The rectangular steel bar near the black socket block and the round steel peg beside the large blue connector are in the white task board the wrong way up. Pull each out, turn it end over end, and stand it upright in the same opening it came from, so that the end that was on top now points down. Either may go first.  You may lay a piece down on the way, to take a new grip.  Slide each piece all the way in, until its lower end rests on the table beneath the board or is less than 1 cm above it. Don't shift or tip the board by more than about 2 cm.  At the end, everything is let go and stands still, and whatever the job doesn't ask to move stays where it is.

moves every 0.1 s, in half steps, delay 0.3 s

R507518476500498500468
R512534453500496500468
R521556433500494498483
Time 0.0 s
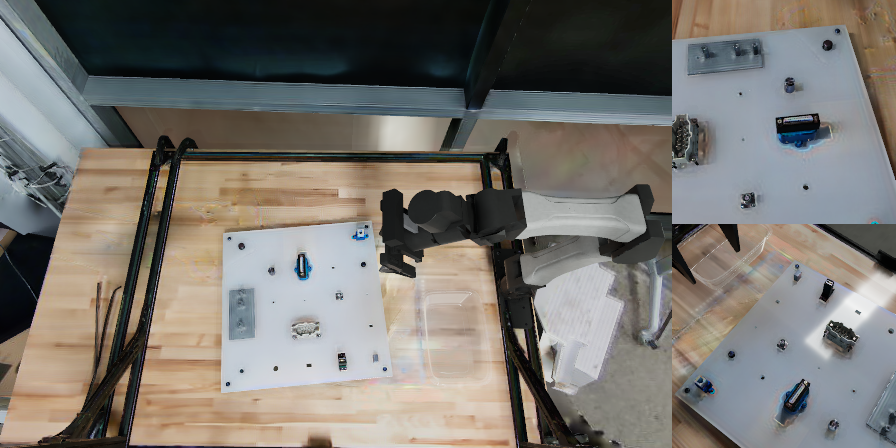C567 R526706326425566504505500600067

R524560457498500492500
R526566461498504490500
R524566455500504494500
R529574439500502494500
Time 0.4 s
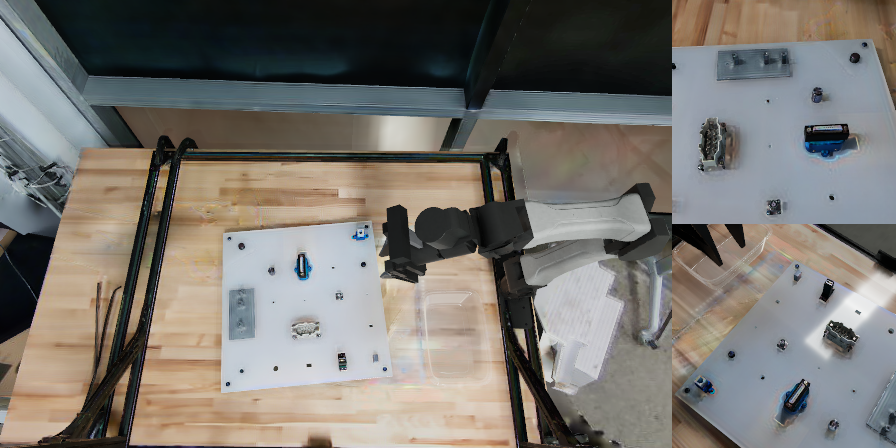C567 R527709317423564499498500600043

R526562461500504492500
R526564465500506492500
R524564459500506494500
R529576443500502494500
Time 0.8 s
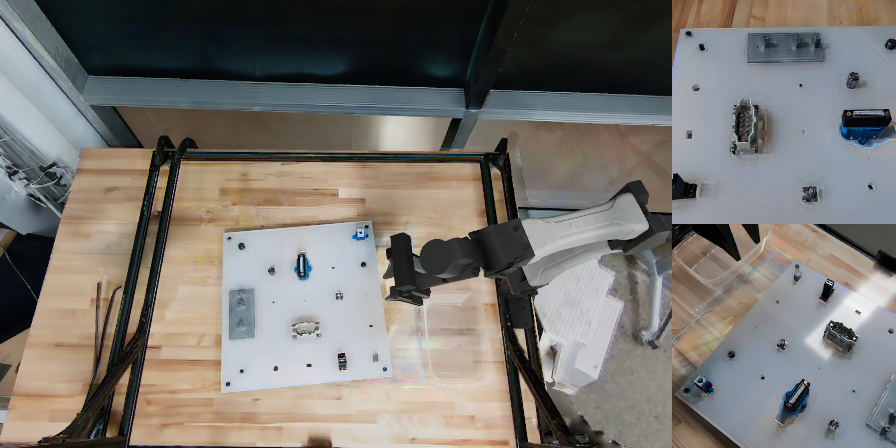C567 R529716308423564497495500600042

R526564465500506492500
R524566467502506492500
R524570461502506492500
R528580449502502490500
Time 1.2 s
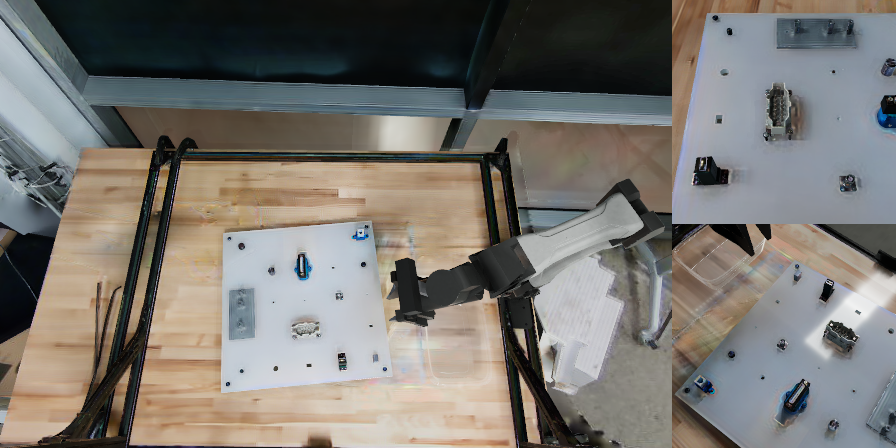C567 R532722299423564494493501600042

R526578467503504488500
R523572477504506490500
R521564481504506492500
R521564479506506490500
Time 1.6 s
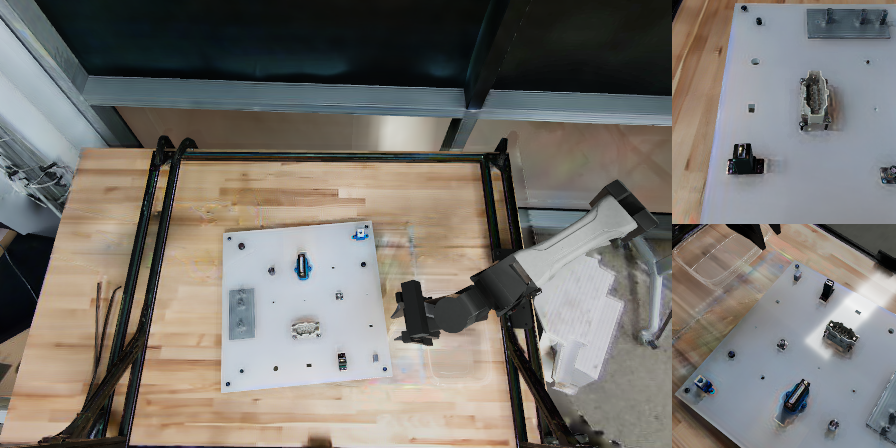C567 R534727290423563492490502600042

R521562485506506490500
R520558489506506490500
R518552495506504492500
R518552495506504492500
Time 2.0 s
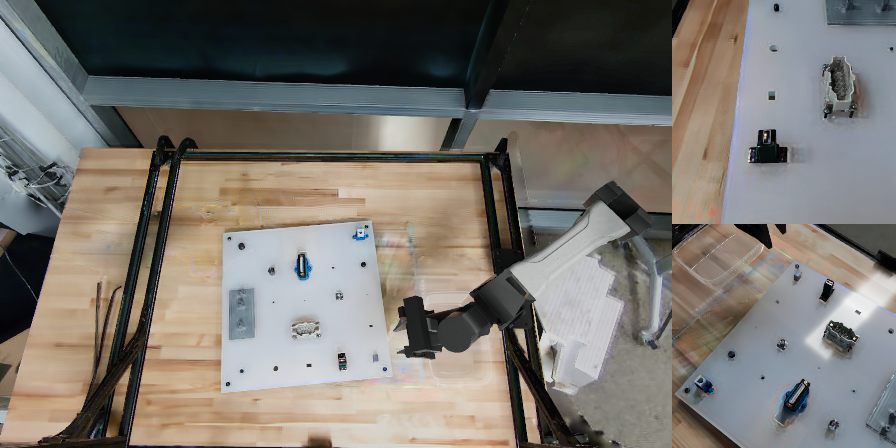C567 R535731285422563491490502600042

R518552497506504492500
R520554497506504490500
R520552499506502490500
R518548501506502490500
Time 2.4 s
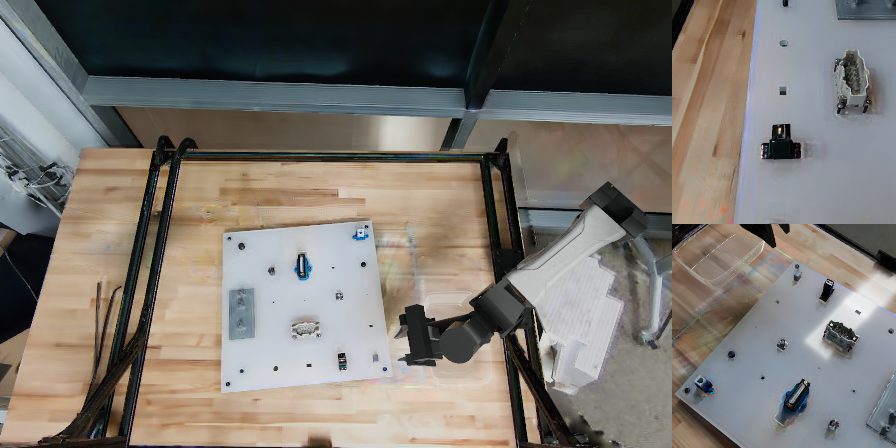C567 R535733282422562491490502600042

R516544505506504492500
R516542507508504492500
R516542509508504492500
R515542511508502490500
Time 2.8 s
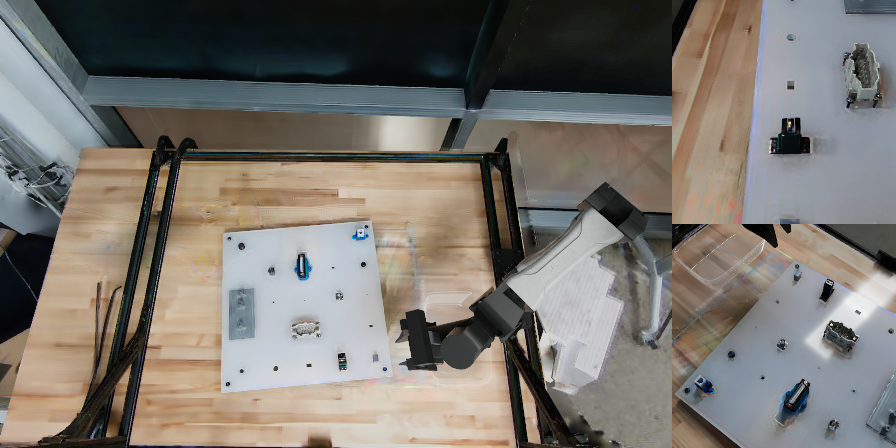C567 R536734281422562491490503599042

R515542511506502490500
R512534509506502492500
R508520506
R504506502
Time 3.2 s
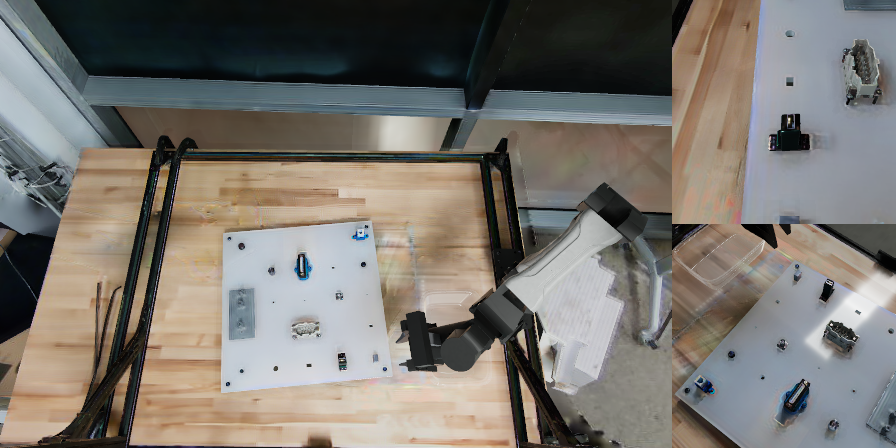C567 R537737282423564492491501600042

R502502500
hold
hold
R484520501499500516500
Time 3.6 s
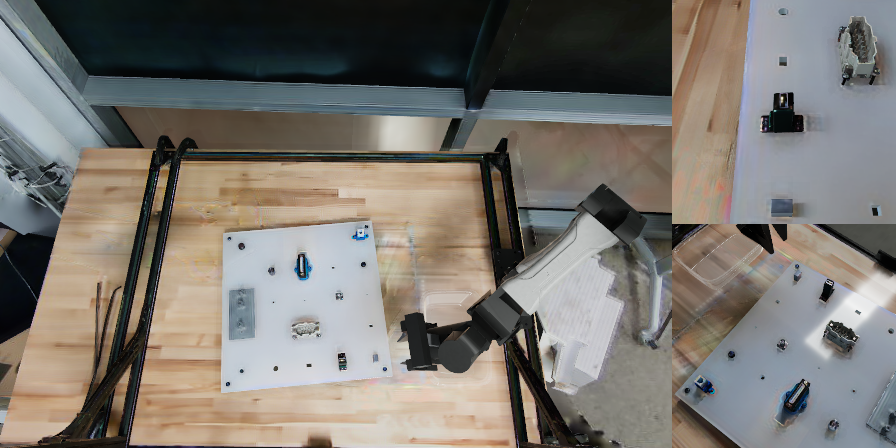C567 R538739282424565494492500600042

R466540500497500532500
R464556510504500534500
R473562519511500528500
R477548519513500523500
R479536515513500517500
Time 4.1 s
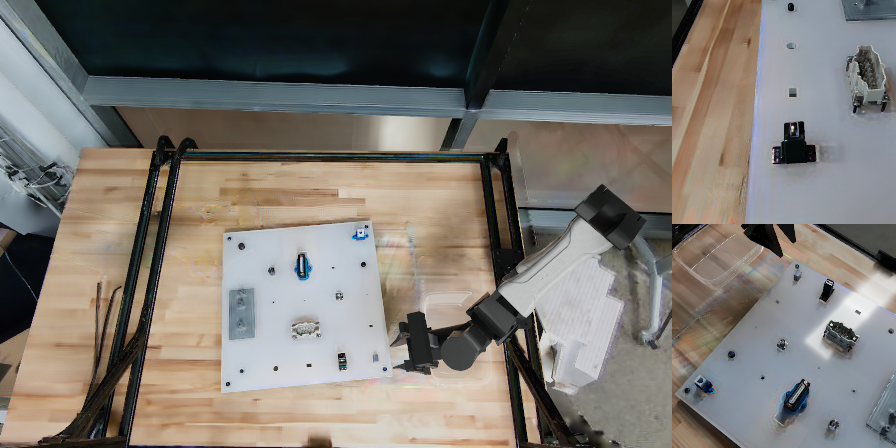C567 R532743280414551490492506599042

R483528513511500512500
R482522511508500508500
R484518509508500506500
R488510507506500504500
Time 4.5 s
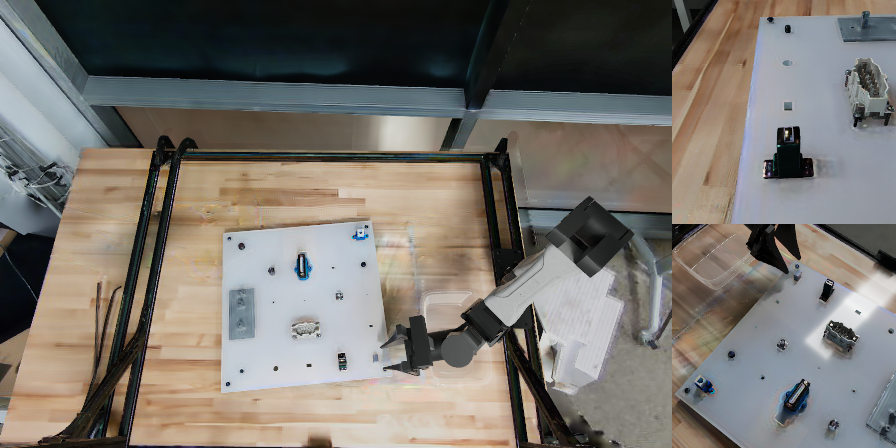C567 R528750280409540491491504600042

R488508509506500504500
R486508507504500504500
R484510507504502504500
R484512509504502504500
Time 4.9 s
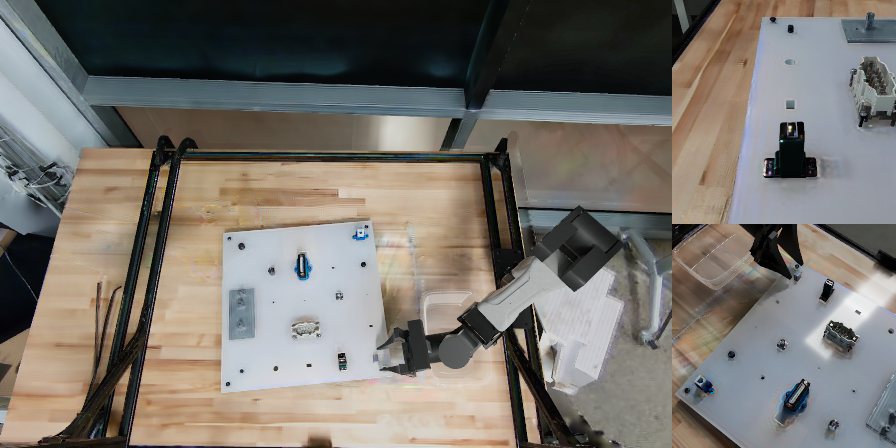C567 R527752280408537490490502600042

R486506509
R490502510
R492500510
R492498510
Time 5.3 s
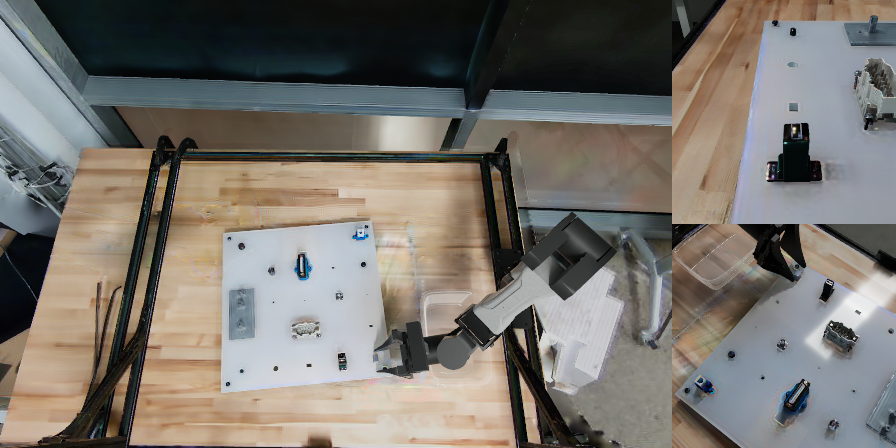C567 R525754279407536490490502600042

R492498510
R492498510
R494498508
R496498504
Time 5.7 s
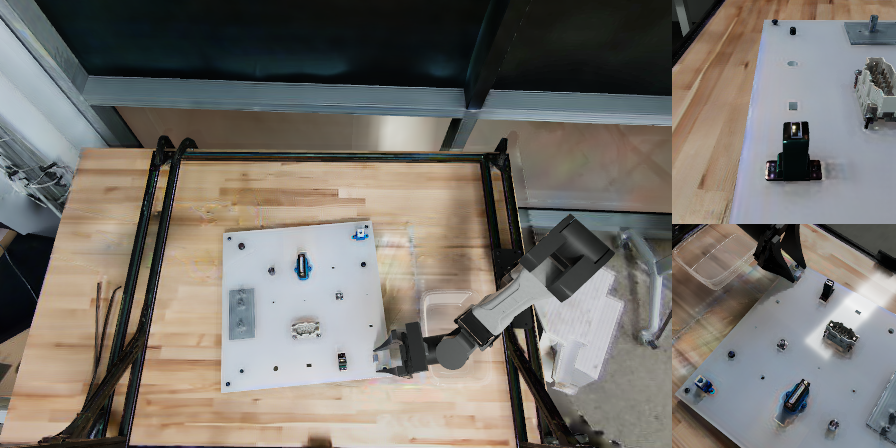C567 R525754280407535491491501600042

hold
hold
hold
R498498498500500500460
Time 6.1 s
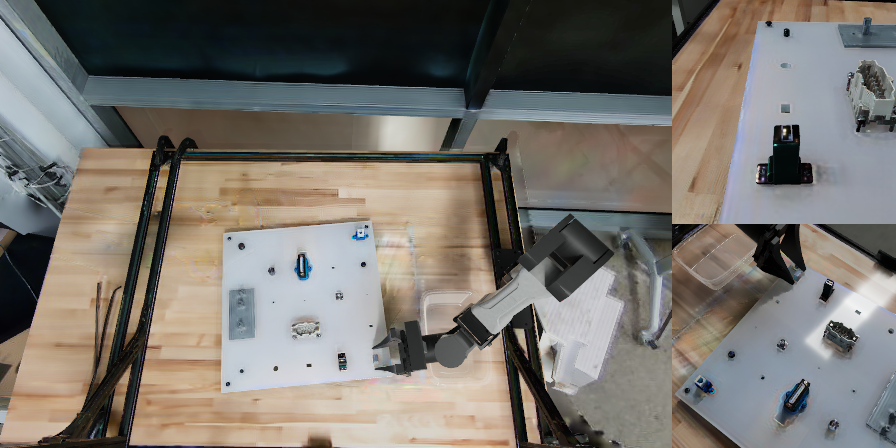C567 R525754281407535491491500600042

R498500498500500500460
R498498498500500500473
R498498500500500500488
R498498500500500500488
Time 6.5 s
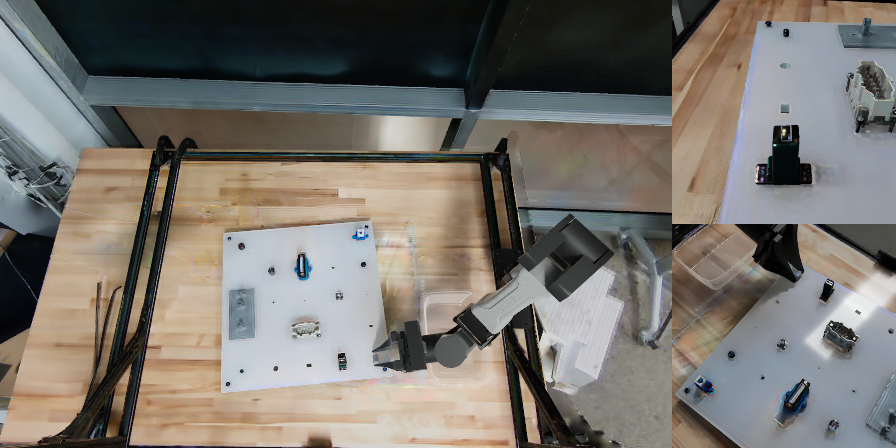C567 R525754281407535491491500600013

R498498498500500500488
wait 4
R498484498496500504490
R496472496494500506490
R496460496492500510490
R494448496491500512490
R496444496491500512490
R498444498490500510490
R500450500492500510490
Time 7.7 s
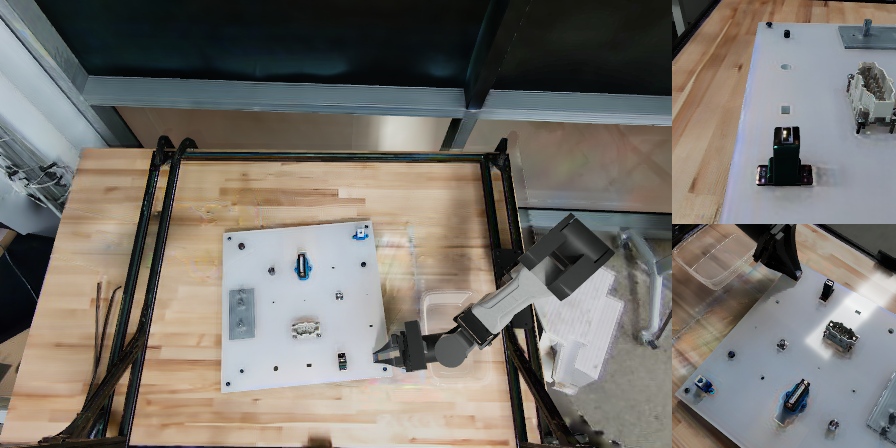C567 R525752281407534491491501600013

R500454500492500508490
R502460500494500508490
R500460500492500508490
R500464500494500508490
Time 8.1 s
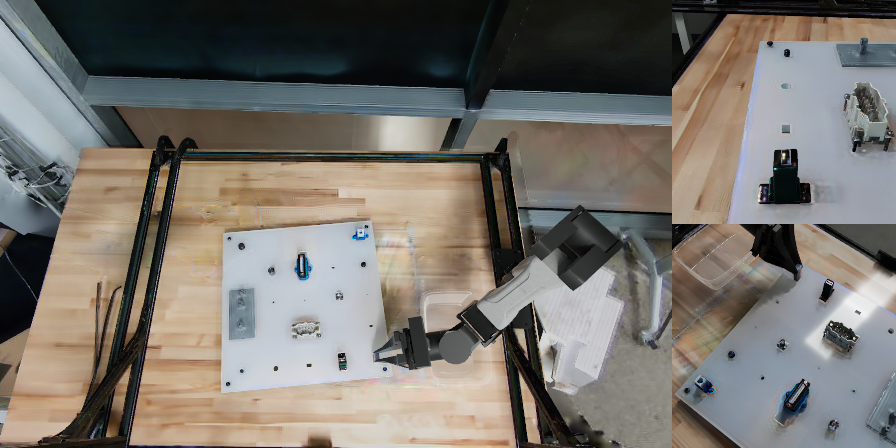C567 R525748281406533490491502600013

R498472500494500506490
R498476498494500506490
R498478498494500506490
R498478498494500506490
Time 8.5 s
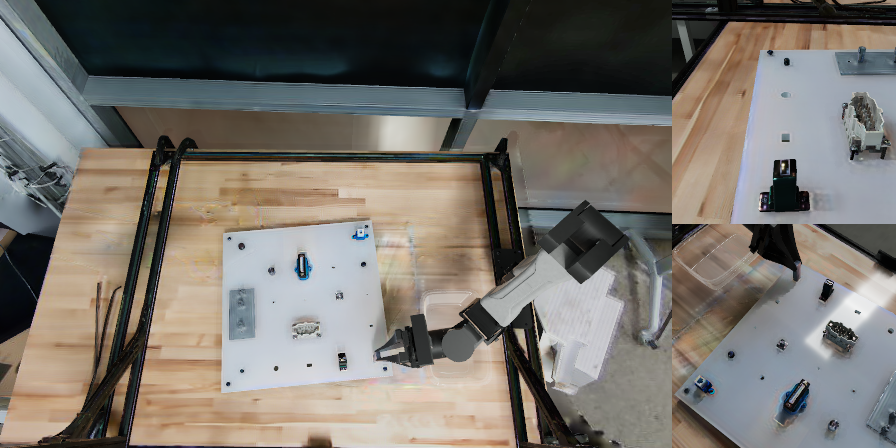C567 R525746281406532490491503600013

R498478498496500506490
R500480498496500506490
R500488498
R500494500
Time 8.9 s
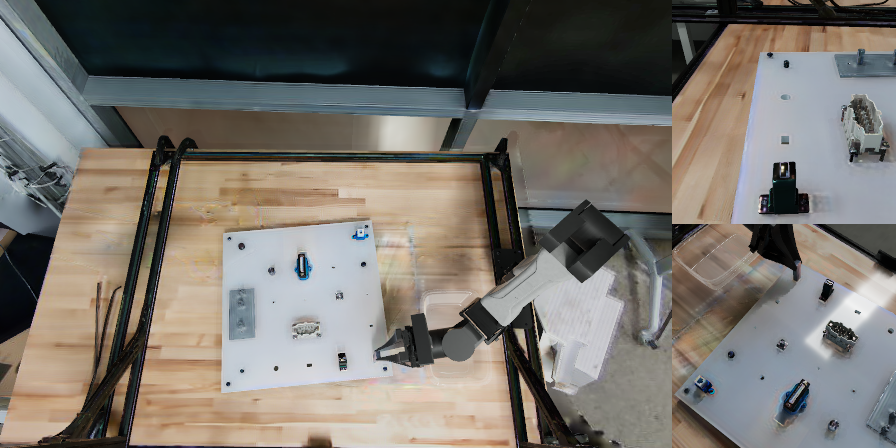C567 R525745281405531490491504599013

hold
hold
hold
hold
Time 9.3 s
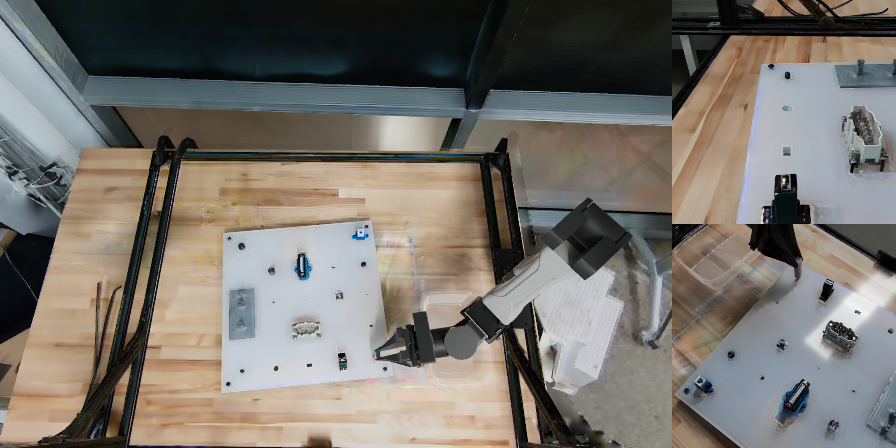C567 R525743281405529490491505599013

hold
R502504500
R502494506505488488490
R503484514511478477490
R493472512509468474490
R480454493501458478490
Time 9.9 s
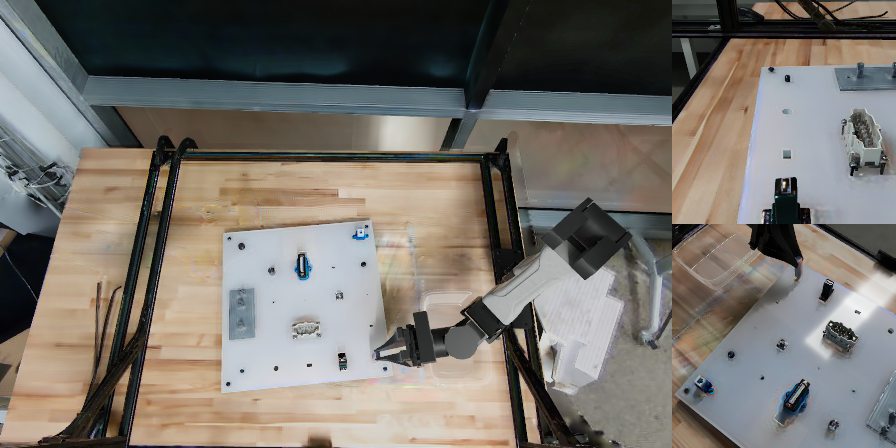C567 R526745284407535490490501599013

R481462485501452476490
R487476485501450474490
R487480485503448472490
R487480487503448472490
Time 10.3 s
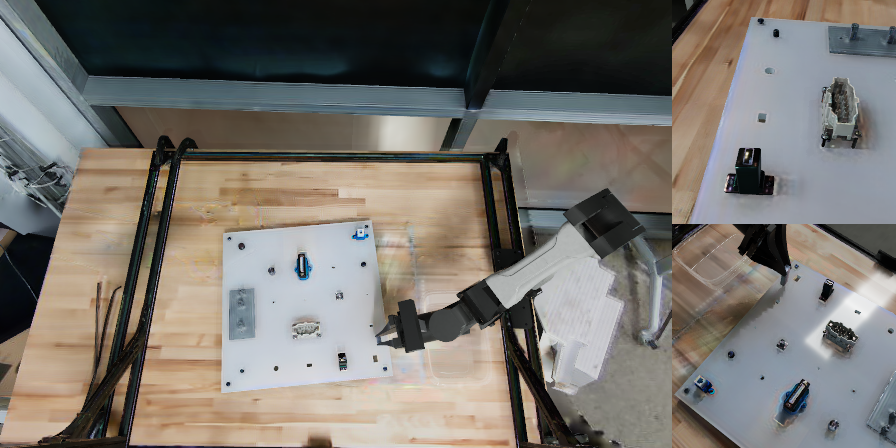C567 R526743290415550484480498598013

R485484489505450474490
R486494493509450472490
R488500497511450471490
R484498501513452473490
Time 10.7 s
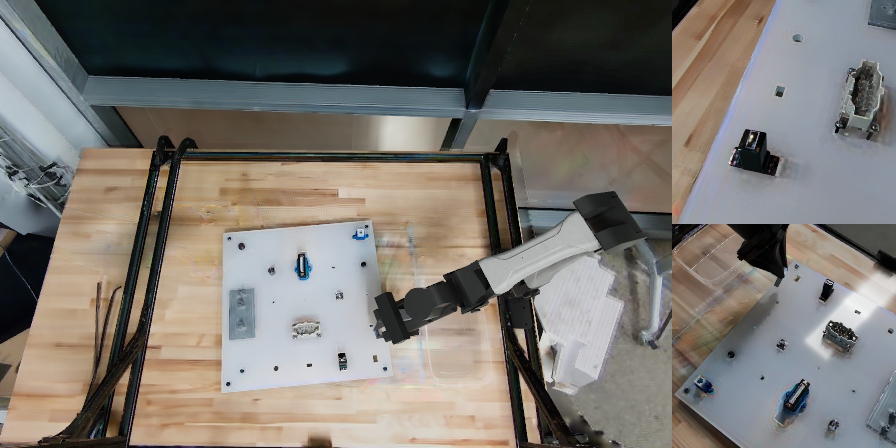C567 R525741293430566472462499592013

R482496505513452477490
R480496507515452479490
R478498509517454479490
R478500511519456479490
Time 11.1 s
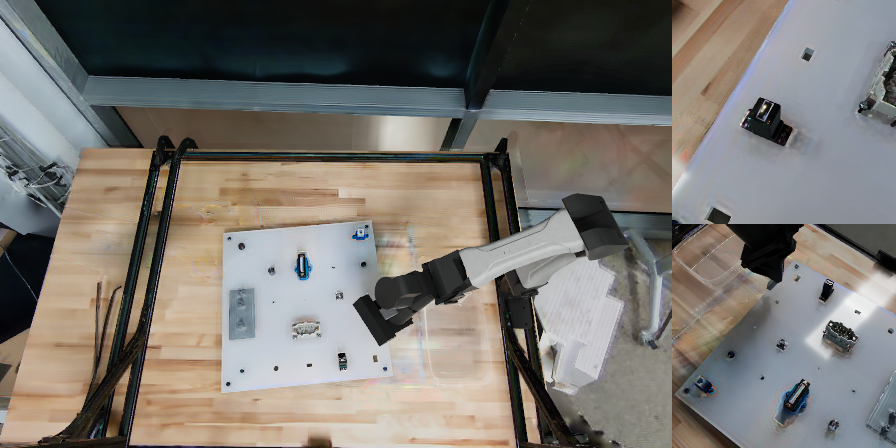C567 R526742296454582466441501581013

R477502515519456481490
R477502519521458483490
R477504521523458483490
R477506523525458485490
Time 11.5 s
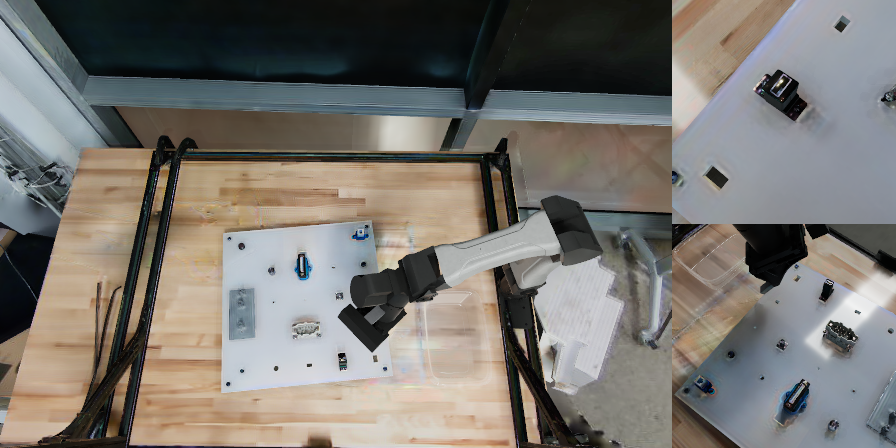C567 R525741299472591468428502569013

R475510527529460487490
R477512529533460486490
R477512531535460486490
R479512529535460486490
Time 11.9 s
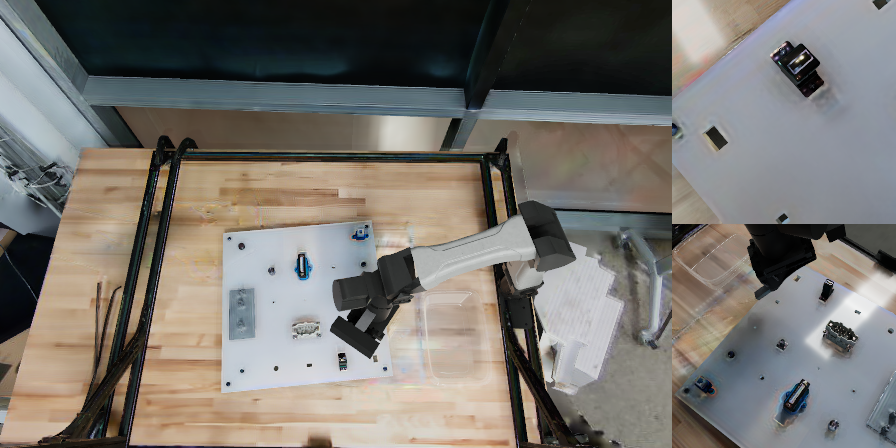C567 R524741303488596476416503554013

R479512529537458488490
R479512529538460490490
R481512531540460490490
R481512531542460490490
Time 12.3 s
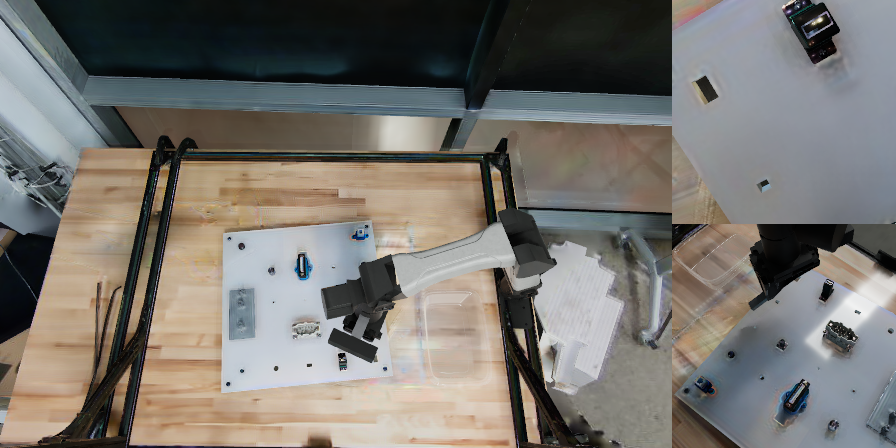C567 R523742308498600491407501537013

R483518529542460492490
R483524529542460494490
R489538523540462494490
R497552518536466492490
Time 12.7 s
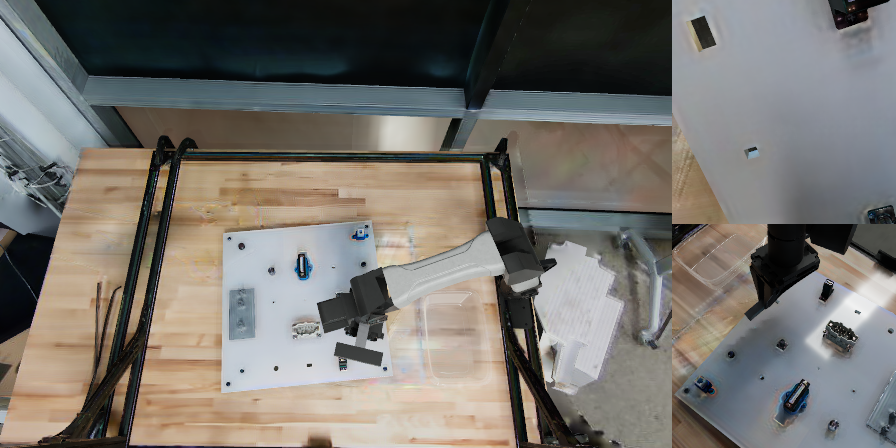C567 R521742312501600510402499518013

R505554514530474489490
R507548512524480489490
R504544508518486489490
R506542506516490491490
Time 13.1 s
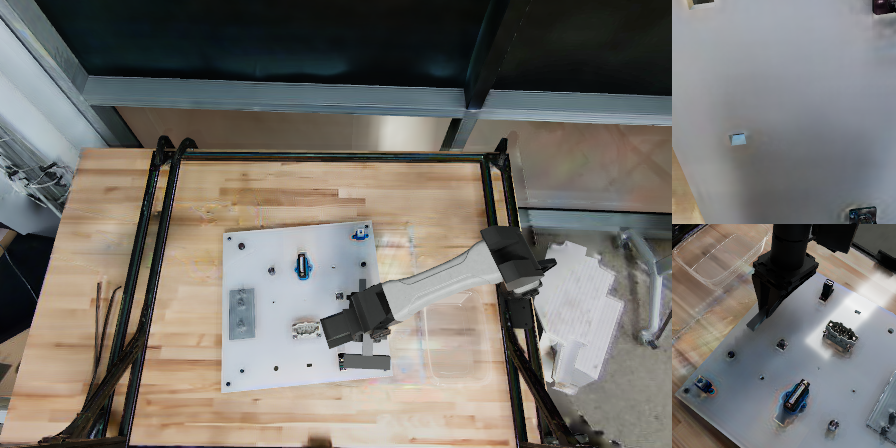C567 R519747315496596526400496500013

R508542502514490491490
R510536502512492489490
R510536502508496490490
R508538500506498490490
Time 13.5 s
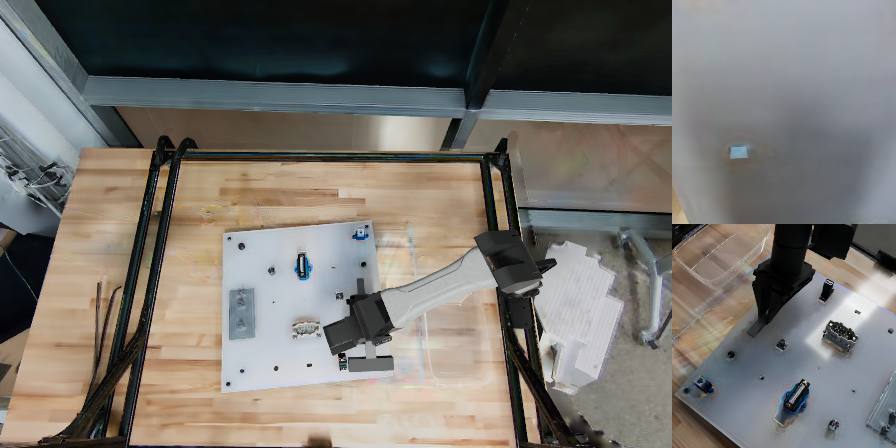C567 R519749316494595531400496495013

R508540500506498490490
R510536502506498490490
R510532502506498490490
R510528500506498490490
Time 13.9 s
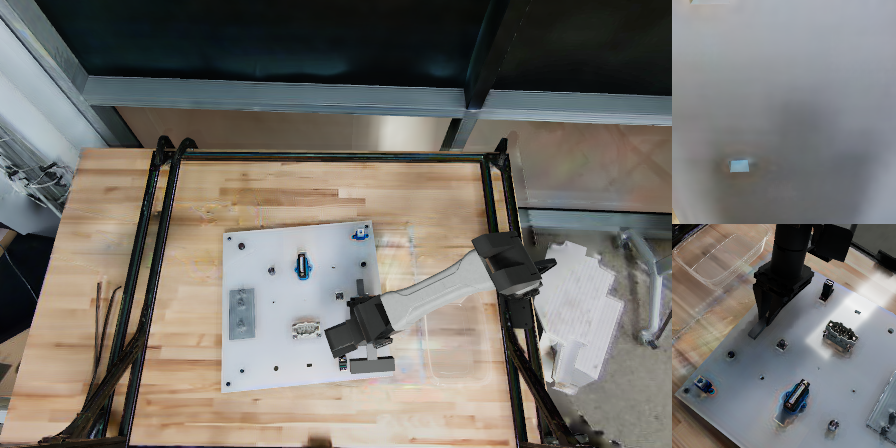C567 R518751316494595532400496494013

R510526500506498490490
R510526500504498490490
R510526500504498492490
R508520500504498492490
R506512498
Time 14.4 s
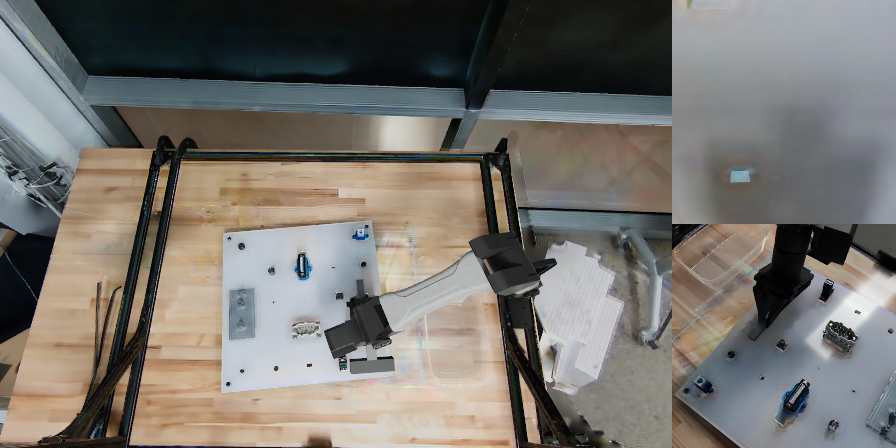C567 R519753316495594533400497494013

R502504498
hold
hold
R500500500500500500530
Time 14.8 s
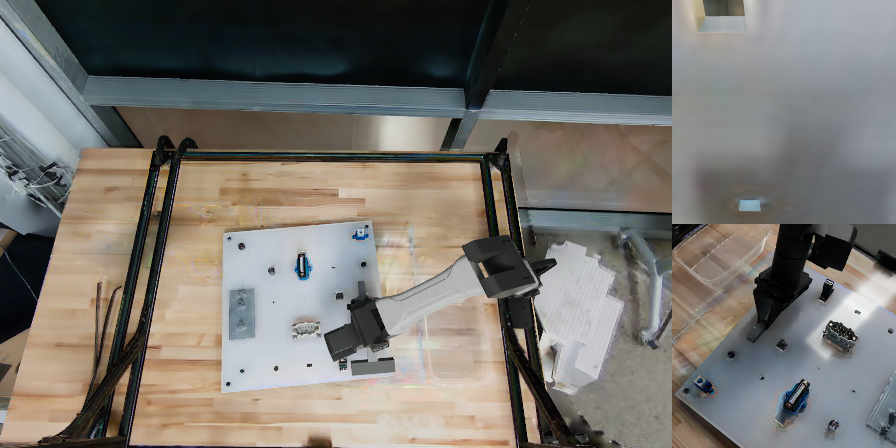C567 R520755316498594534400500493013

R498500498500500500530
R500500498500500500527
R498500498498500500505
hold
hold
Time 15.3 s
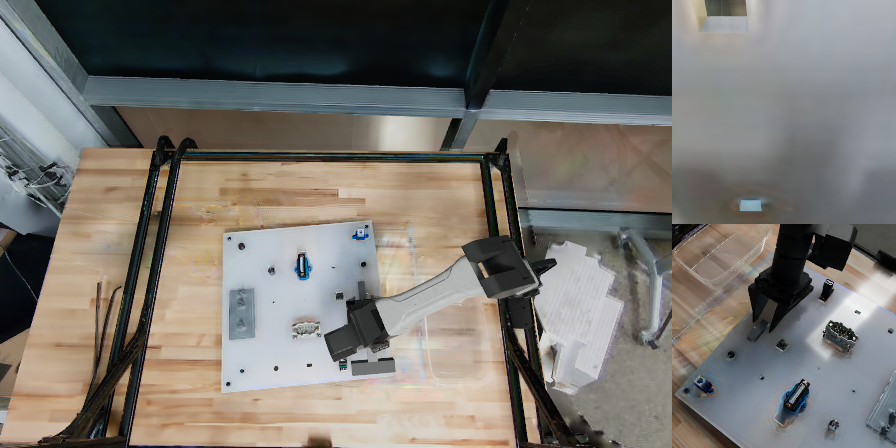C567 R520755316498594535400501492045

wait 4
R498496500
R498490498
R496480498
R494472498
R494468502488502501500
R496464506476502501500
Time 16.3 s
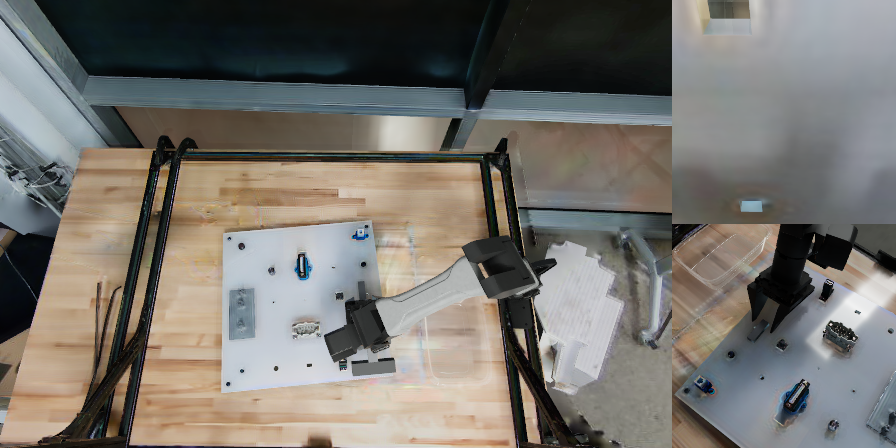C567 R520755316498594534400501492043

R499464512464502500500
R499454516456500502500
R497446512452500504500
R496446506450498504500
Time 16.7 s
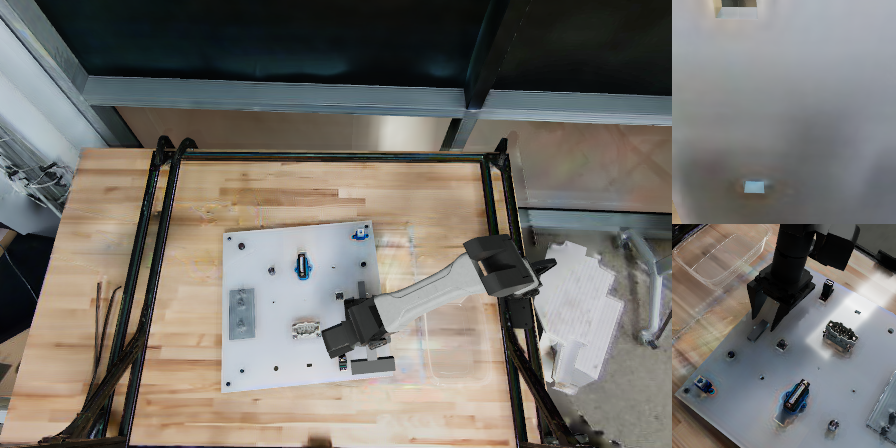C567 R520754317503596527400505493043

R496458496462542510500
R494466490477586513500
R495472486489624513500
R504486490494644506500
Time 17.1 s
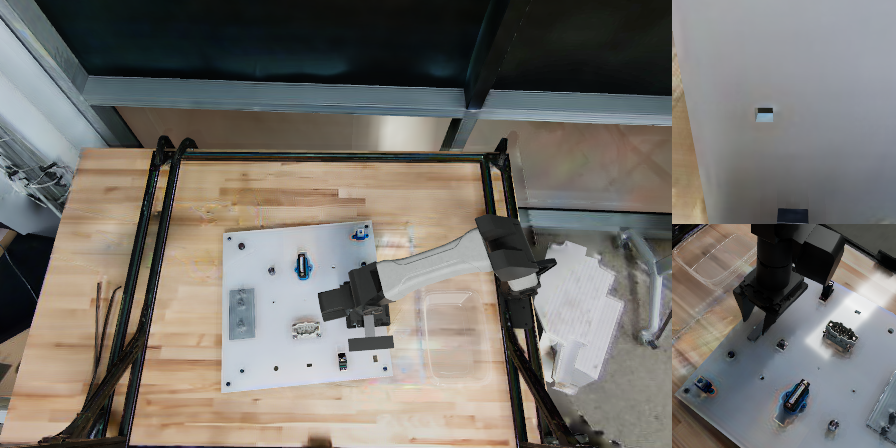C567 R520749321505600506400505497043

R512500497496656500500
R514502499498662498500
R510496496500664500500
R506494494500664500500
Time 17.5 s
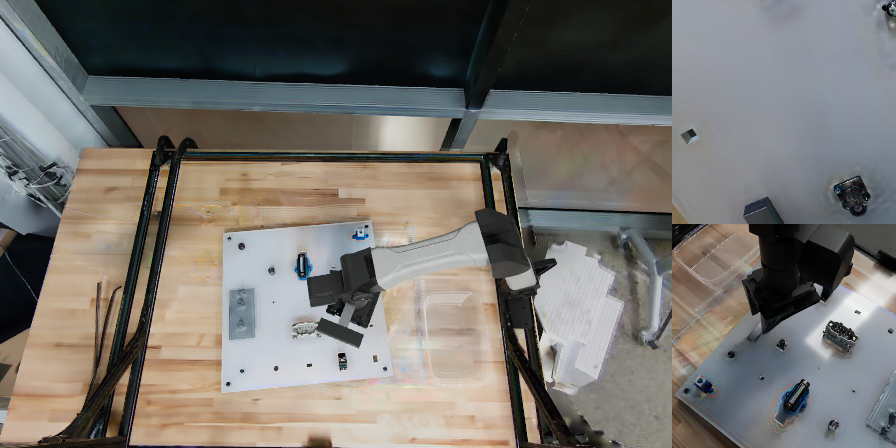C567 R518746319501600501416501555043

R506494492500664500500
R504496492500664500500
R502496492500664500500
R500498490500664500500
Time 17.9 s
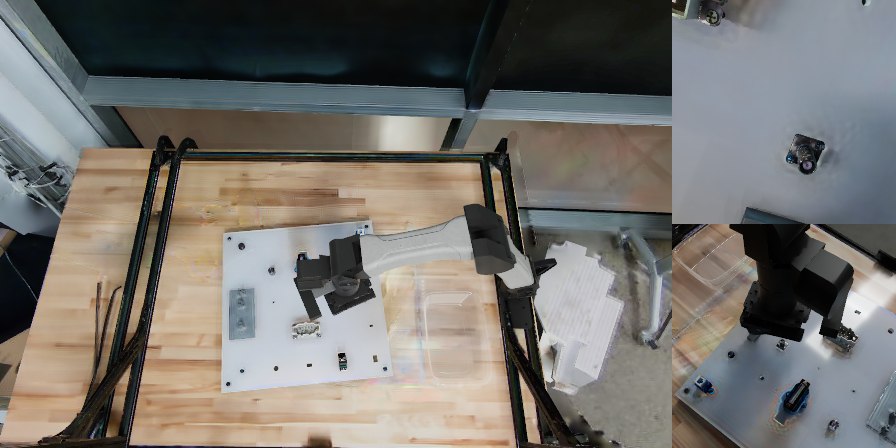C567 R519746320502600500479500598043

R504498492500666498500
R504492492500666500500
R498480494502666506500
R494470494504664510500
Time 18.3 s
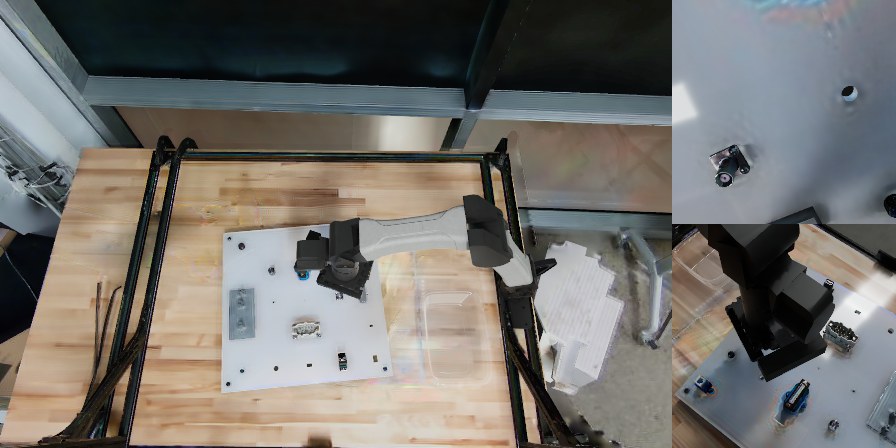C567 R520748319505600500554498584043

R492462498490620504500
R492460502476576501500
R496460506464542500500
R498458502458522500500
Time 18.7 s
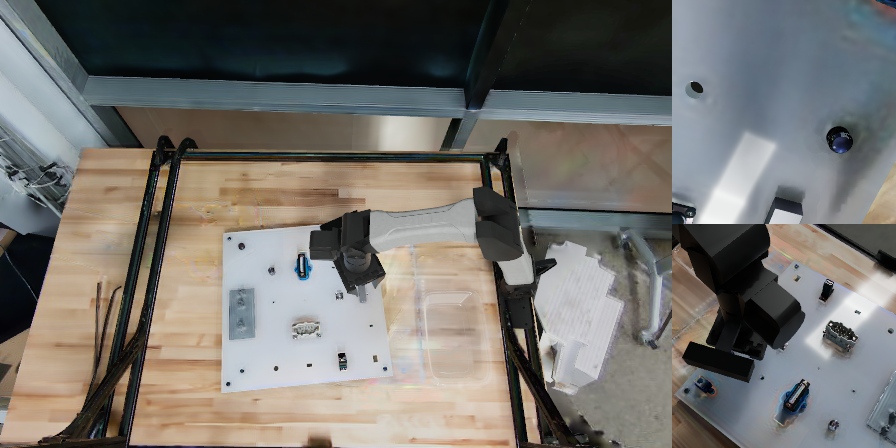C567 R520748318504600496598497522043

R494454496456510502500
R490458492454504504500
R492474492466500504500
R496486492480500503500
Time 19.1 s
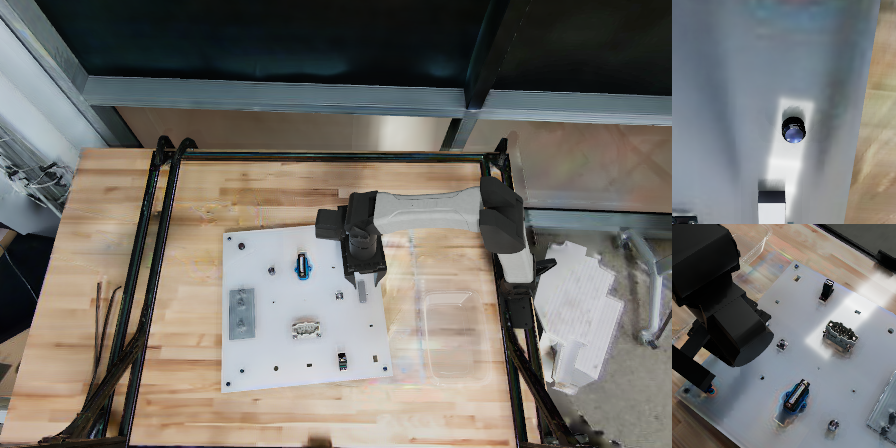C567 R520743320505598479600497508043

R496488492490500504500
R498488496494500504500
R498490498
R498492500
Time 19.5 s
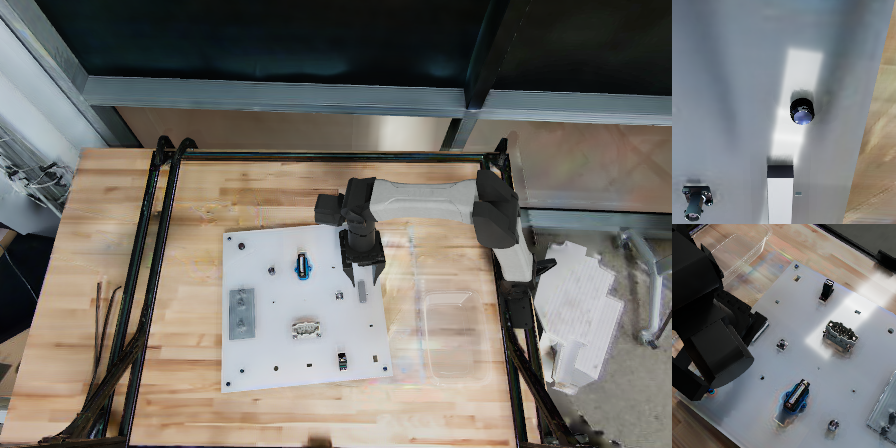C567 R519741320504594467600498508043

R498494502
R500494504
R500494504
R500494502
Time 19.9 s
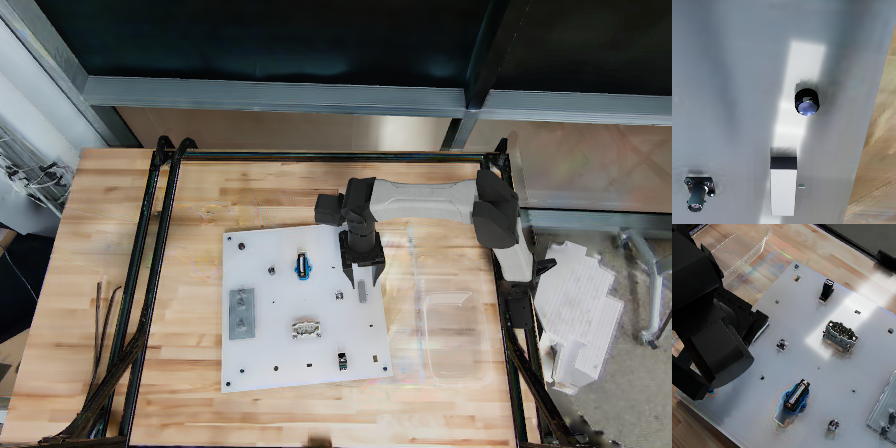C567 R519741319504594465600499508043

R500494500
R500496500
R500496500
R500496500
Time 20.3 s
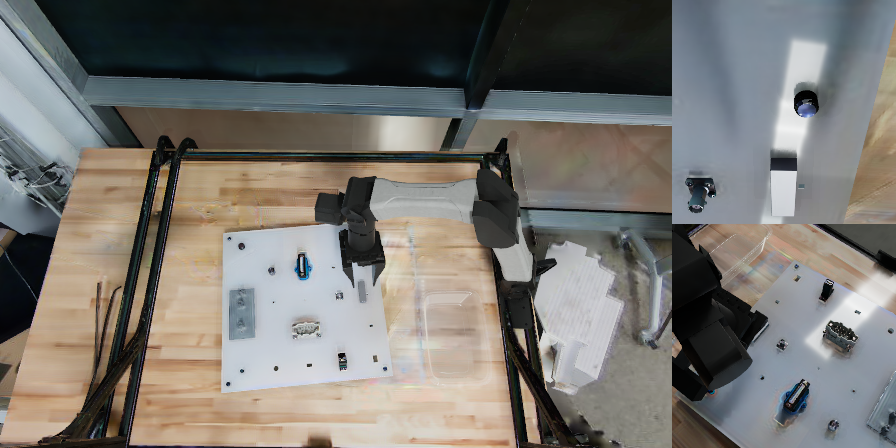C567 R519740319503594465600499508043

R500496500
R500496500
R500496500
R500496500
R500496500
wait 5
R500518504
R498536508
R503552512500502496500
R511560512500502492500
R514554509500502490500
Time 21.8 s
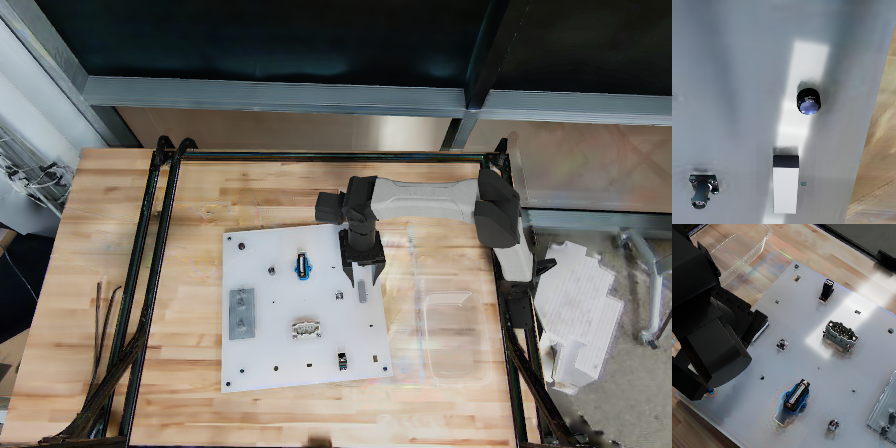C567 R518741320501594466600502508043

R514556505499502488500
R514556503497502488500
R516554503497502488500
R516554501497500486500
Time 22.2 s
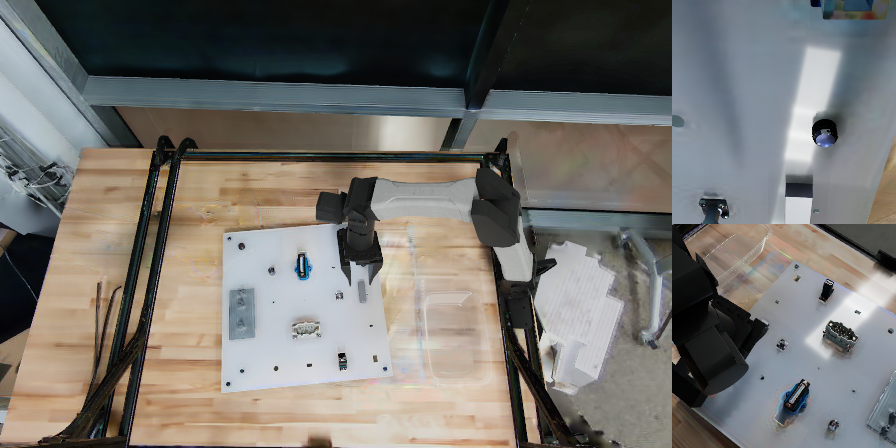C567 R517744321498594466600504507043

R516554499497500486500
R514554499497500486500
R518558499497500484500
R518560499497500484500
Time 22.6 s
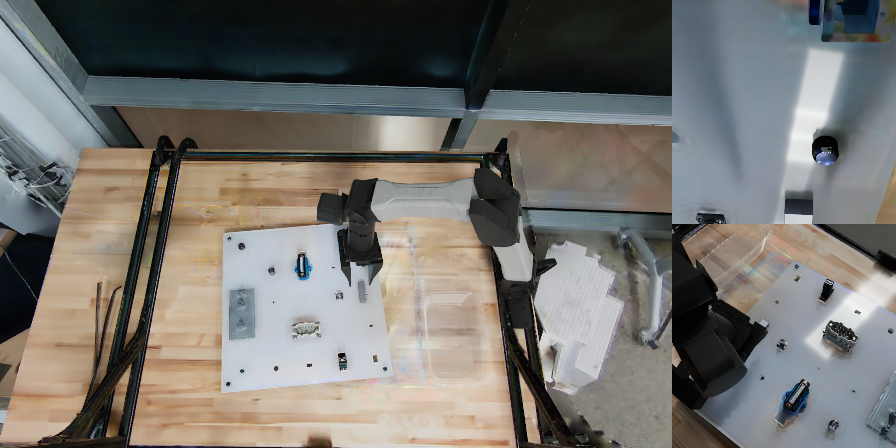C567 R517746322497594466600506507043

R518558499497500484500
R518552499497500484500
R518548499497500486500
R518544499497500486500
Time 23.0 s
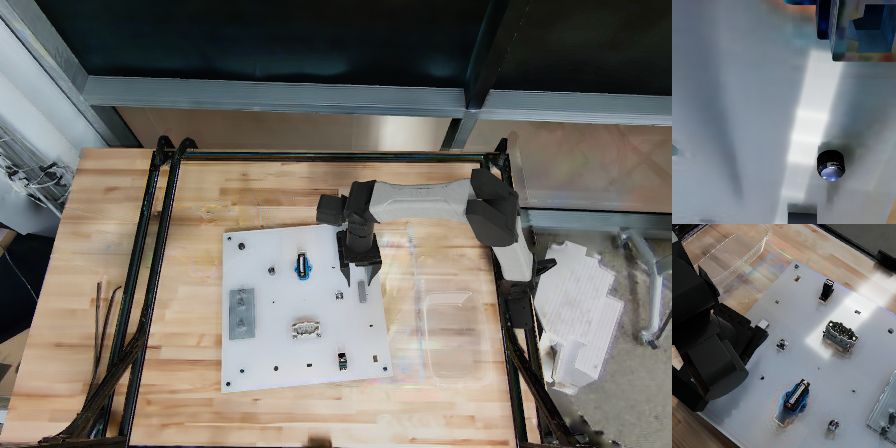C567 R517749322498594466600505507043

R518544499497500486500
R518542499497500486500
R518542499497502486500
R516536499497502488500
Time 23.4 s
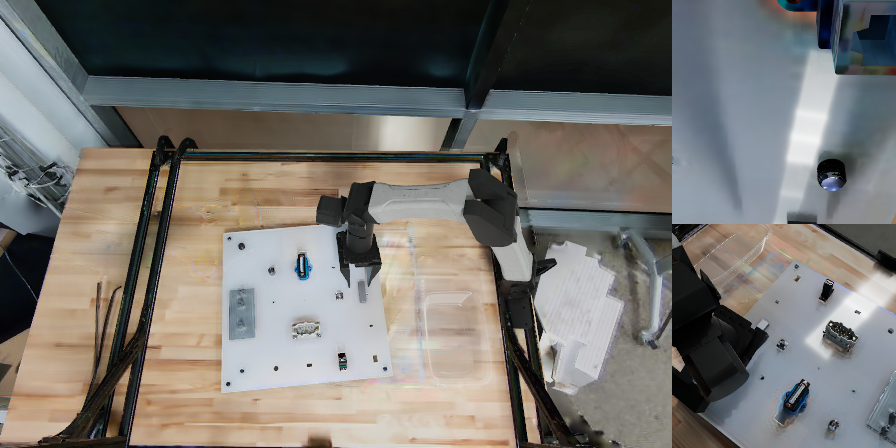C567 R517749322498594466600505507043

R510522500500500492500
R502506502
hold
hold
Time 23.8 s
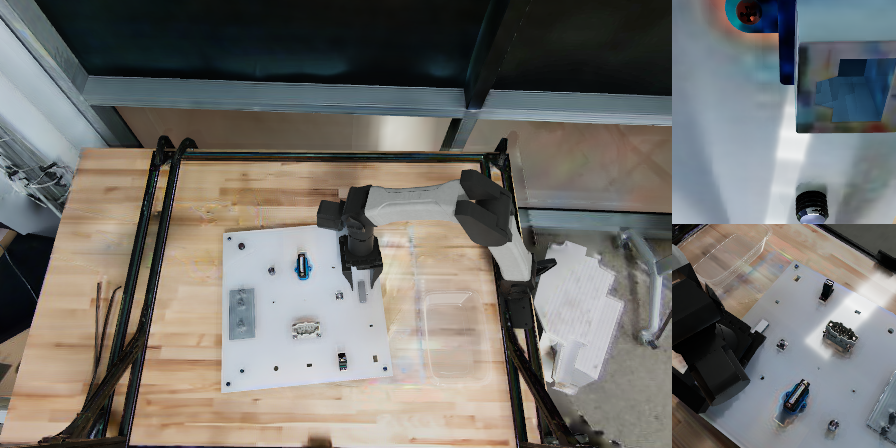C567 R519755321503593465600499507043

hold
R498500500502500500460
R498498500500500502460
R498498500500500502474
R498498500500500502488
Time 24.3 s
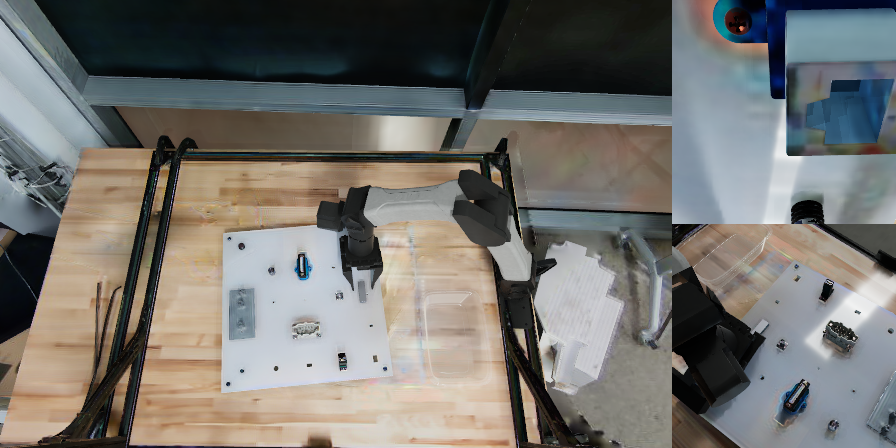C567 R519755322504594465600499507027

R498498500500500502488
R498498500500500500488
hold
hold
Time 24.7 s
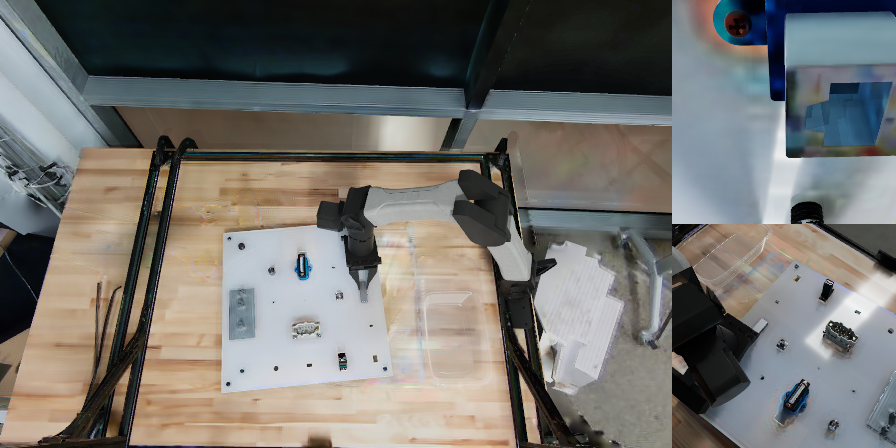C567 R519755322504594465600499507013

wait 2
R498484500506496502490
R498472502510492502490
R498454504524484505490
R496438502532474509490
R496436492539466512490
R493434488541462516490
R495444484541462516490
R499454482539460514490
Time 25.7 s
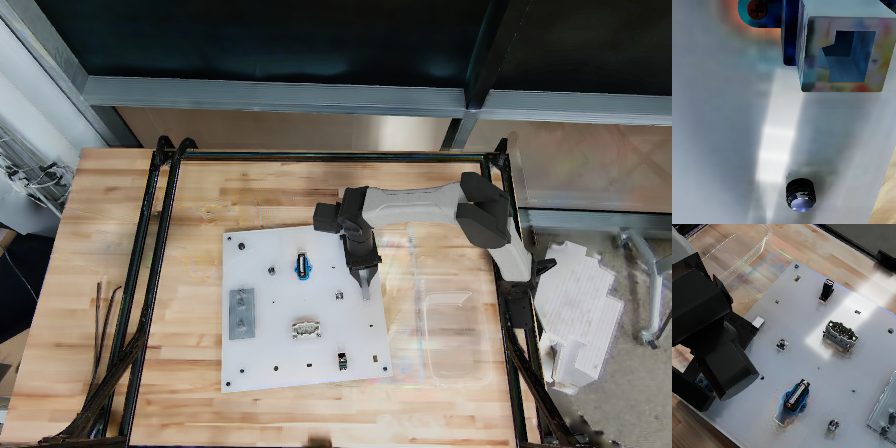C567 R520751322509597478598495517013

R503464478537460514490
R503466478537460514490
R503464476535458516490
R503464476535458516490
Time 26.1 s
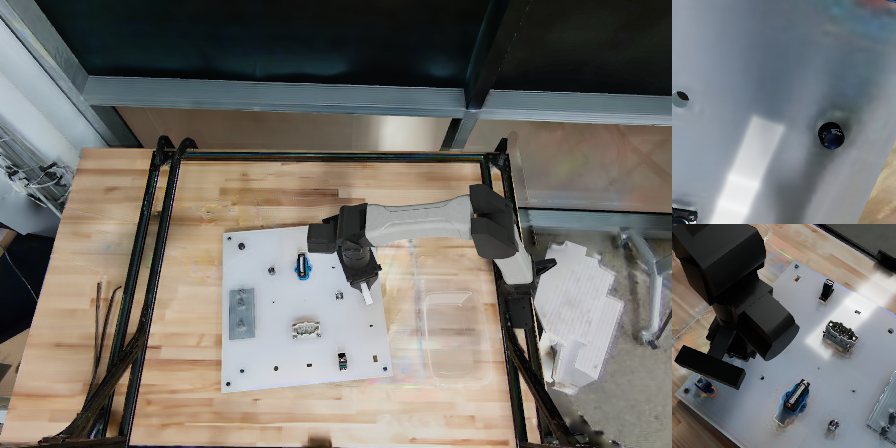C567 R521748317508600500592493539013

R503466476535458518490
R505470478533458518490
R509472478533458518490
R513474479533458518490
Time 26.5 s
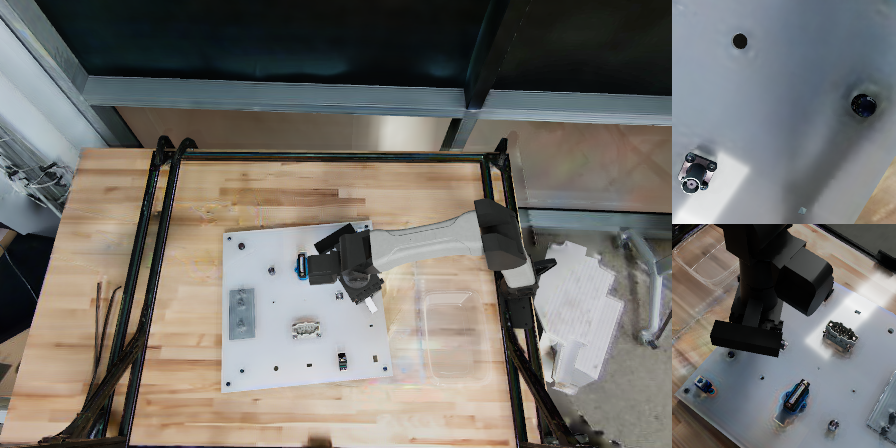C567 R521746311500599517581490558013

R513476479531458521490
R513474479531458521490
R513474479529458521490
R513474479529458521490
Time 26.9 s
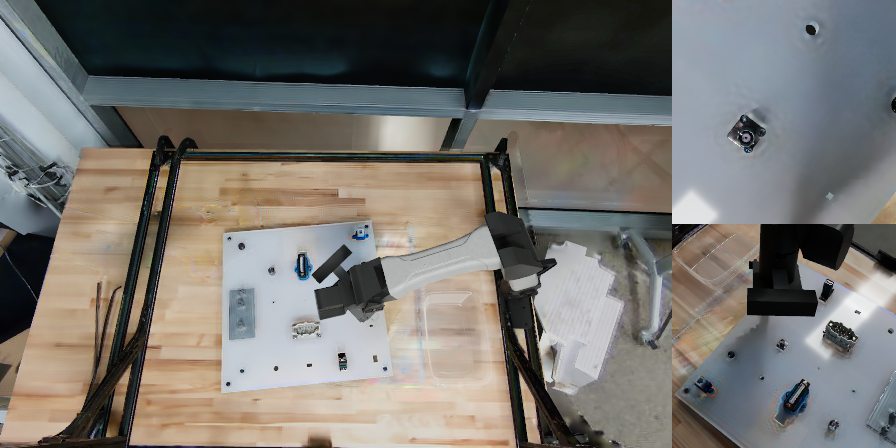C567 R521746306488595528569488571013

R515474479527458523490
R515474481527458523490
R515472481525458523490
R513472481525458523490
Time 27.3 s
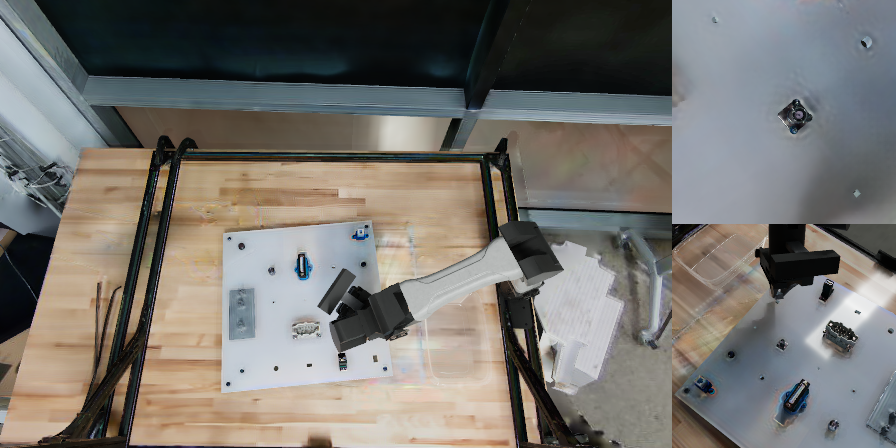C567 R522746300468588536551484585013

R513474481525458525490
R515474481523458525490
R517476481523456525490
R517476481523456523490
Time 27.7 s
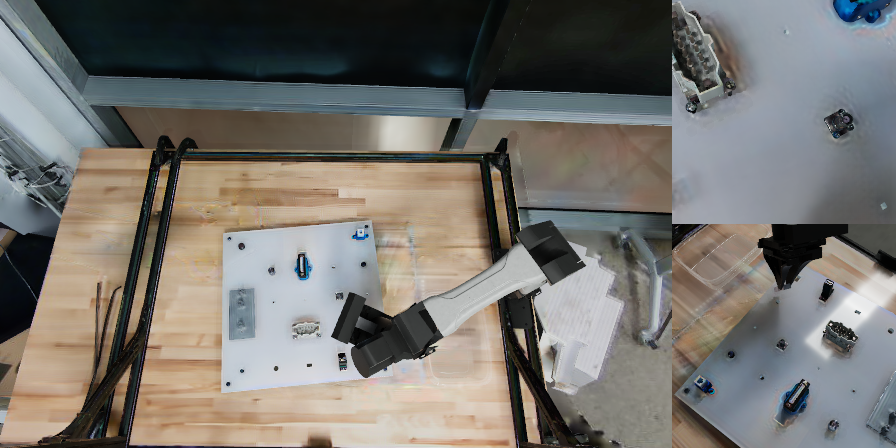C567 R522745295450579535535482592013

R519478481521456523490
R519478481521456523490
R519482481521456525490
R519484479521456525490
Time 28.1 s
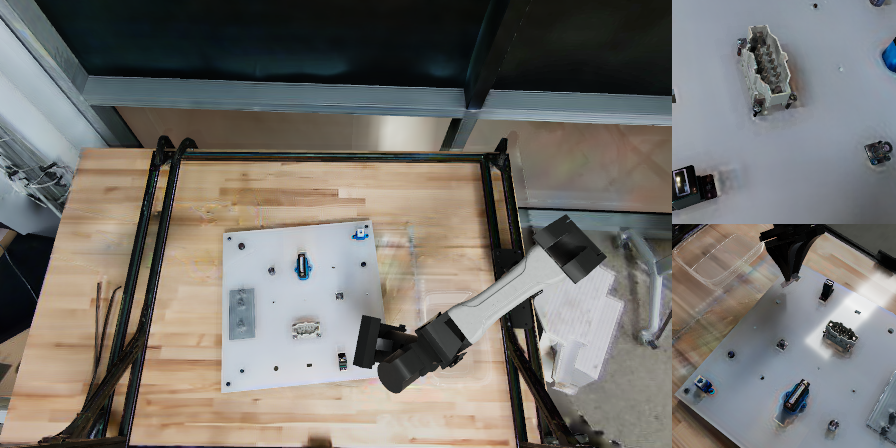C567 R522744289432568527517479596013

R521494481519464521490
R523502483519472517490
R519504485515480515490
R518502493513486511490
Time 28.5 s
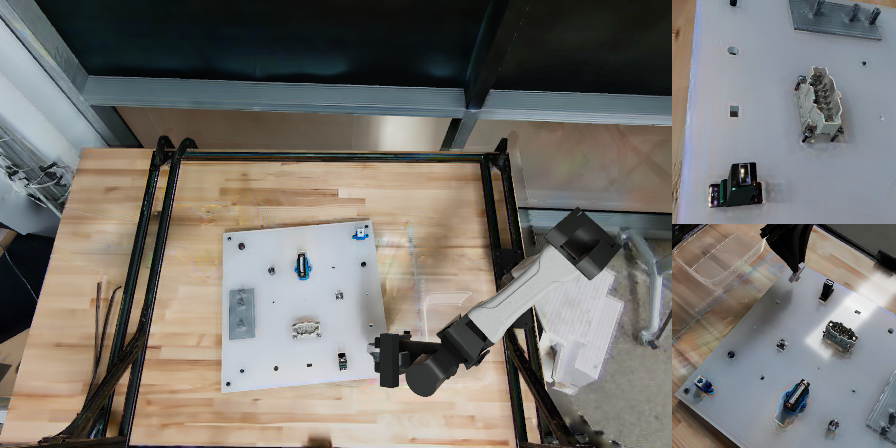C567 R522743284417555513499475597013

R514502497510492508490
R514504497508496508490
R512508493506496508490
R514514493506496506490
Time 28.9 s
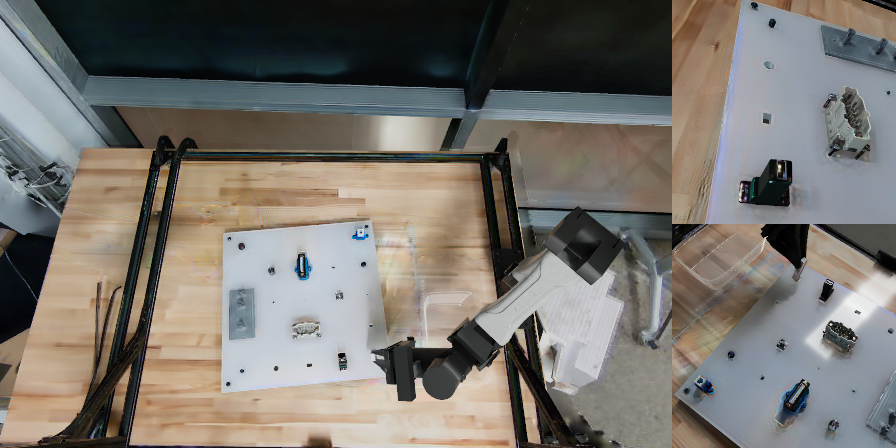C567 R524744281413548508492470595013

R516522495508498504490
R516522499508498502490
R514516503506500500490
R512510507
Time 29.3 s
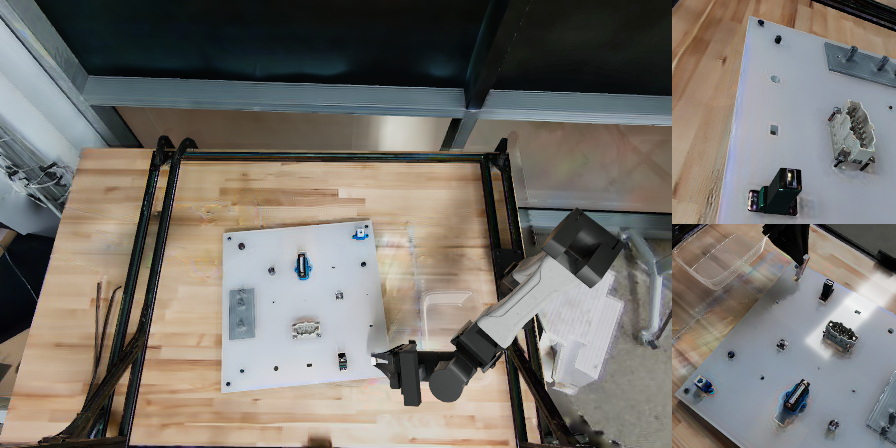C567 R523744279410543507492469595013

R510508506
R510508504
R510508504
R508508504
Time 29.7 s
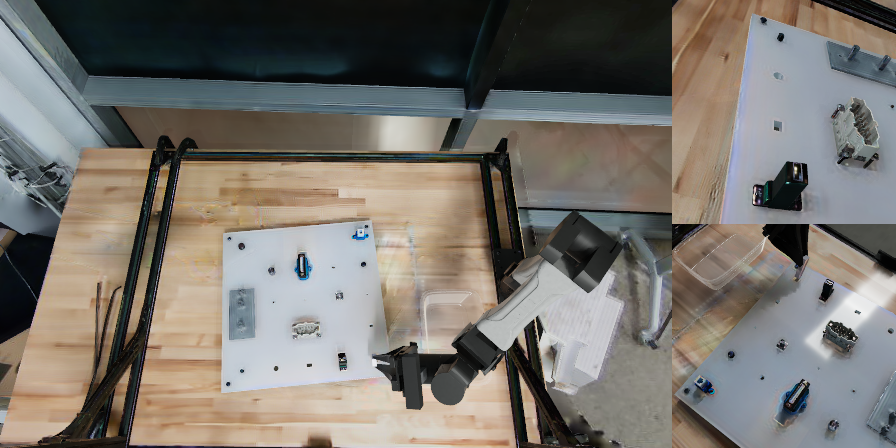C567 R524745278410543507493468594013

R506504502
hold
hold
hold
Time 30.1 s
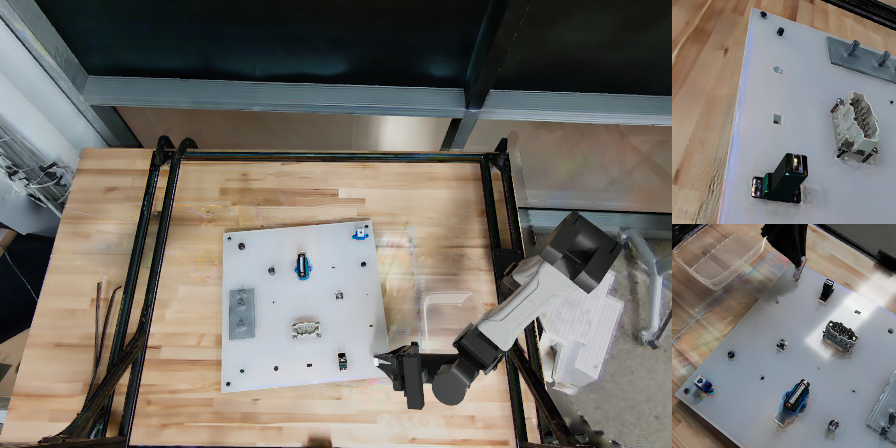C567 R525746279410543508492466594013

hold
R500504500
R500510498502500498490
R502516500
R502520500504500496490
R500518500
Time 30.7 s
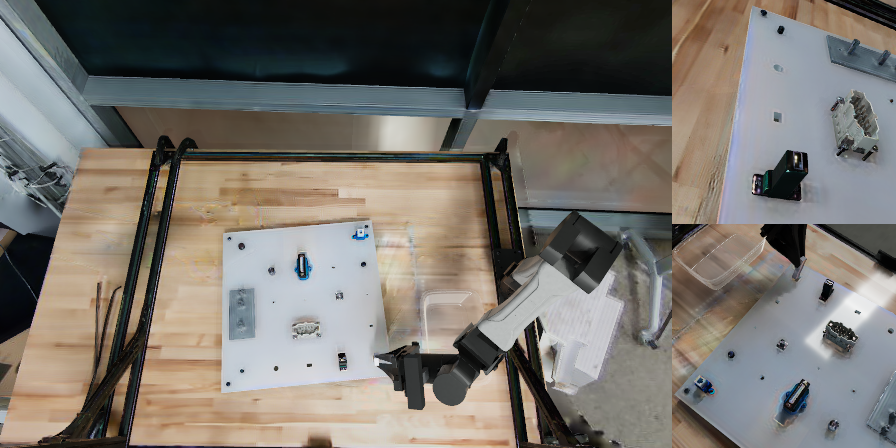C567 R525746279410543508492466594013

R500516500
R502516500
R502516500504498496490
R502516500504498496490
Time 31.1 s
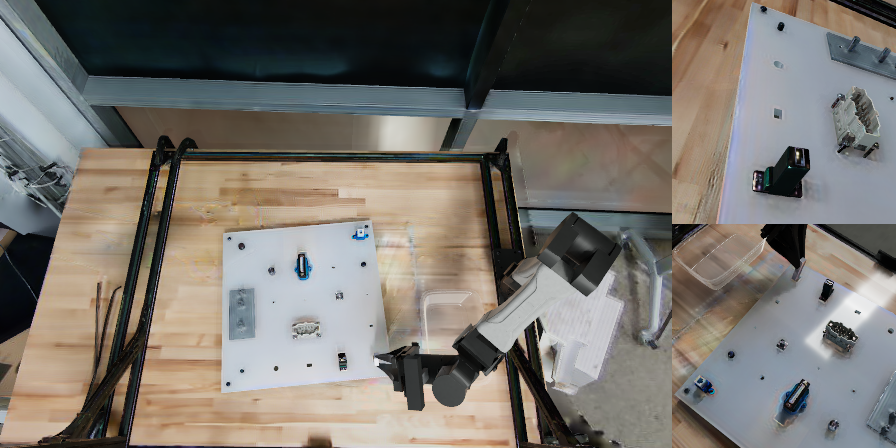C567 R525747279410543509493466594013

R502516500504498496490
R502516500502498494490
R502514500502498494490
R502514500
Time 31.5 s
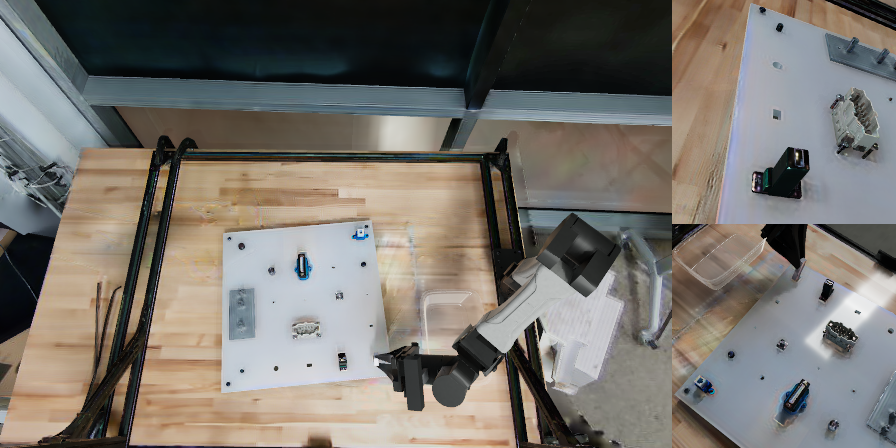C567 R525747279410542509493465593013

R500516496
R498518494500498496490
R498520490
R499520488498496496490
R499514486496496498490
R501514482496494498490
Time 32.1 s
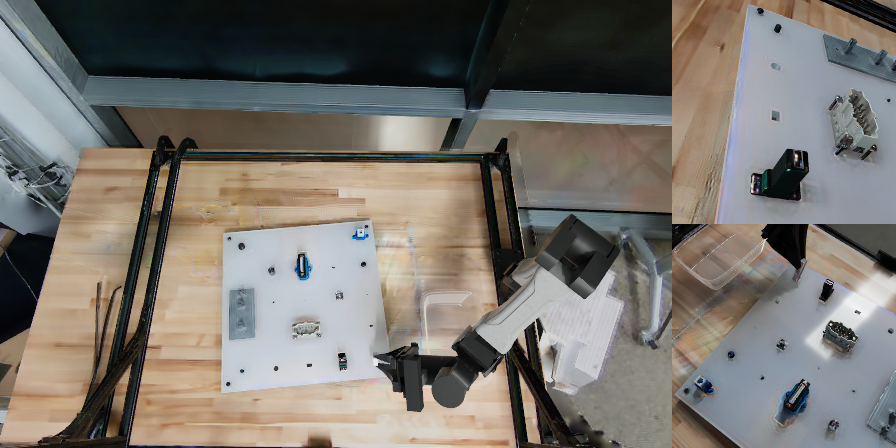C567 R525748279410542510494464593013

R501514484494494496490
R501512484494494496490
R499512484492494496490
R499512484492494496490
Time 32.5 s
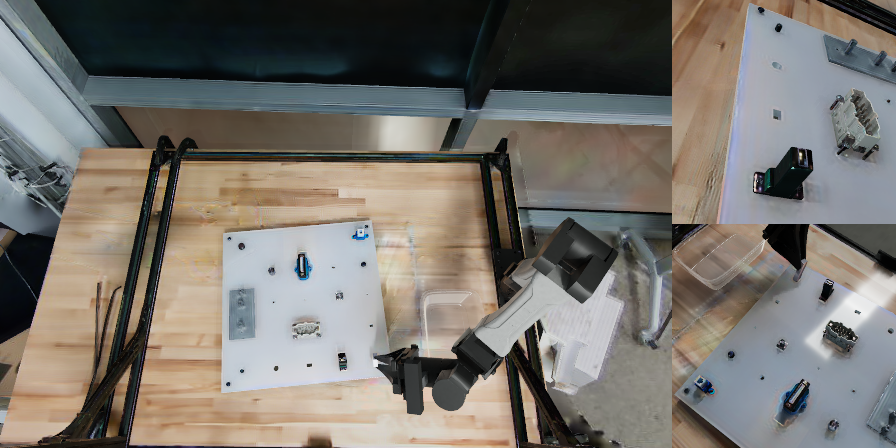C567 R525748279409541511494462592013

R499512484492494496490
R499512486492494496490
R499512486492494496490
R501512486492494496490
R505510484488494497490
R511508483482494497490
R511508483482494497490
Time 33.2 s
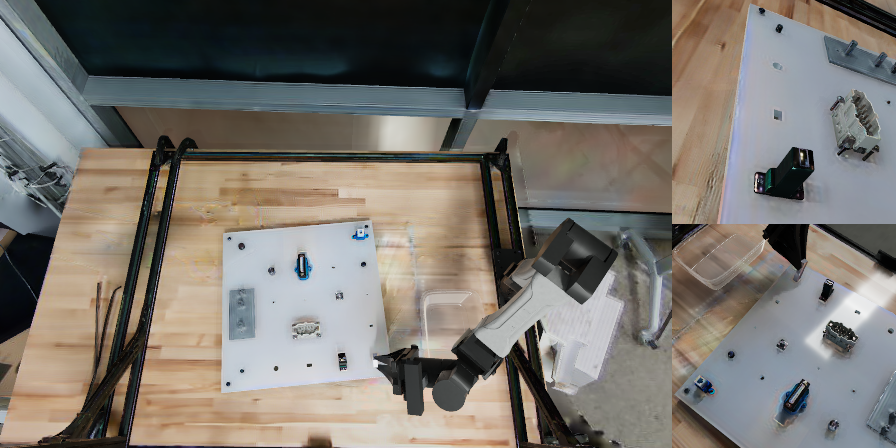C567 R525748279409541511494462592013

R514510489474494499490
R514512495468492501490
R516514499462490500490
R516518499462488498490
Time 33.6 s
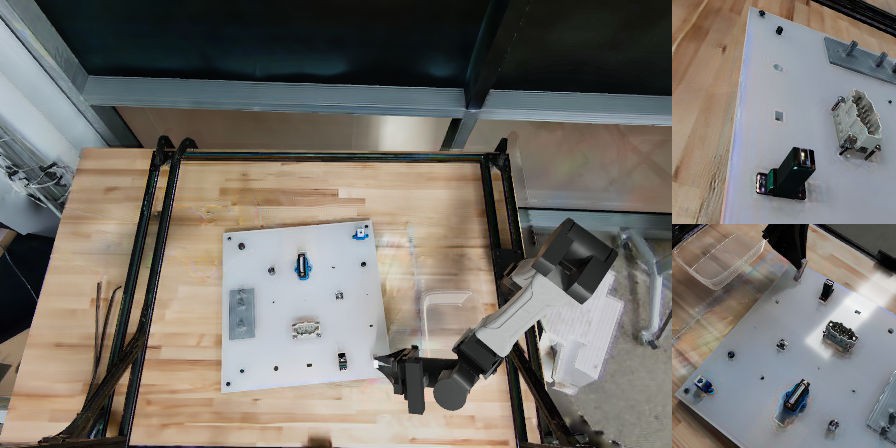C567 R525748278408539509495466594013

R516518497470490495490
R516518497472490495490
R514520499470490497490
R514522501470490497490
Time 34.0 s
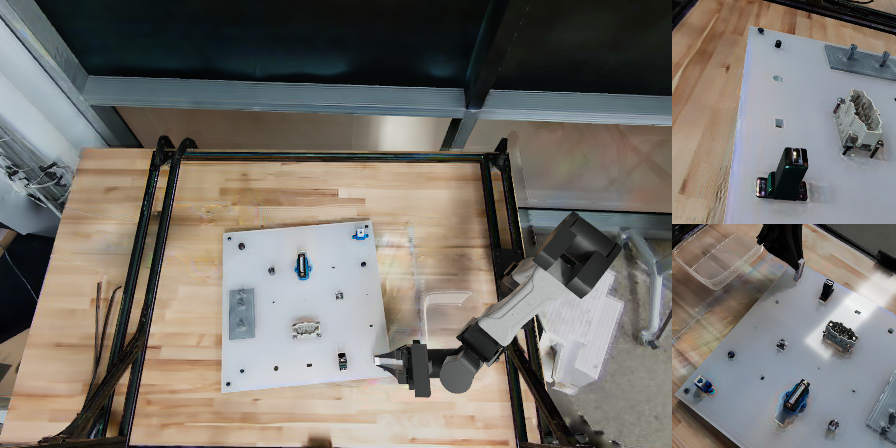C567 R526748279406535502495481598013

R514522501472490497490
R510522500480492495490
R508522498490494494490
R504524498494496494490
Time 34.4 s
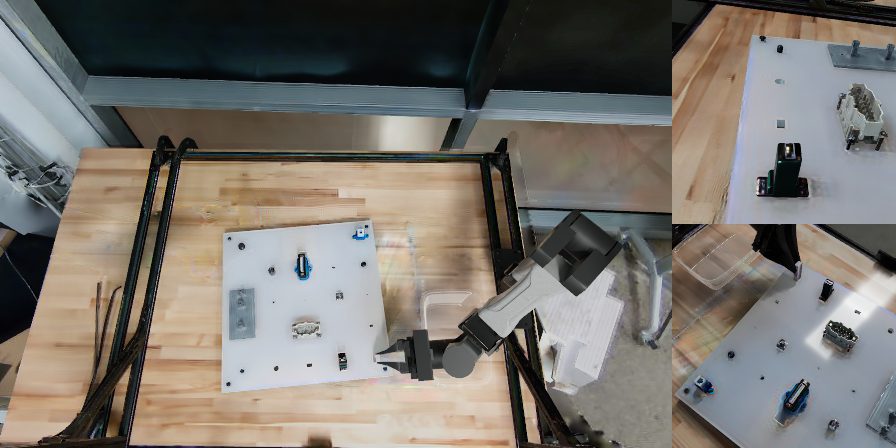C567 R526750280406533495493495600013

R502522498496498494490
R504516498496498494490
R500500500500500500490
R500500500
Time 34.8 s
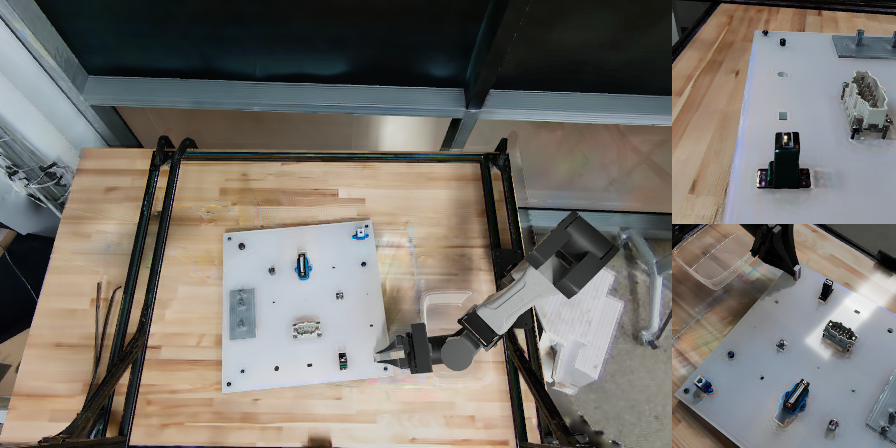C567 R526753281406534494492497600013

hold
hold
hold
hold
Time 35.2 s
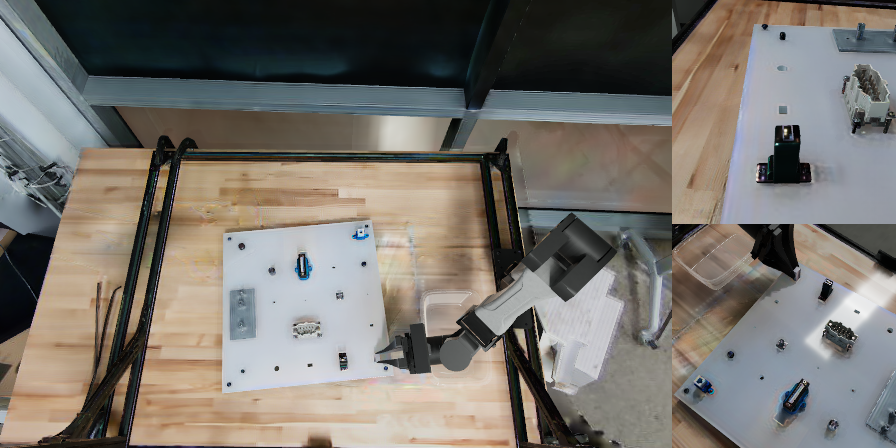C567 R526753281406534494493497600013

R500496502500500500530
R500496500500500500530
R500496500498500500527
R498496496498498500505
R500496492
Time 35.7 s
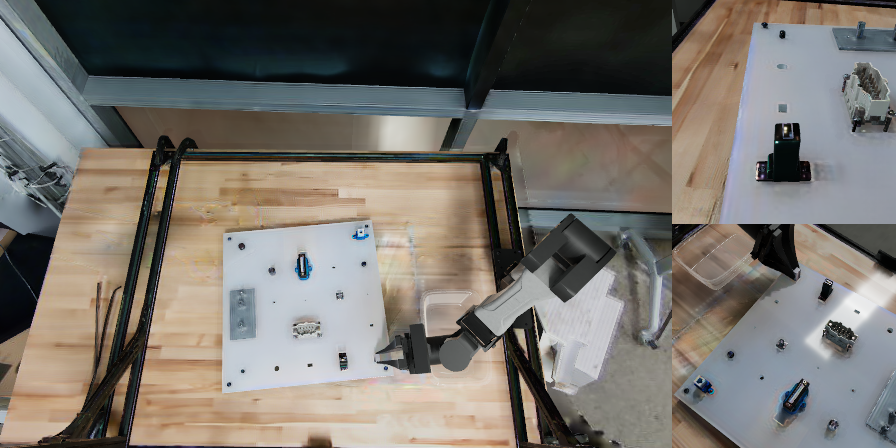C567 R526754282406534496494496600037

R500496494
R500496496
R500496496
R500496496
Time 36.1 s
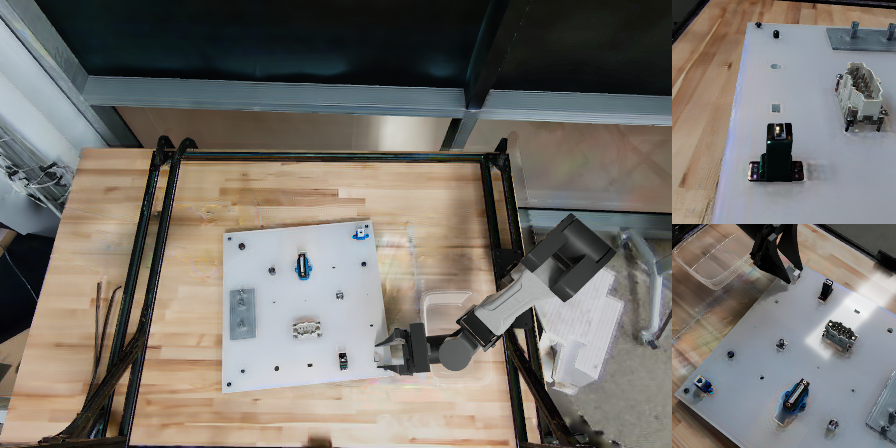C567 R526754282406534496494496600042

R500496496
R498496498
R500490500
R502484500
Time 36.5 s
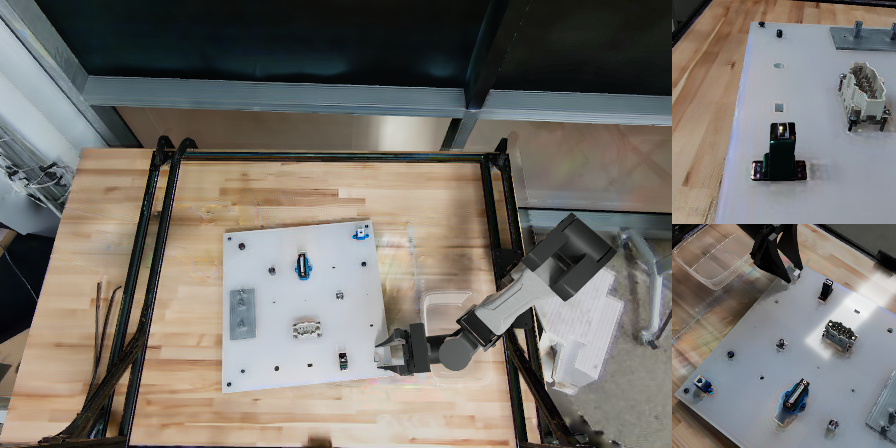C567 R526754281406535494493497600042

R506470500498502498500
R508458500496502496500
R490440508494512494500
R467424514490522494500
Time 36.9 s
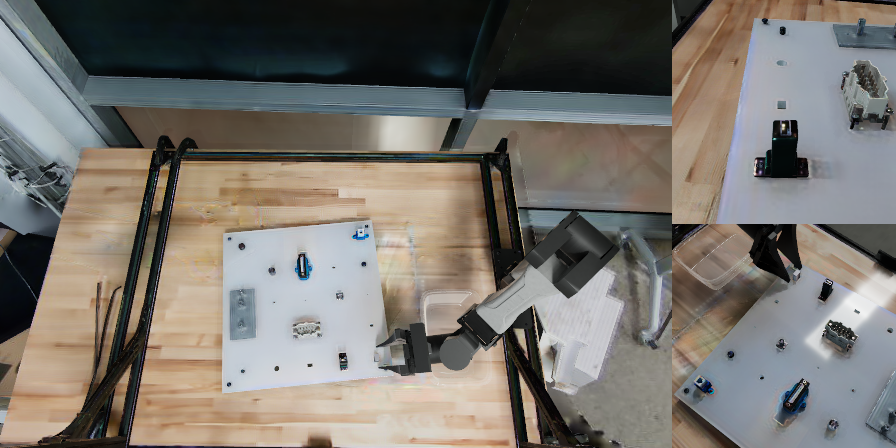C567 R529753282408539494492495600042

R437410521484532501500
R419412534484540503500
R429432531486536505500
R430442535490538502500
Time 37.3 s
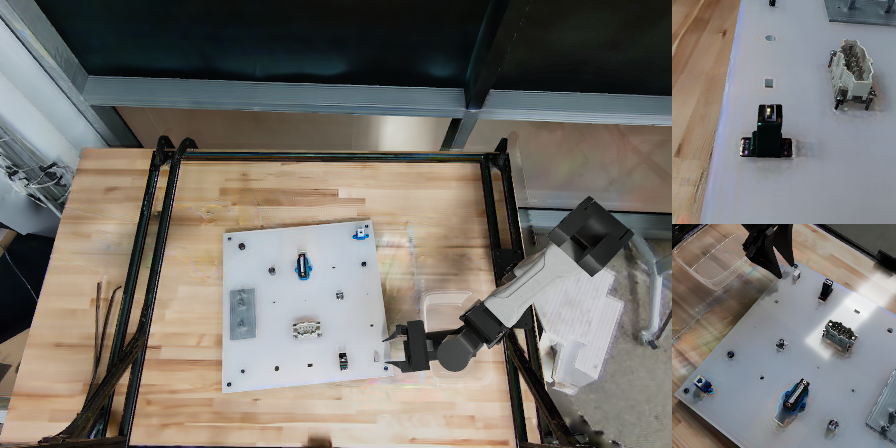C567 R528748285412548500497494600042

R430454545494540498500
R436462543496538500500
R430460547494540502500
R424464550496542498500
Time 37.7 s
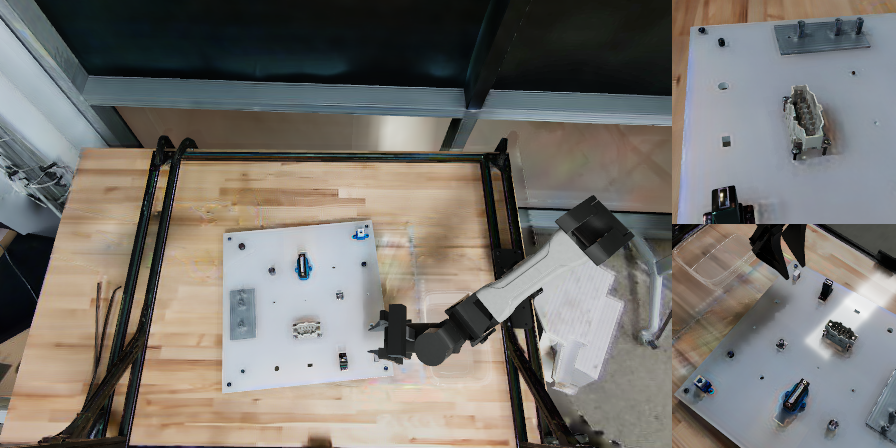C567 R519740290416553512513498599042

R428468547496538500500
R424470548496540504500
R422476552496542502500
R424482550498540502500
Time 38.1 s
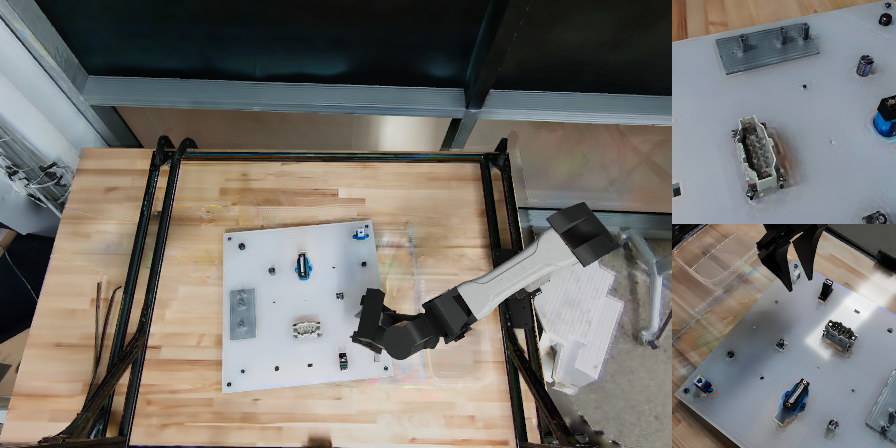C567 R510736297422558525530499595042

R420488554498540504500
R418494554498540504500
R416498554498540506500
R417504558500540506500
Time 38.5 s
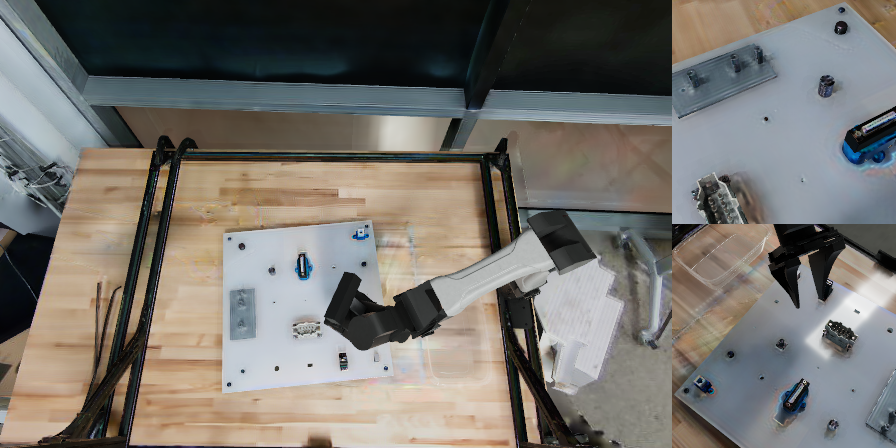C567 R501734303430561536545499589042

R417508558502540506500
R419510556502538506500
R438508545504530508500
R446508539504526508500
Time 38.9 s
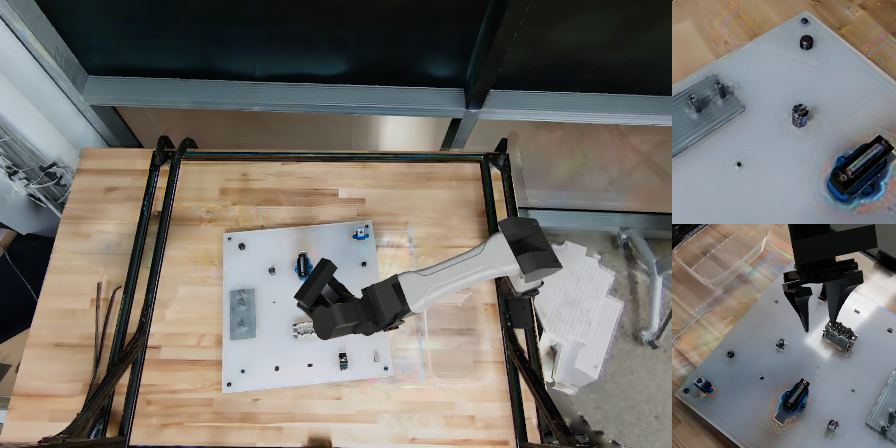C567 R489735311438564546560500580042

R452506536504524506500
R450508534504524506500
R456510536504522506500
R462510534506520506500
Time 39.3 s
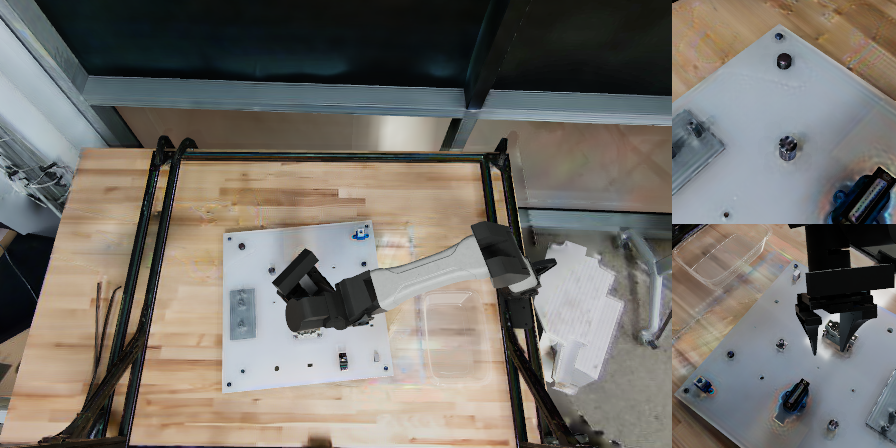C567 R481737315444565552568500573042

R467508530506516506500
R469508527506516506500
R471508527506514504500
R471508527508516504500
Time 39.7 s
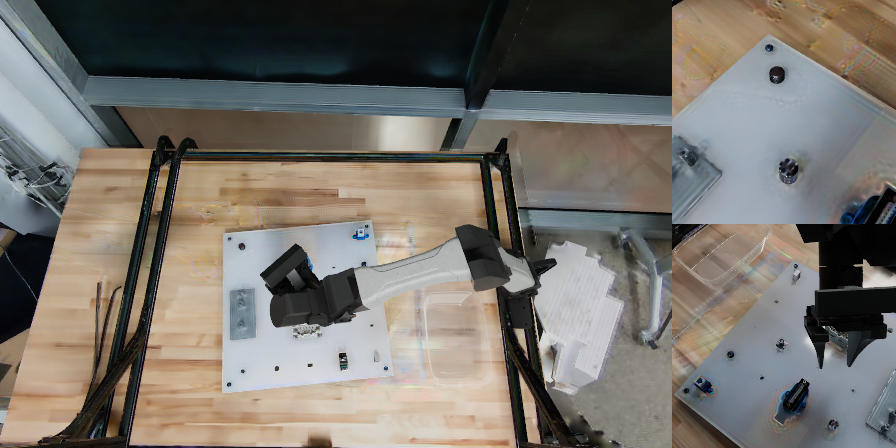C567 R477738318448565555573501568042

R471510527508514504500
R477510525508512506500
R483510523508510504500
R487508521508510504500
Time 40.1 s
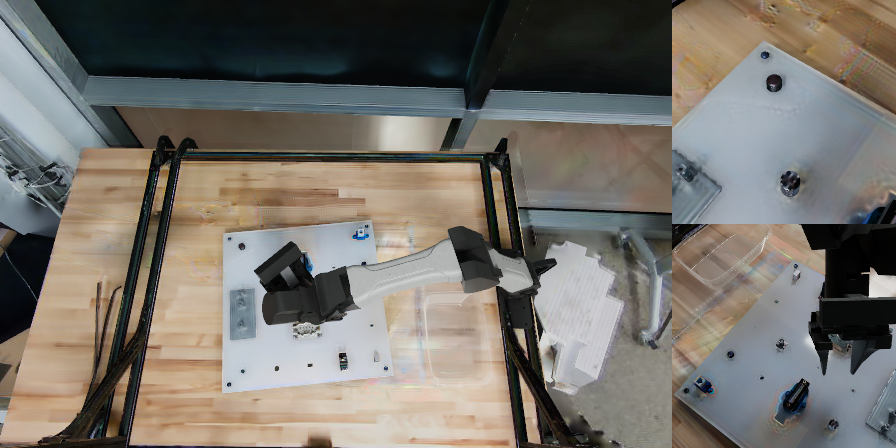C567 R474738319450566557576501565042

R487508519508508504500
R487508519508508504500
R487508519508508504500
R489508517506506504500
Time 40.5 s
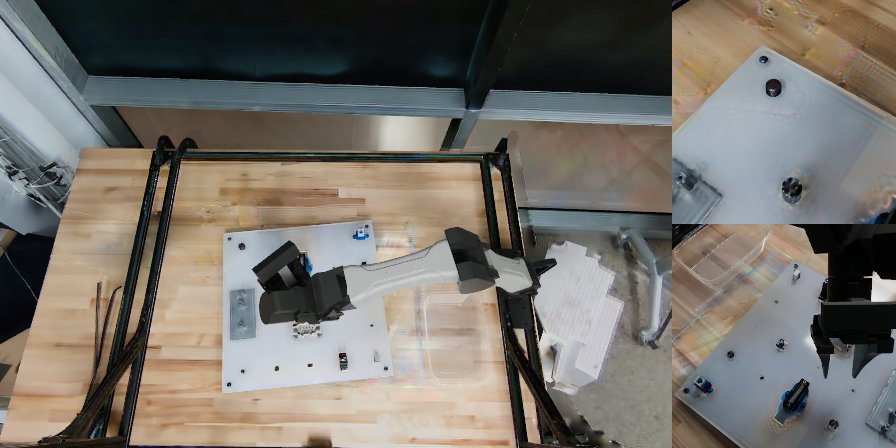C567 R474738320450565557576501565042

R491502512504504502500
R494496506
R496496502
hold
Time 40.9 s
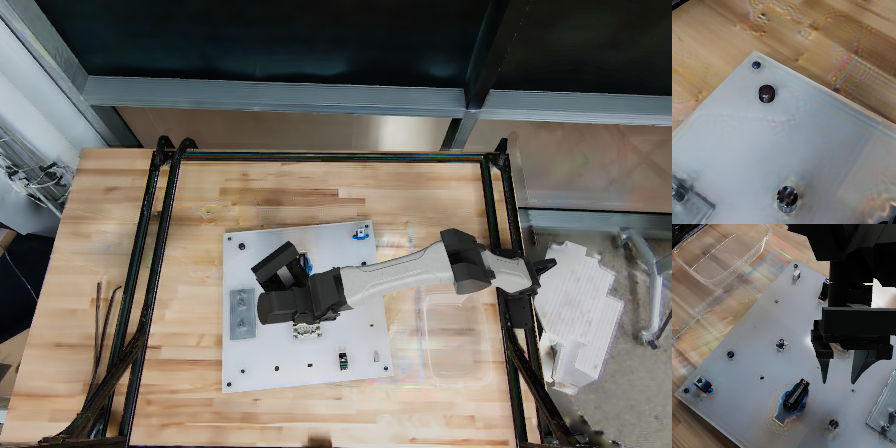C567 R472740322451563560578500563042

hold
R502502498
hold
hold
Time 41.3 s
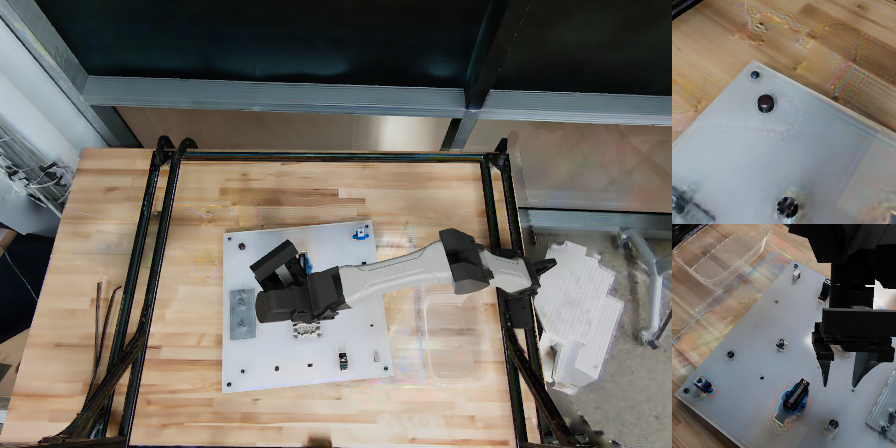C567 R472739322451562561578500562042

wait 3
R492516508508508506500
R483530519517518513500
R477544527525526517500
R482552535529530515500
R482546535529530515500
R479526527527526517500
R479508521523522519500
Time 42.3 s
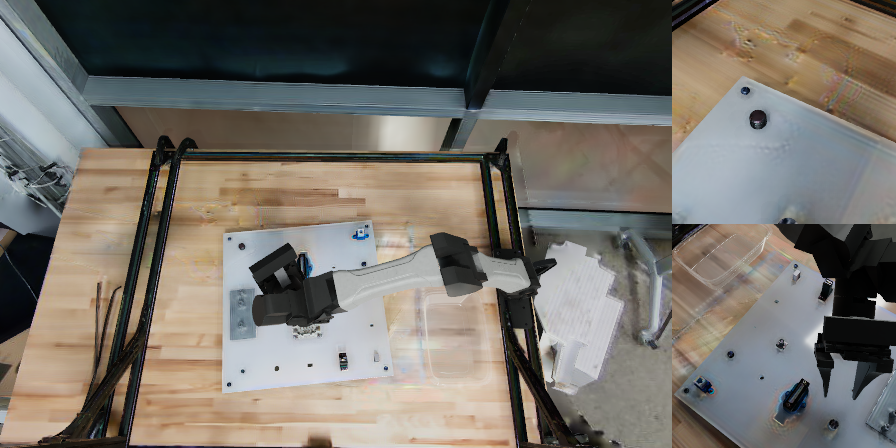C567 R469746326455554571584499554042

R483498517517516517500
R487498513513512515500
R488500509511510512500
R492502506508506508500
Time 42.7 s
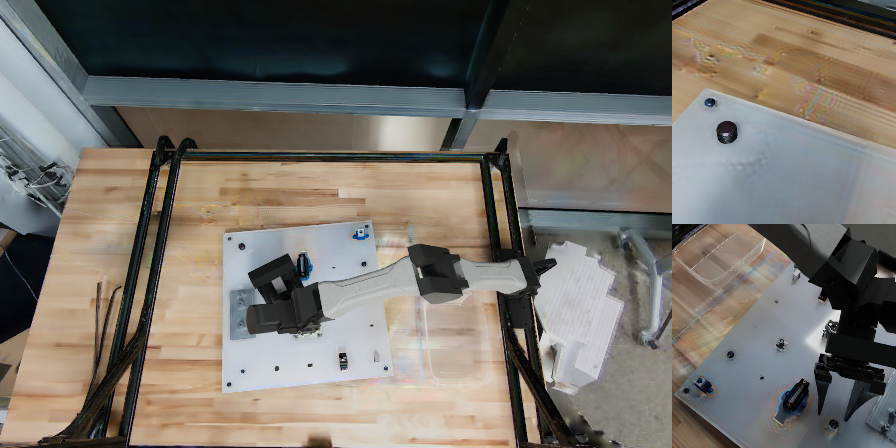C567 R466752331461542582590498544042

R494506506506506506500
R494508508504504506500
R494512510504504506500
R496510506504504504500
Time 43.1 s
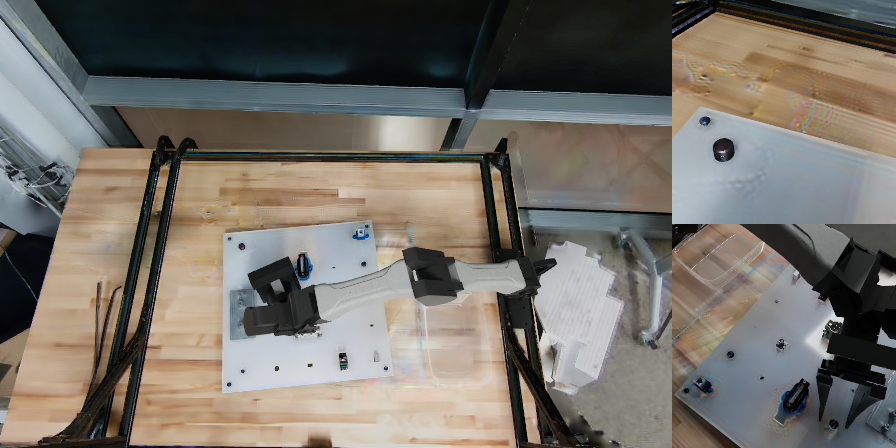C567 R465753332462538584591499541042

R502510506
R504512506
R502506504
hold
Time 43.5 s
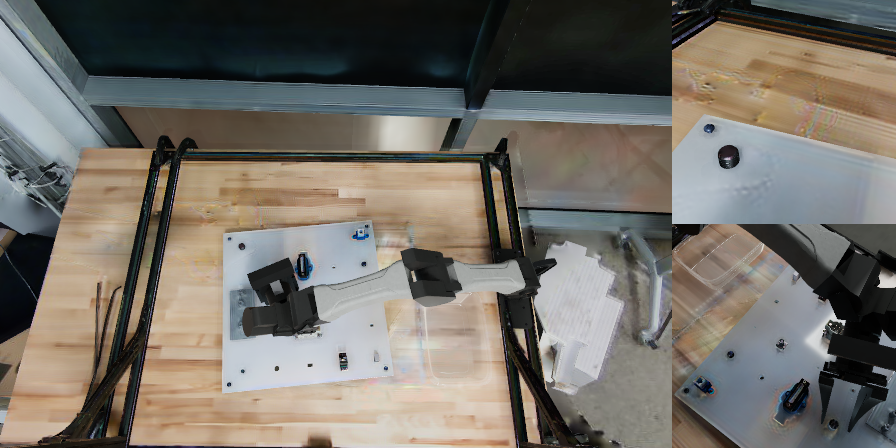C567 R464754333462536585592501540042

hold
R500500502502502500460
R500500502500500500460
R500502500500500500473
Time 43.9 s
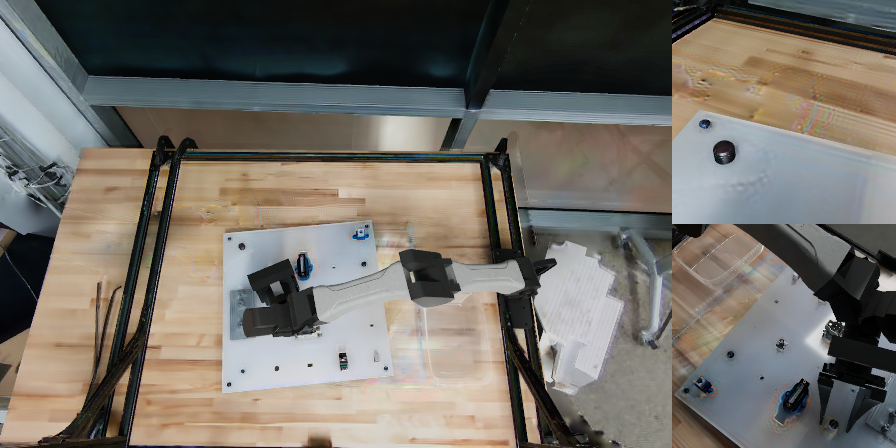C567 R464754333463536586592500540042

R500502498500500500488
R500502500500500500488
R500502500500500500488
hold
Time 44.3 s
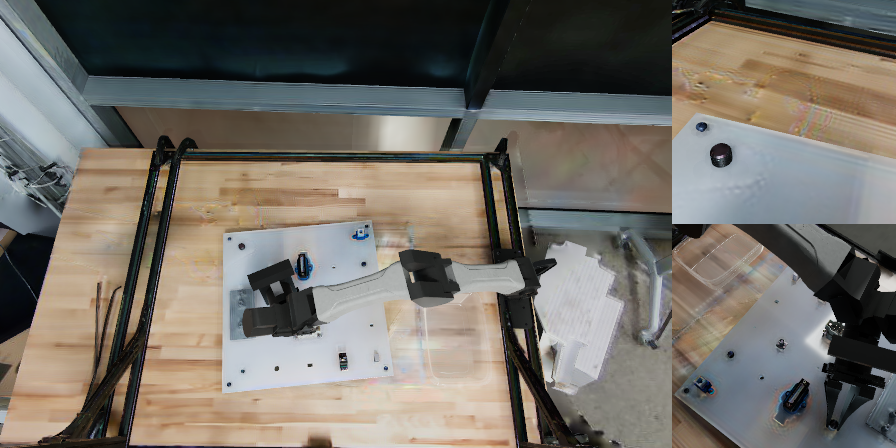C567 R464754333463535586592500539013

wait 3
R496474498498500506490
R494446498497500512490
R494432498497500514490
R494420498497500516490
R494408498497500518490
R494398498495500520490
R494386498495500522490
R492380498495500524490
R492392498495500522490
R494404498495500520490
R494412498495500520490
R494414498495500520490
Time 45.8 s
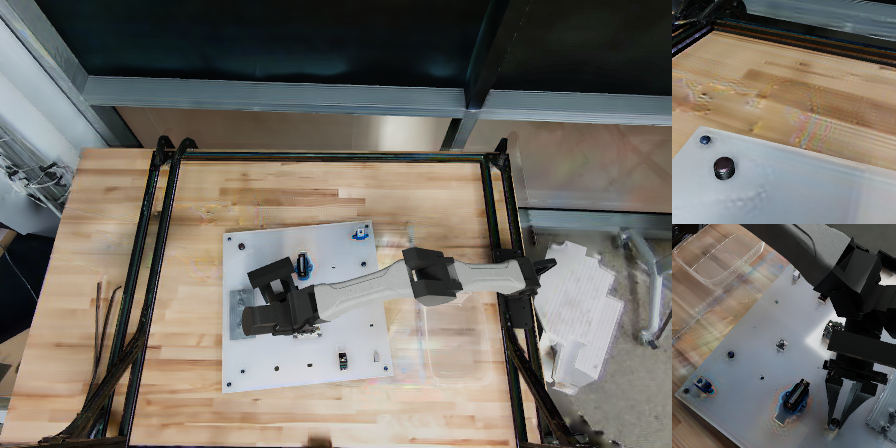C567 R464749333463535586592502539013

R494416498495500520490
R494416498495500520490
R494422498497500518490
R496442498497500512490
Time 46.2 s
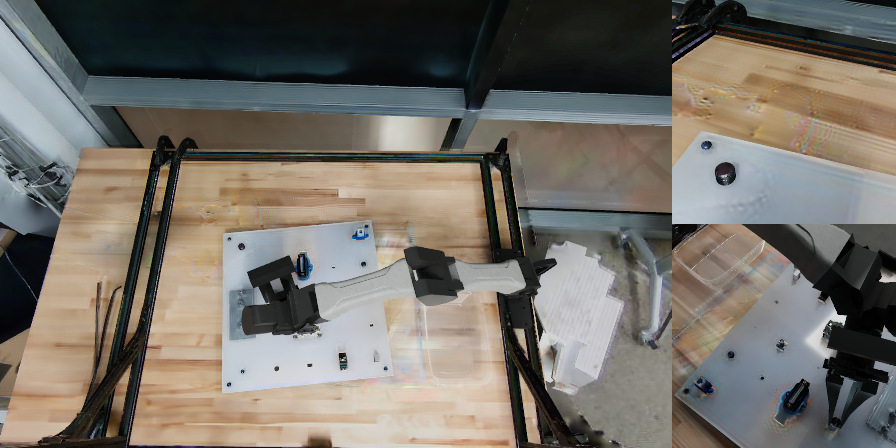C567 R464748333462535586592502539013

R502476498
R502506500
R500518500
R498516498
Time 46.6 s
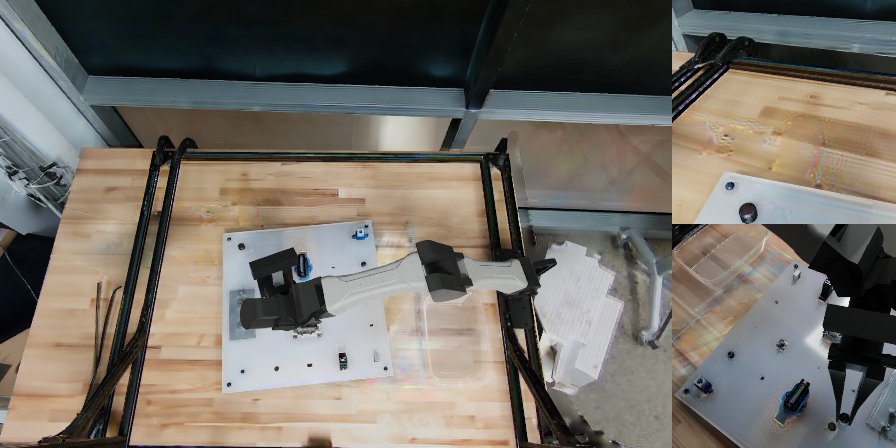C567 R462736333459533585591513539013

R498514498
R498516498
R498516498
R500520500
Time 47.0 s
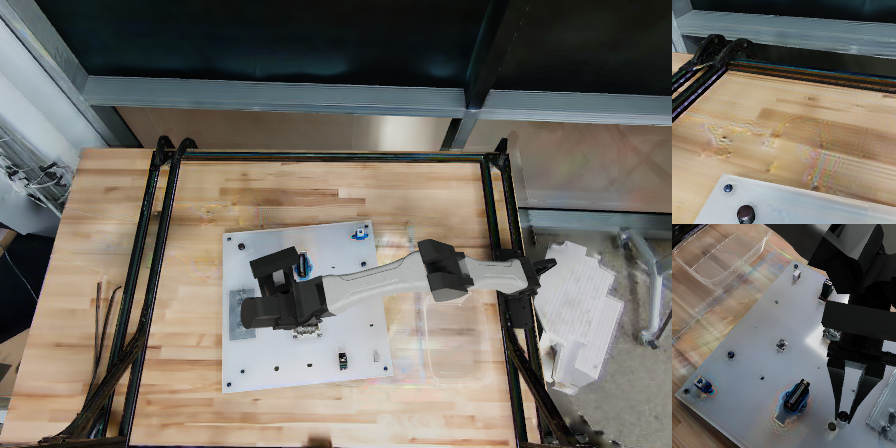C567 R463736333459533585591512539013

R500522500
R500518500
R500512500
hold
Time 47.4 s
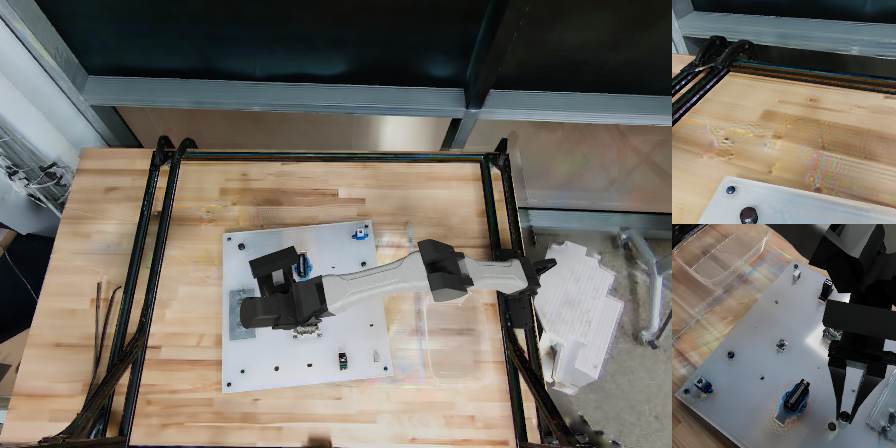C567 R463736333459533585591512539013

hold
R500496500
R500496500
R500496500
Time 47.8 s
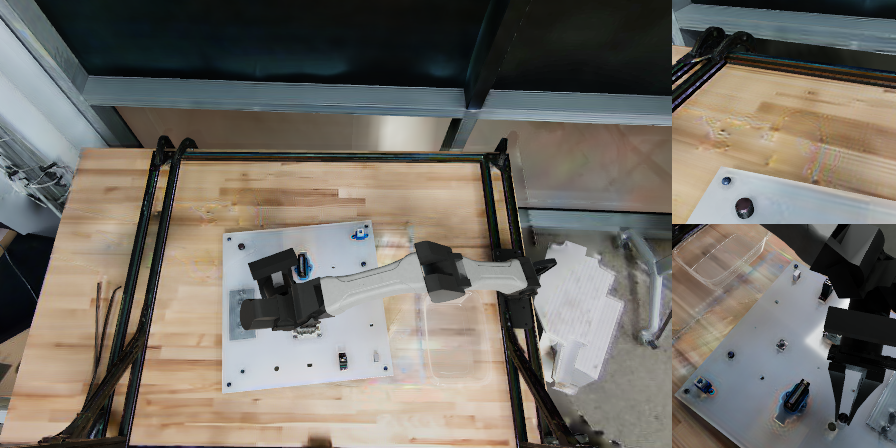C567 R462738333460534585591511539013

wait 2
R508488496496486492490
R514480489493474484490
R527472485489462476490
R531450485487456477490
R531436485487452481490
R531440485487450483490
R535460482487448483490
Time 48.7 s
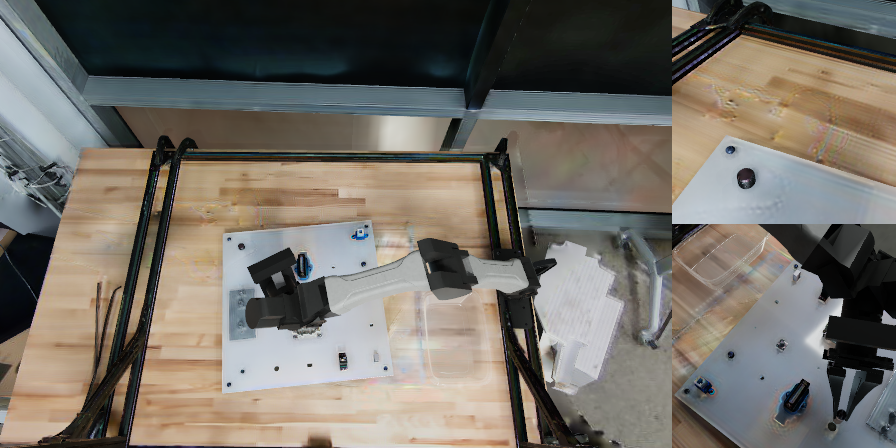C567 R465741331452542577586502552013

R539480480487446481490
R541490478487444481490
R541488476487444483490
R541482474487444485490
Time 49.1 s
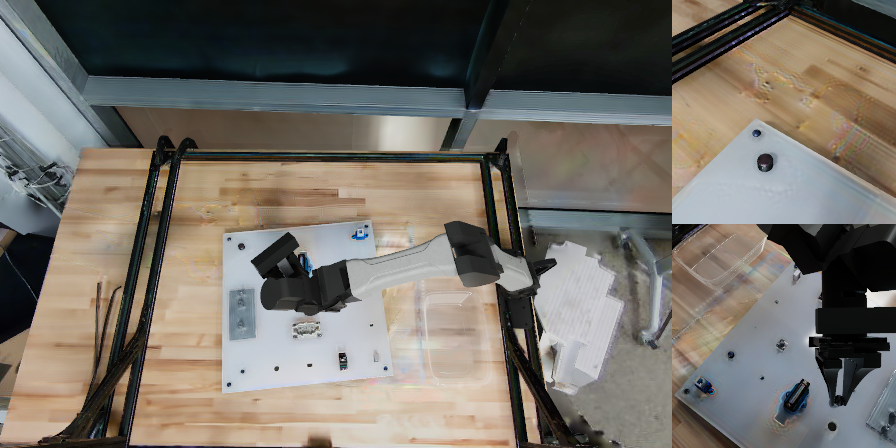C567 R469735329440551561571500570013

R541478472487444487490
R541476472487442487490
R541478472489442486490
R543482472489442484490
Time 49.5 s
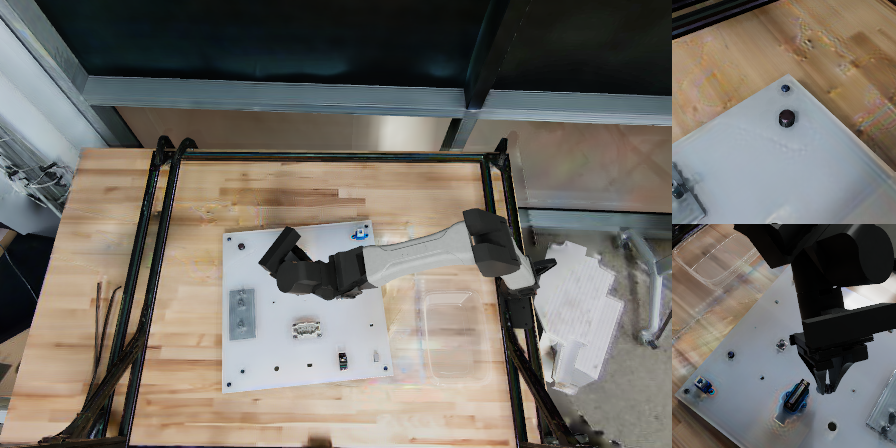C567 R475737327434562541551498586013

R549486470491444484490
R549486470493442484490
R549484470493442484490
R547482472495442486490
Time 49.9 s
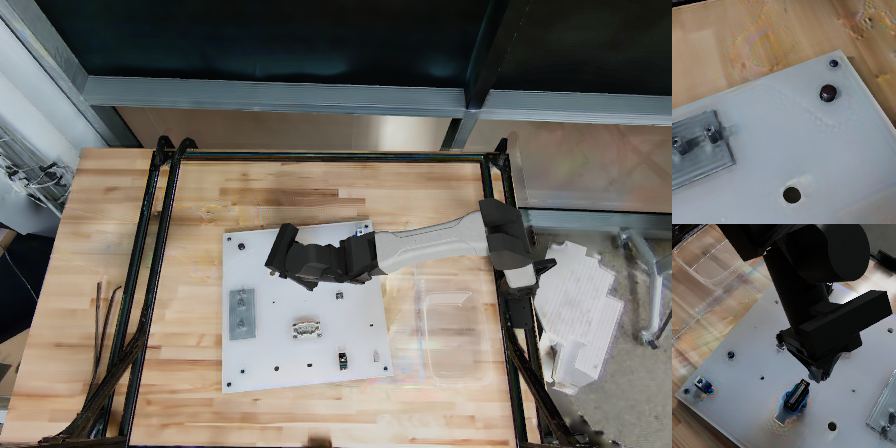C567 R479736324432570520527499596013

R545478472495444488490
R539470474498444490490
R535462474498444492490
R525454477500444496490
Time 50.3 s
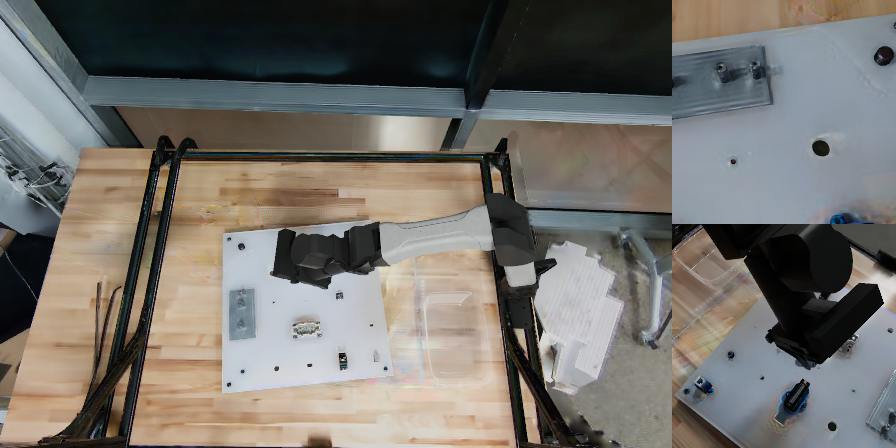C567 R487739322440580501501500600013

R521458479502444498490
R523468481504446494490
R525480483504446492490
R523490485506448490490
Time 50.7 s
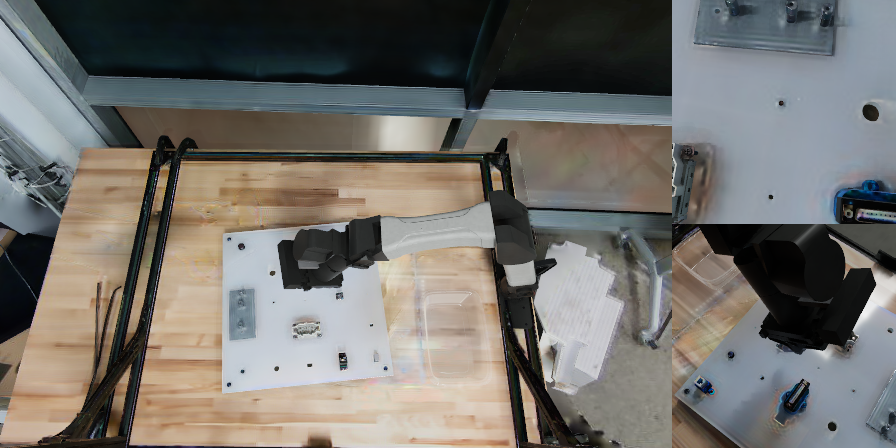C567 R494737319452586486475501597013

R523504485507448488490
R525514485511448483490
R525514487513448485490
R521512483515448487490
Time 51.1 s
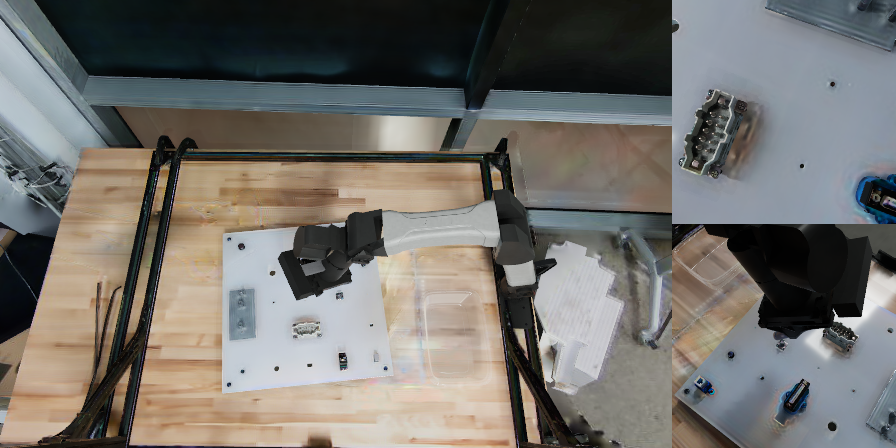C567 R500734317464591479452502588013

R523510481515448487490
R521512485519448487490
R522514493523450487490
R522516499527452487490
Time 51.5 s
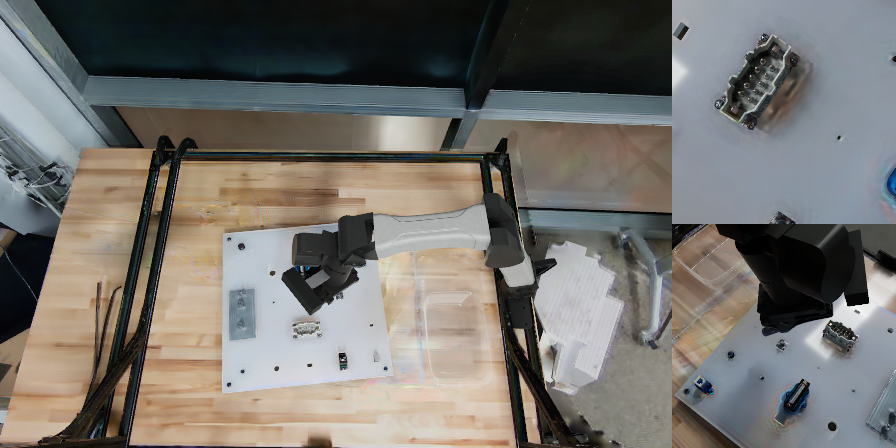C567 R505736316480595477432503574013

R522516501530452489490
R522516503532454489490
R524516505532454489490
R526520507533456488490
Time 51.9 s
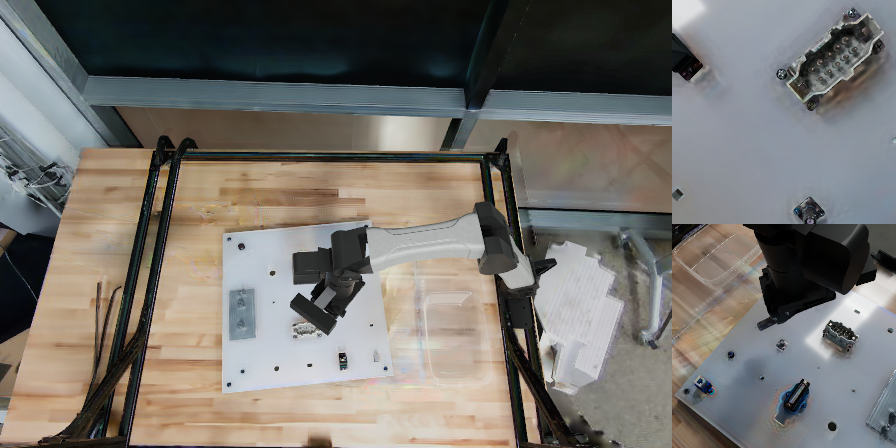C567 R510738314494599485415503553013

R530524509535456488490
R539528510539456486490
R541526512539456488490
R537524512540456492490
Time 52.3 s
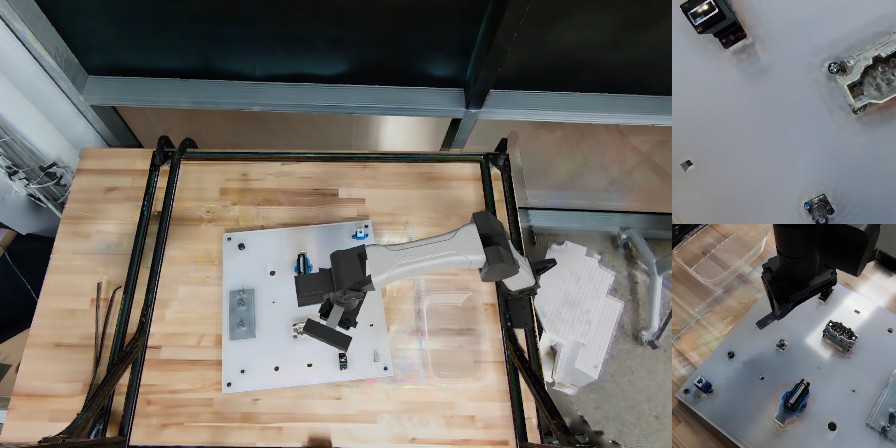C567 R512739313499600497406500535013

R531520515540456496490
R521518515536460502490
R513514515532466505490
R509504516526472507490
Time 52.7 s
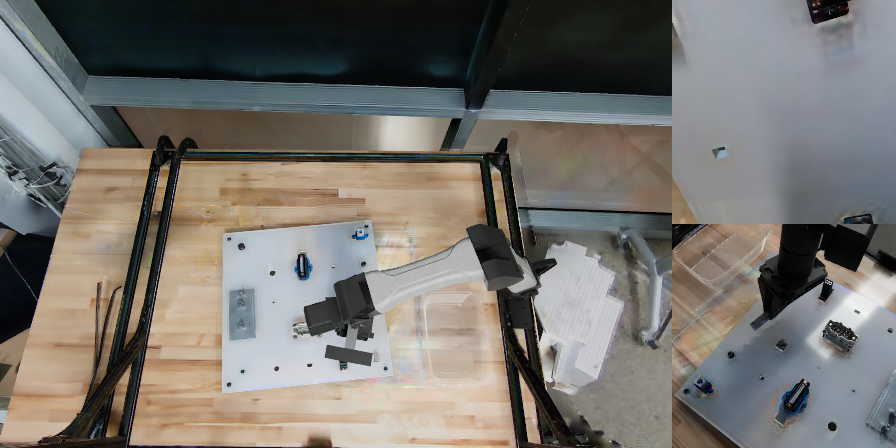C567 R518747313506599515401504514013

R509500516520480507490
R507498512516484505490
R506496510512488505490
R506496506510490506490
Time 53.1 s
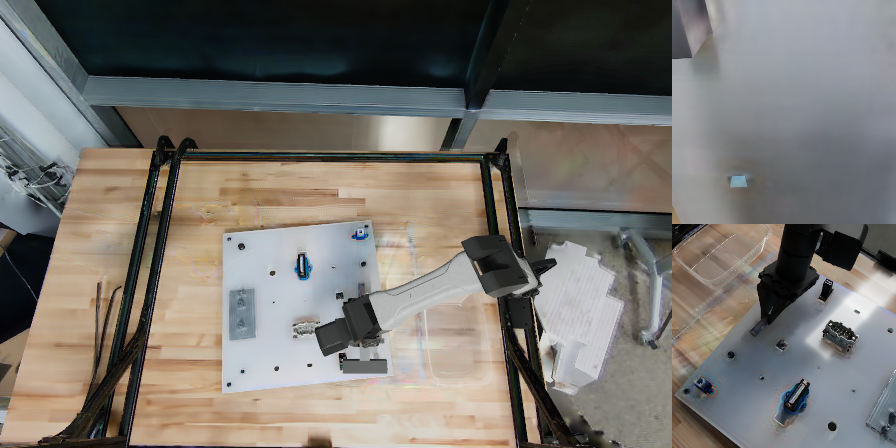C567 R519753314503596528400503499013

R510496506508492504490
R510498506508494504490
R510502506506496504490
R510502504504496504490
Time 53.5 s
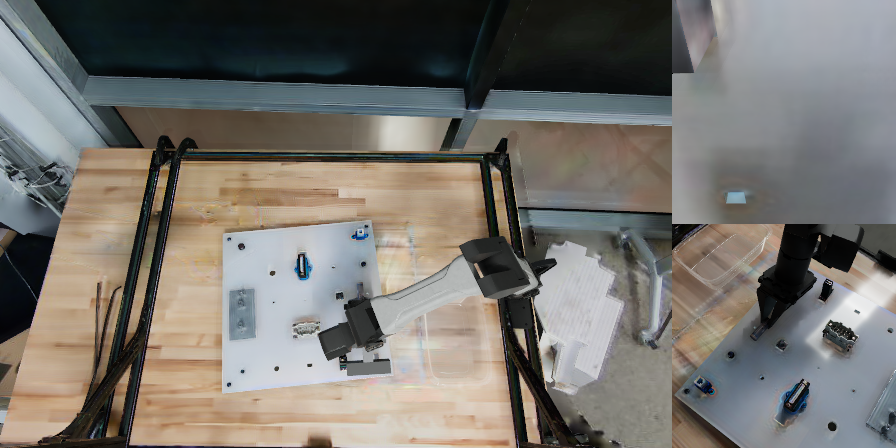C567 R519754315501595532400503494013

R512500503
R512498503
R514498503
R514498501
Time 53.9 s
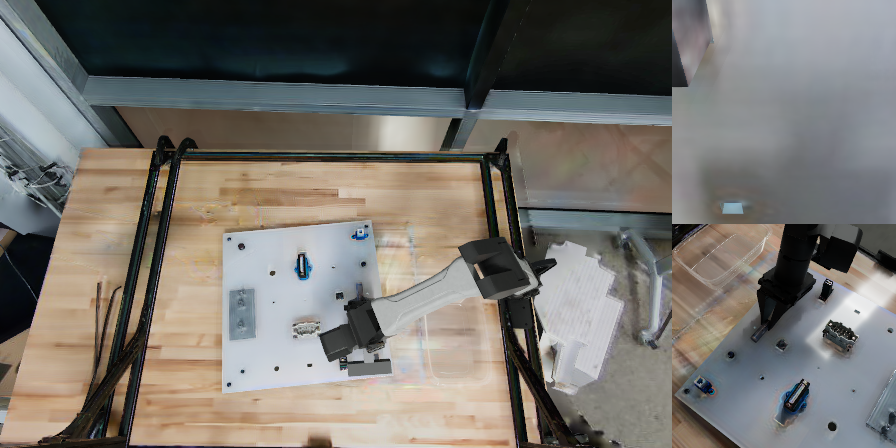C567 R518755315499594533400501493013

R514498501
R514498501
R514498501
R510498500
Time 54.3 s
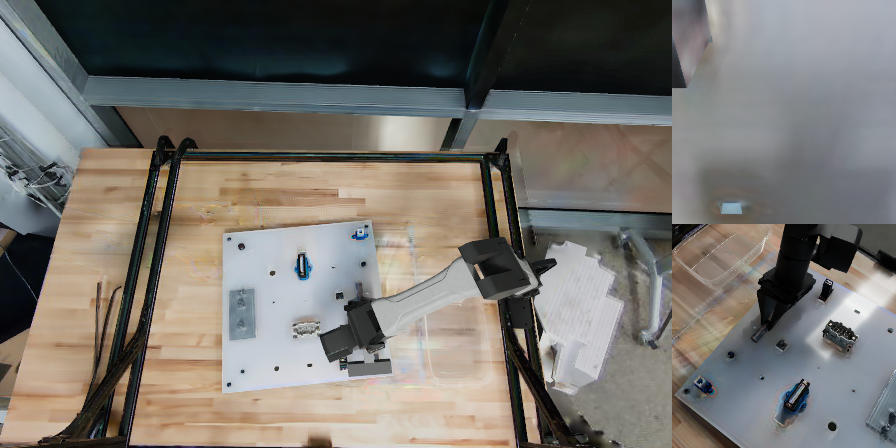C567 R518755315498594533400500493013

R504498498
hold
R502498498500500500530
R500498498500500500530
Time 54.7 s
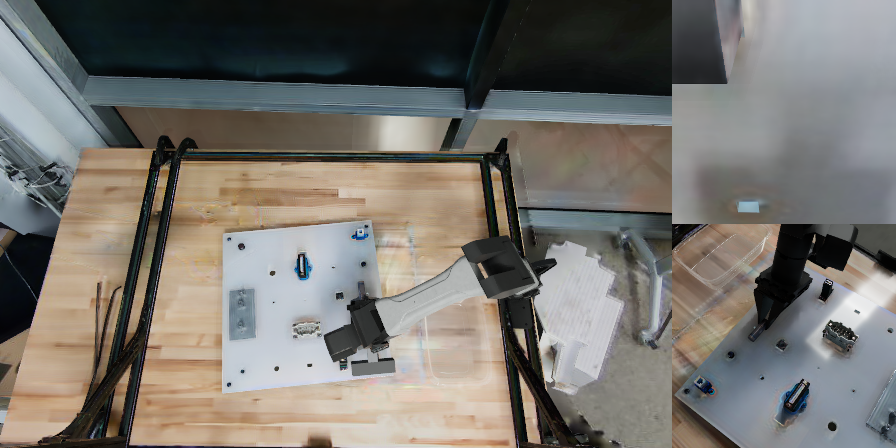C567 R520755316498594534400501492013

R500498498500500500527
R498498500498502500505
hold
hold
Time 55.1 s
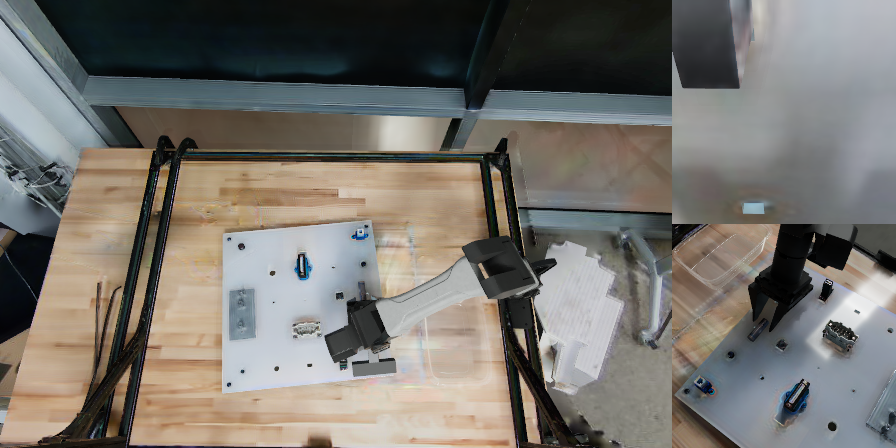C567 R520755315498594535400501492044

R496498500
R496498498
R496500498
R496498498
R494494498
R494488498
R494480498
R496474500
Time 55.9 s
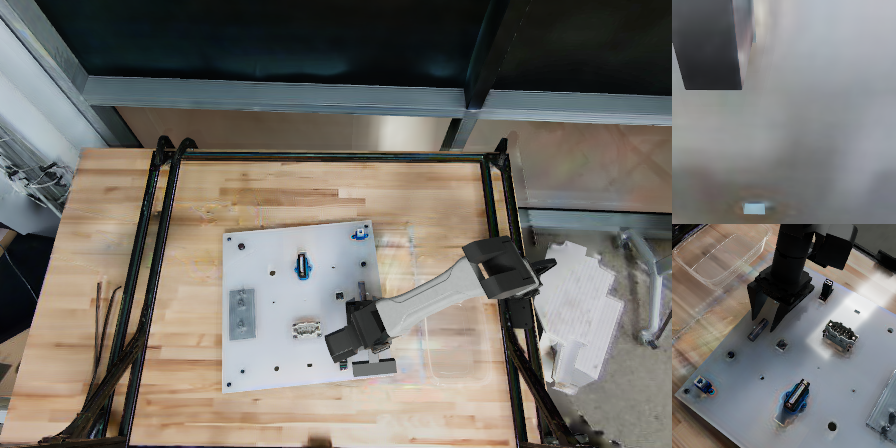C567 R520755315499594534400501492042

R494470504490500500500
R492466510480500501500
R495464516468498499500
R493464518460498498500
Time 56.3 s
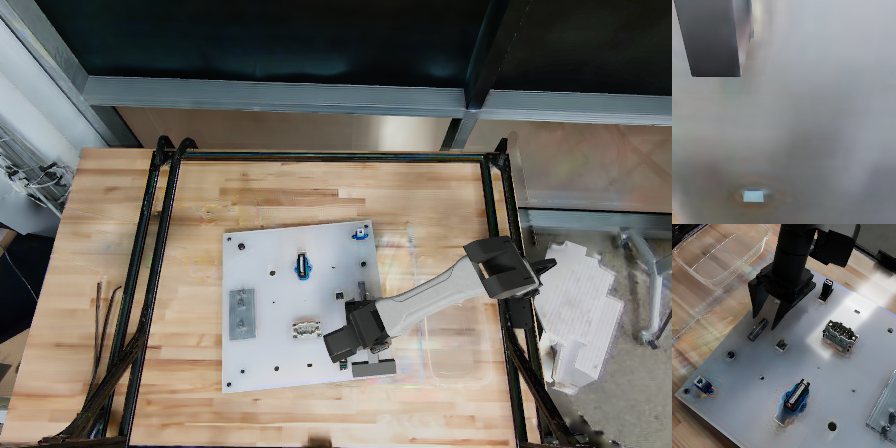C567 R520753314499595532400502492042

R495468514456494496500
R494474510454494496500
R496484500466536502500
R496492492480582503500
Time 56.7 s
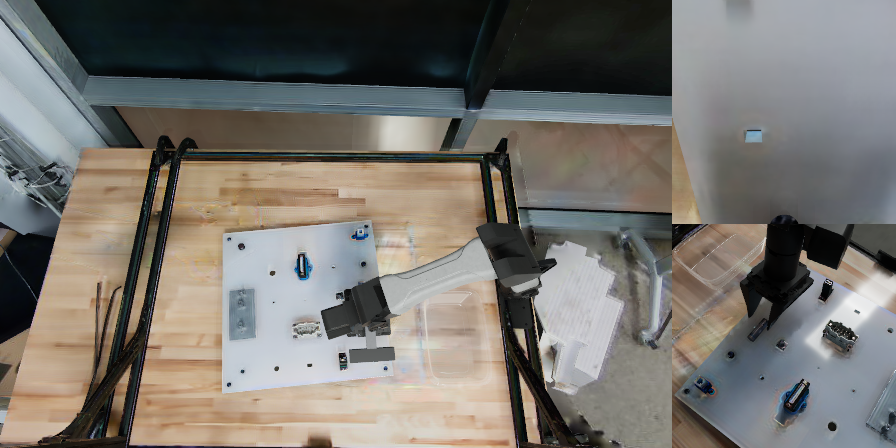C567 R519747319501599515400501495042

R498496490490618502500
R504512492496640496500
R514528499498652490500
R514530501500658490500
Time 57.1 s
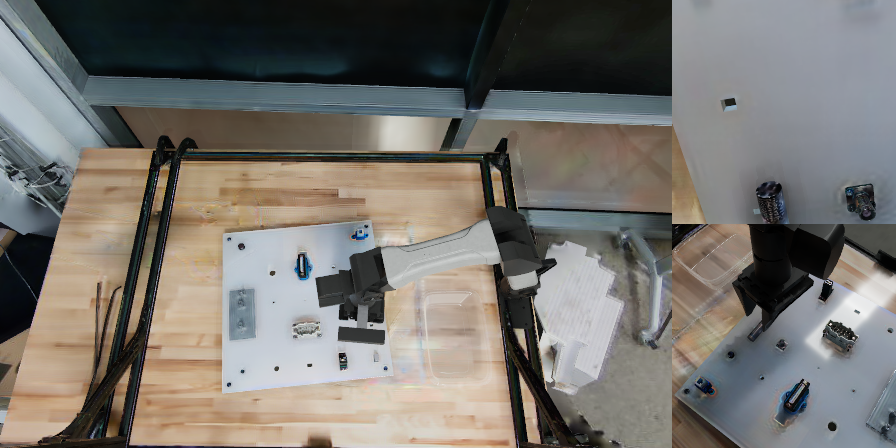C567 R517742319497600500403497523042

R512526501500660492500
R508522498500660492500
R506522498500660492500
R504522496500660490500
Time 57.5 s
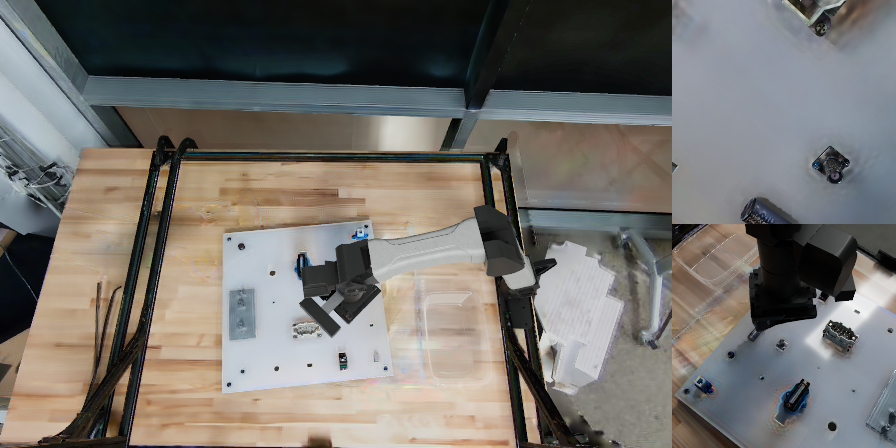C567 R518743319498600499444500583042

R504524494500660490500
R502524494500660490500
R506524496498660490500
R508522496498660490500
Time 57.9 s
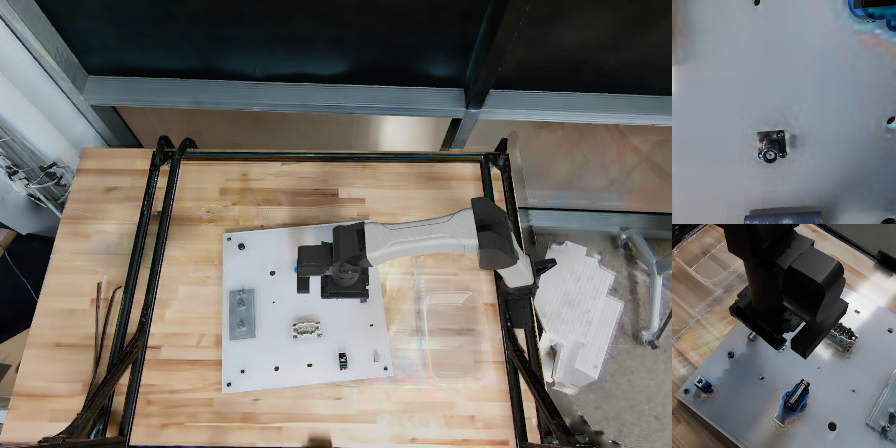C567 R518743319498600499519502598042

R504510498500662494500
R498498498502662498500
R496490500490616494500
R496488504476572493500
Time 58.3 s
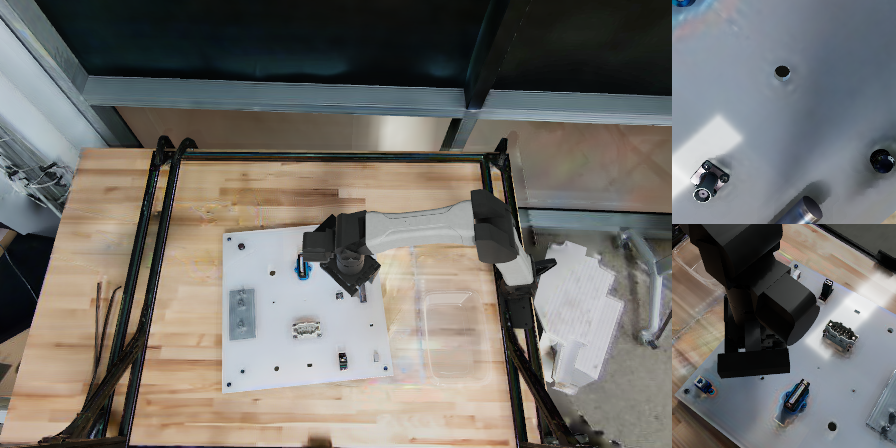C567 R520746318502600498583499556042

R500488508466536492500
R506486506460516492500
R502482500458506494500
R496484496456500496500
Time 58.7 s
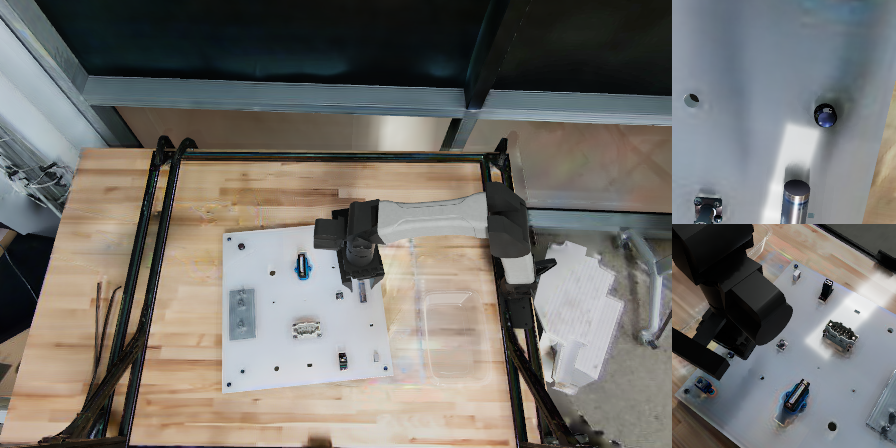C567 R519742320501599487600500510042

R496498494468496495500
R498514494480494495500
R500518494490494496500
R502518498494496494500
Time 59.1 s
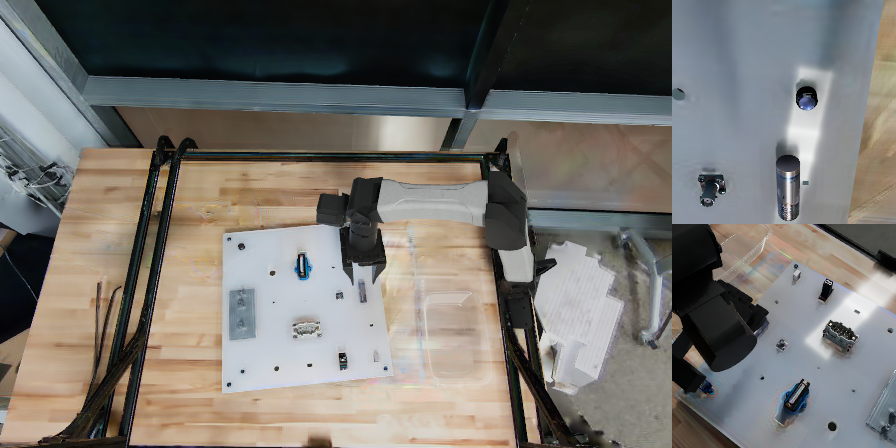C567 R518737320501595470600501506042

R502520502498496494500
R502520504498496494500
R502518504
R502512504
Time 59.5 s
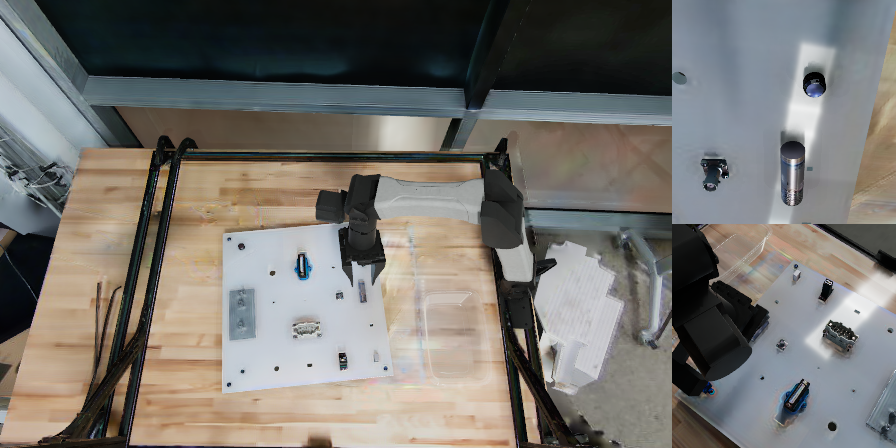C567 R518737319501594466600502507042

R500504504
hold
hold
hold
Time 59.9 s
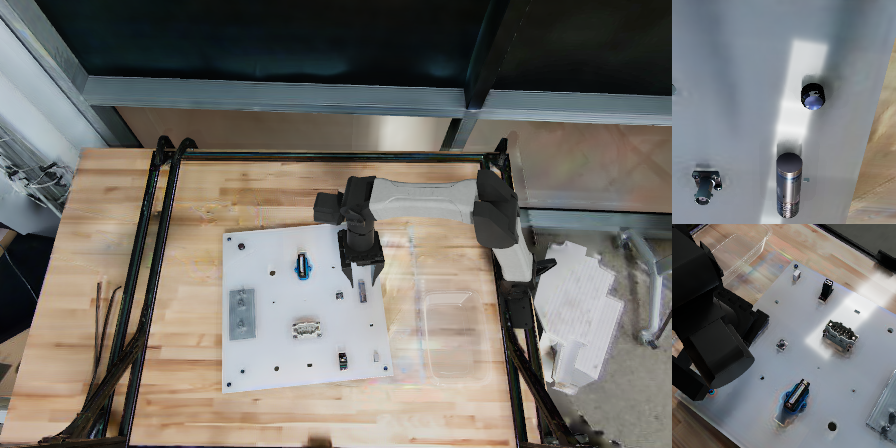C567 R518739319503594465600500509042

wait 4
R500518504
R502536508
R504552510
R514560507500502494500
R518550503500502492500
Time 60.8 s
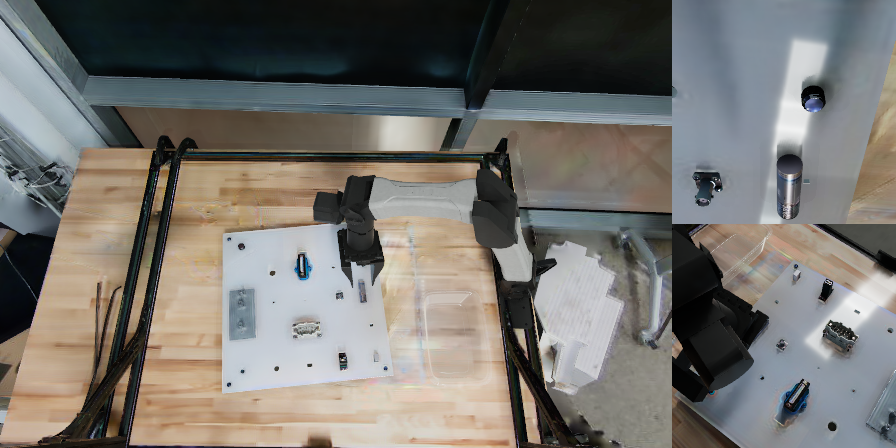C567 R517740320502594465600501508042

R518542499500500494500
R512536499
R514532499
R514532499
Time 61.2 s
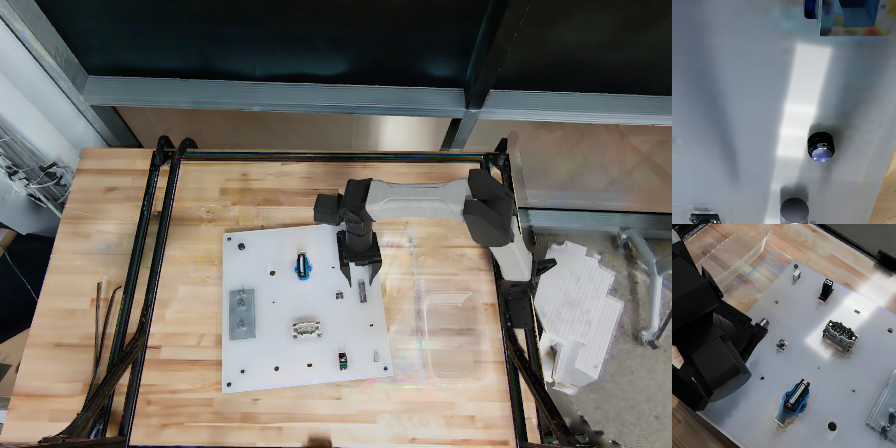C567 R517747321502594465600501508042

R514532497
R514530497
R516530497
R516530497
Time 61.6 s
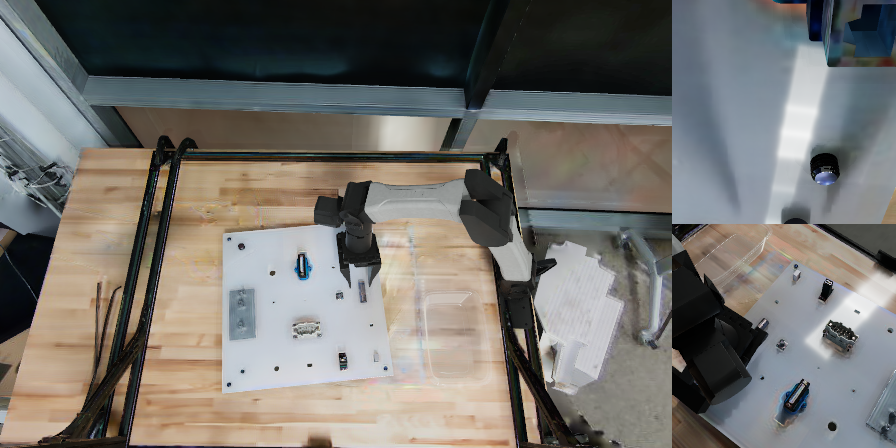C567 R517750322501594465600501508042

R514530497
R516524497
R514520497
R514516497
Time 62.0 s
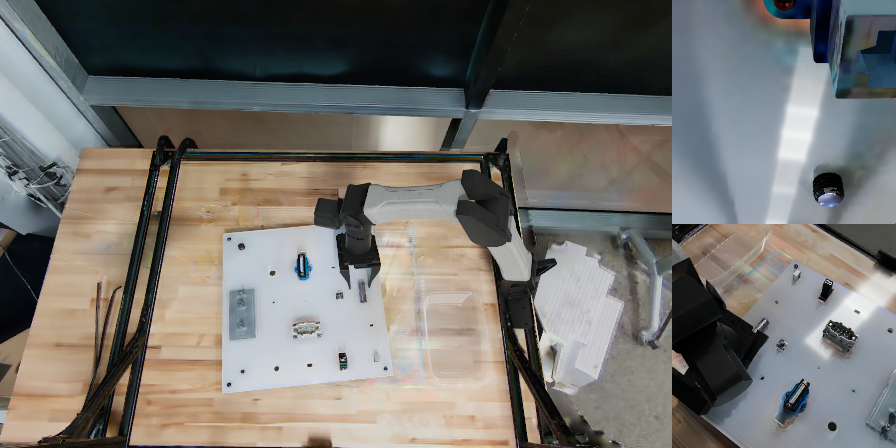C567 R517752322501594465600501508042

R514516497
R514516497
R514516497
R512510499
R506506500
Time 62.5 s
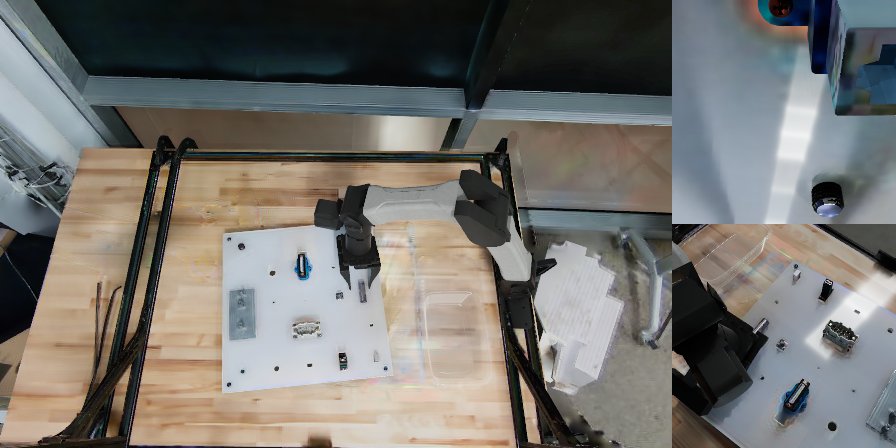C567 R518753321502594465600501508042

R502504500
hold
hold
hold
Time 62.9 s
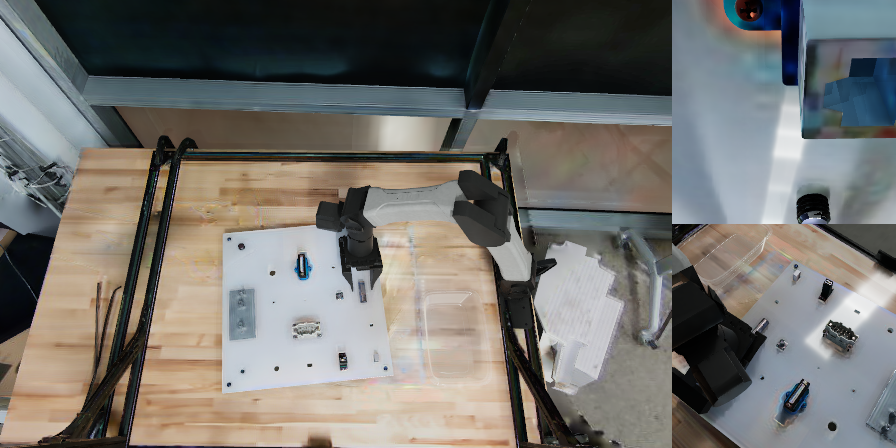C567 R519754321503593464600499508042

R500500500502500500460
R500500500500500500460
R500500500500500500474
R500498500500500500488
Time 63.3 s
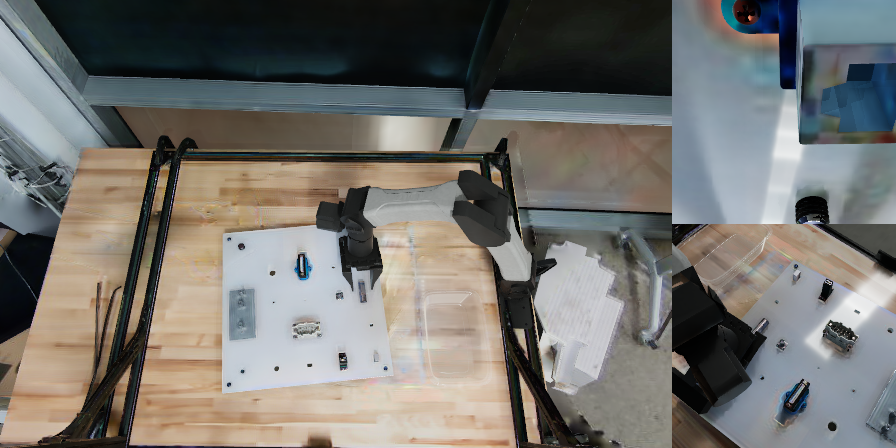C567 R519755321504594465600499508027

R500498500500500500488
R500498500500500500488
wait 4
R498488500502500500490
R498478500506500500490
R494456502520496503490
R488434507532496509490
R472422503543488516490
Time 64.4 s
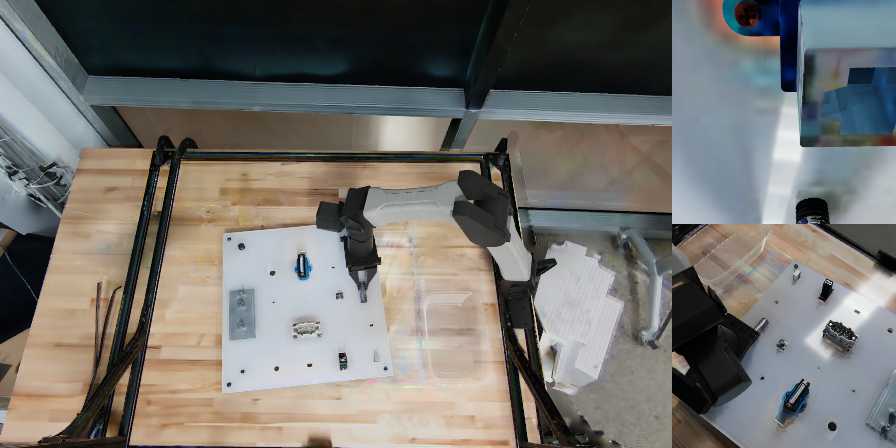C567 R520755321505594465600498508013

R460410502549484522490
R448418502549480528490
R446432503547476528490
R448442502543474528490
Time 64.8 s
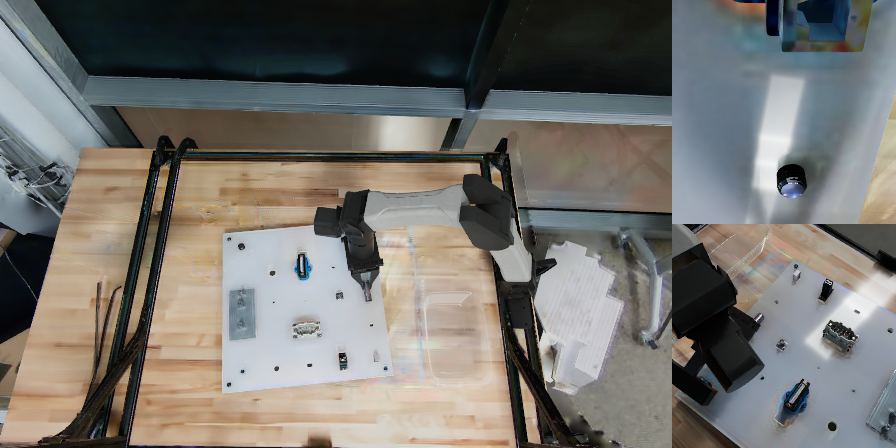C567 R520750321508598482599494515013

R448444500541472528490
R448446500541470528490
R446446499541468530490
R442446499540466532490
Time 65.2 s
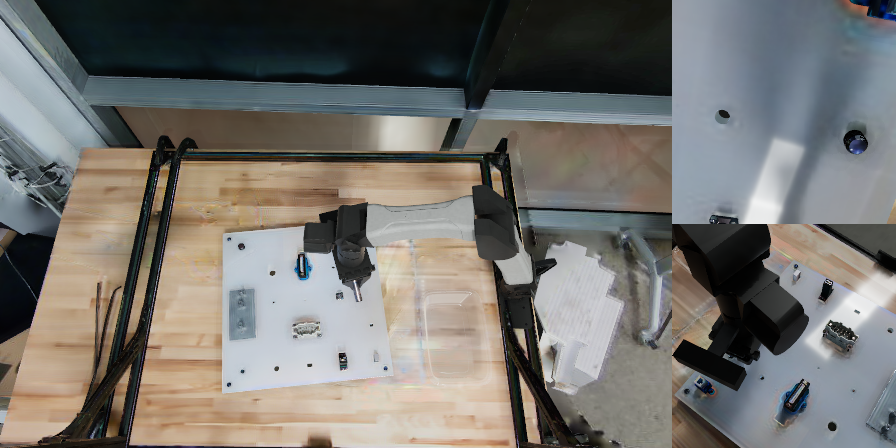C567 R514745320500600504596499529013

R442446499538466532490
R440444501538468534490
R438440501538468536490
R438440505540470534490
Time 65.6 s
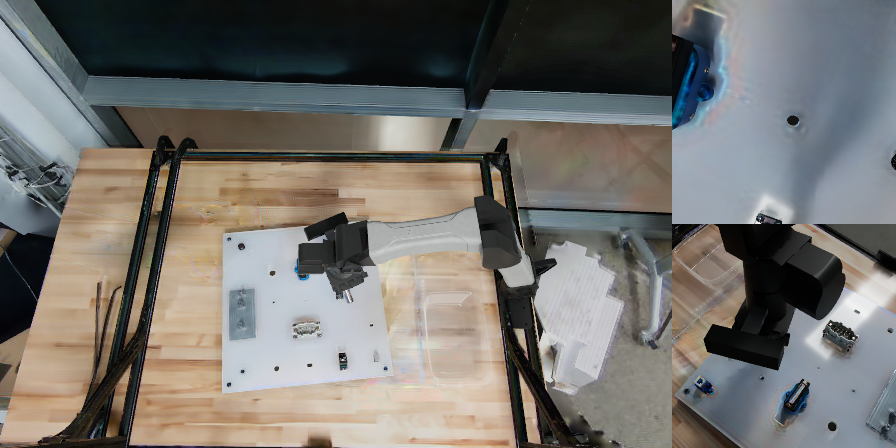C567 R507743318486597521589502546013

R442440509542472532490
R441446517545474530490
R441452523547476528490
R442466535551480520490
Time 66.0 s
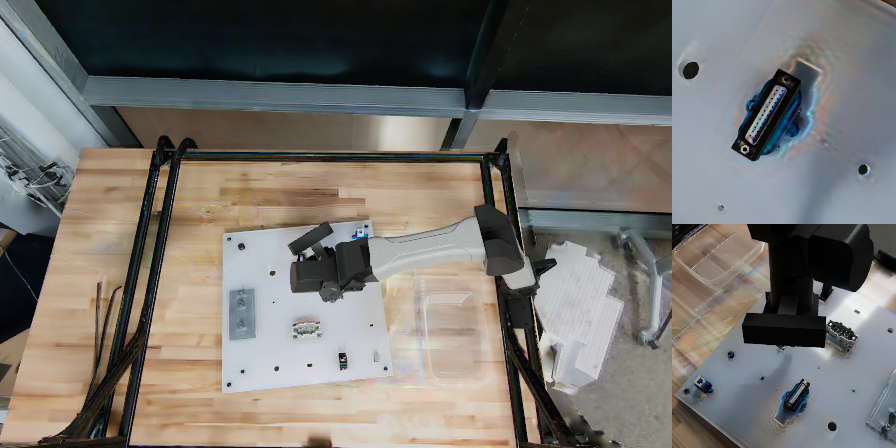C567 R495741318466588535579507560013

R440476543553484514490
R436492549554488509490
R432508549556492503490
R454506536544494500490
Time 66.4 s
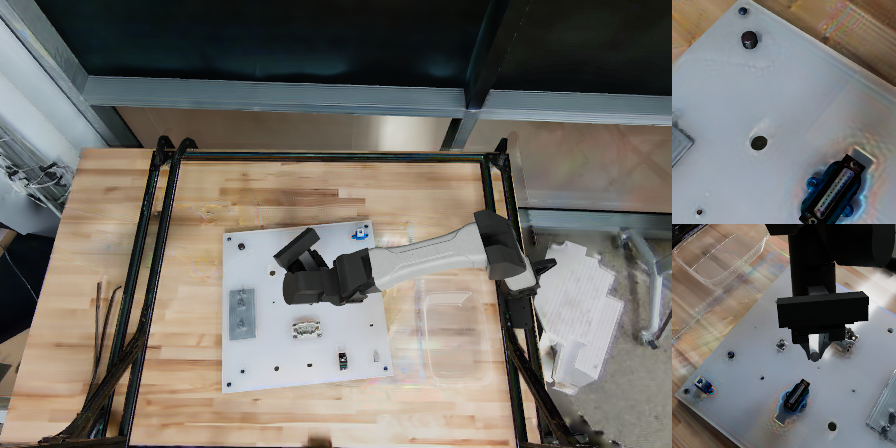C567 R483735321448571548571505570013

R450494534542494502490
R443478533538494506490
R443478531536494506490
R457492522534500496490
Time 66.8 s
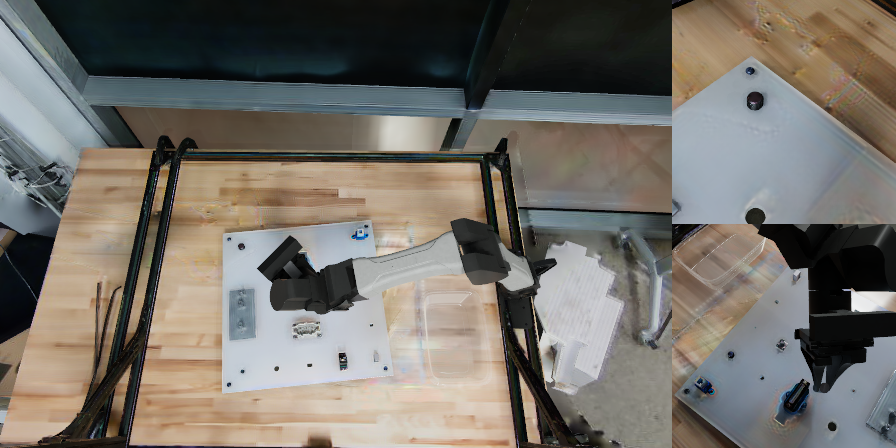C567 R474741328445557560568490573013

R467500514528504493490
R470500507524506495490
R476494501518506497490
R480490495514506497490
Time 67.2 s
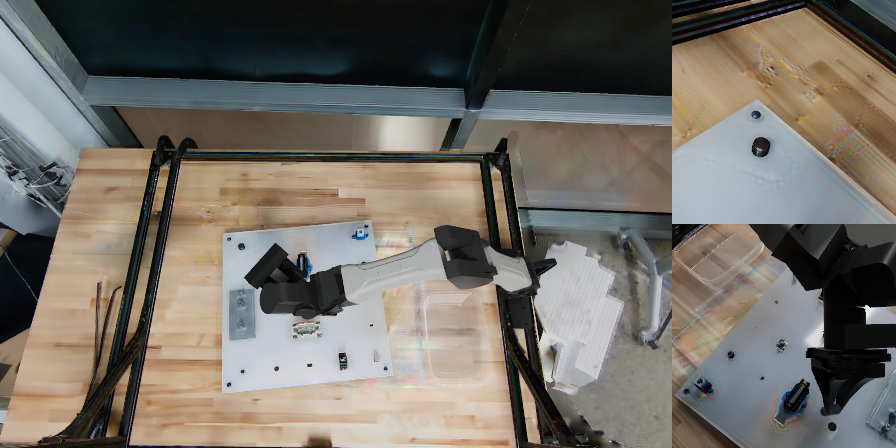C567 R466743332443547568567478571013

R480486491510506500490
R479488489508506502490
R481490487508508502490
R481494487508508502490
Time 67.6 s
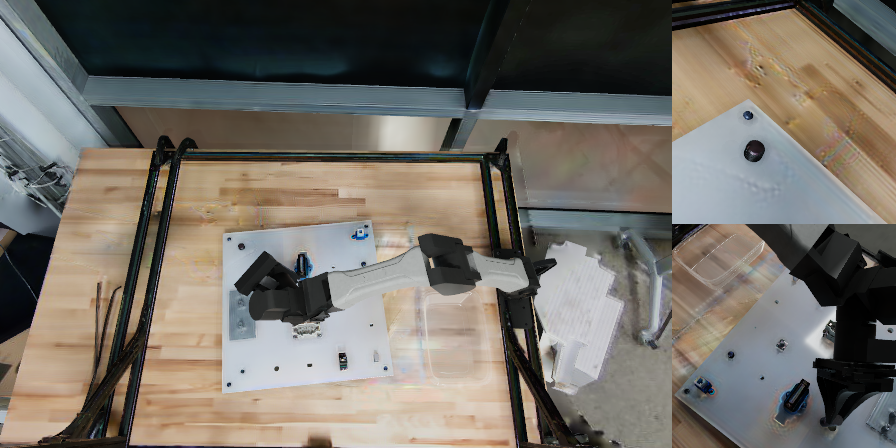C567 R465746333448544573567468567013

R481492487504506506490
R485488489502504508490
R490482490500502508490
R490480490498502510490
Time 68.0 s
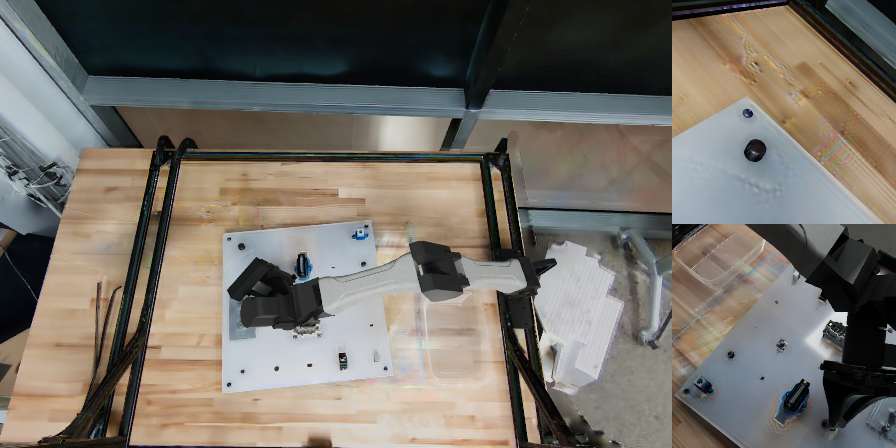C567 R463748333452543576567462563013

R490480490498502508490
R490480490498502508490
R490484490498500508490
R496494492
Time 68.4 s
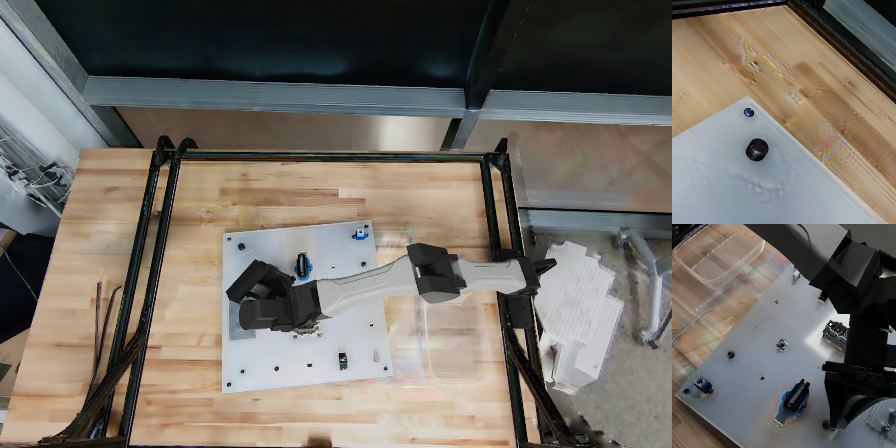C567 R463747333453543577568462563013

R498500496
hold
hold
hold
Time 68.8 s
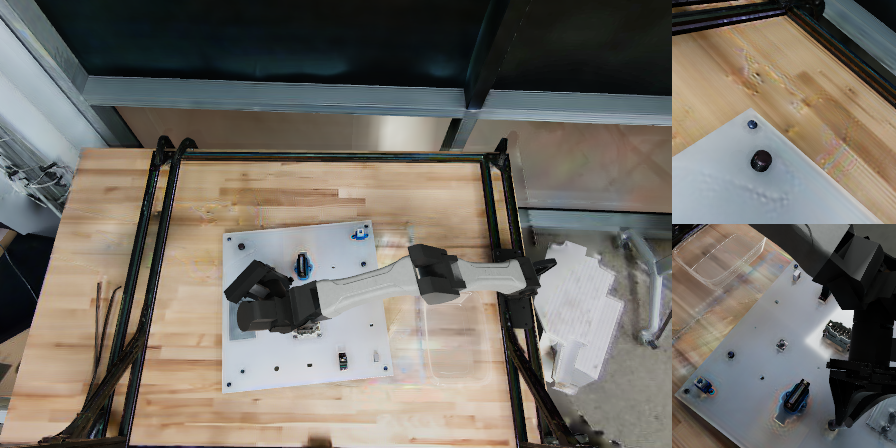C567 R462745331451541577569465563013

R502508500
R502514498500500496490
R504516500
R504522500
R502524500502500494490
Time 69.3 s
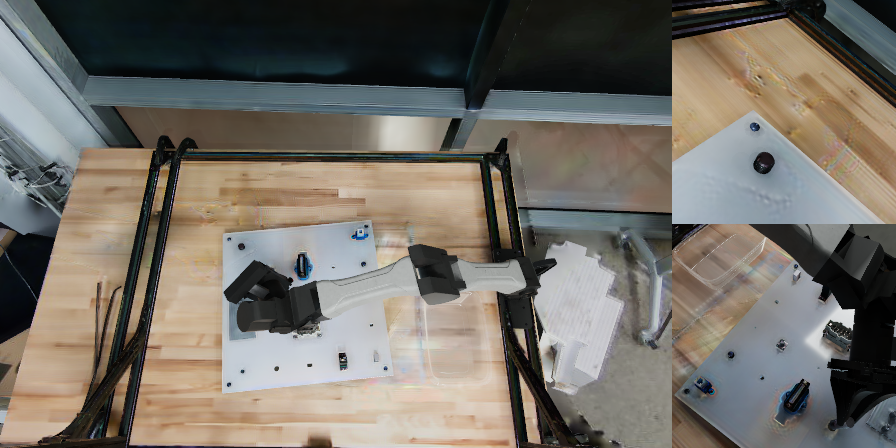C567 R461745331451541577570466563013

R502520500
R502522500
R502520498
R502512498
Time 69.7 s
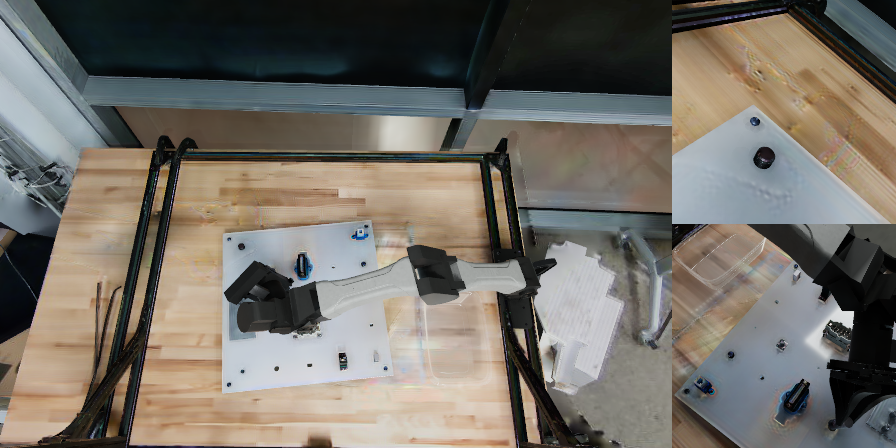C567 R462748331452542577569464563013

R502512498
R502514498
R502512498
R502514498
R502512498
R502512498
R502512498
R502512498
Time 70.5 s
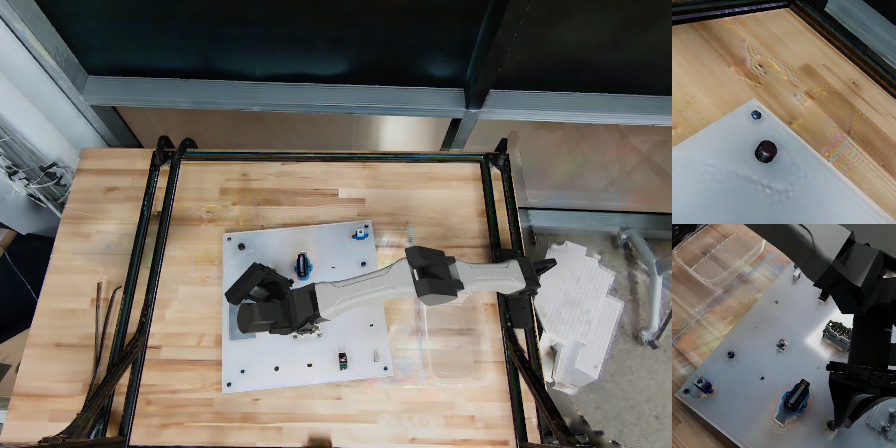C567 R462748331452542577569464562013

R502512498
R502510498
R502510498
R502510498
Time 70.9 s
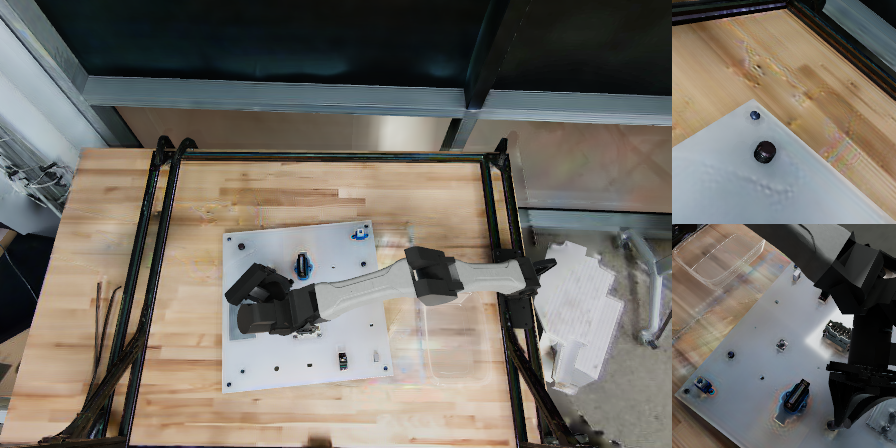C567 R462748331452541578570463562013

R502510498
R502510498
R502510498
R502510498
R502510498
R502510498
R502508498
R502508498
R502508498
R502508498
R502508498
R502508498
R498508498496496498490
R494510496494496498490
R494510498490502508490
R494510498487510517490
R498510500483520527490
R502508506482526533490
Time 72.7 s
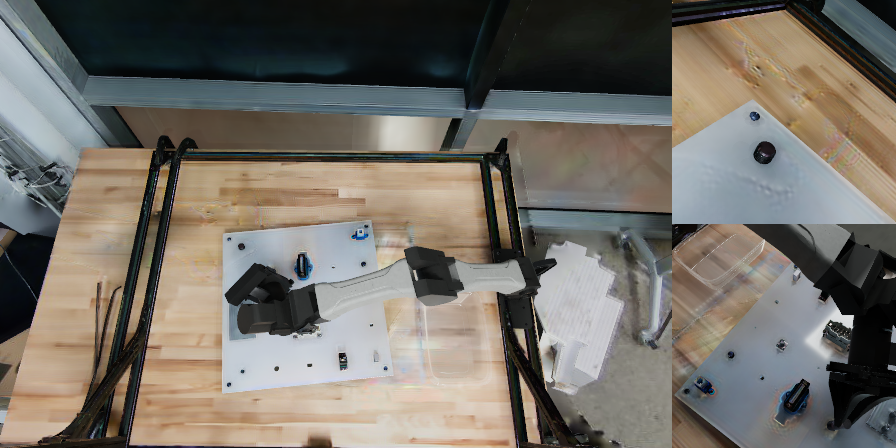C567 R462749331452541578570464562013

R504508506480530539490
R506510506480532539490
R508512508482532541490
R508510508484532543490
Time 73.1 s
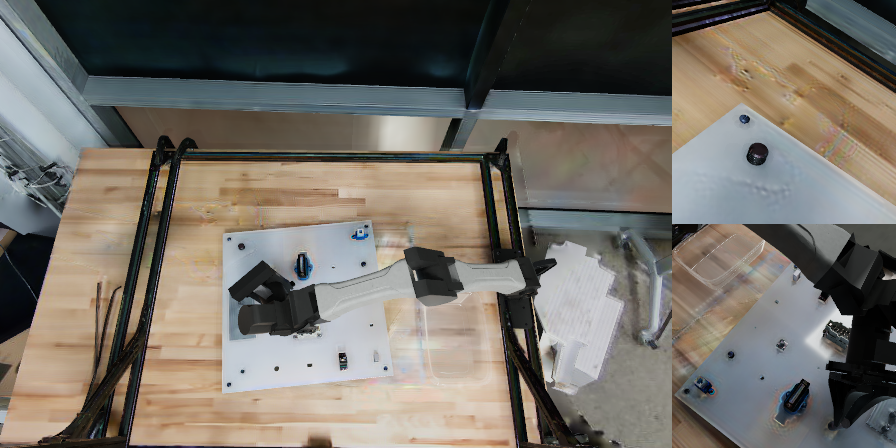C567 R462749332456538582582479554013

R508514508489524531490
R504510506495518520490
R502498504499512512490
R498490504500508510490
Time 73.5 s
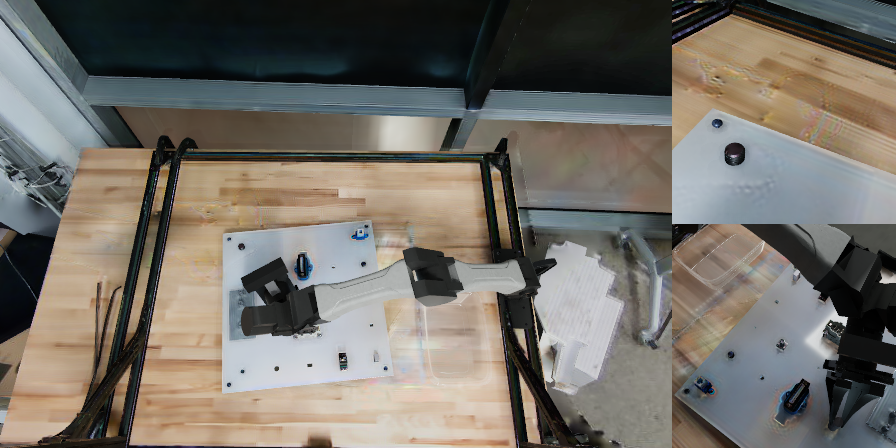C567 R464753332461538584590495544013

R496492502502504508490
R498494502504504504490
R500494504
R498494504
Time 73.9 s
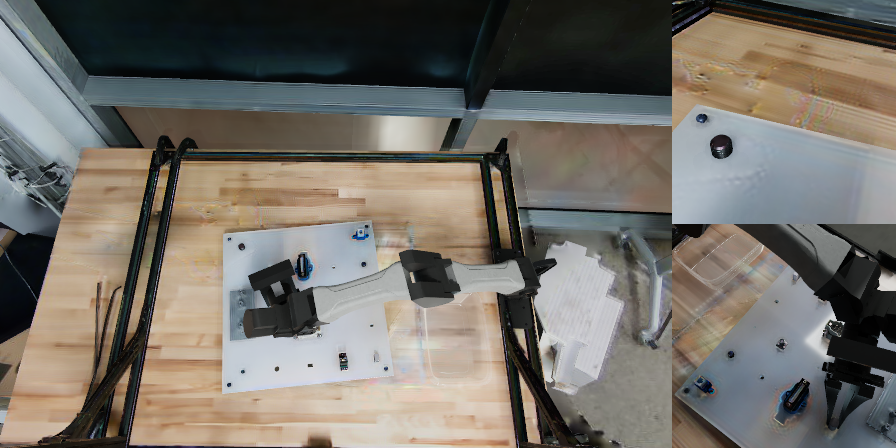C567 R464755332463537585592500539013

R496494504
R496494504
R498494504
R498494504
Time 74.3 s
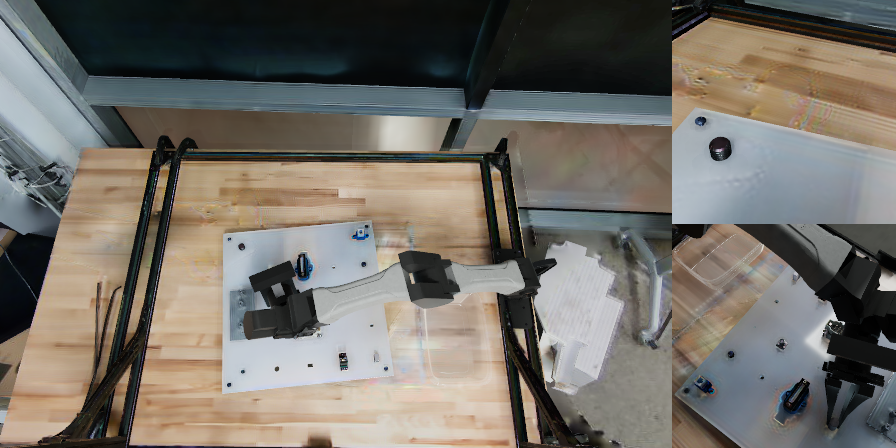C567 R464755332464536586592501539013

R498494504
R498494504
R496494502500500502526
R496494504500500502526
R498494504500500500523
R500496508
R500494508
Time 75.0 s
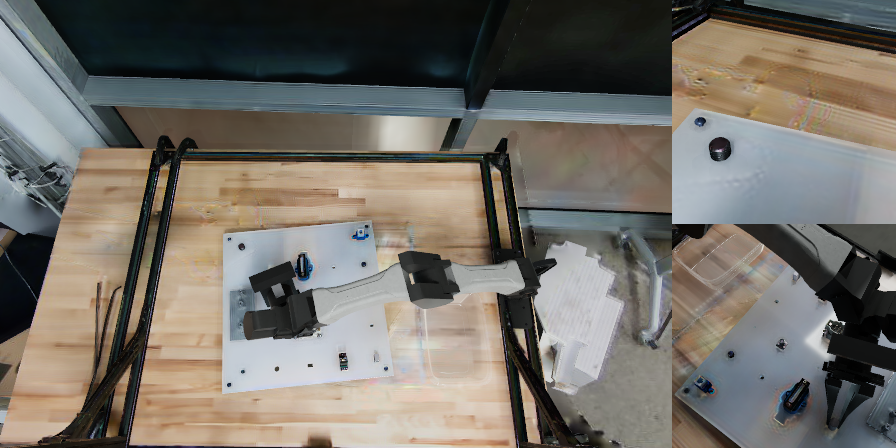C567 R464755332463535586592501539037

R500494506
R498494504
R500496504
R498496502
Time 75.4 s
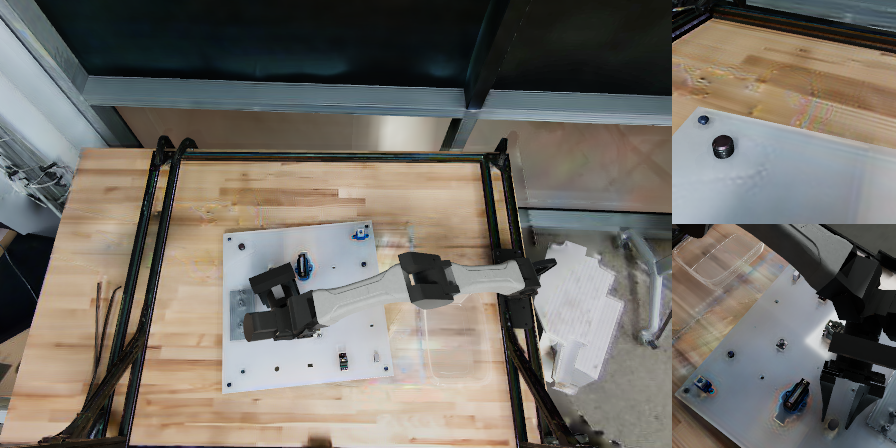C567 R464755332463535586592500539038

R500496502
R496466502498500506500
R492438500497500512500
R492422500497500516500
R490404500495500520500
R490392500495500522500
R490380500495502526500
R490370504497504528500
R490366504499504530500
R502376492493496522500
R515386477485488513500
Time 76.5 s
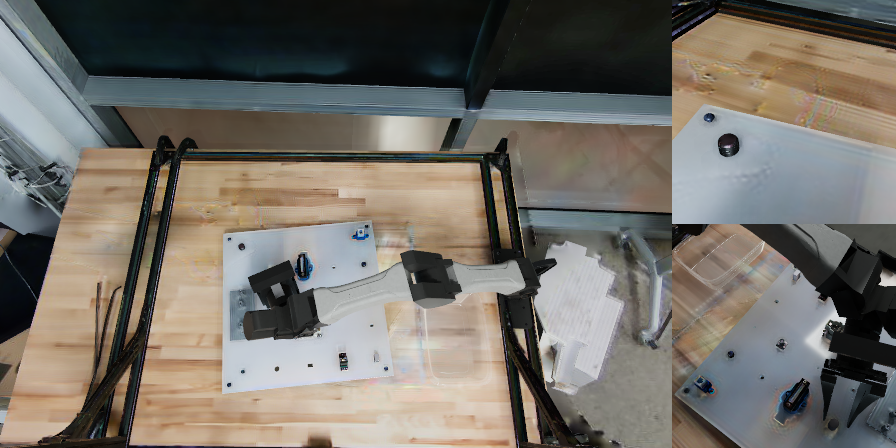C567 R464753331462538584591501541038

R524398465480482505500
R528406457478478501500
R526416455480478499500
R522422453482478499500
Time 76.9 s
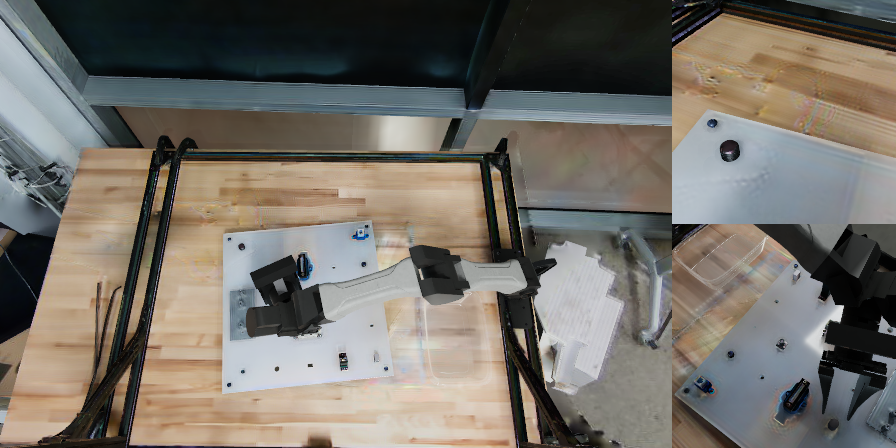C567 R467748329459544580589501545038

R516426455484480503500
R509424468488486509500
R507422476492490510500
R507420480494492510500
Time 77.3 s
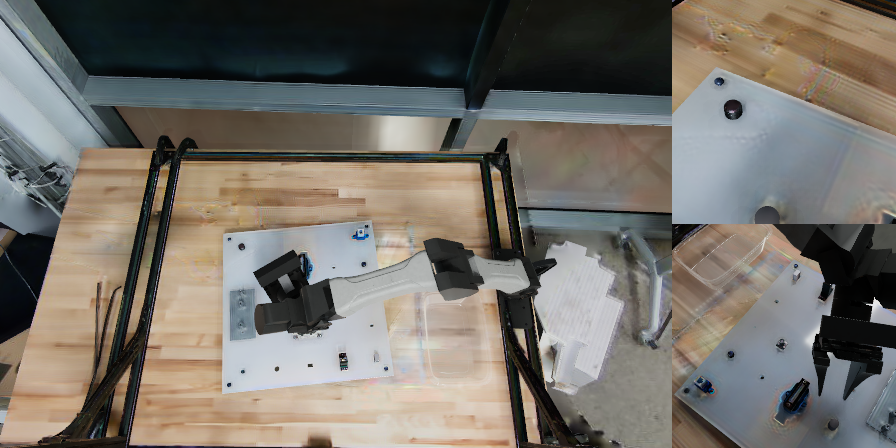C567 R473747323457558569584497555038

R507420480494492510500
R505418478495492512500
R505416478495492512500
R505416480495494512500
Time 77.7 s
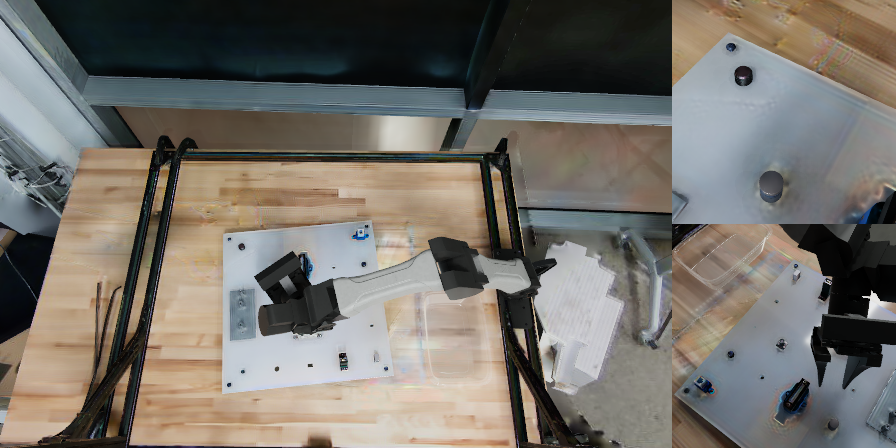C567 R475748321457562565581495558038

R501418484497496514500
R495416488497498518500
R492414490499498522500
R490412494501500522500
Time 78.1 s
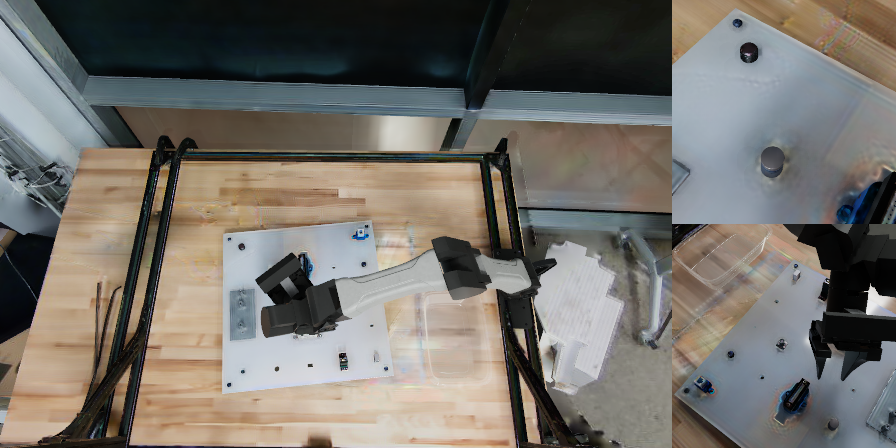C567 R478748318458567562579493561038

R490412494501500522500
R488414495501500522500
R488414495501500522500
R490420496501502522500
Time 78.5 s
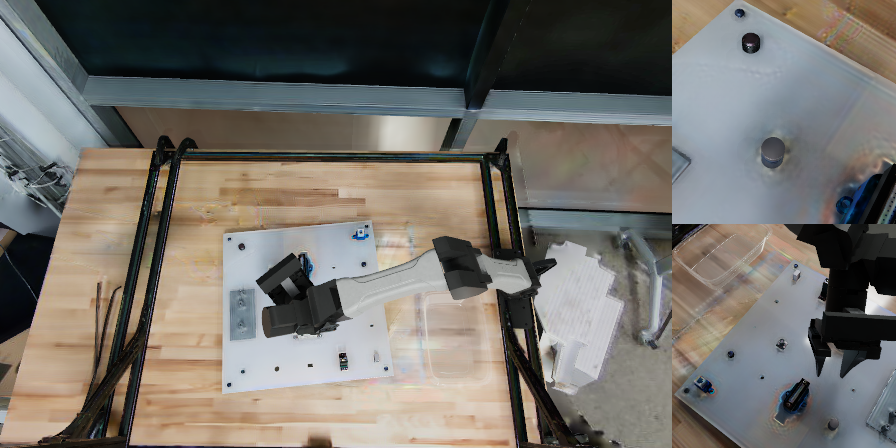C567 R478748318458567561578493562038

R490436500501502518500
R496462506502502510500
R498490508
R500506506
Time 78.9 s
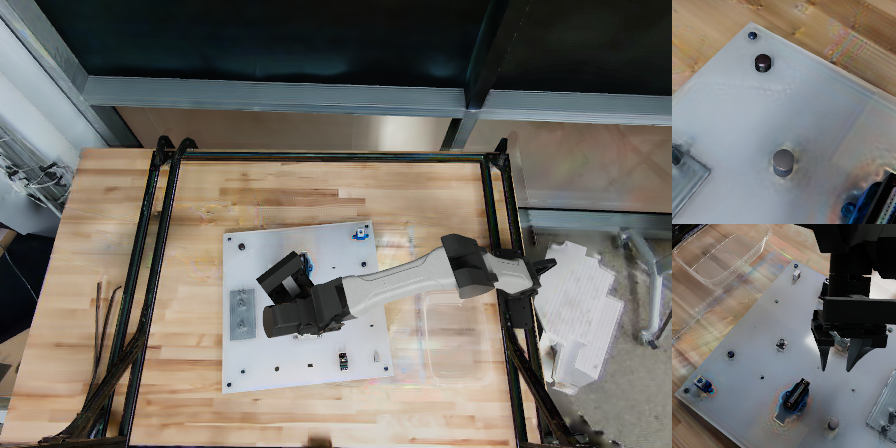C567 R476738316451564560578501563038

R500508504
R500508502
R500508502
R500508502
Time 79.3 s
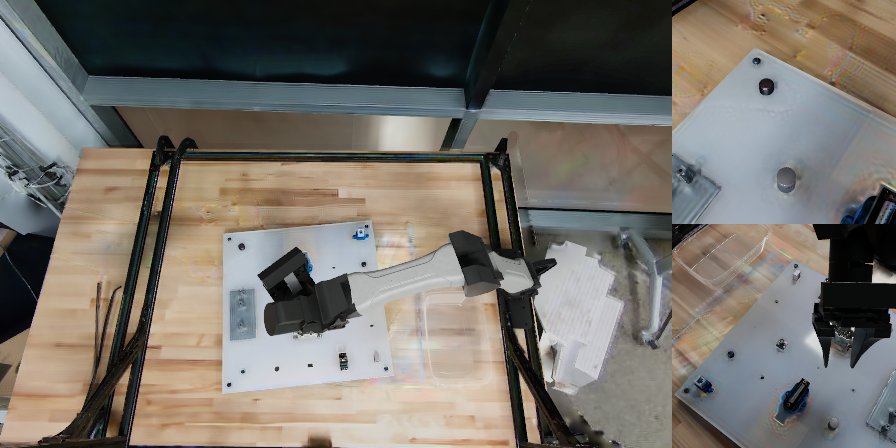C567 R476736317451563561578501562038

R500508502
R500508502
R500508500
R500508500
R500508500
R500508500
R500508500
R500508500
R500508500
R500508500
R500508500
R500508500
R500508500
R500506500
R500506500
R500502500
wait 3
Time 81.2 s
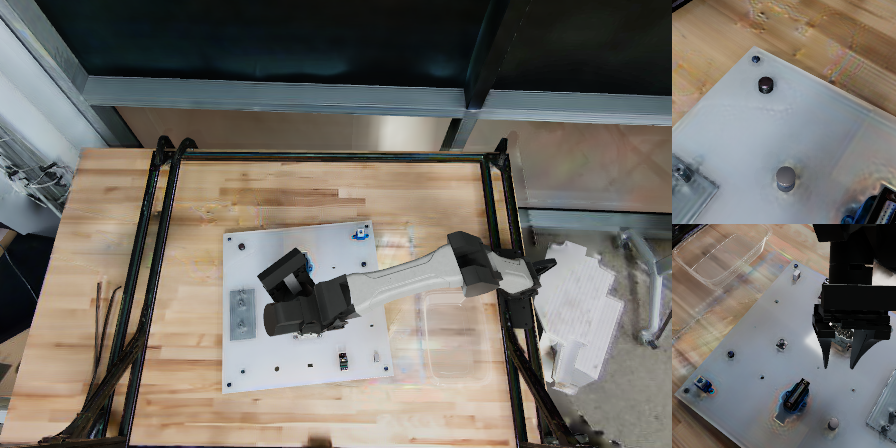C567 R476737317451563561578500562038

hold
hold
hold
hold
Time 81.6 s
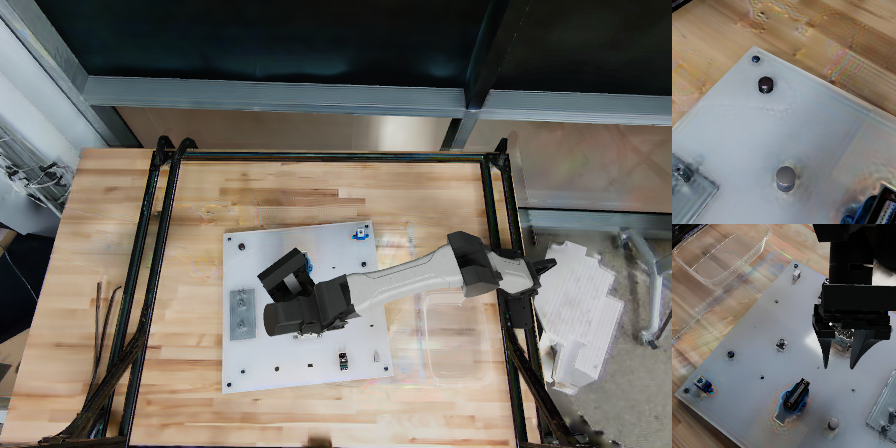C567 R476737317451563561578500562038

done
